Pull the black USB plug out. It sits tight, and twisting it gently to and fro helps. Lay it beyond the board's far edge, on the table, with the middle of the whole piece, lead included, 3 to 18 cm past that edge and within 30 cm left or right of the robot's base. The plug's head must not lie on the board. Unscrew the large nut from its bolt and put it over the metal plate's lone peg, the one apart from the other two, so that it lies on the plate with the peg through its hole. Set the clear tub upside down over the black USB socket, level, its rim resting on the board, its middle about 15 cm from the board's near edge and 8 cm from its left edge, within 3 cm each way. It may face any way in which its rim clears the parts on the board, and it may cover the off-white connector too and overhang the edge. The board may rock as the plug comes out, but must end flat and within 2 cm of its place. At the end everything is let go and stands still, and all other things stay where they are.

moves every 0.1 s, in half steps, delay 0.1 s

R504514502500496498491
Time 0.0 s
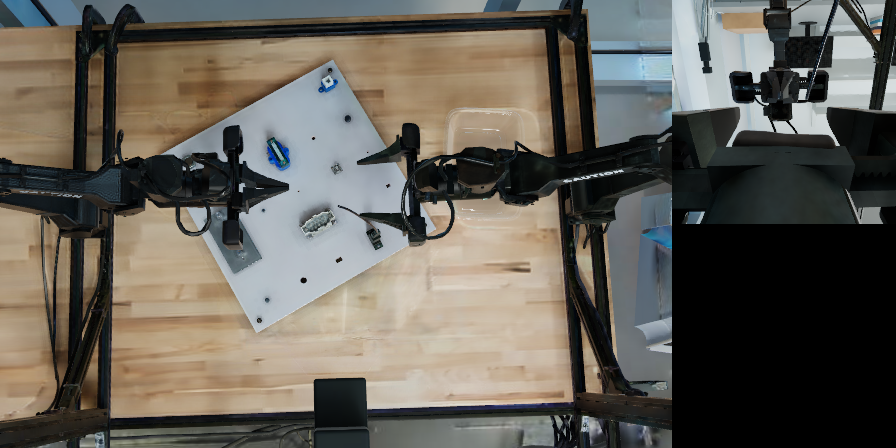C580 R506821322401508494506498400080

R510528504502492496491
R518552505504484492484
R522566507504480490489
R522560507502482492494
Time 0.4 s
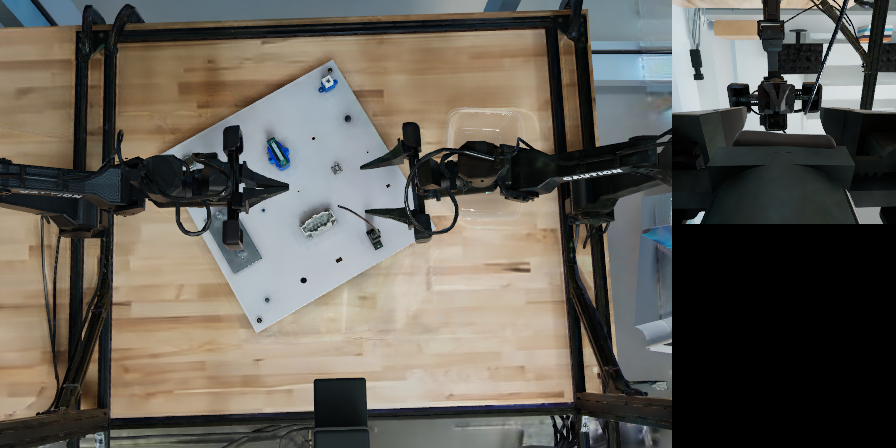C580 R509828323402512487513499401065

R522560509502484492490
R522568509504482490490
R524574509504478490494
R516544505502486494500
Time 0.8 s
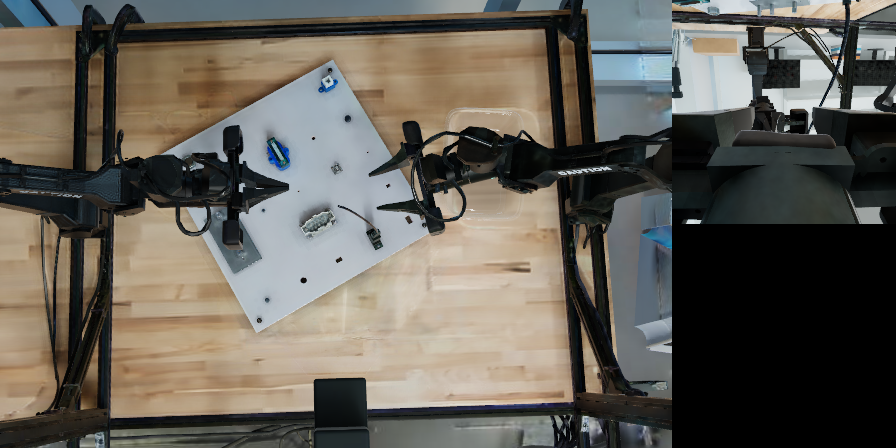C580 R513841325405518475526500403052

R516544505502488494492
R520560505502484492492
R524572507504480490495
R520566491502480494500
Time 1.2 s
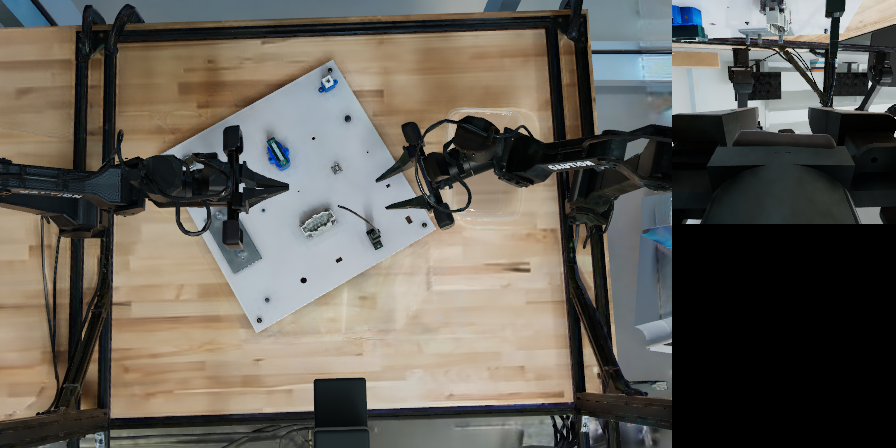C580 R517851326409522464536500407045

R515562481500482496500
R511548480500486496500
R503532478500492500500
R501524474498494502500
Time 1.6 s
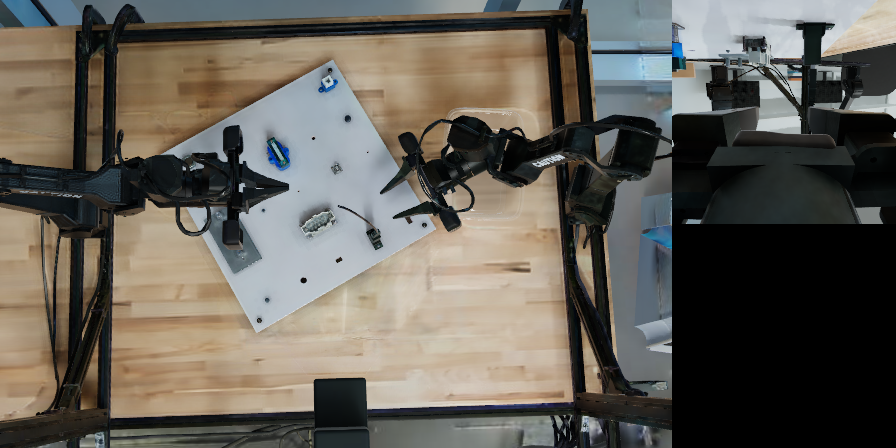C580 R520862323414525455547500412045

R499518474
R499516482498498500500
R499514486500498500500
R500510490
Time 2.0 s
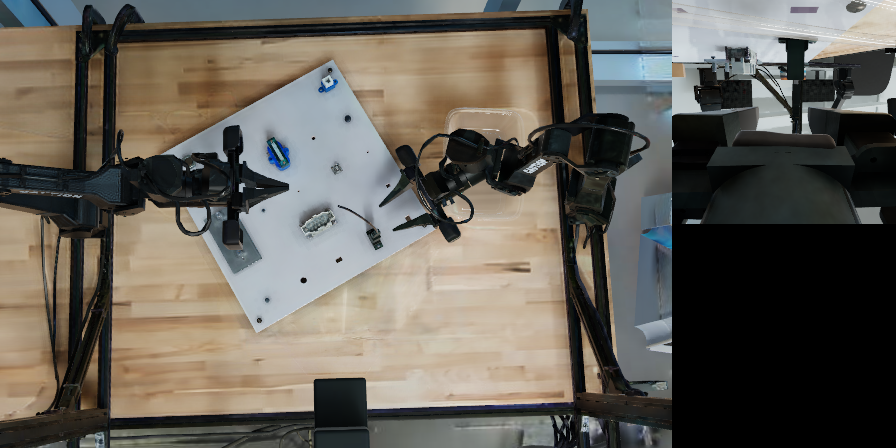C580 R519865318415523452549500413045

R500508490500498500500
R500508490
R500508490498498502500
R500508490
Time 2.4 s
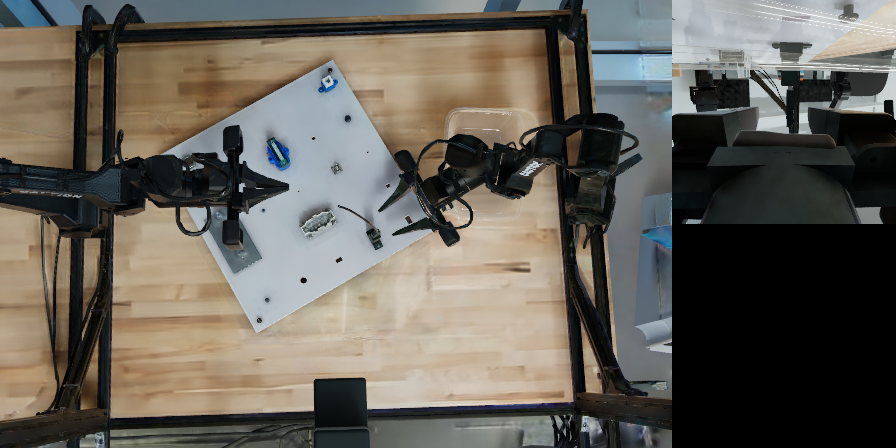C580 R519866316416523451550501414045

R500506492
R500506494
R500504498
hold
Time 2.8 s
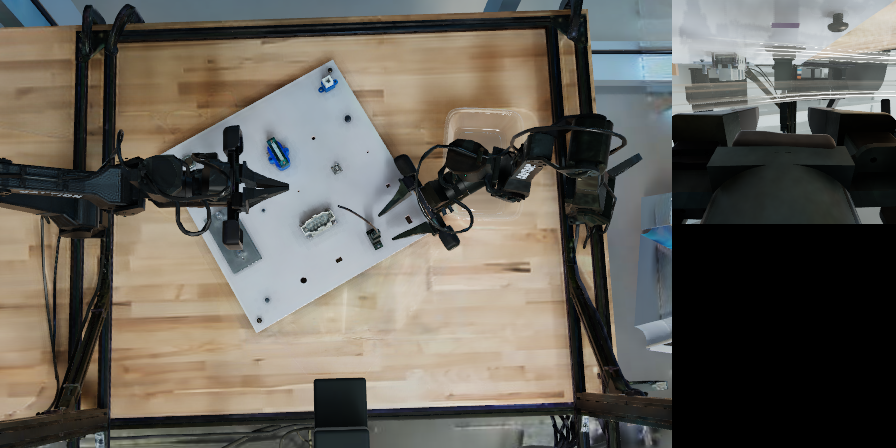C580 R519867315416522450551500414045

hold
hold
R494502498500500500485
R488502493500500500485
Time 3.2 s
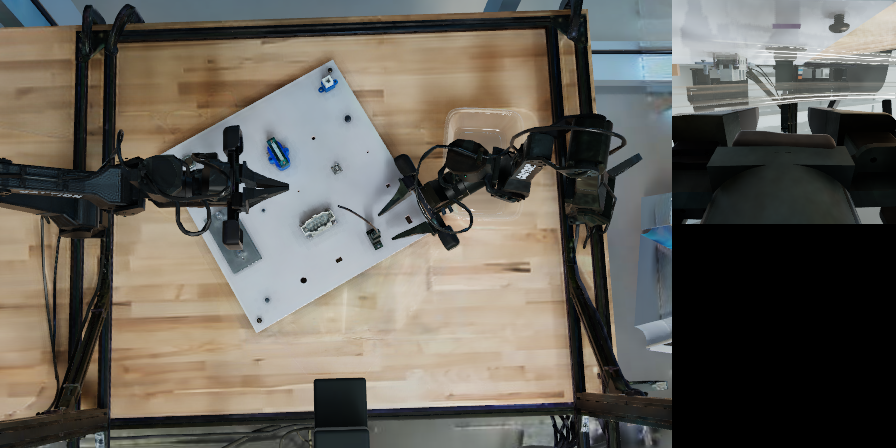C580 R519867315416522451551500414042

R477500485498500500484
R469500481498500500491
R471502483500500500495
R480502489
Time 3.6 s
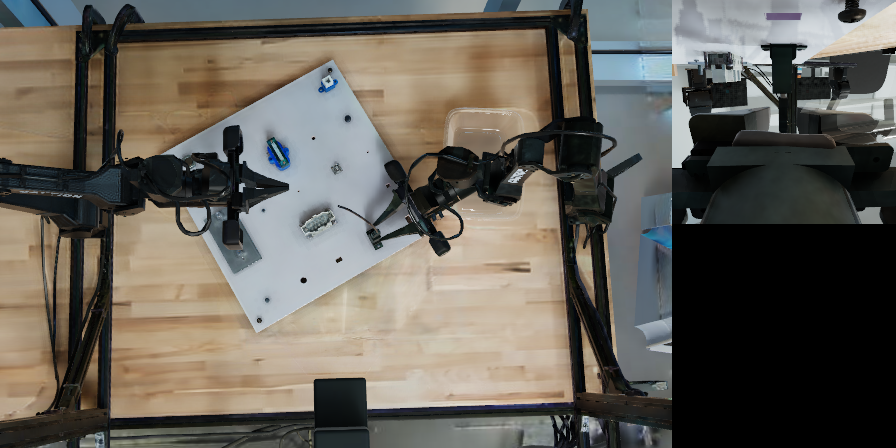C580 R515868312416521450551500414023

R490500496500502500478
R496500498500500500478
R500502498500500500490
R500500500500500500494
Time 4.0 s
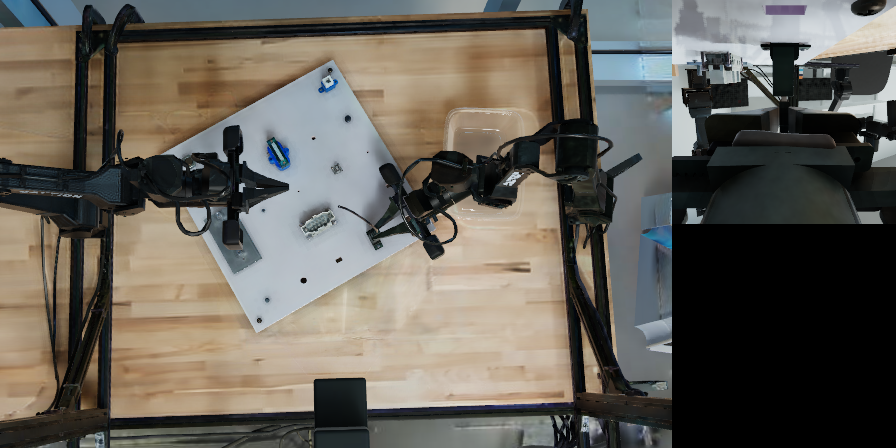C580 R513868311416522451550500414007

R500500500500500500494
R500500500500500500494
R500500500500490498494
R500498498500480498494
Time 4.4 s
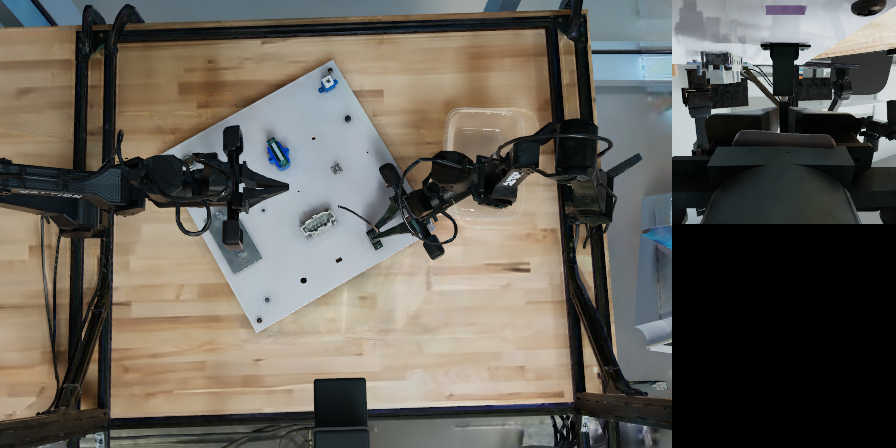C580 R513868311416522450551500414007

R500494500500494500494
R500494500500516502494
R500492500500526500494
R498490502500524500494
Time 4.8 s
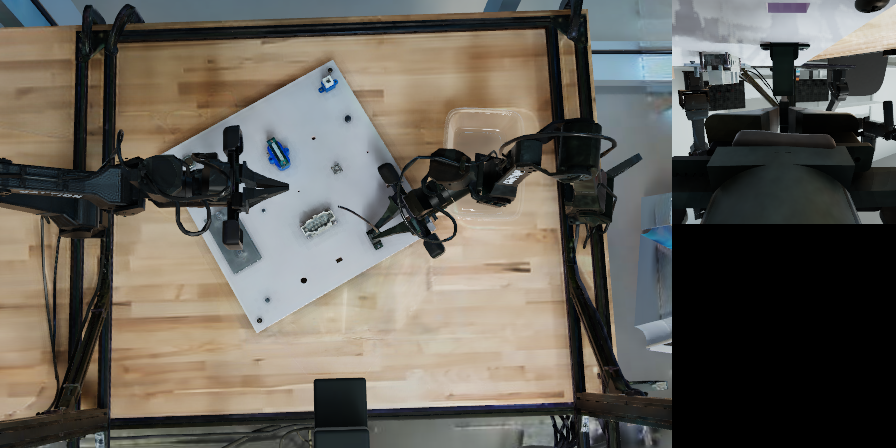C580 R513868311416523451550499413007

R498490500500504502494
R500490498500484502494
R500488498500474502494
R498486496500474504494
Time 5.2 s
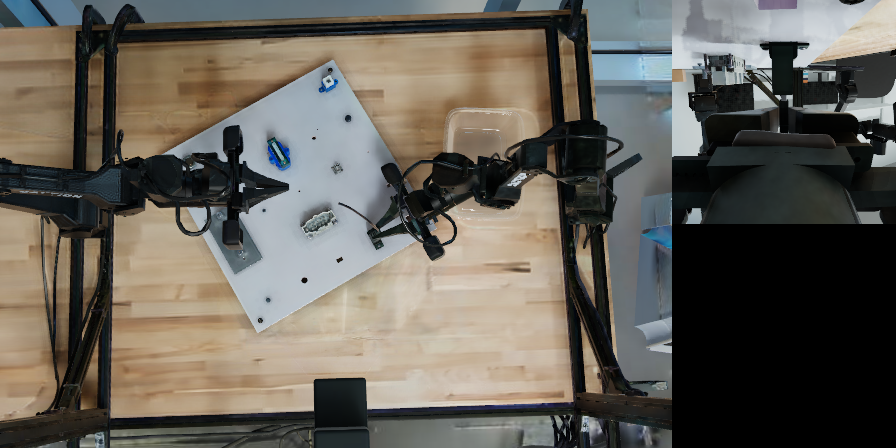C580 R513868311416524451550498413007

R498486498500494504494
R498486500500514504494
R498484498500524504494
R496482500500524504494
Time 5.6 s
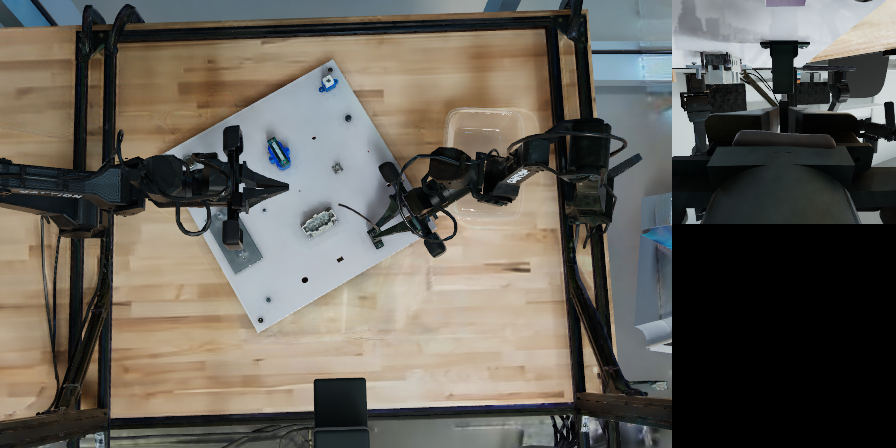C580 R513867311416524452550499413007

R498486500500504502494
R498486498500484504494
R496476498500484504494
R496468500500494504494
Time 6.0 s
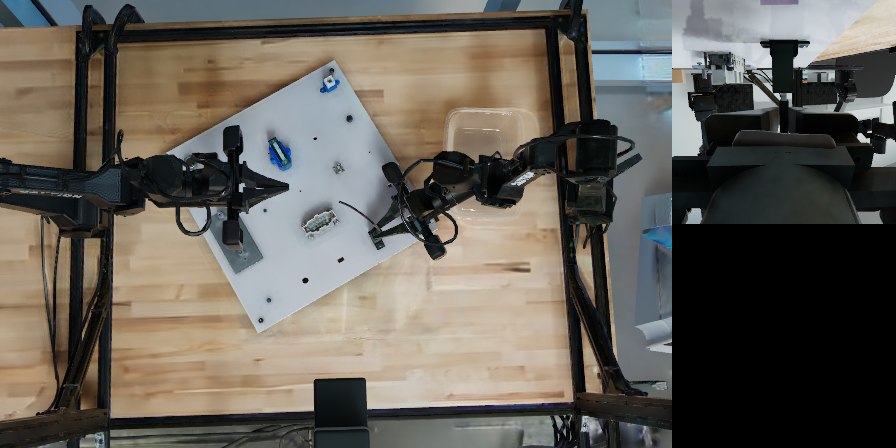C580 R513866311416525452549498413007

R496474498
R498482498
R498486498
R498490500
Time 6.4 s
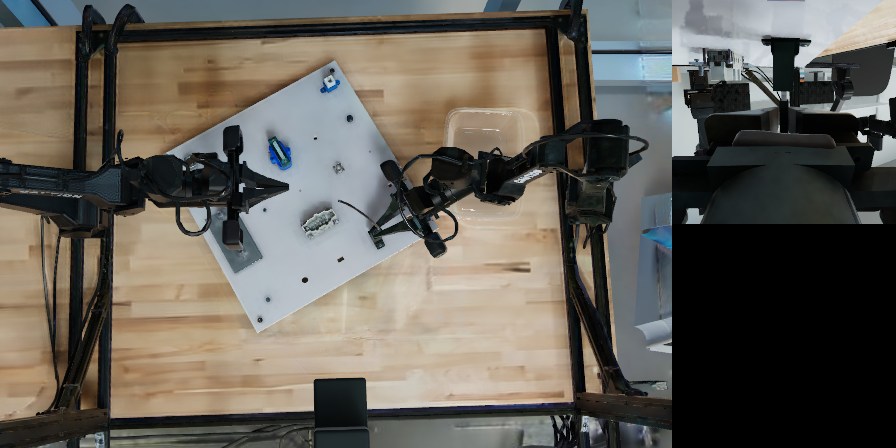C580 R513863311416525451550498413007

R498490498
R496490498
R496490498
R496490500
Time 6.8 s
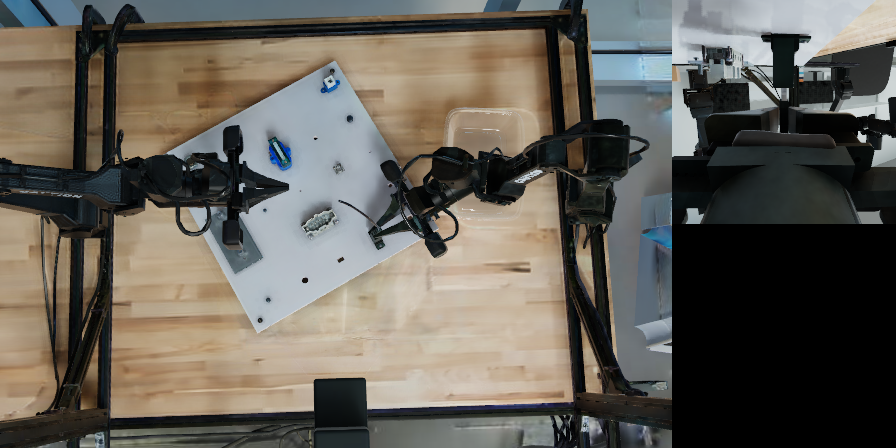C580 R513862311416523451550498414007

hold
hold
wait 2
R488500489502502496507
R479500477504504492500
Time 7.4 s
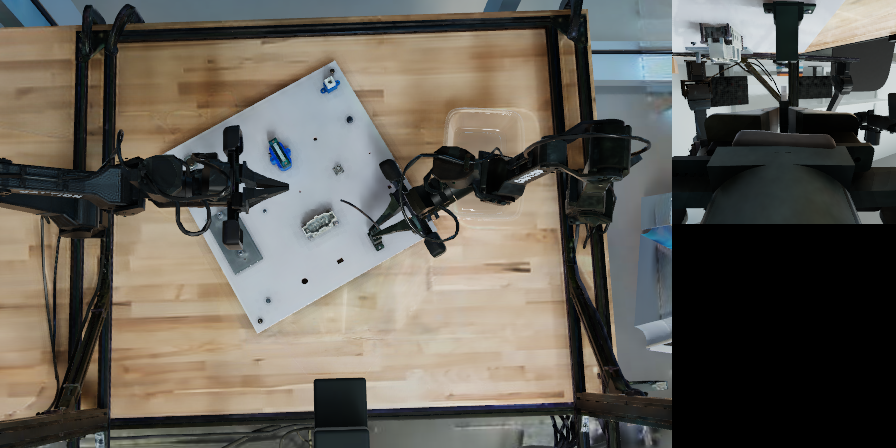C580 R512861311416522450551499414007

R464500462507506488500
R454502454507508486500
R456500456507508486500
R456502456507508484500
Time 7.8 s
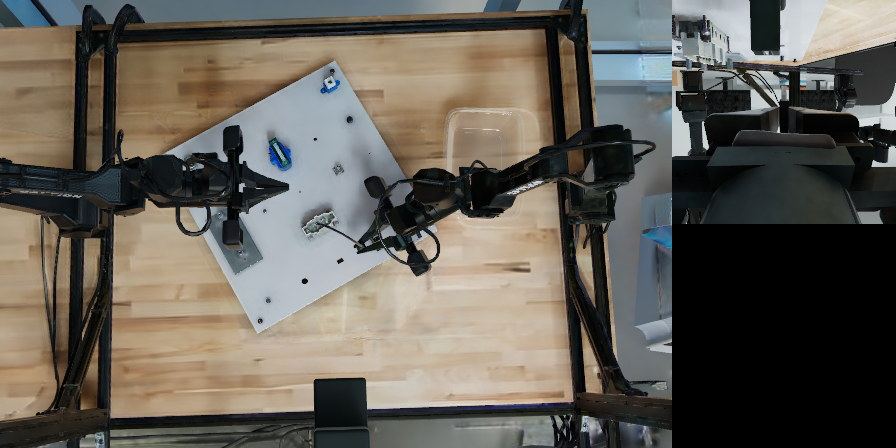C580 R505861303416531455547500412007

R452504454509508482500
R448504450509508482500
R469502471504506490500
R465506474504506490500
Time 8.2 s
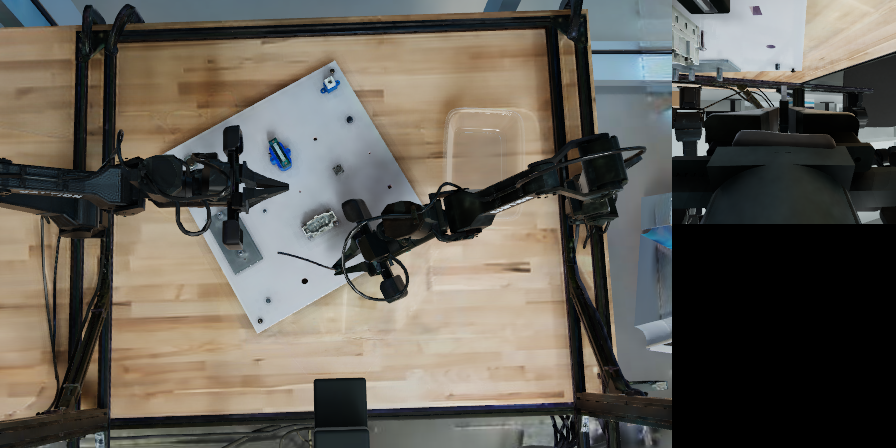C580 R496862294418543461543500410007

R451512468507506486500
R442512461507508484500
R439516467507508486500
R435520473507506486500
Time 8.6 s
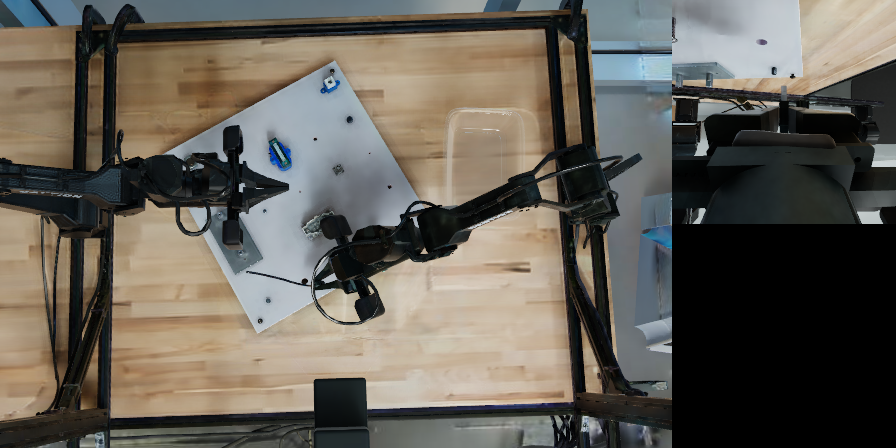C580 R487864287421551467539500408007

R437522475507506486500
R463514484504504492500
R471512487504504494500
R465512486504504492500
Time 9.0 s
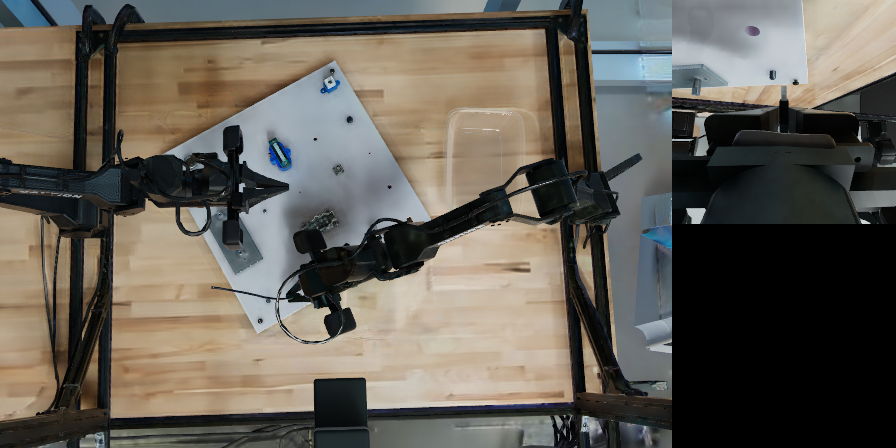C580 R477868283424558472536501407007

R463512486504504492500
R472510489502502494500
R476508493502502496500
R482506493
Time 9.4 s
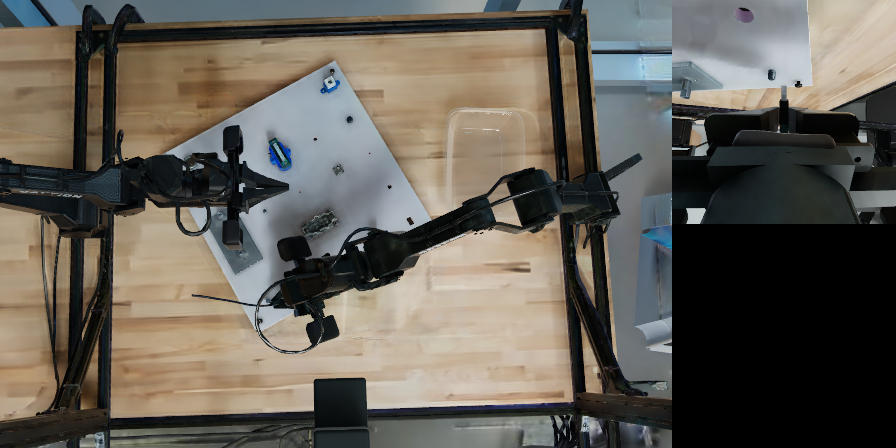C580 R470871281426563474534502406007

R486504493502502496500
R488506495
R488504497
R490506496500502498500
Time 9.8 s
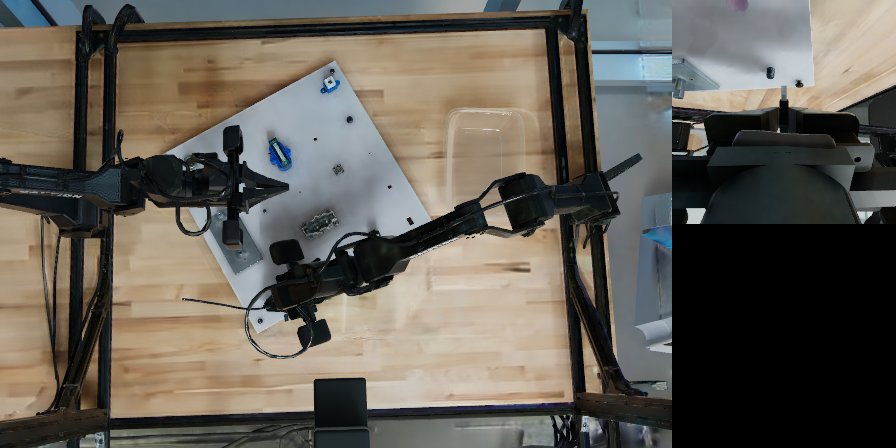C580 R467872280427564476533502406007

R490504496
R490504496502502498500
R494502498
hold
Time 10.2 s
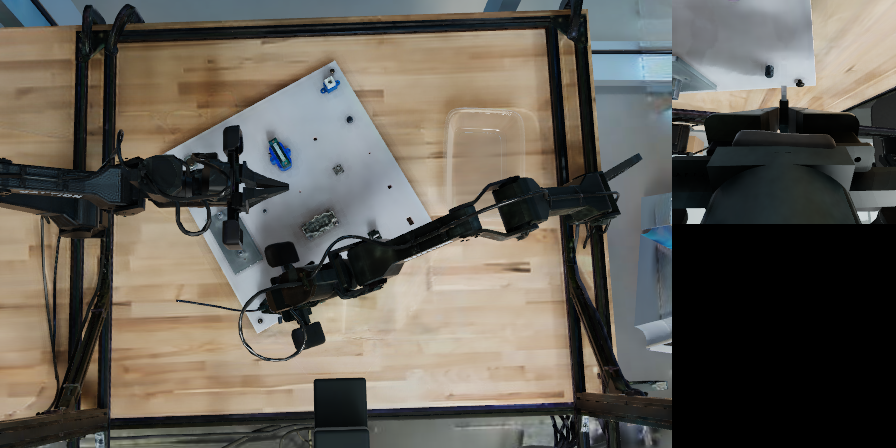C580 R465872279428565477532502405007

hold
hold
R490510504500500498509
R478516507
R472522503
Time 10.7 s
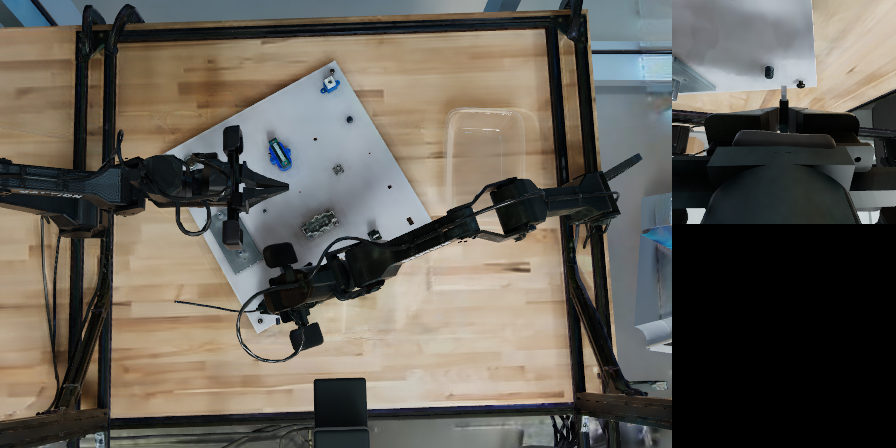C580 R465873279428566477532503405007

R472524495
R474520489
R474512491
R476514493
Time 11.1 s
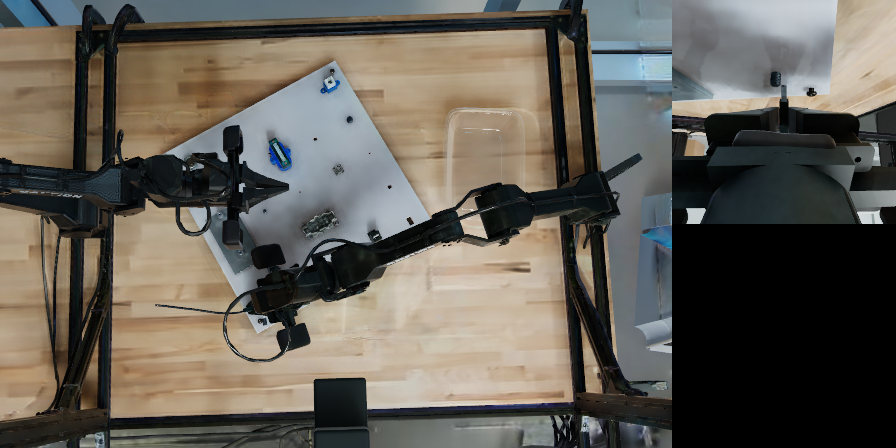C580 R458877278428566478532503405007

R476514493
R476518493
R474516491
R484510495
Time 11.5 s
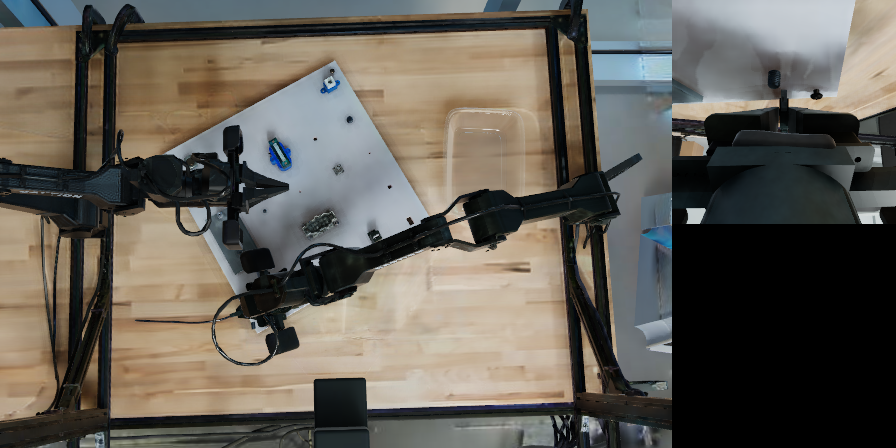C580 R454880277428566478532502405007

R486508495
R484510495
R484510495
R488510497
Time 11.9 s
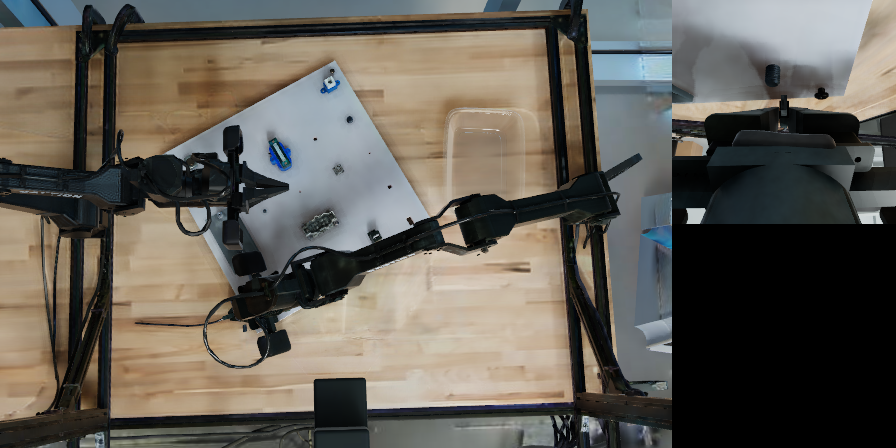C580 R450881276428565478532502405007

R494510498
R494508498
R492510498
R490510496
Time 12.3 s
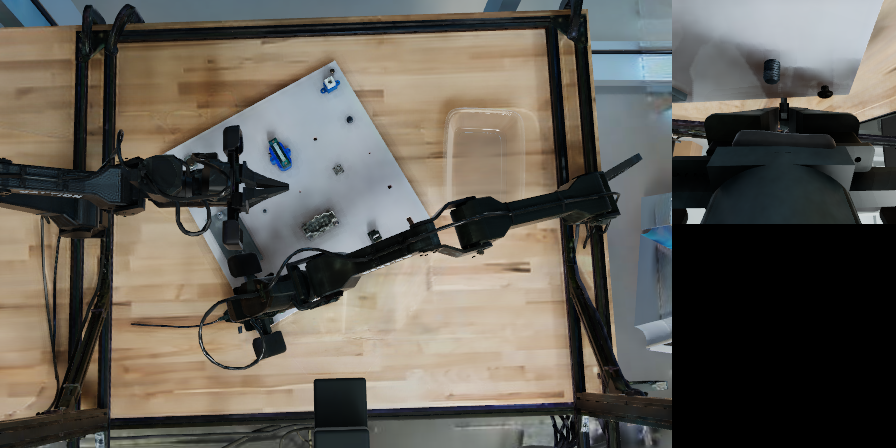C580 R448882275428565478532503405007

R490512496
R494502498
hold
hold
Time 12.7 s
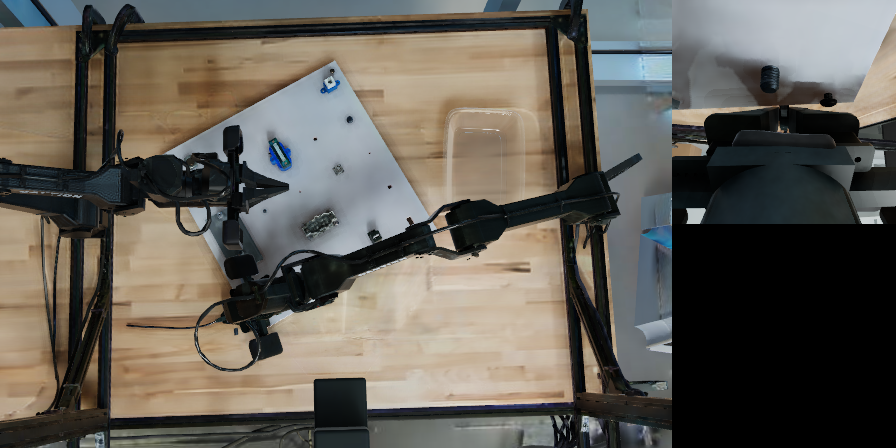C580 R447884275428566478532503405007

hold
hold
R500500500500500500517
R500500500500500500517
R500500500500500500511
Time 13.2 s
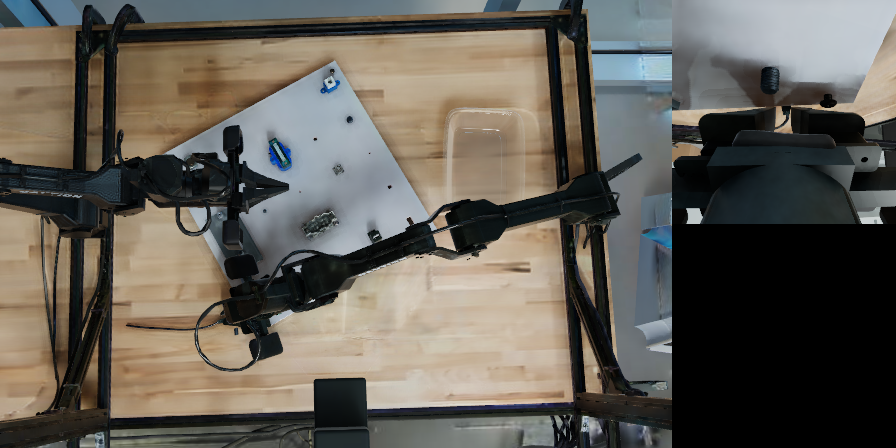C580 R447884275428566478532502405018

hold
hold
hold
hold
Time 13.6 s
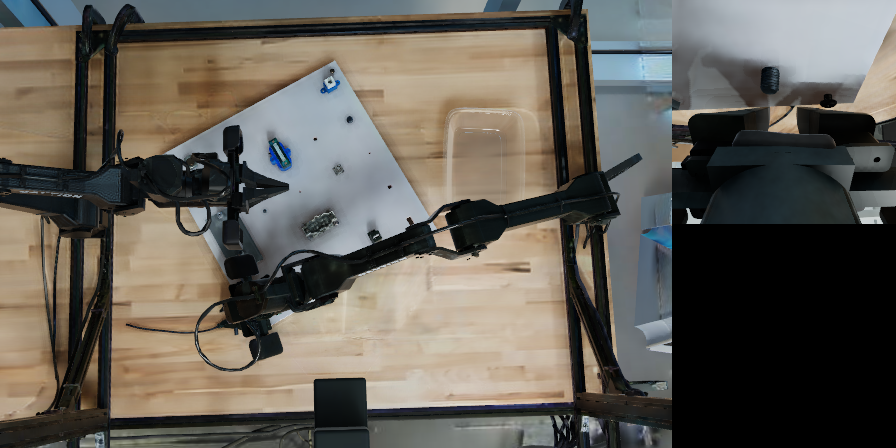C580 R447884275428566478532502405024

R506492502
R512482507
R525468523498502502500
R534456538498504504500
R536462552498506510500
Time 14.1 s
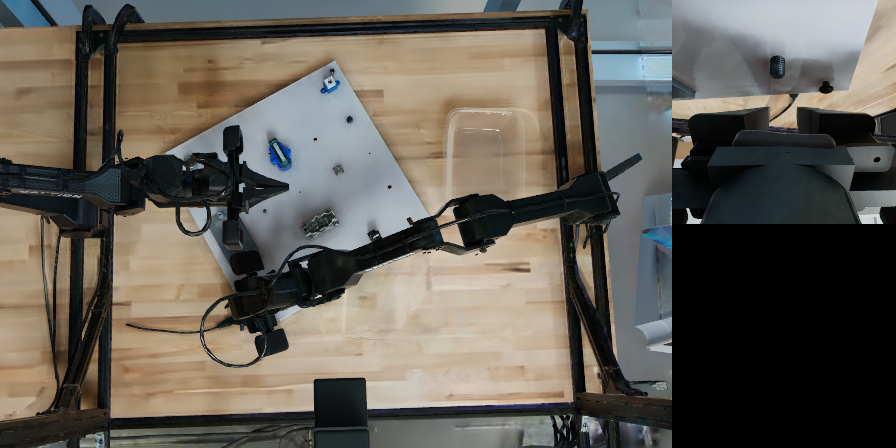C580 R450879278428566478531502405024

R533470560497508514500
R529480557495510512500
R527480559495510512500
R525480565495512514500
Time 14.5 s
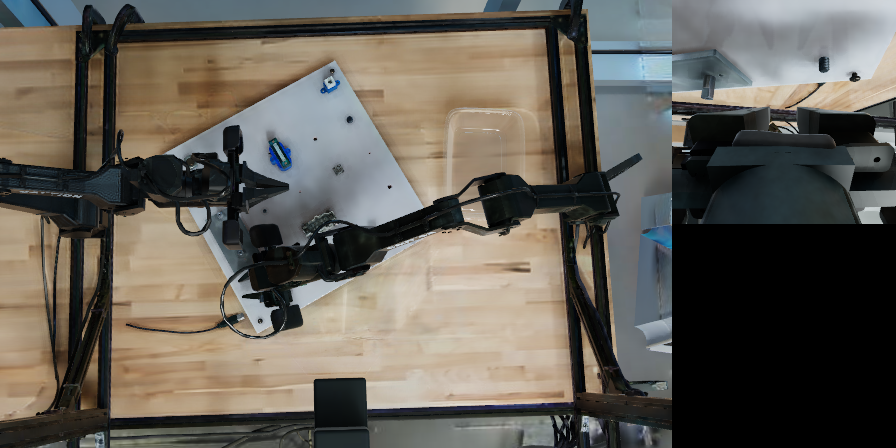C580 R457873289422559481526502403024

R527482567495512516500
R516488545498508510500
R516490543498508510500
R517484557497510512500
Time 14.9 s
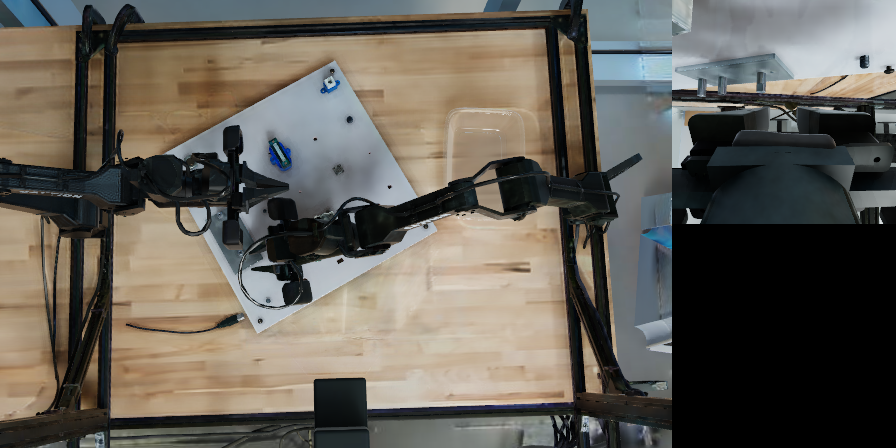C580 R461870300416551485519502402024

R519484569495512514500
R501486568495512512508
R487492567498512510508
R481494559498510508505
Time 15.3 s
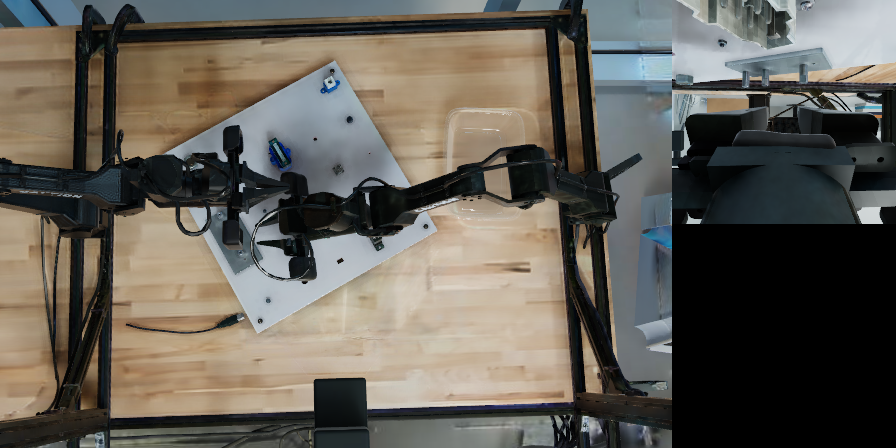C580 R462867313410544491510501401029

R471500557500510504506
R459502554500508502505
R453502560500510502500
R470502537500506500500
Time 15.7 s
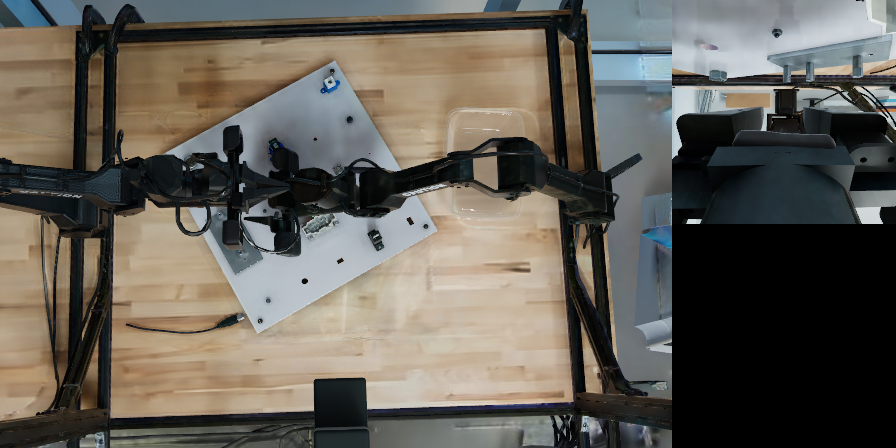C580 R456867325409541497503500400036

R470502535500506500505
R462504546500508502505
R455504562500510502500
R470504539
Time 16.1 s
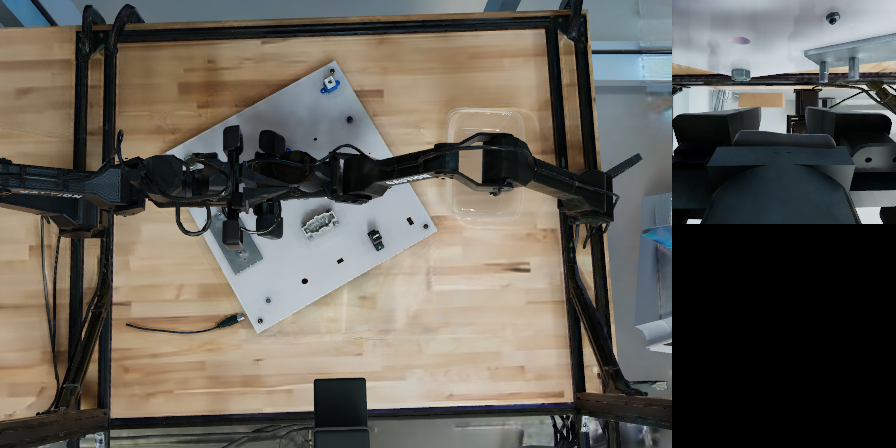C580 R448868334409540502498500400040

R468504535500506502500
R464508536500506502500
R462508542500506500500
R475506529
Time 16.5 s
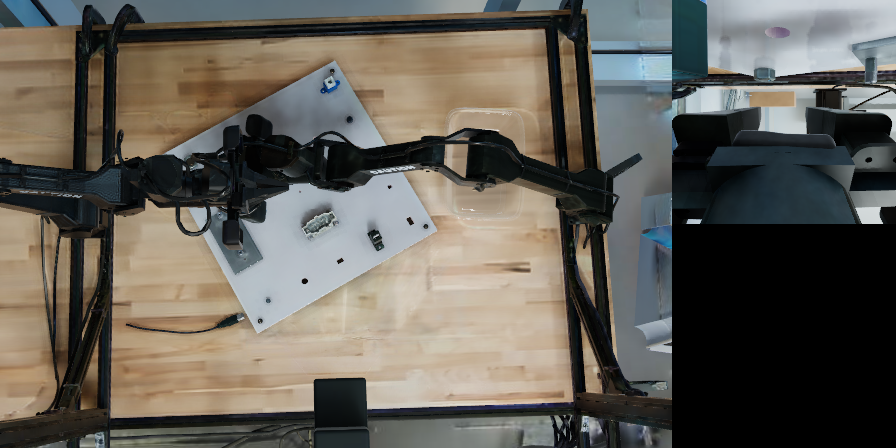C580 R442870342408540506494500400040

R479510517500502500500
R479514513
R479514511500502500500
R484510509
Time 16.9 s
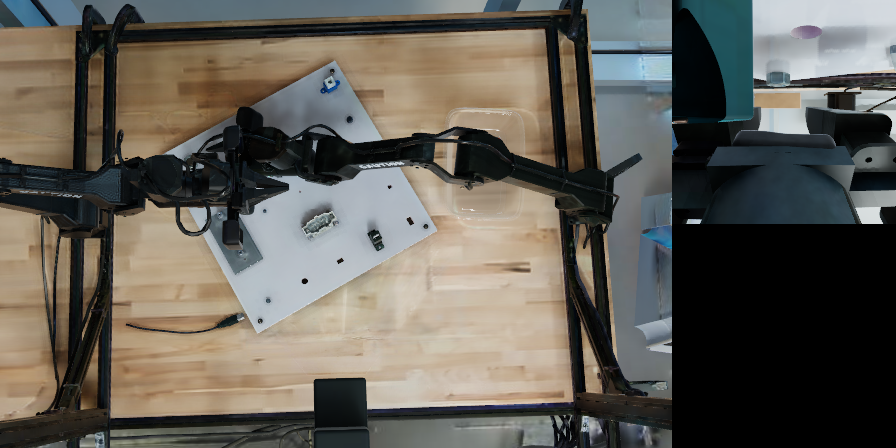C580 R438872345409540507492500400040

R488506509
R492506508
R492506506
R492508504500502498500
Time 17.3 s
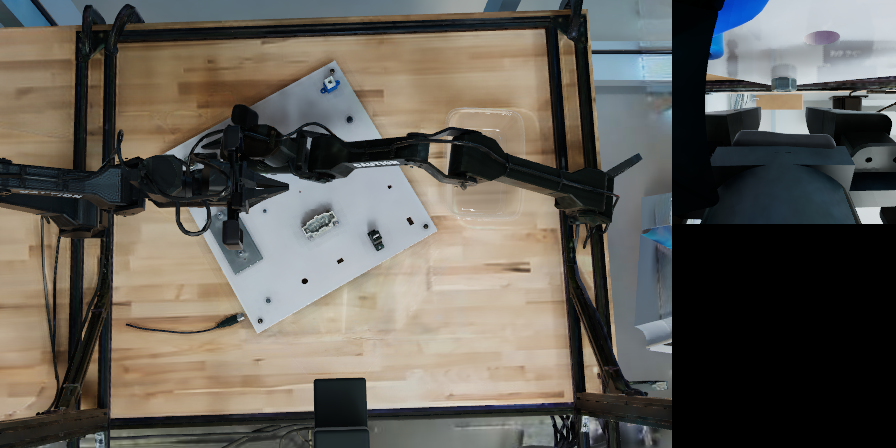C580 R435874347409540508492500400040

R490508504
R492506502
R496506502
hold
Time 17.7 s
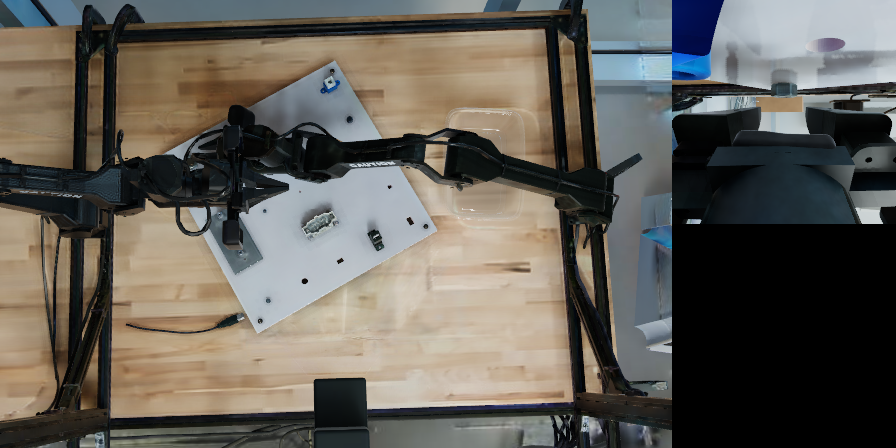C580 R433876347409541508492500400040

hold
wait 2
R496502502
R492506500
R486512497500500498500
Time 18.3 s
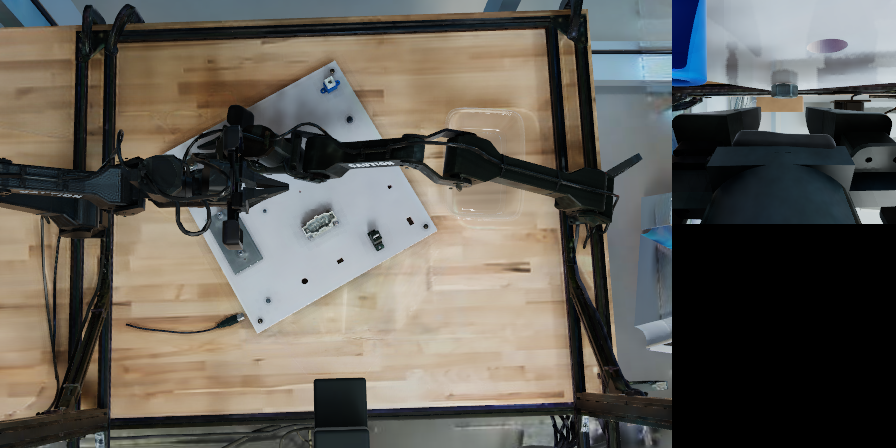C580 R433876347409541508492500400041

R484516497
R486512497
R492506498
R492508498
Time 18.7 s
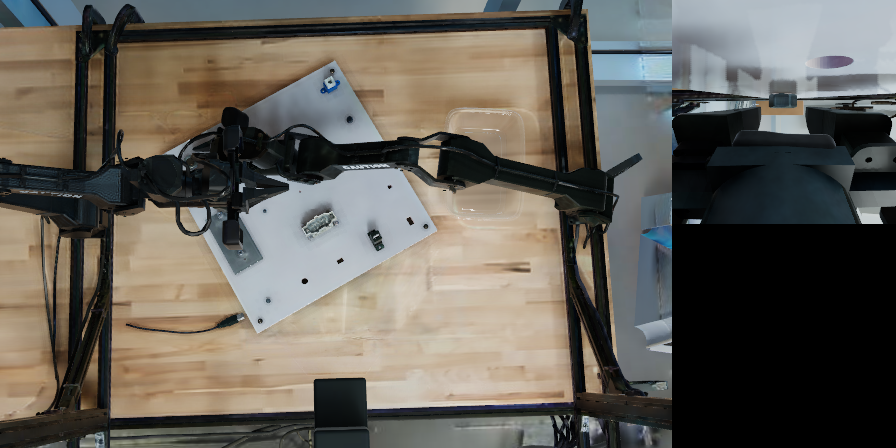C580 R430878347409542508491500400041

R492508498500500498500
R494508500
R498502500498500498471
R500500500500500500471
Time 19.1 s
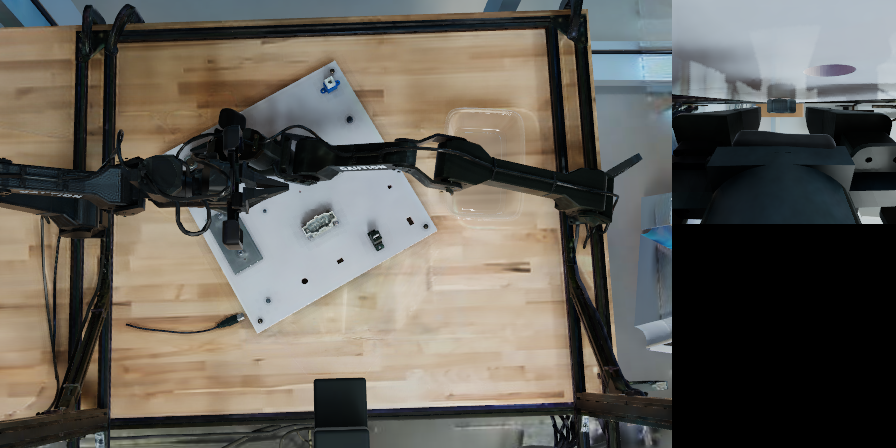C580 R429879347410543508491500400035

R500500498500500500482
R500502498500500500486
R500502498500500500486
R500502498500498500486
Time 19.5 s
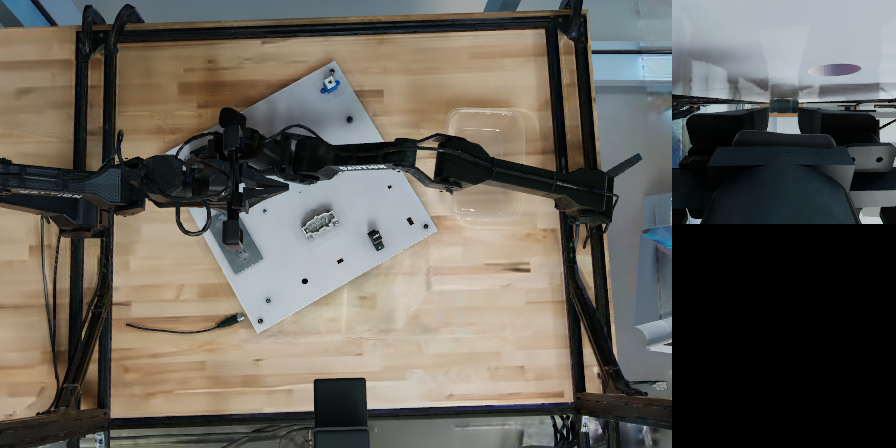C580 R429879347410543508491500400026

R500500498500482500490
R500504498500466498490
R500500498502458500490
R500500498502458500490
R500500496500474500514
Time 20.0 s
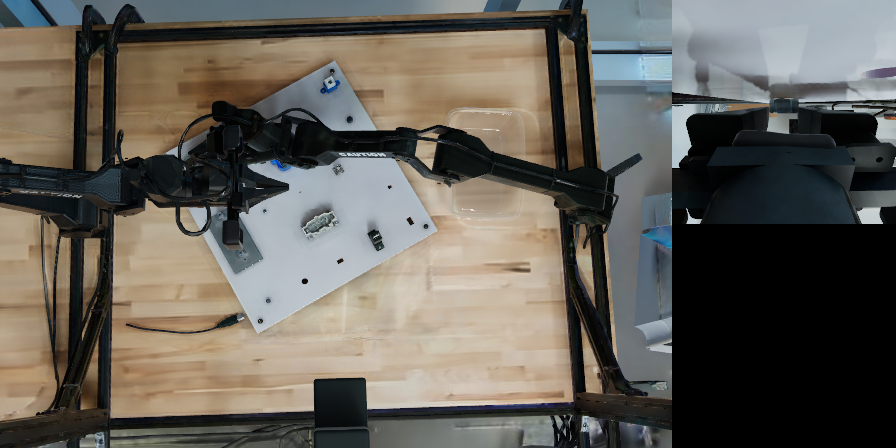C580 R429879347410543489512499401026

R500502496500492500511
R500502498500500500508
hold
hold
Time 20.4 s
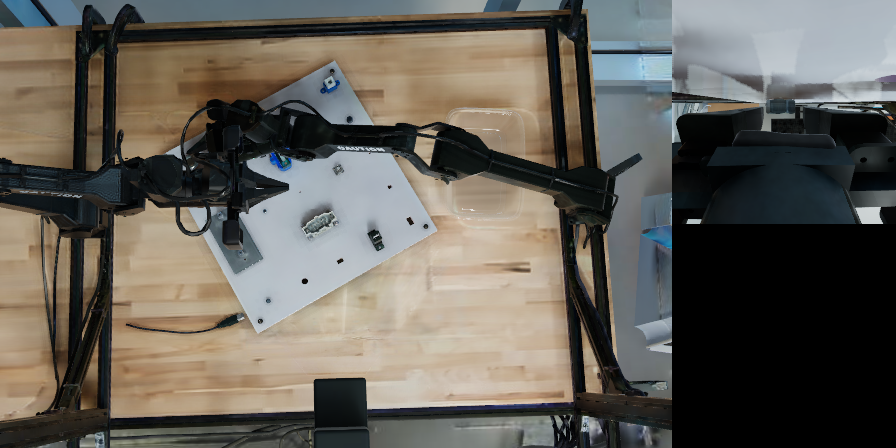C580 R429880347411542482520500402036

hold
R500500498500516500500
R500500500498534500500
R500502500498544500500
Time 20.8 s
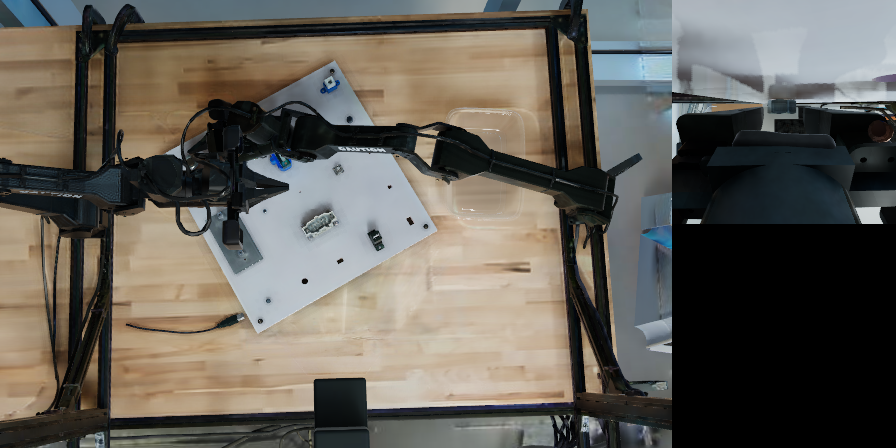C580 R429880347410543487514500401036

R500500500498542500500
R500500502500524500475
R500500502500508500475
R502502502500500500485
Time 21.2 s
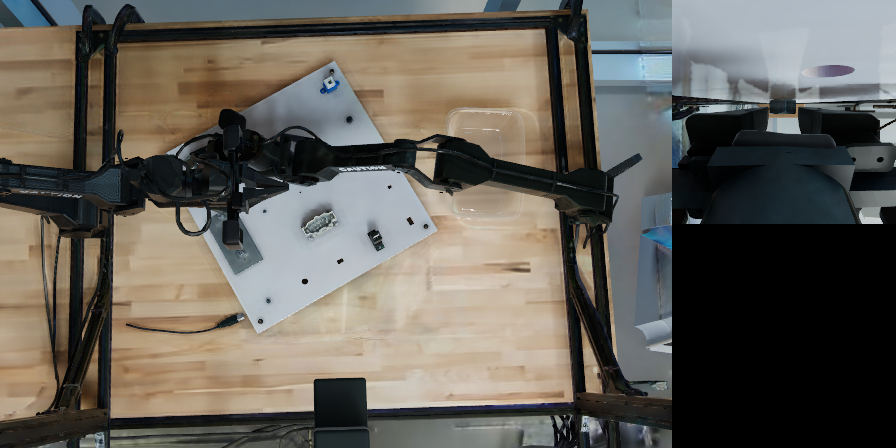C580 R429880347410543508491500400025

R500500500500500500489
R500500498500500500489
R500498500500500500489
R500502500500484500490
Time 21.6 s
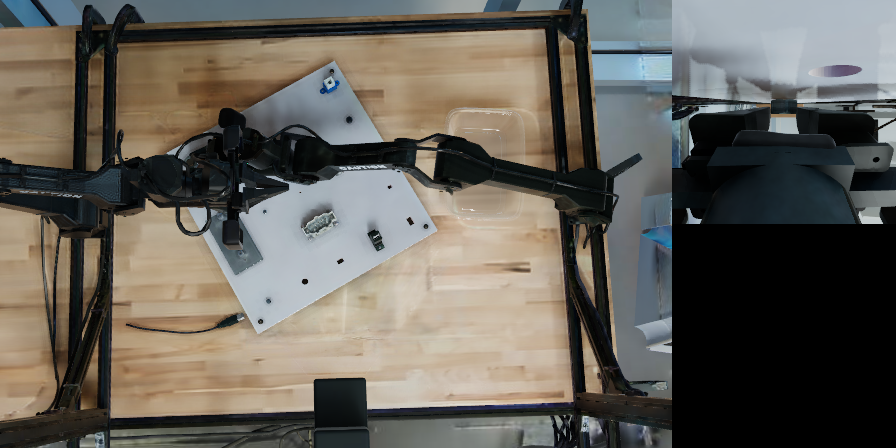C580 R429880347410543508491500400023

R500502498500466500490
R500500500502458500490
R500500498502458500490
R500500498500476500490
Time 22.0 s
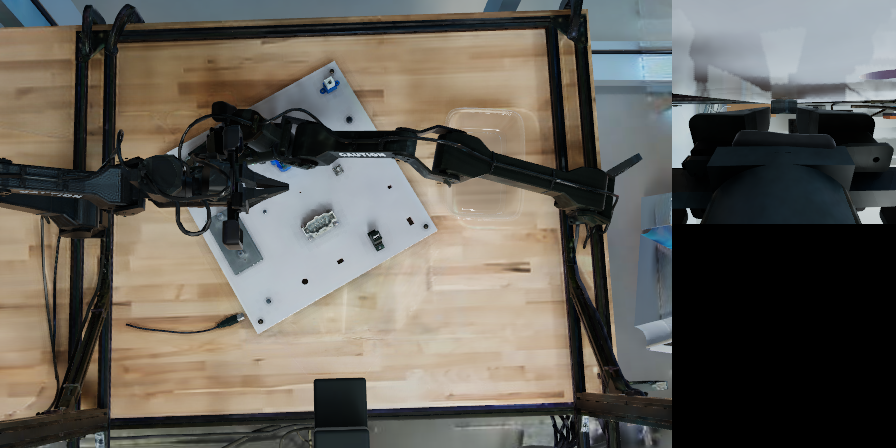C580 R429880347410542488513499401023

R502500498500492500490
hold
hold
hold
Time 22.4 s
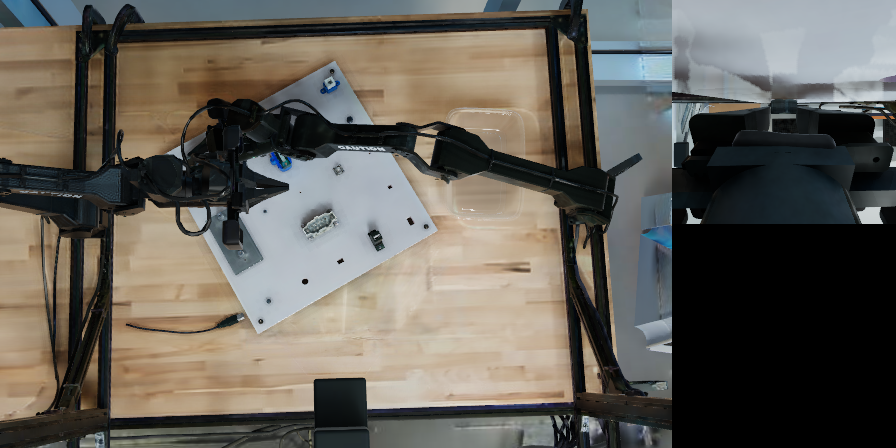C580 R429880347411542482519499402023

hold
R500502498500500498514
R500502498500498498514
R500498500500500500511
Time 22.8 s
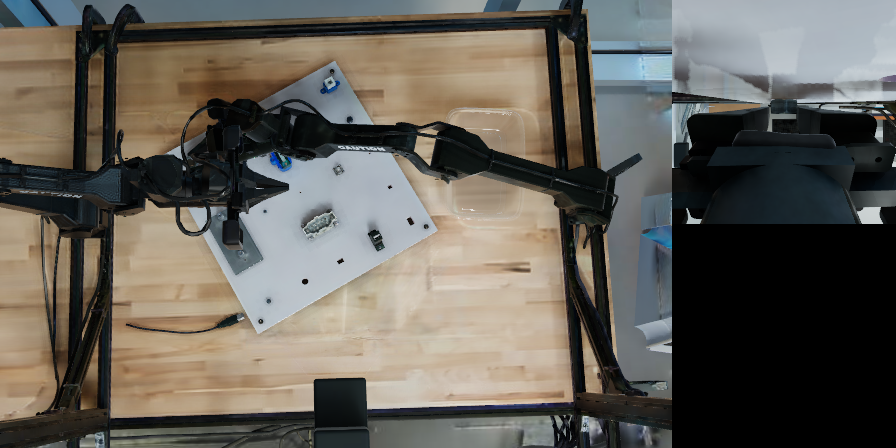C580 R429880347411543482520499402030

R498498502
hold
R500498504
hold
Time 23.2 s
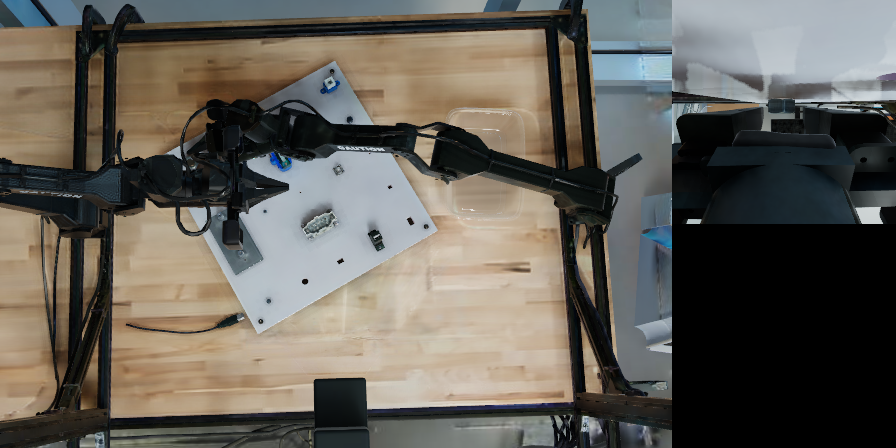C580 R429880346411543481520499402036

R500502500500516500500
R500500500500534500500
R500500502498542500500
R500498502498542502500
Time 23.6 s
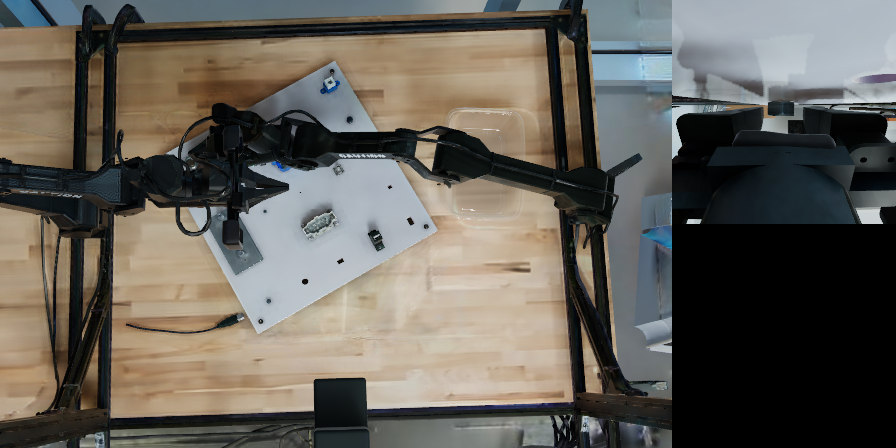C580 R429880346410543495506500400036

R500496504500526502475
R502498502500510500475
R502496502500500500485
R502498502500500500488
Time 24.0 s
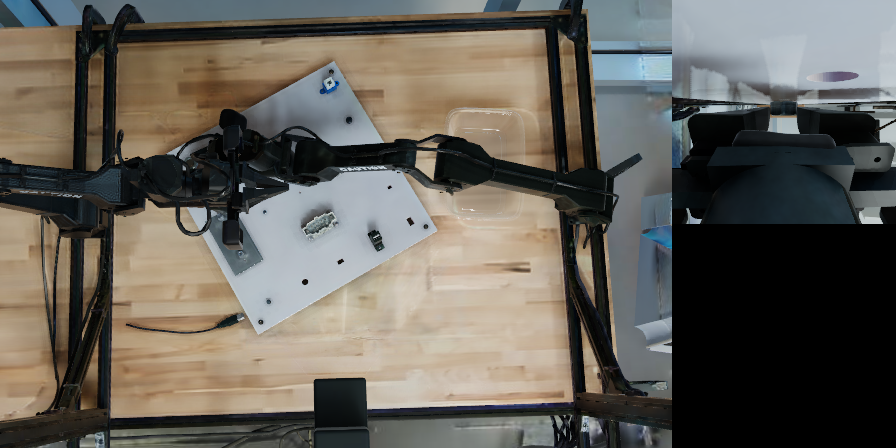C580 R429880347410543508491500400024

R500498502500500500488
R500498502500500500488
R500498502500482500490
R500498502502466500490
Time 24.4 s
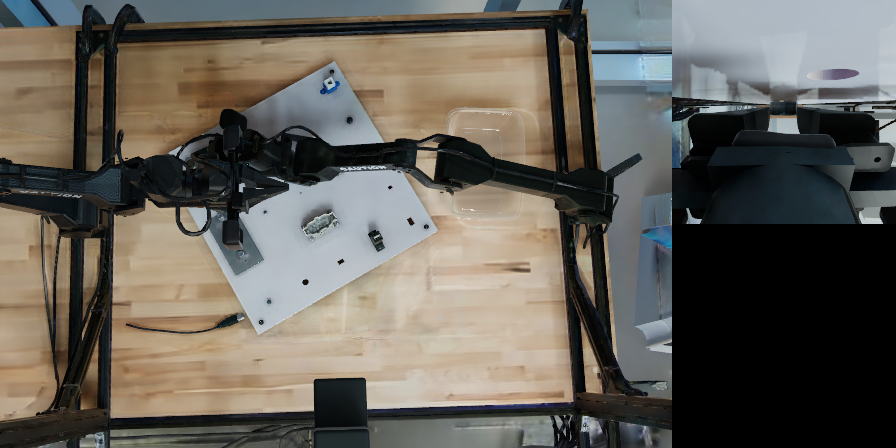C580 R429880347410543507492499400024

R498498500502458500490
R500498498502458500490
R500498498500476500514
R500498498500492502513
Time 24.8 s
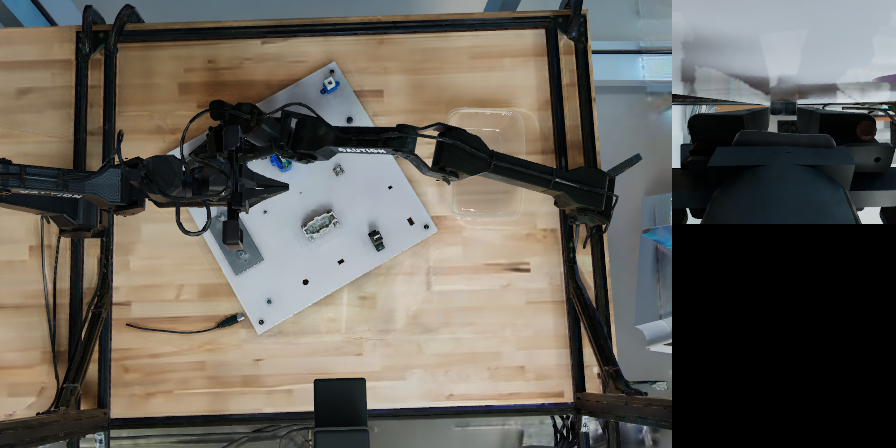C580 R430880347411543483519499402025

R498498498500500500510
hold
R500498504
hold
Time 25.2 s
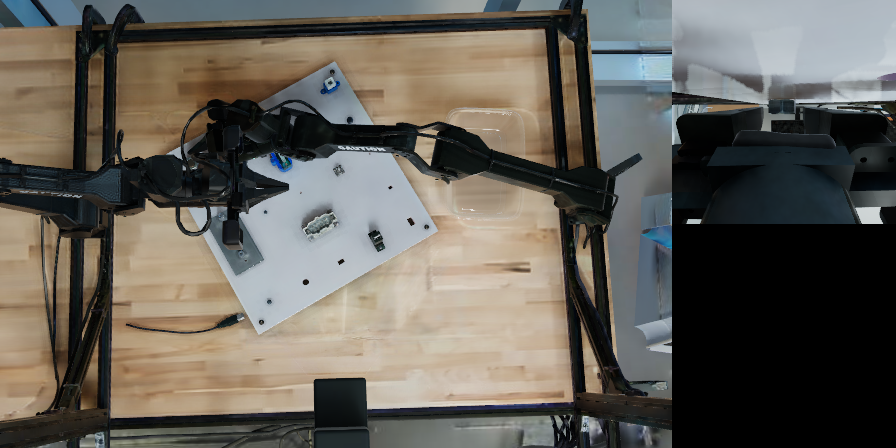C580 R429880346412543482520499402036

hold
R500498502500518502500
R500498500498534502500
R500500502498542500500
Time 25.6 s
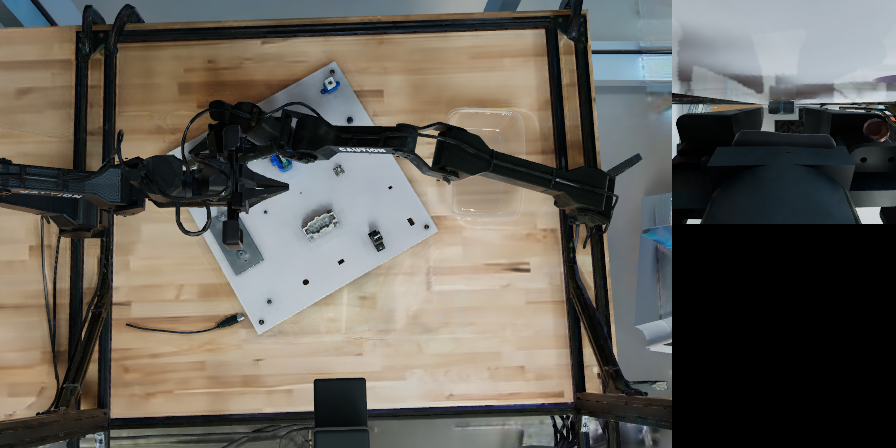C580 R430880346410543488513500401036

R500498504498542500500
R500496506500526502475
R500498504500510500475
R500498506500500500485
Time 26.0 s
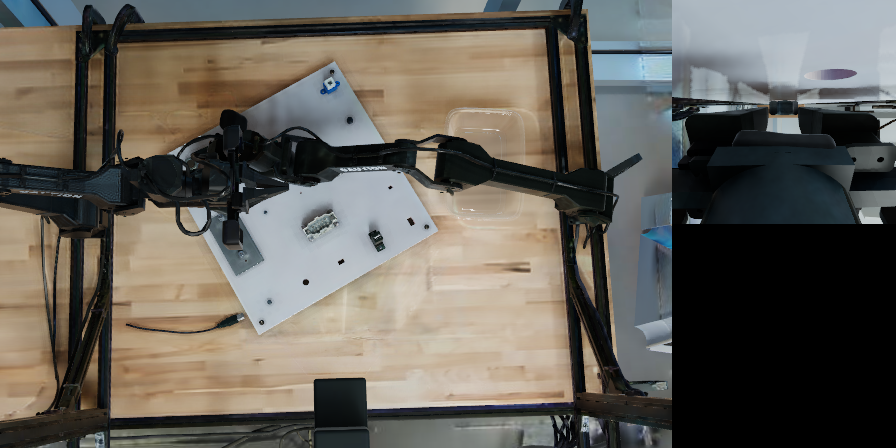C580 R429880346410543508491499400026

R500498502500500500486
R500500502500500500486
R500498502500500500486
R500498502502484500490
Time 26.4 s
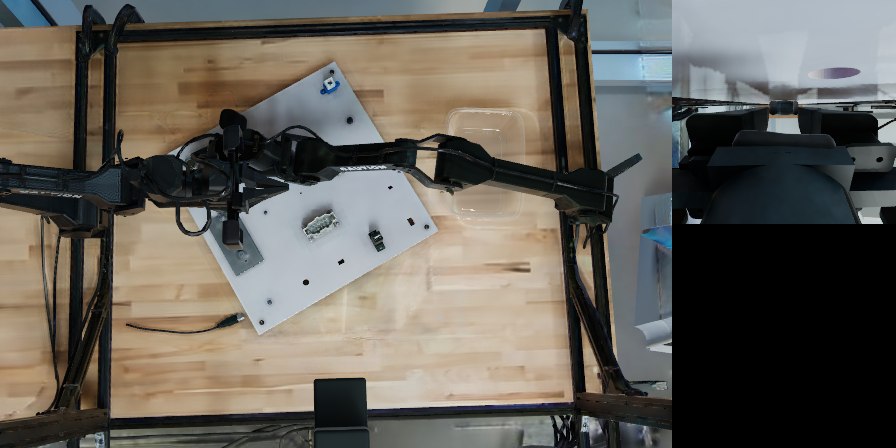C580 R429880346410543508491499400026

R500498502502468502490
R500496502502458502490
R500498500500458500490
R498496502500476500514
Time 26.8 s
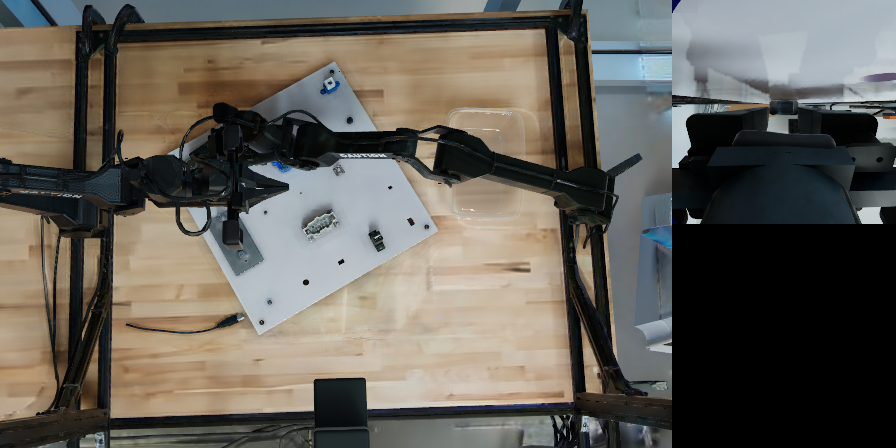C580 R429880346410542488513499401026

R498498500500492500511
R500500500500500500508
hold
hold
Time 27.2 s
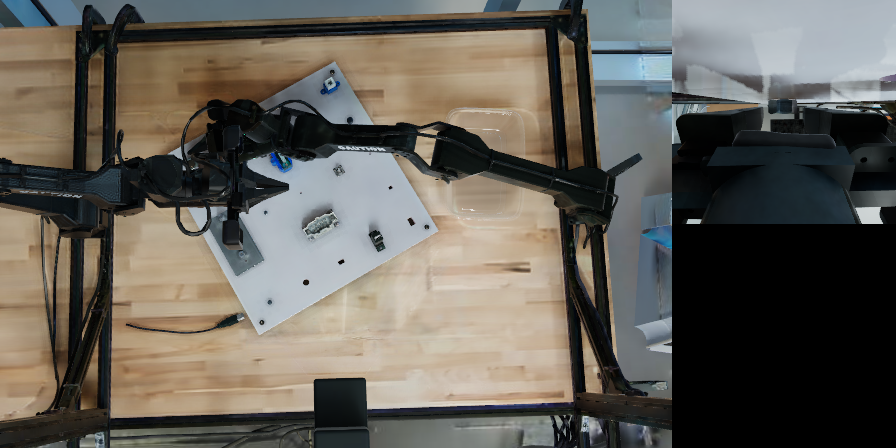C580 R429880346412543481520499402036

hold
R500500502500518500500
R500500500500534500500
R498500500498542500500
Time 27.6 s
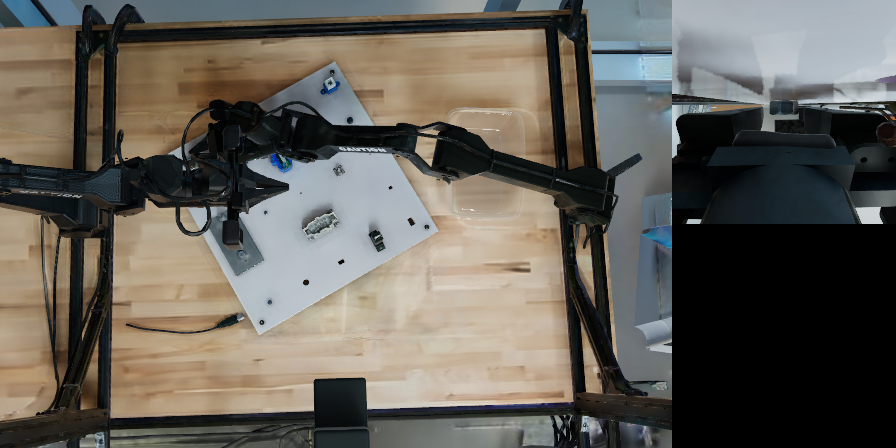C580 R430880346411543487514499401036

R500498502498542502500
R500498504500526502475
R500498502500508500475
R500498502500500500485
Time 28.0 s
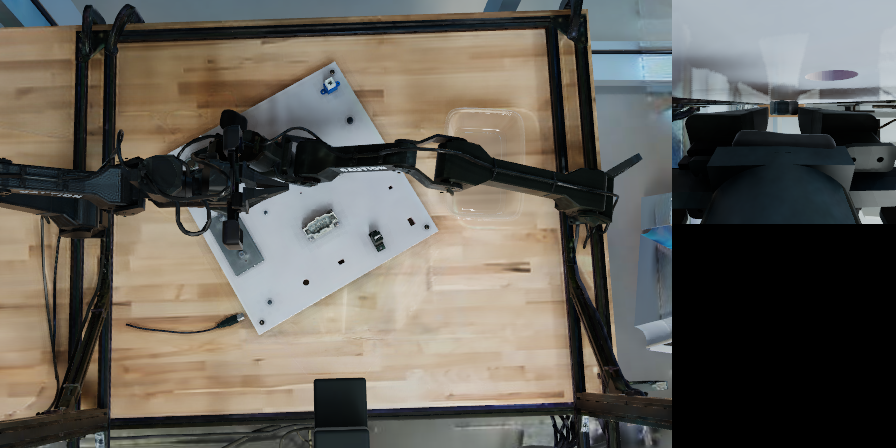C580 R429880346410543508491499400026

R500500502500500500486
R500498500500500500486
R500498502500500500486
R498498500502484500490
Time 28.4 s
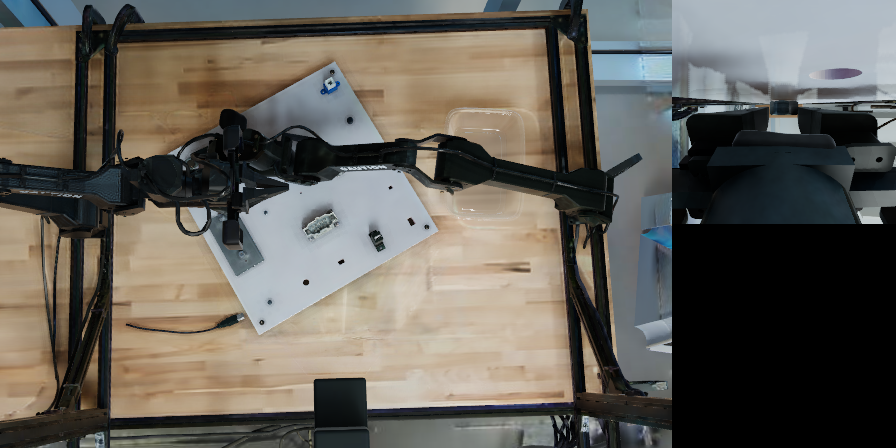C580 R429880346410543507492499400026

R498498498502466500490
R500498502502458500490
R500498500500458500490
R500500500500476500514
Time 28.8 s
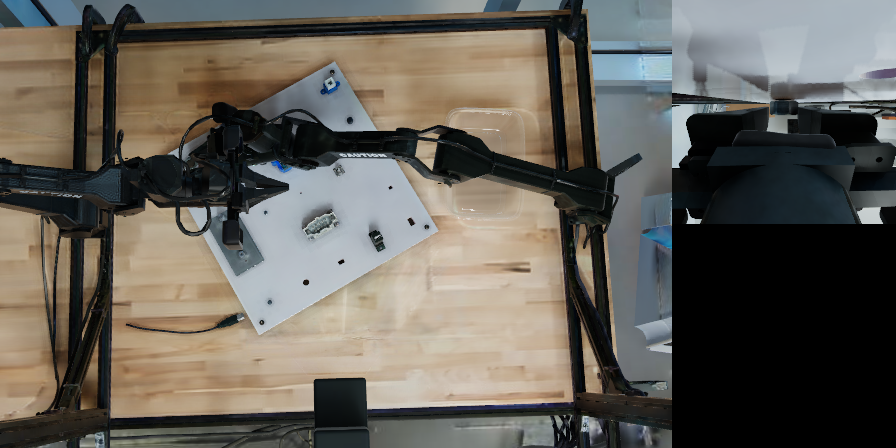C580 R429879346410543488513499401026

R500498500500492500511
R500502500500502500508
hold
hold
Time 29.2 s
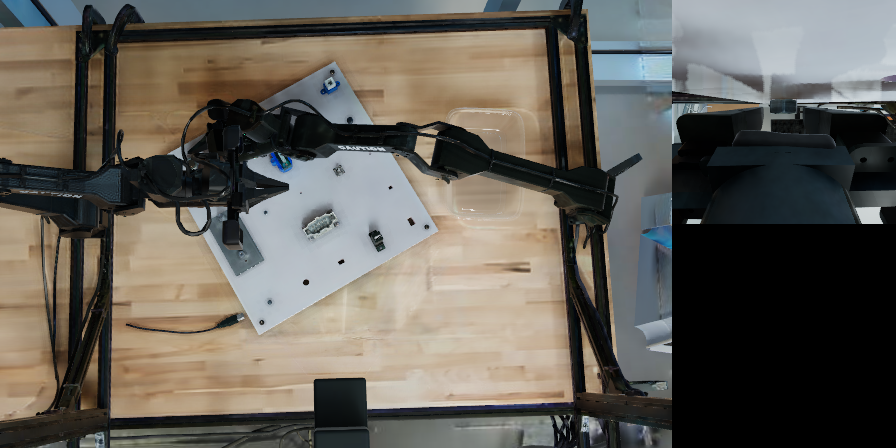C580 R429880346411543482520499402036

hold
R498500502500512500500
R496498502498526502500
R494502500498532502500
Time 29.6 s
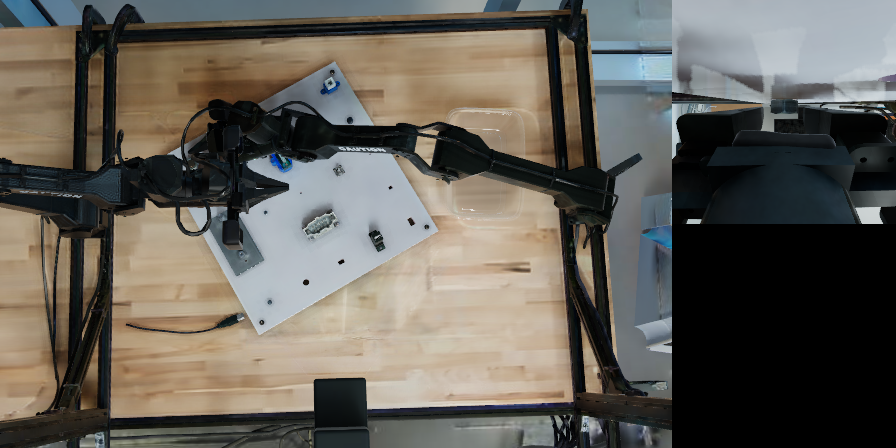C580 R429880347411542486515499401036

R494500500500530502500
R496500500500518502475
R498498502500506500475
R500498500500500500485
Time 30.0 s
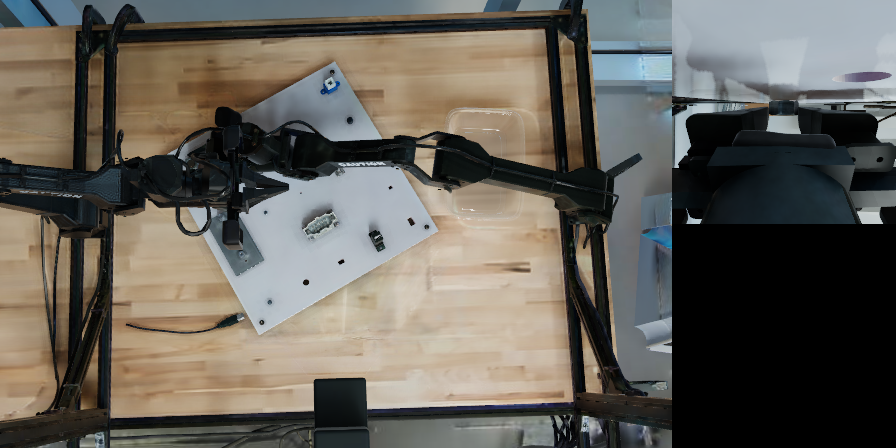C580 R428880346409542502498500400026

R500498502500500500486
R500500502500500500486
hold
R500498500502488500490
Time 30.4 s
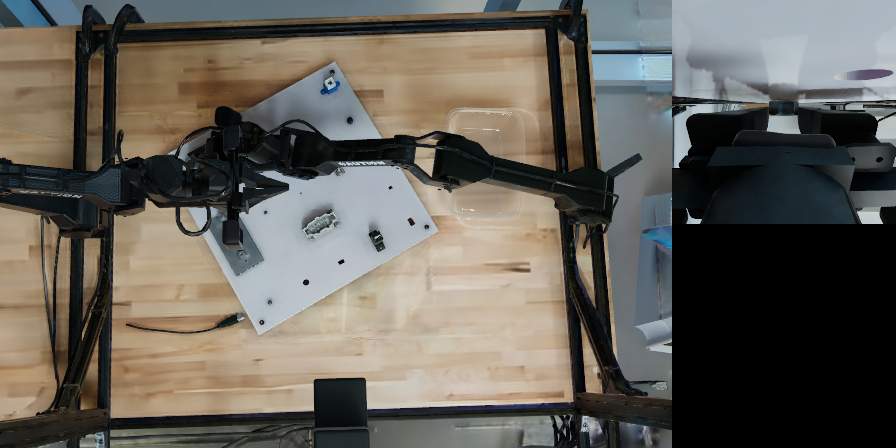C580 R428880346409542501499499400026

R500496498502474500490
R500490500500478500490
R500486498500490500490
R498488498
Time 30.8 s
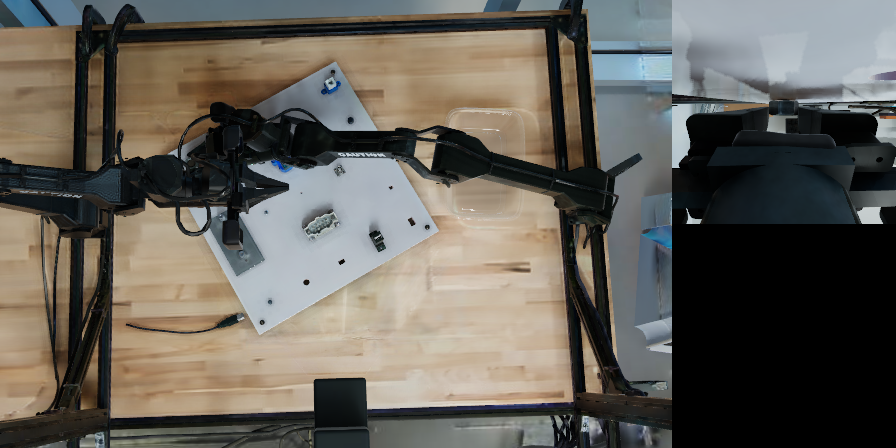C580 R429880346410542490511499401026

R498490500
R498490500
R498490500
R498490500
R498490500
R498490500
R498494500
R498494500
R500496500
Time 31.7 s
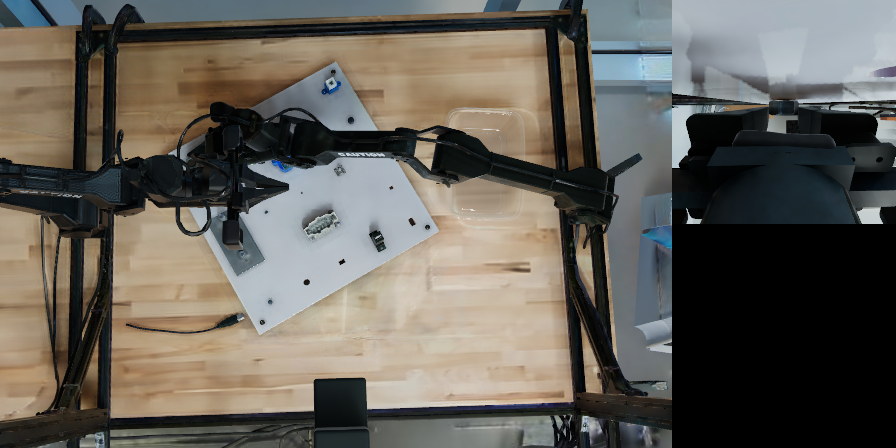C580 R429880346410543490511499401026

R498494500
R498494500
R498494500
R500494500
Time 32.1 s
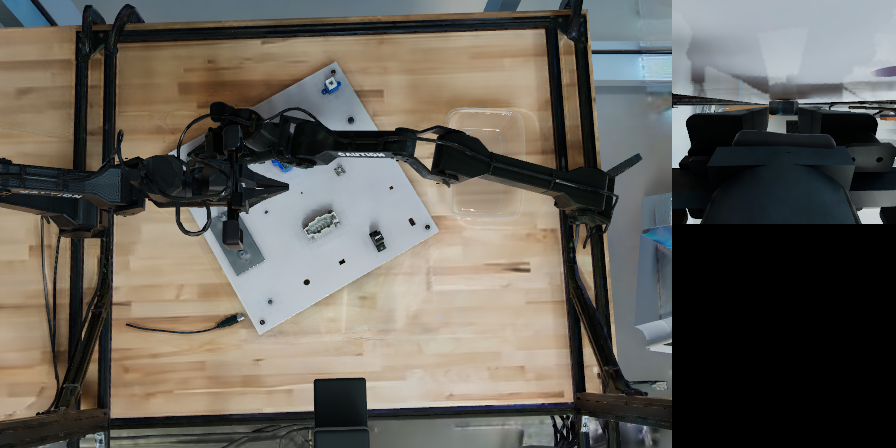C580 R429880346410543490511499401026

R498494500
hold
R500496500
R500494500
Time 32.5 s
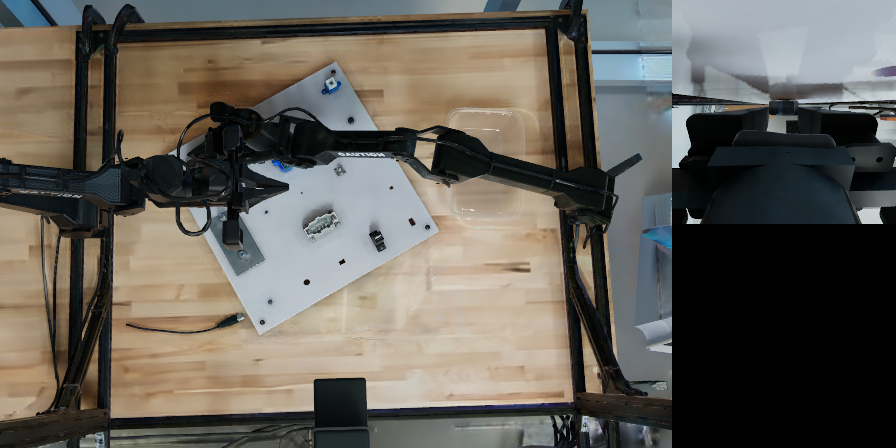C580 R429880346410543490511499401026

R500496500
R498494500
R498494500
R500502498500494502490
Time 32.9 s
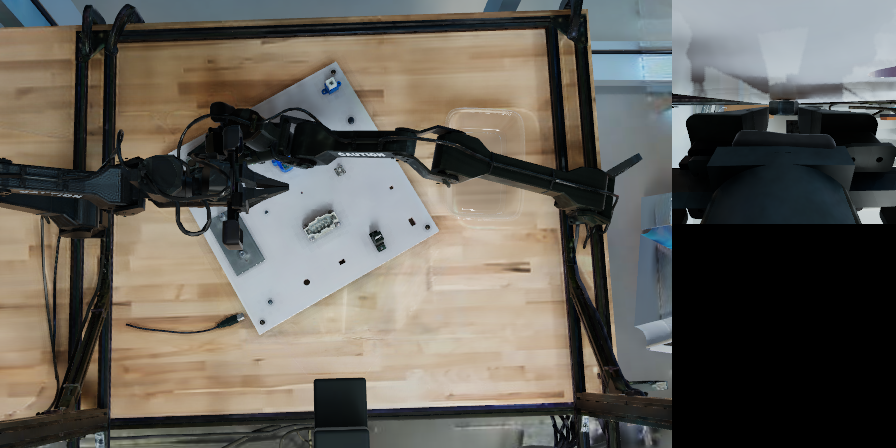C580 R429880346410543490511499401026

R502510496500488502490
R500506496500490502490
R500504496500496500514
R500504498500498500511
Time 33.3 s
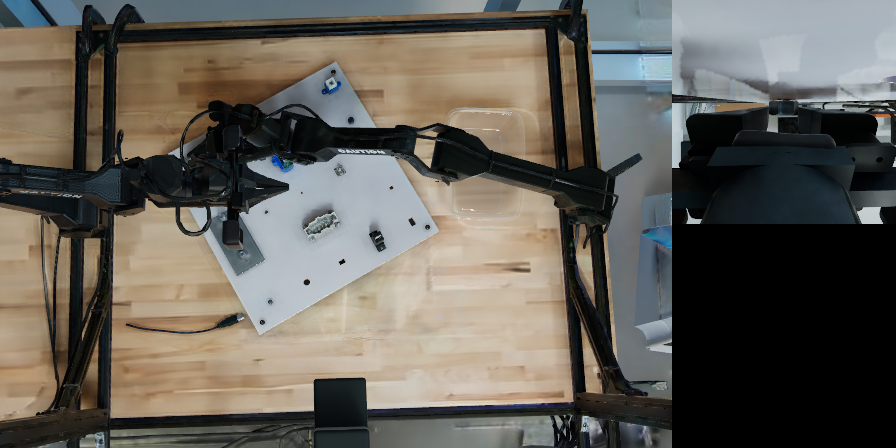C580 R429880346410541485516499401027

R500502498500500500508
R502506500
R502510500
R500508498
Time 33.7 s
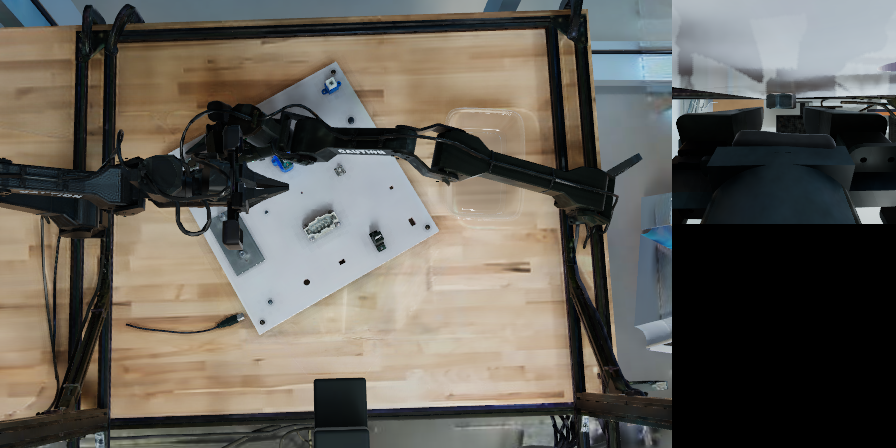C580 R428878346410540484517499401036

R504508500500512496500
R508512502500524496500
R506512502500530496500
R504510502498530498500
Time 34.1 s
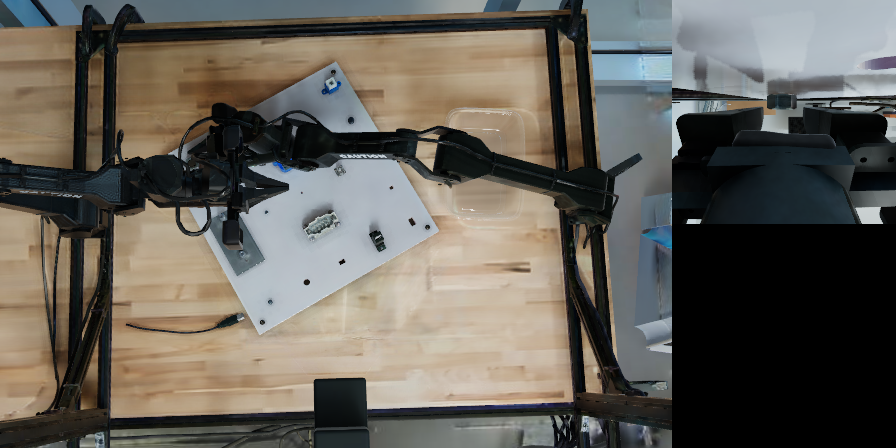C580 R429879346409542494507500400036

R502506502498518498475
R502510500500506498475
R502508502500500500485
R502512494
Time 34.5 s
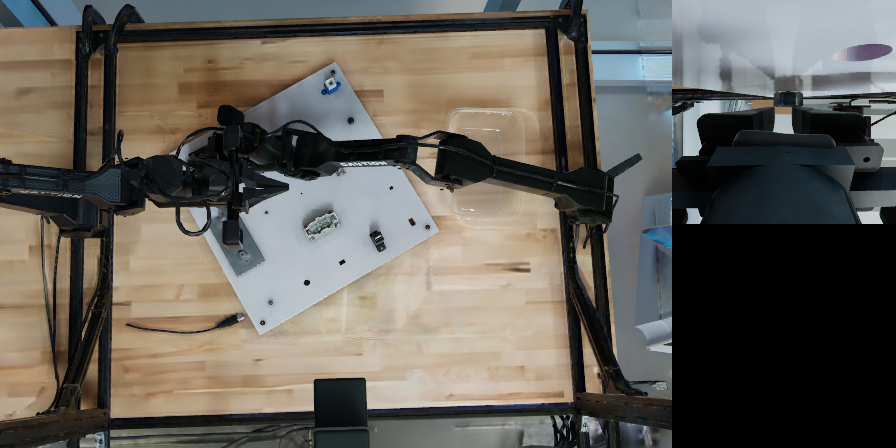C580 R429878347409541504495500400013

R502512498
R502512500
R502512500
R502512498500486496500
R502512498502474496500
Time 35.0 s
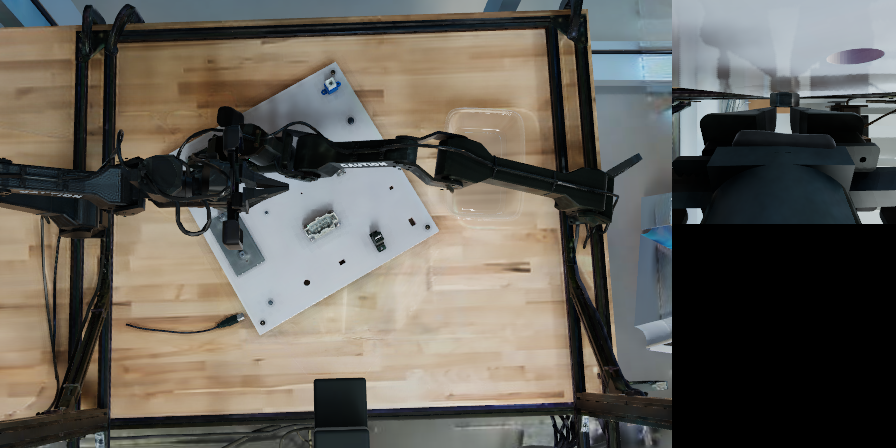C580 R429878346409541502497499400012

R502510498502466498500
R502512498502466498500
R504512500500480498525
R502510498500494498525
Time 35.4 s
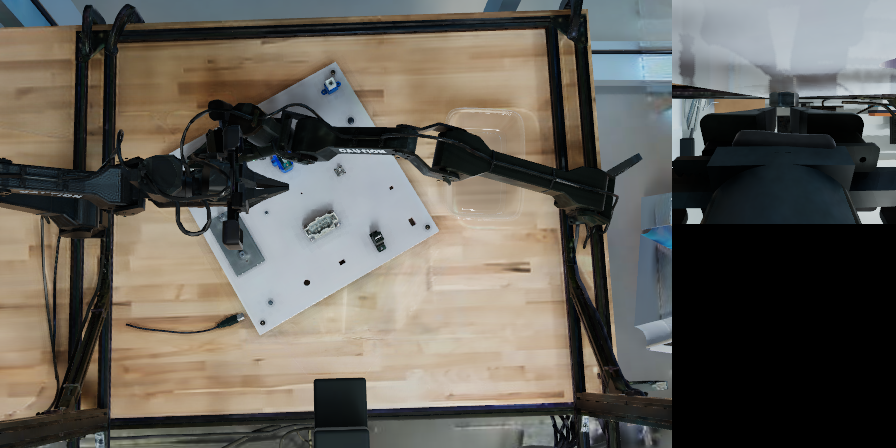C580 R429878346410541483518500402016

R502510498500500498515
R502510498
R502510500
R502510500
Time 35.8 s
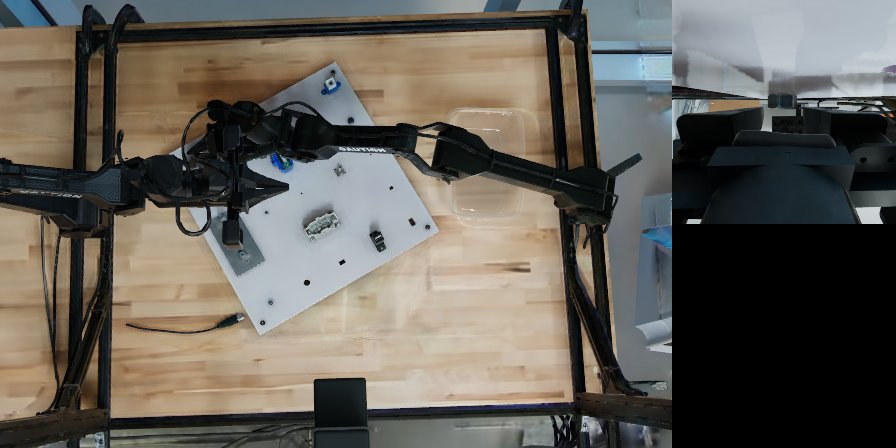C580 R429879346411541482519500402036

R502510498
R502510500498514498500
R500508502498528498500
R498506502498534500500
R498504502498530500500
R500506500500516500475
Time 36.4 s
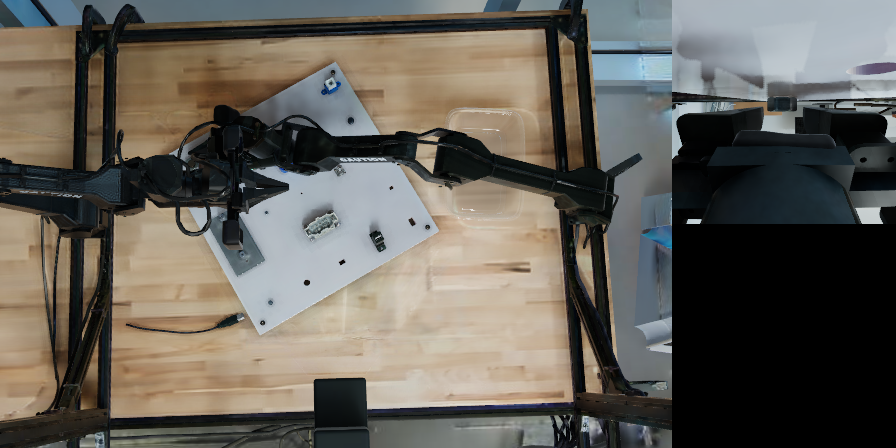C580 R429879346409541497503499400036

R502506500500506500475
R502504502500500500485
R500506500500500498486
R500506500500500498486
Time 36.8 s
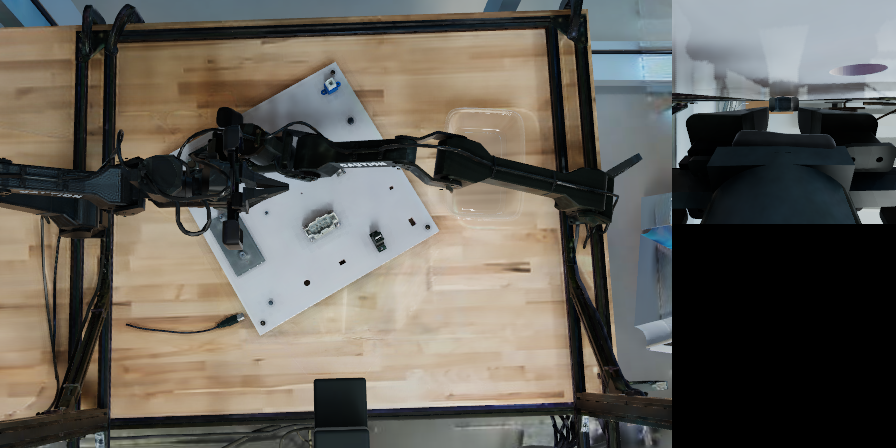C580 R429879346409541502498499400026

R500506500
R500506498500486500490
R500504498502472500490
R502504498502472498490
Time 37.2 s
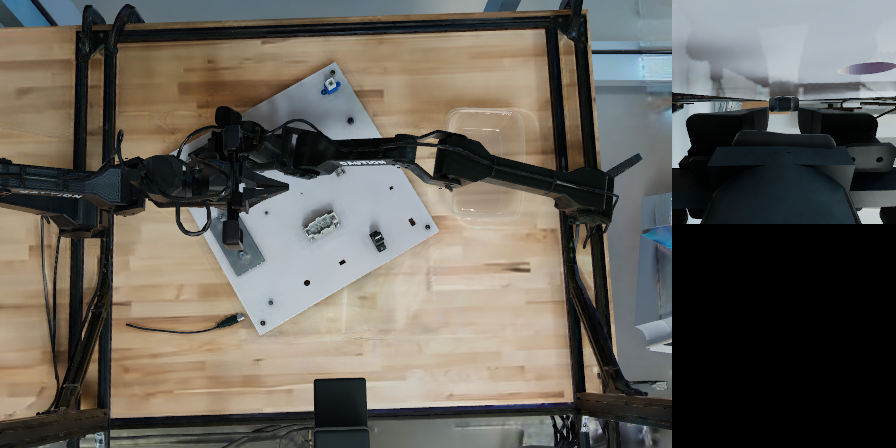C580 R429879346409541497503499400026

R502500498500478498490
R502498498500488498490
R502494498
hold
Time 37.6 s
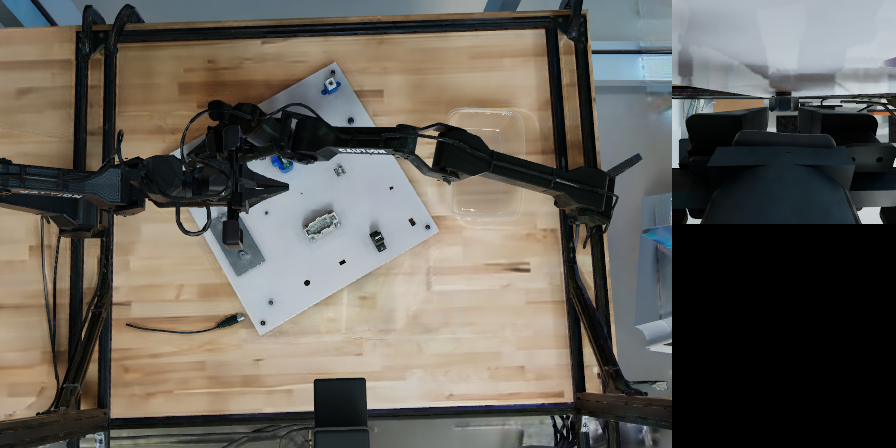C580 R429878346410541484517499401026

hold
R500506500
R500506500
R500504500
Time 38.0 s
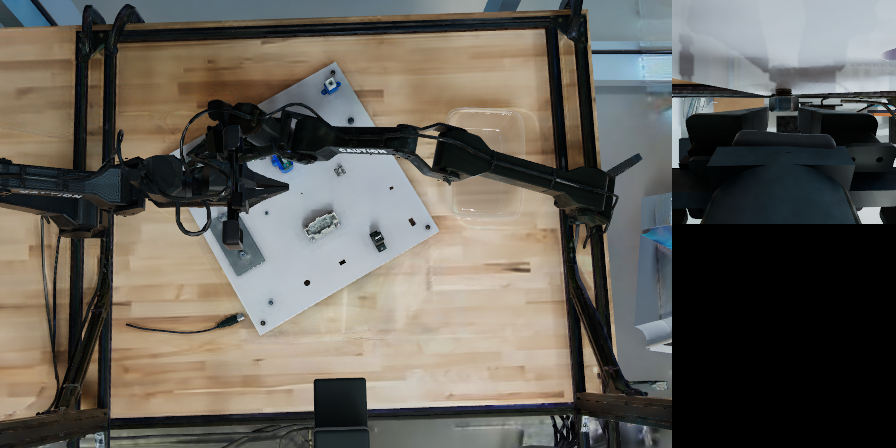C580 R429877346410541485517499401026

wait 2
R500490500
R502480500
R502472500498500504490
R500474500498500506490
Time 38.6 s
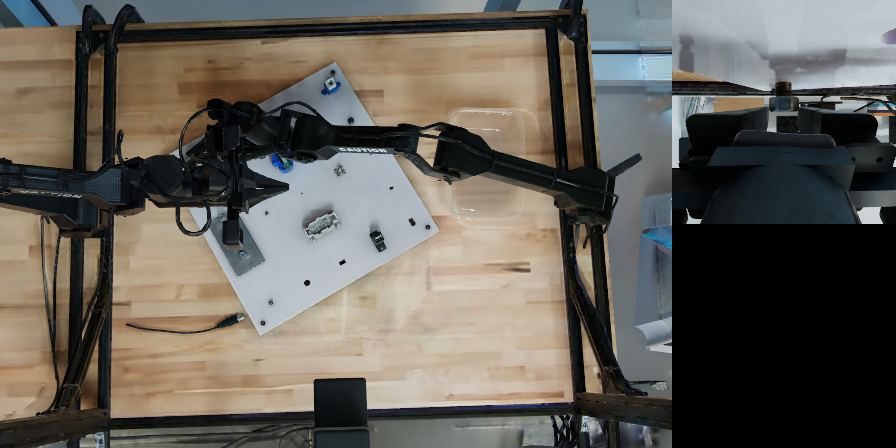C580 R429875346410541485517499401026

R506484492500498506490
R513490487500496506490
R531492469498488506490
R546492452498482506490
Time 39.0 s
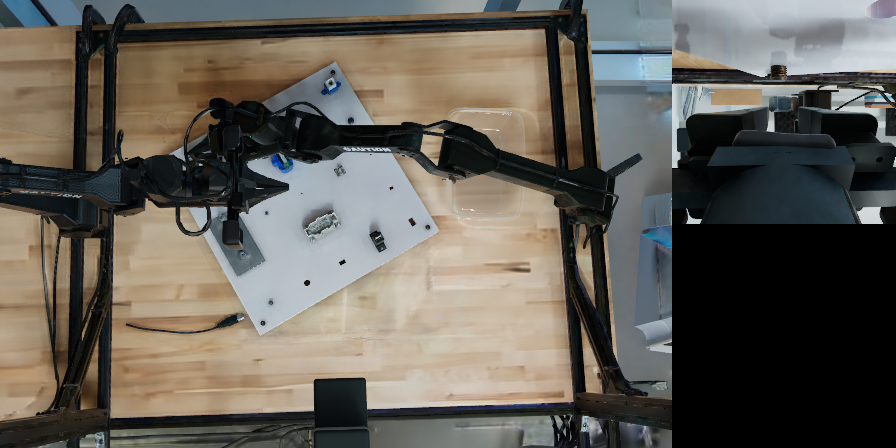C580 R430872345409538483518500402026

R536496464500486506490
R534498460500486502490
R540496452500482500490
R547498442500480500490
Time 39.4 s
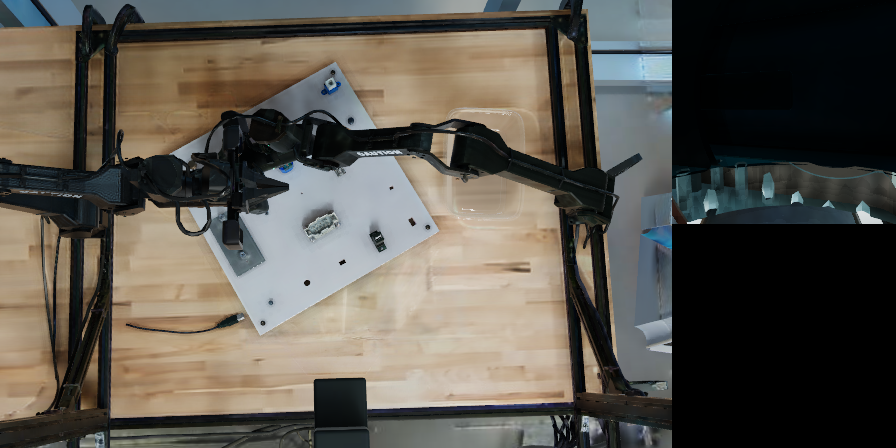C580 R439871336410535472529499404026

R541498436502480500490
R537502436502480496490
R535498436502480496490
R531500435502484494490
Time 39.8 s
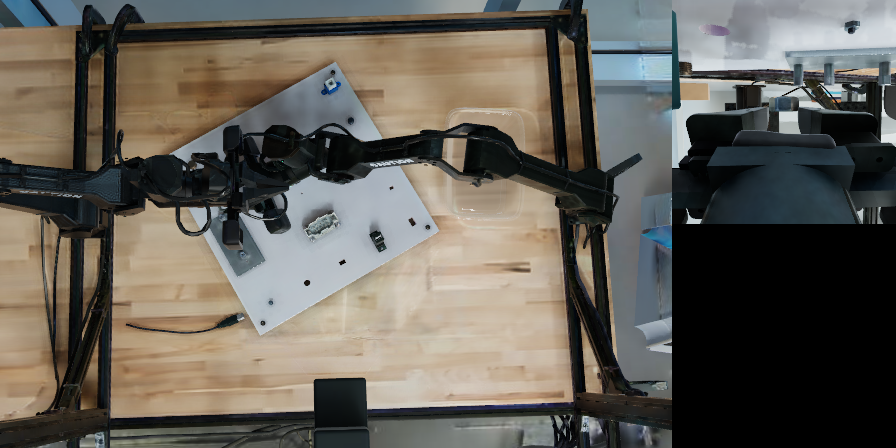C580 R447870323416536460542499409026

R525502435502488494490
R519502443502492496490
R512502461502494498490
R509502472502498496490
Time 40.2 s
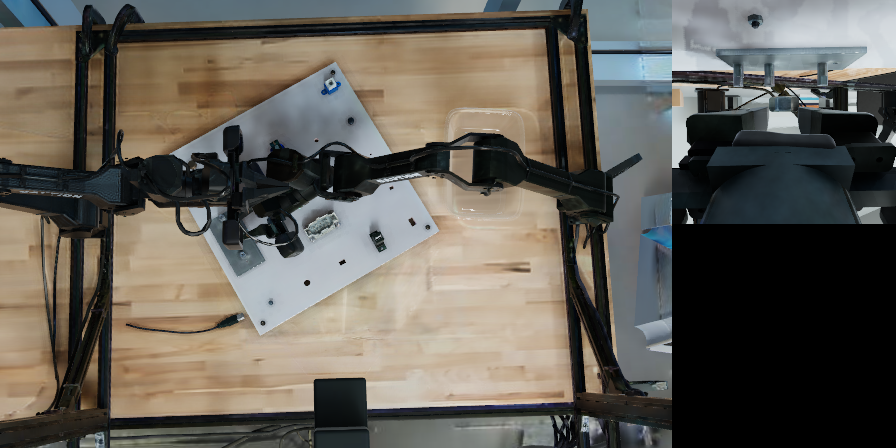C580 R451870311420539454550499413026

R509502474
R509506476
R507506482500498498490
R507504486
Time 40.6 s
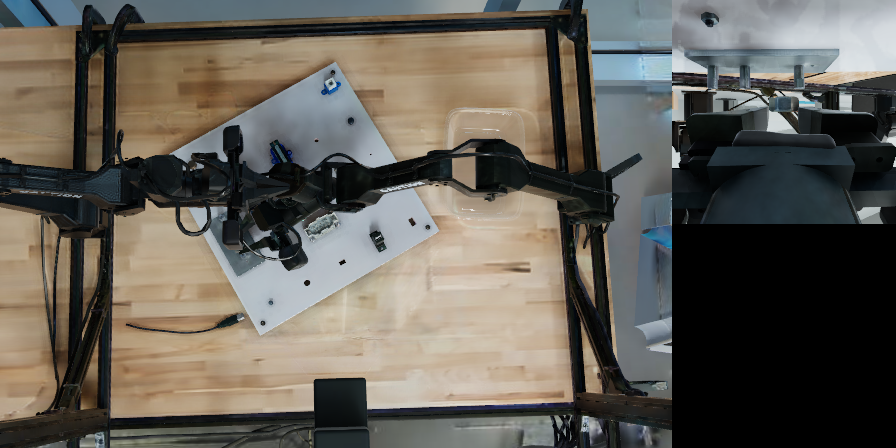C580 R453871306421541453551499414026

R505500488
R505502488
R504502492
R504504492
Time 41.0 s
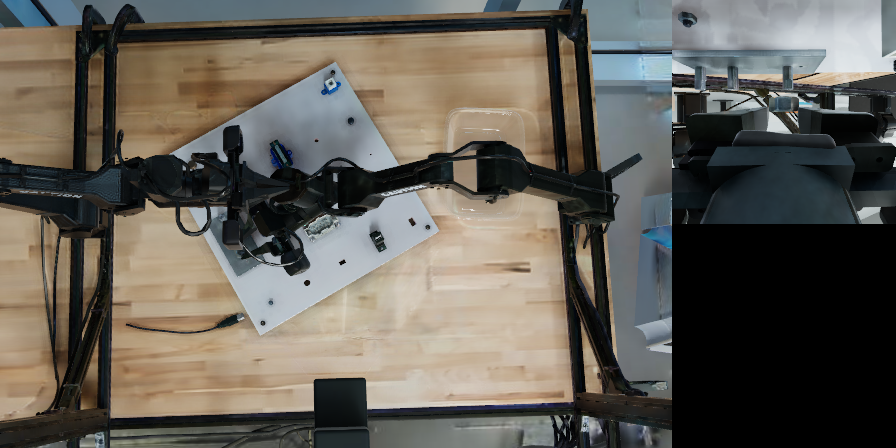C580 R454871304422541453551499414026

R504502490
R502502496
hold
hold
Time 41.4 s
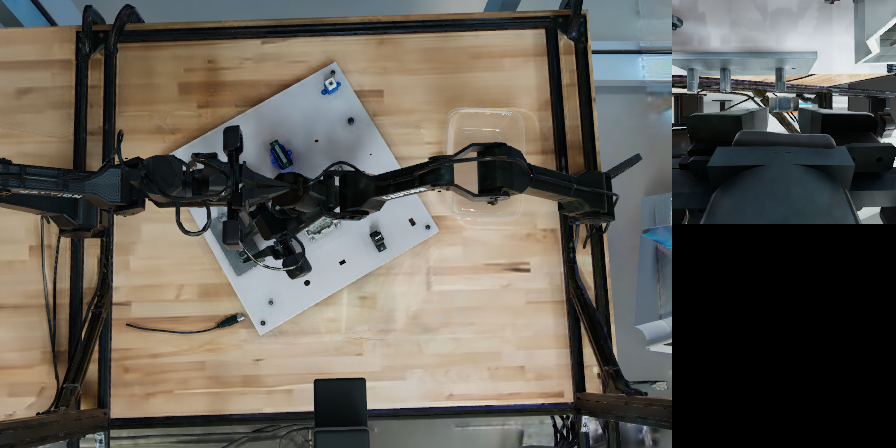C580 R455871303422541453551499414026

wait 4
R500504498
R498508496
R498516498
R498520500
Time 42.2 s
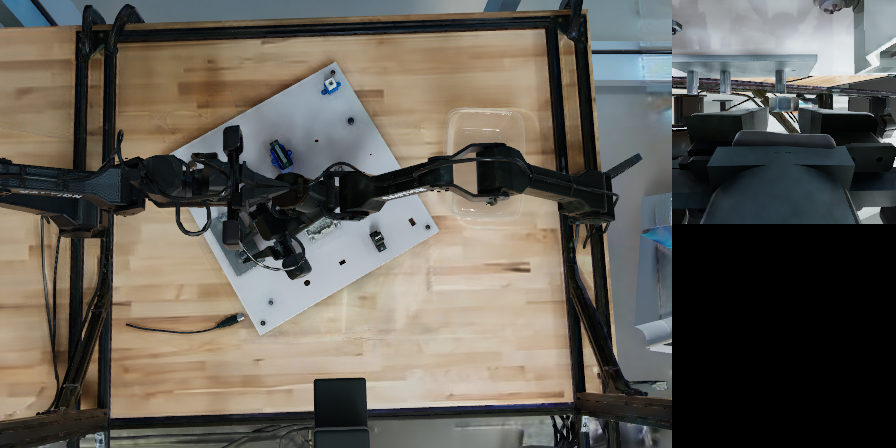C580 R455872302422541453551499414026

R498516500
R498512500
R500510502
R500514502
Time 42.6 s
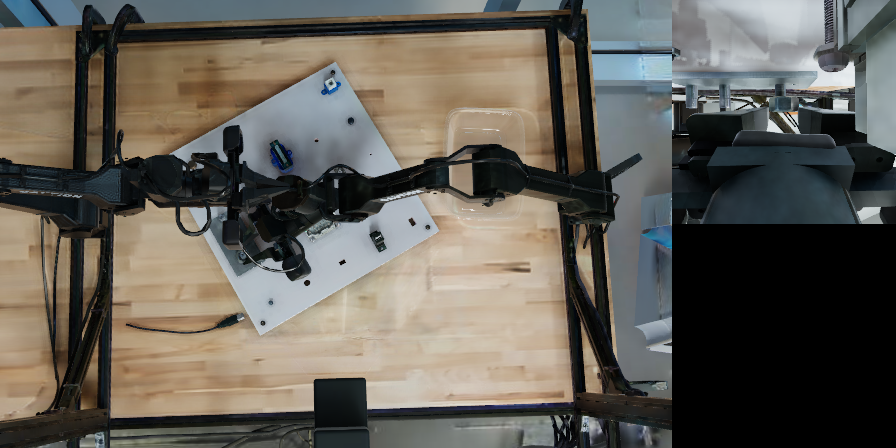C580 R454875302422541453551499414026

R500514500
R500512500
R500506500
hold
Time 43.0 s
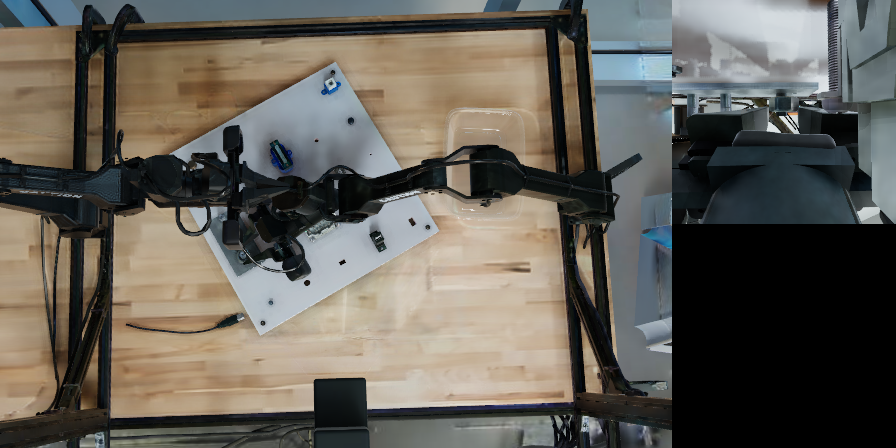C580 R454877302422541453551499414026

hold
hold
R500502500502500500515
R500502500500500500515
R500502498500500500512
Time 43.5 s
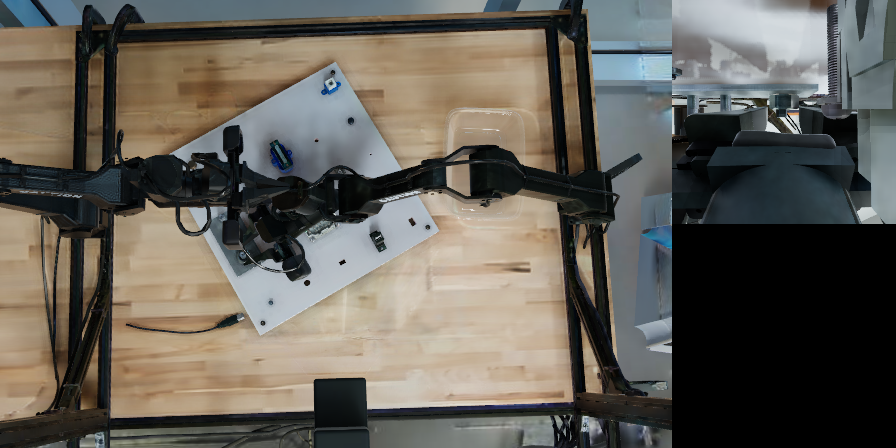C580 R454877302422541453551499414033

hold
hold
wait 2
R506488502
R512478507
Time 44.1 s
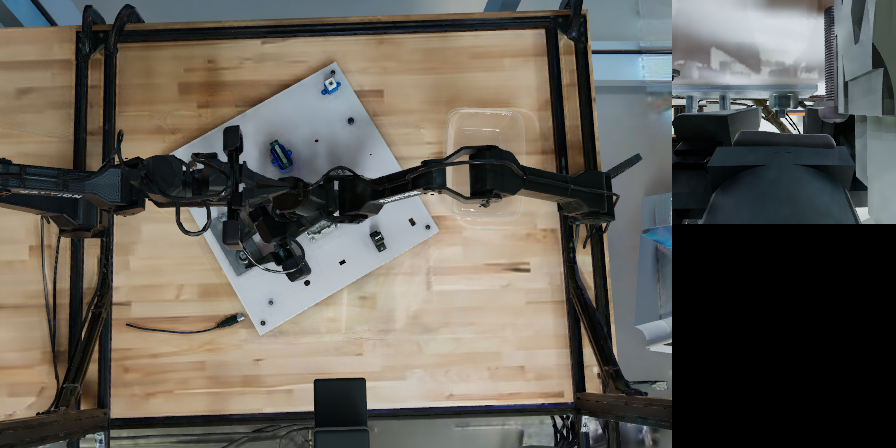C580 R454877302422541453551499414040

R531460513504502494500
R549450514506506490500
R561454513509510484505
R564464509511514482505
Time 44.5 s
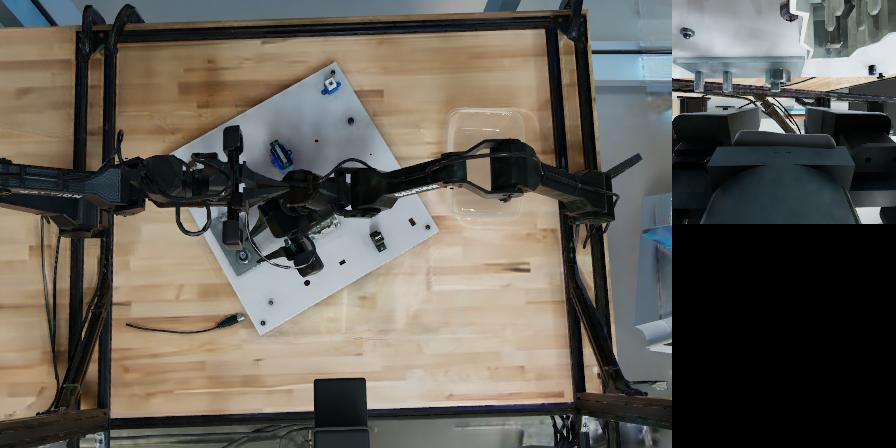C580 R462869304423546456549499413041

R564472509511514482500
R564472507511514482500
R568474507511514480500
R568472509513514481500
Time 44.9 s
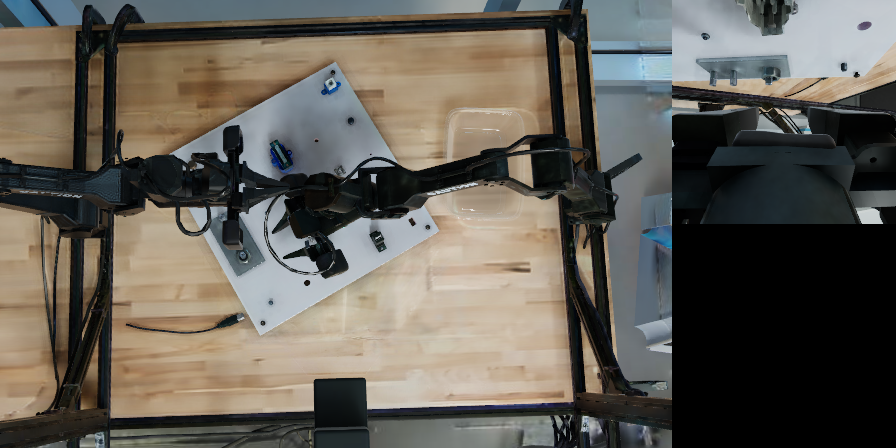C580 R473863306425557466542501409044

R568472509513514481506
R568470509513516479506
R568470509511516480500
R570476507511514480500
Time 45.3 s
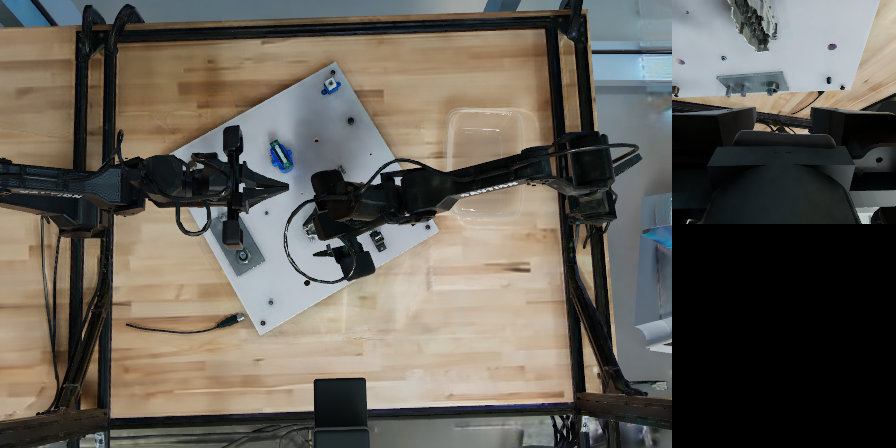C580 R488856308432571480532505405050

R572484509513514481500
R572488509513514481500
R574496509511514482500
R574506507511514482500
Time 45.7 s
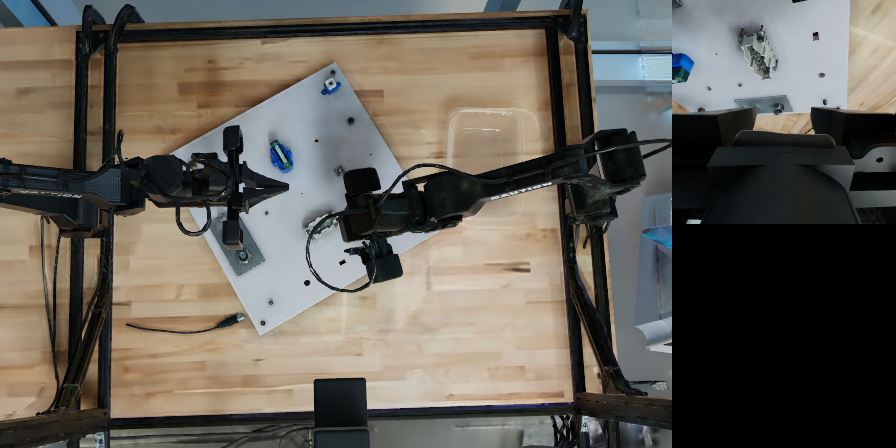C580 R503853309441581493524509403050

R576510508511512482500
R550506506509508488500
R550506506507508488500
R562510507509512486500
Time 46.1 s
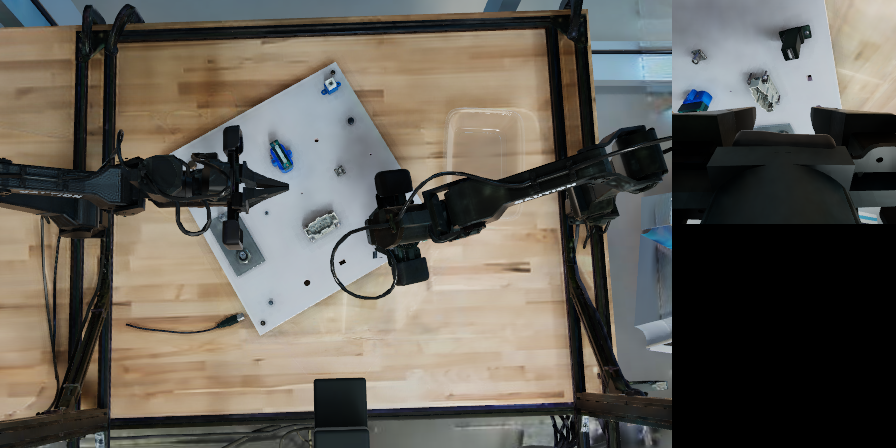C580 R515854311450586503518514403050

R574512507511514484500
R550508506507508488500
R552508506507508488500
R564510507509510486500
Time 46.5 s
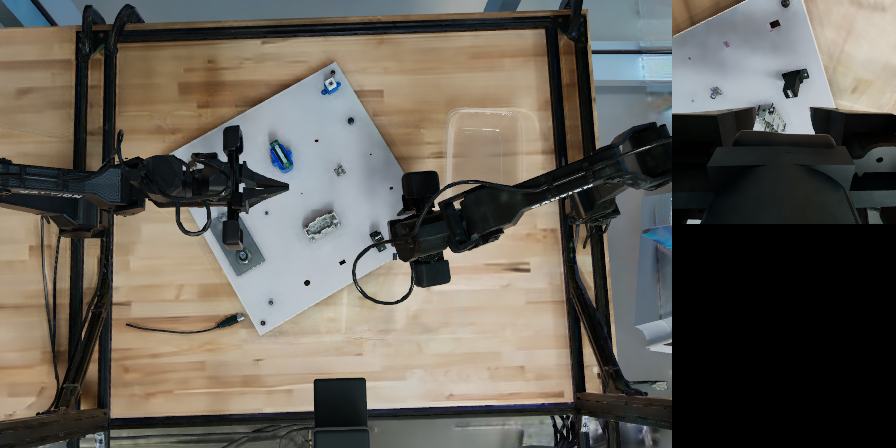C580 R527856312458590511513518403050

R576512508511512482500
R550506506509510488500
R550506506509508488500
R562510507509512486500
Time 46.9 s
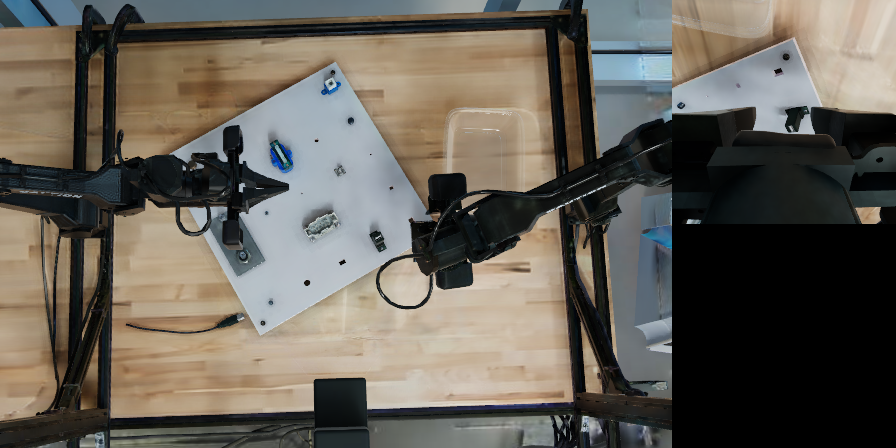C580 R539857313468593519509523403050

R574512507511512484500
R552508504507510488500
R550508506507508488500
R560512509511510484500
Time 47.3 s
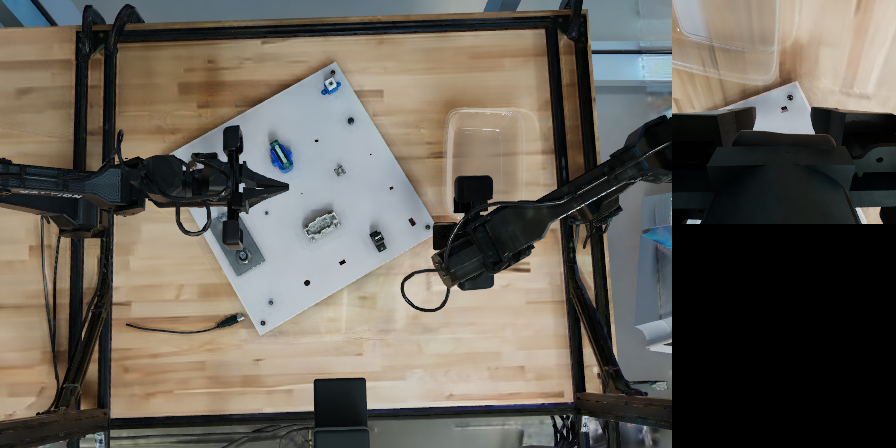C580 R551859314479594528504529404050

R562514509511512484500
R542508506506510490500
R528514507506508490500
R524522509507508488500
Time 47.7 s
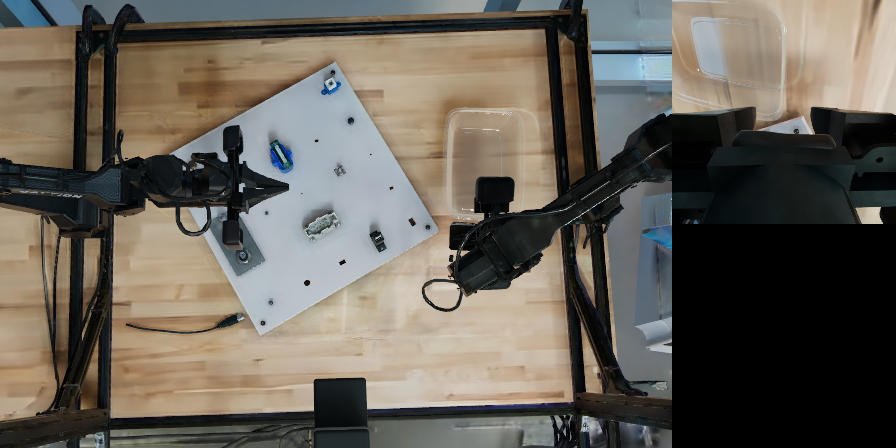C580 R561861316489593535500535406050

R520522511507508488500
R516518509506508490500
R514512507506506492500
R508508504502504496500
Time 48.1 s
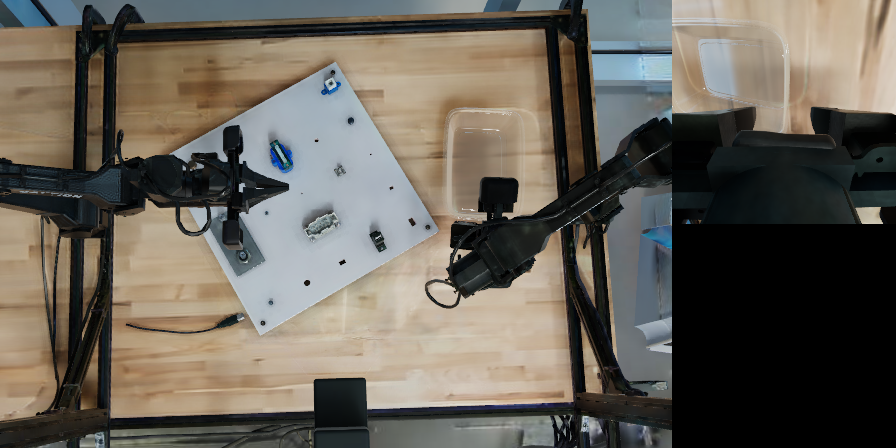C580 R565865318498592539498539408050

R504508504502502496500
R500510504
R502512506502504496500
R500512506502504496500
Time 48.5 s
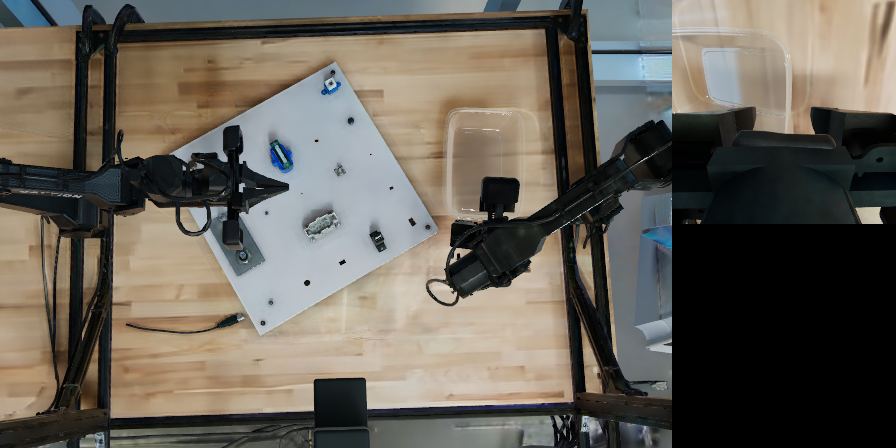C580 R566867319501591541497541409050

R500508506504504496500
R500504502
hold
hold
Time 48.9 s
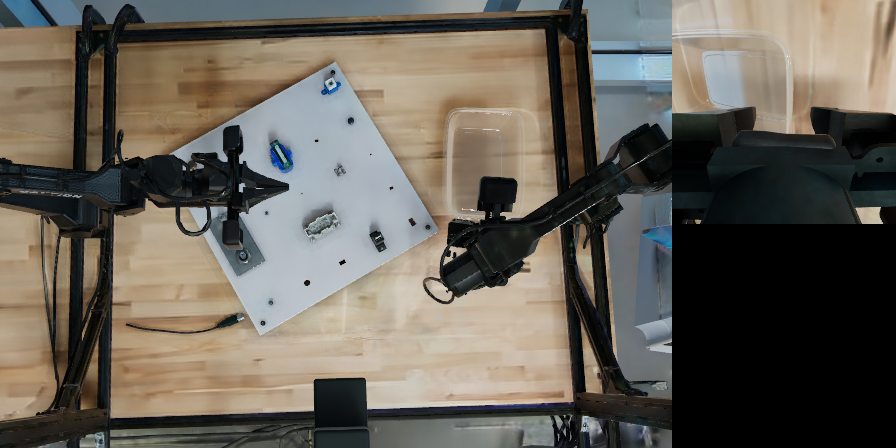C580 R566868319504590543496543410050

hold
R500512504500500500495
R500522510500500500495
R501540518500500500492
R501552524500500500494
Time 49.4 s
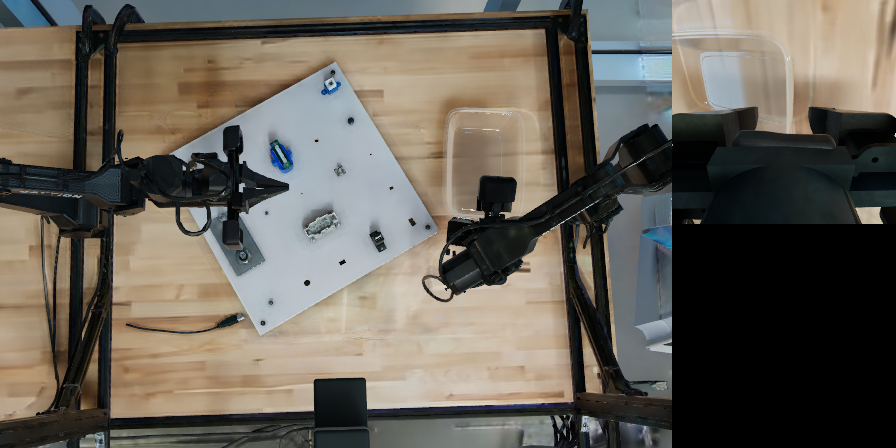C580 R566871321504590543496543410045

R501546522
R499534516
R502518508500498498460
R502506502500498498460
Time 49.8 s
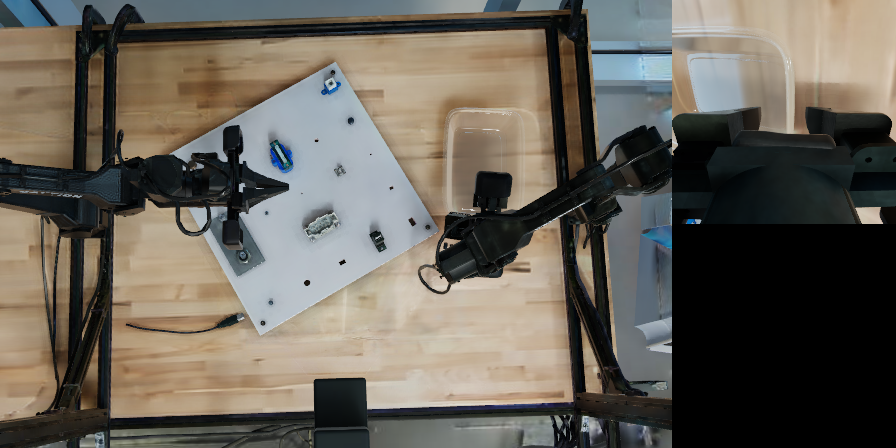C580 R566879324504591542496542410034

R500500500500498500474
R500500500500500500494
hold
hold
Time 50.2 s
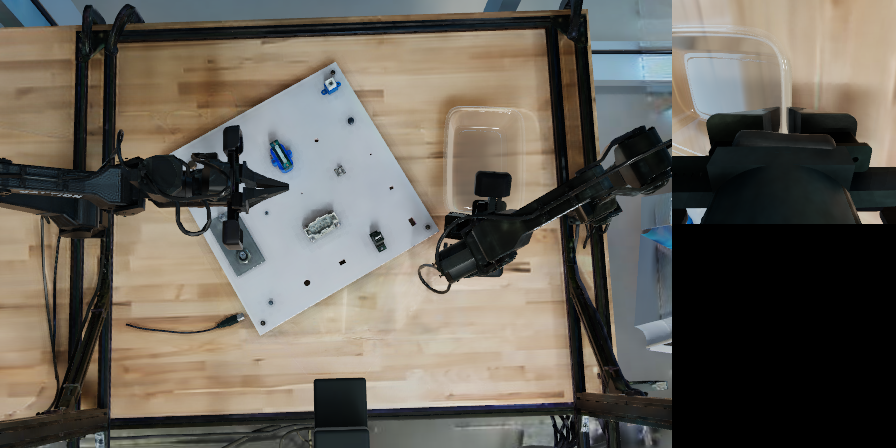C580 R566879325504590542497543410005

hold
R496484498496500502496
R494468498494502504496
R486442495488504507496
R482422495481506511496
R480420495475508515496
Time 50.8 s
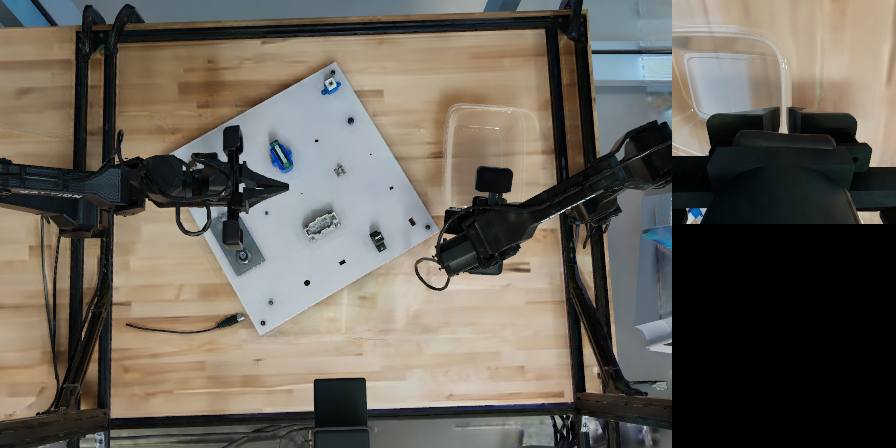C580 R564871324501593537493537407005

R482430495473508517496
R482442493469508519496
R482448493467510520496
R484450493467510518496
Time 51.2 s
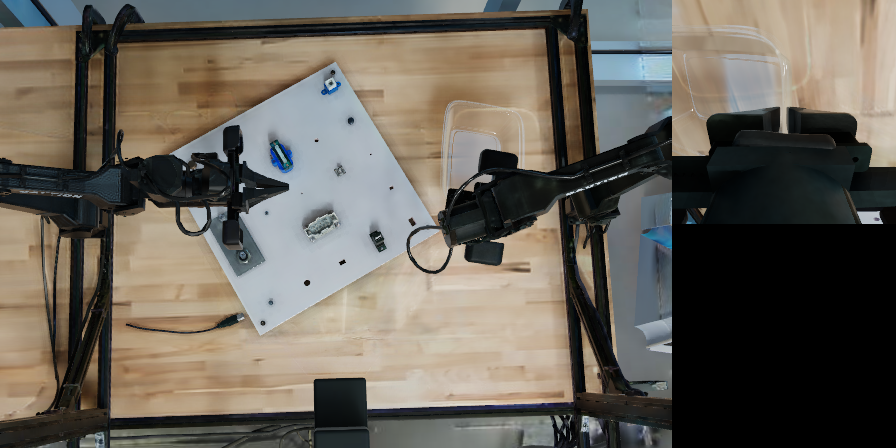C580 R560858323492598518484517403005

R482450493467510520496
R482450493467510520496
R482450493467510520496
R480448491467510520496
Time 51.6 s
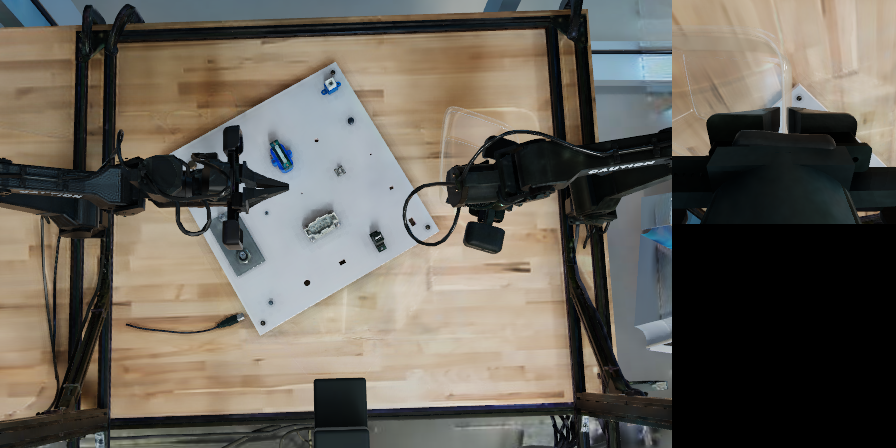C580 R557848322479598497475491403005

R482448491467510520496
R482448493467510520496
R480448493467510520496
R480448493467510520496
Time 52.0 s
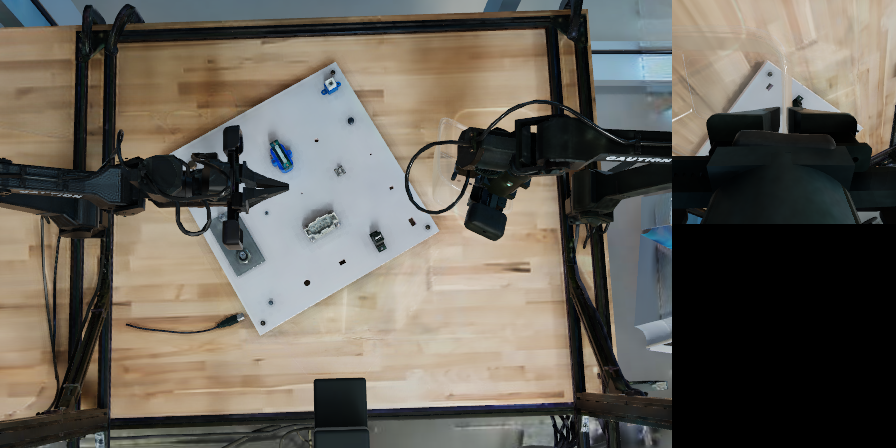C580 R553838320465591477471466411005

R480448491465510520496
R480450493467510520496
R480452497467510520496
R476464503467510520496
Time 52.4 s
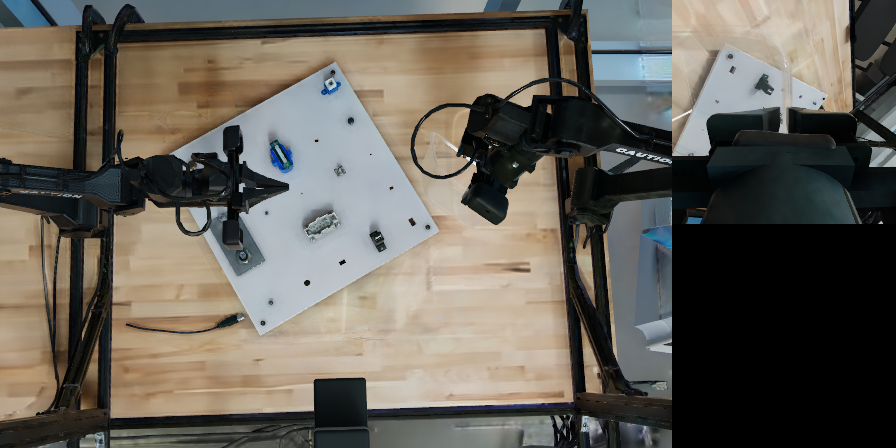C580 R549828319451577460471442424005

R474474505467510520496
R472486509467510520496
R469488511467510520496
R469488513467508520496
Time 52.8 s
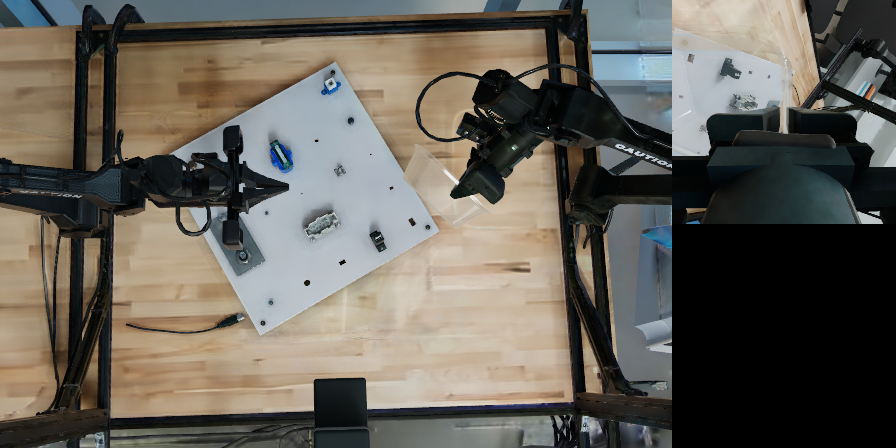C580 R543824320437559449475423441005

R469488513467510520496
R469488513467510520496
R469488515467510518496
R469486515467508520496
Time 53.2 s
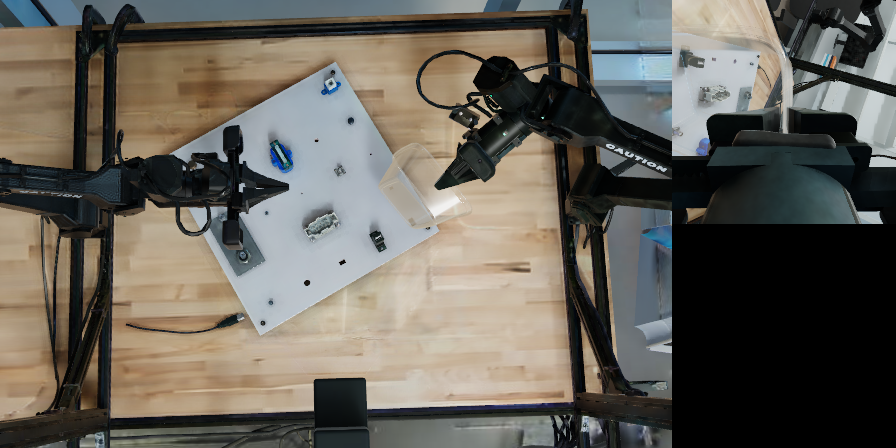C580 R537822323426537443483409463005

R469488515465510520496
R469488513467510520496
R467490511467510518496
R456494498473508517496
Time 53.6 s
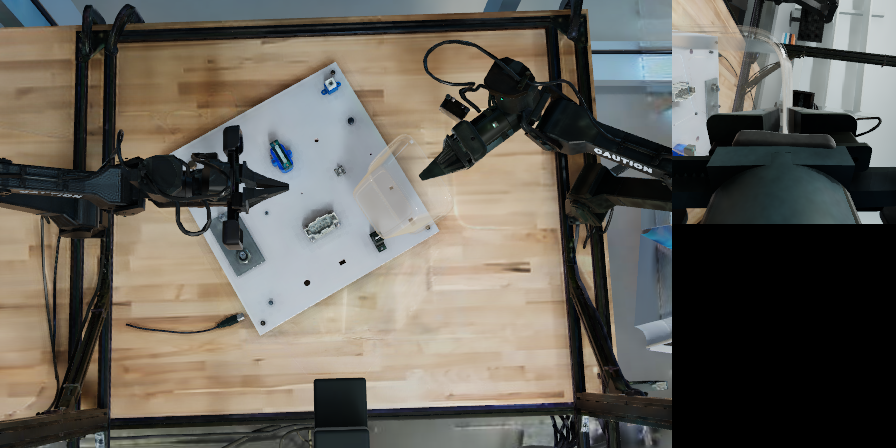C580 R530819326419512443495401486005

R447500486479506513496
R439506473486504509496
R437508467490504508496
R447508472494504506496
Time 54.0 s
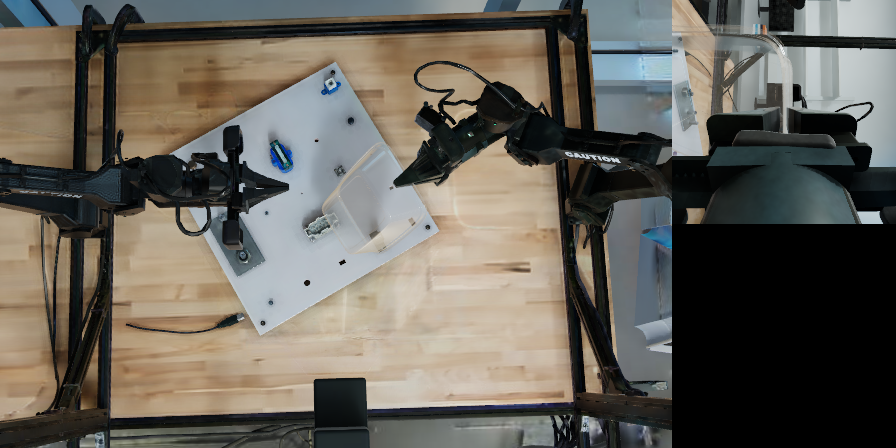C580 R519820322416499445502400499005

R447508472496502504496
R443510467494502504496
R451508468494500504496
R455516474496502504496
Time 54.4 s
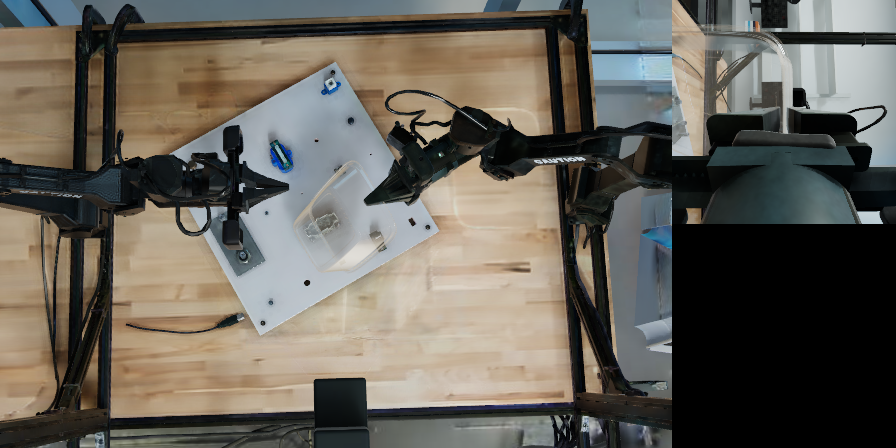C580 R508823316415495447504400503005

R457522476
R463522478498502502496
R471520487
R479520487
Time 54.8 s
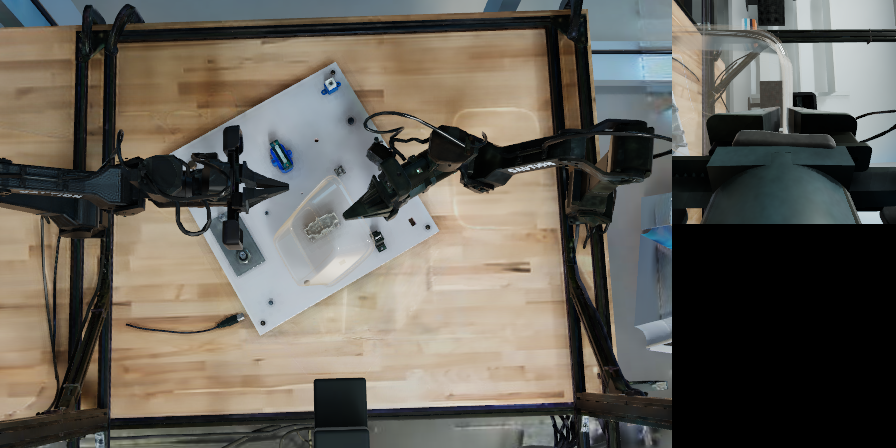C580 R500827311415493448506400504005

R482516489
R486514491
R490512496
R492508496
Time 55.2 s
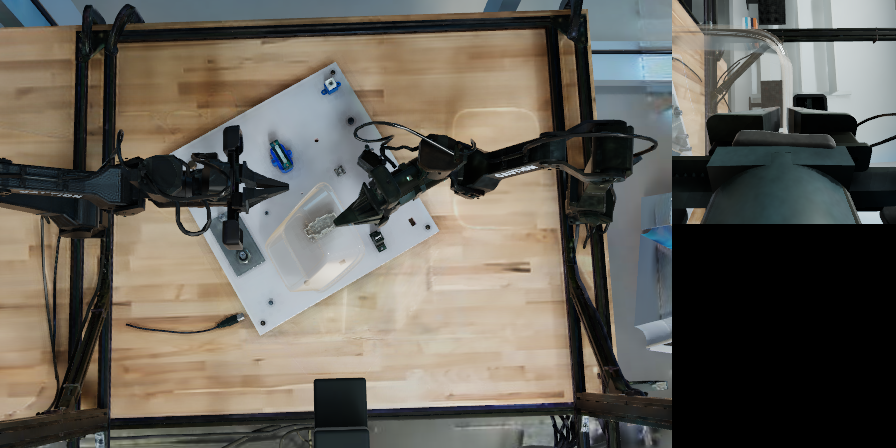C580 R497831309415493448505400505005

R492506496
R492506496
R492506496
R492508496
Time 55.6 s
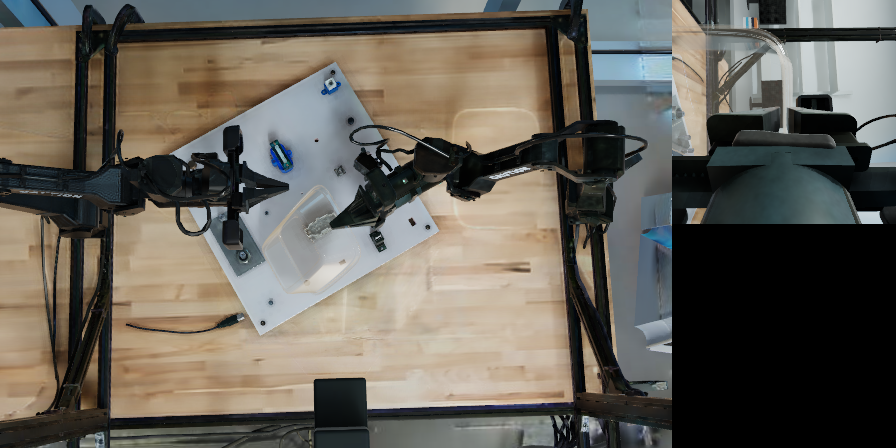C580 R496833308415493448505400505005

R494504498
hold
hold
hold
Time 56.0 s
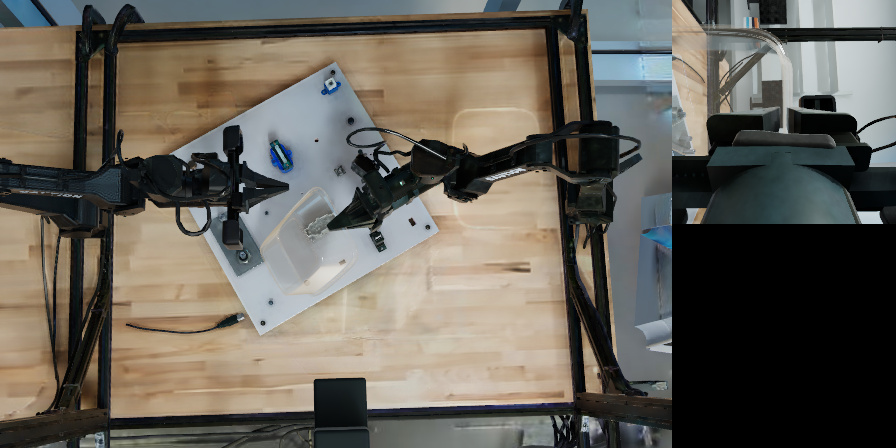C580 R495834308415493448505400505005

hold
R504506500498500502496
R508514500498500504496
R512520501498502506496
R510520502496502506496
R518520509500500496496
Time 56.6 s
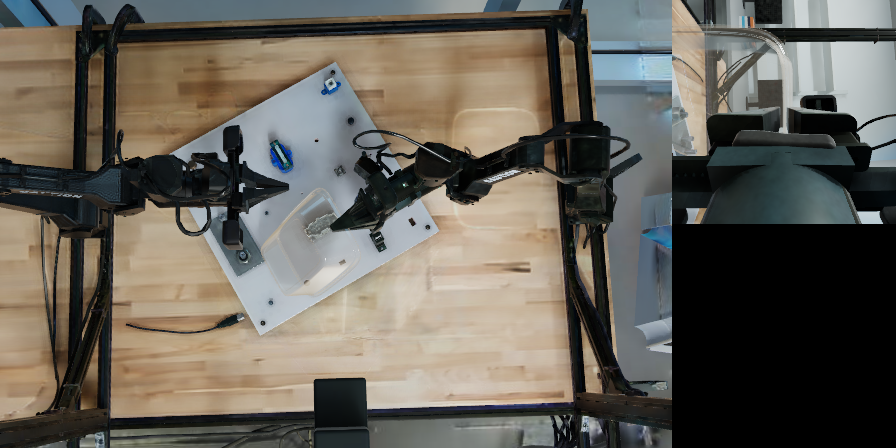C580 R496836308415490448508400505005

R525520513505500488496
R533528520513500477520
R539538522517500469520
R537548522520500461540
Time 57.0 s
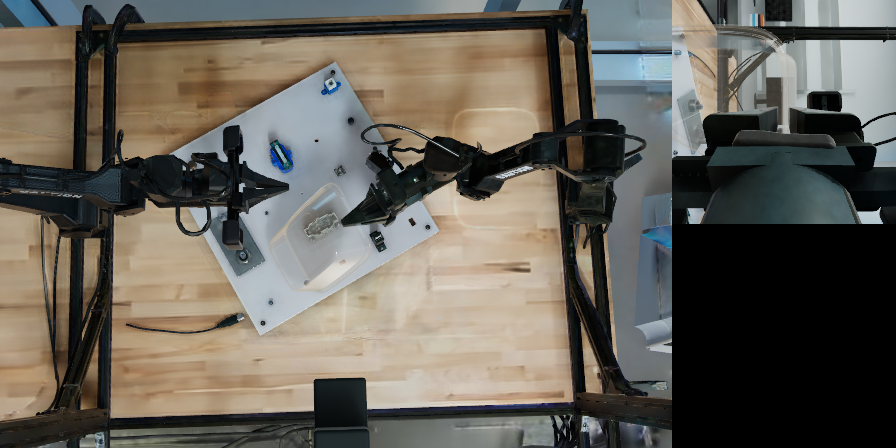C580 R500838311414495449504400503009

R533542518522500463529
R525548513522500465539
R524554511520498465525
R520562511520498467521
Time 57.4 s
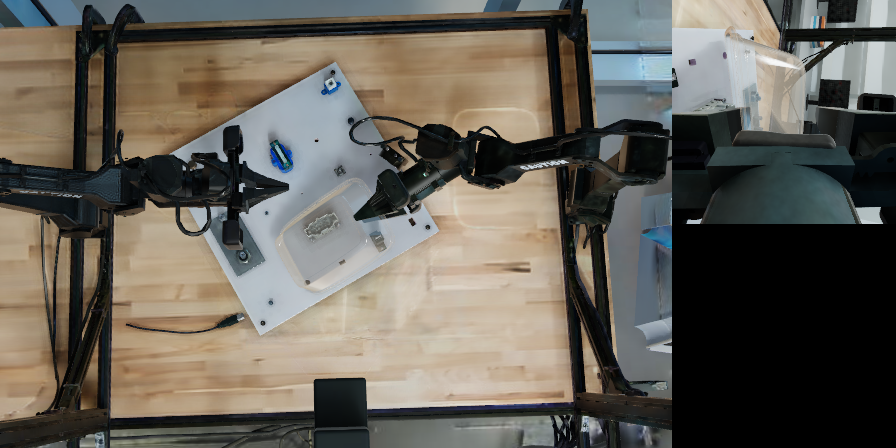C580 R507848314417526450477403488059

R517570513519500469509
R516568511515500475505
R516562509511500478500
R516550509507500486500
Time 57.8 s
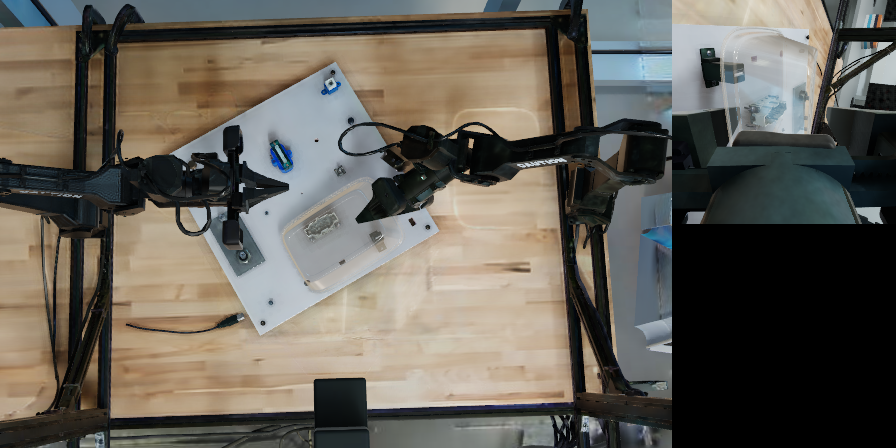C580 R512862317426550455456413475079

R514542509504500492500
R518536509
R520532511
R525522515500500498500
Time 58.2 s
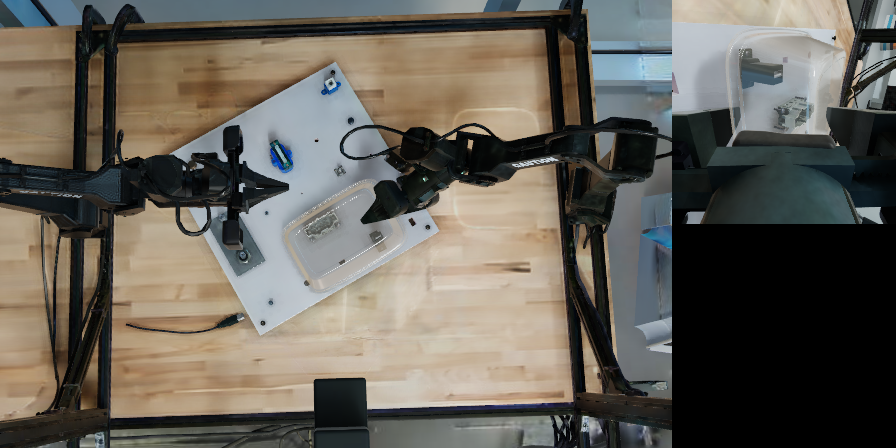C580 R515870319429555456452416473079

R531512517
R537498522502500496500
R541488522
R541458522507500488500
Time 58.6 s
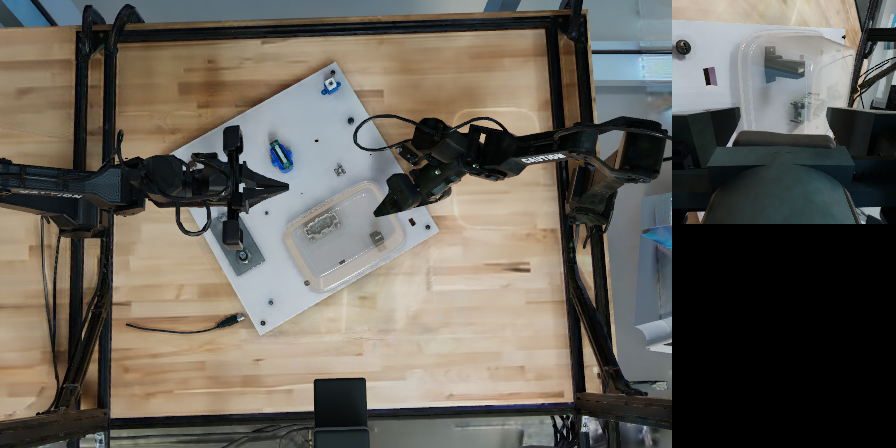C580 R521871323429556457451417472079

R541434518511500480500
R533434514511500480500
R524448511509500484500
R510472506504500492500
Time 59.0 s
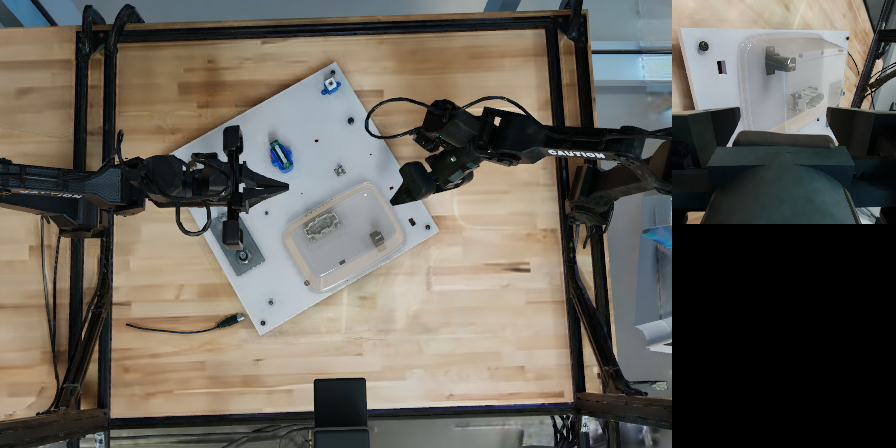C580 R528861326436565460443424468079

R504492502
hold
hold
hold
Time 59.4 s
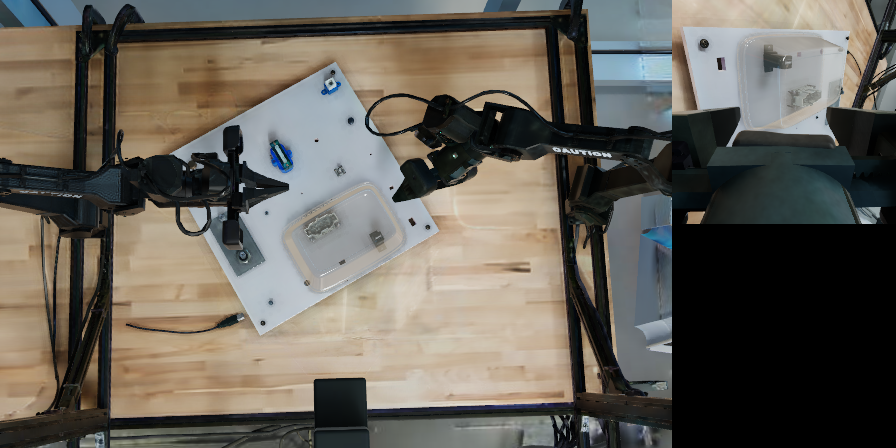C580 R529857327438568461441427466079

hold
hold
hold
hold
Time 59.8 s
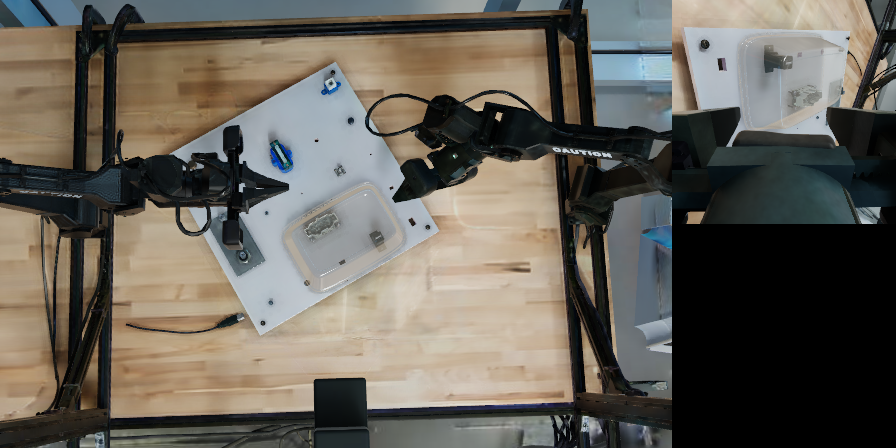C580 R529857327438568461441427466079

hold
hold
hold
hold
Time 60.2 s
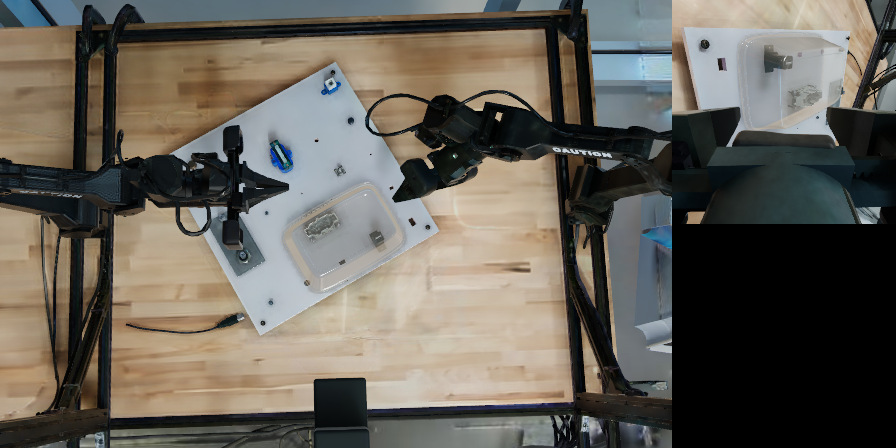C580 R529857327438568461441427466079

hold
hold
hold
hold
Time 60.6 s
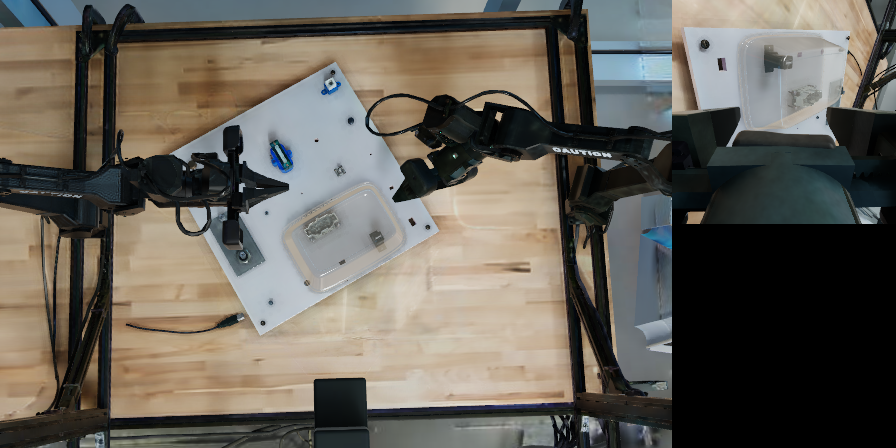C580 R529857327438568461441427466079

done
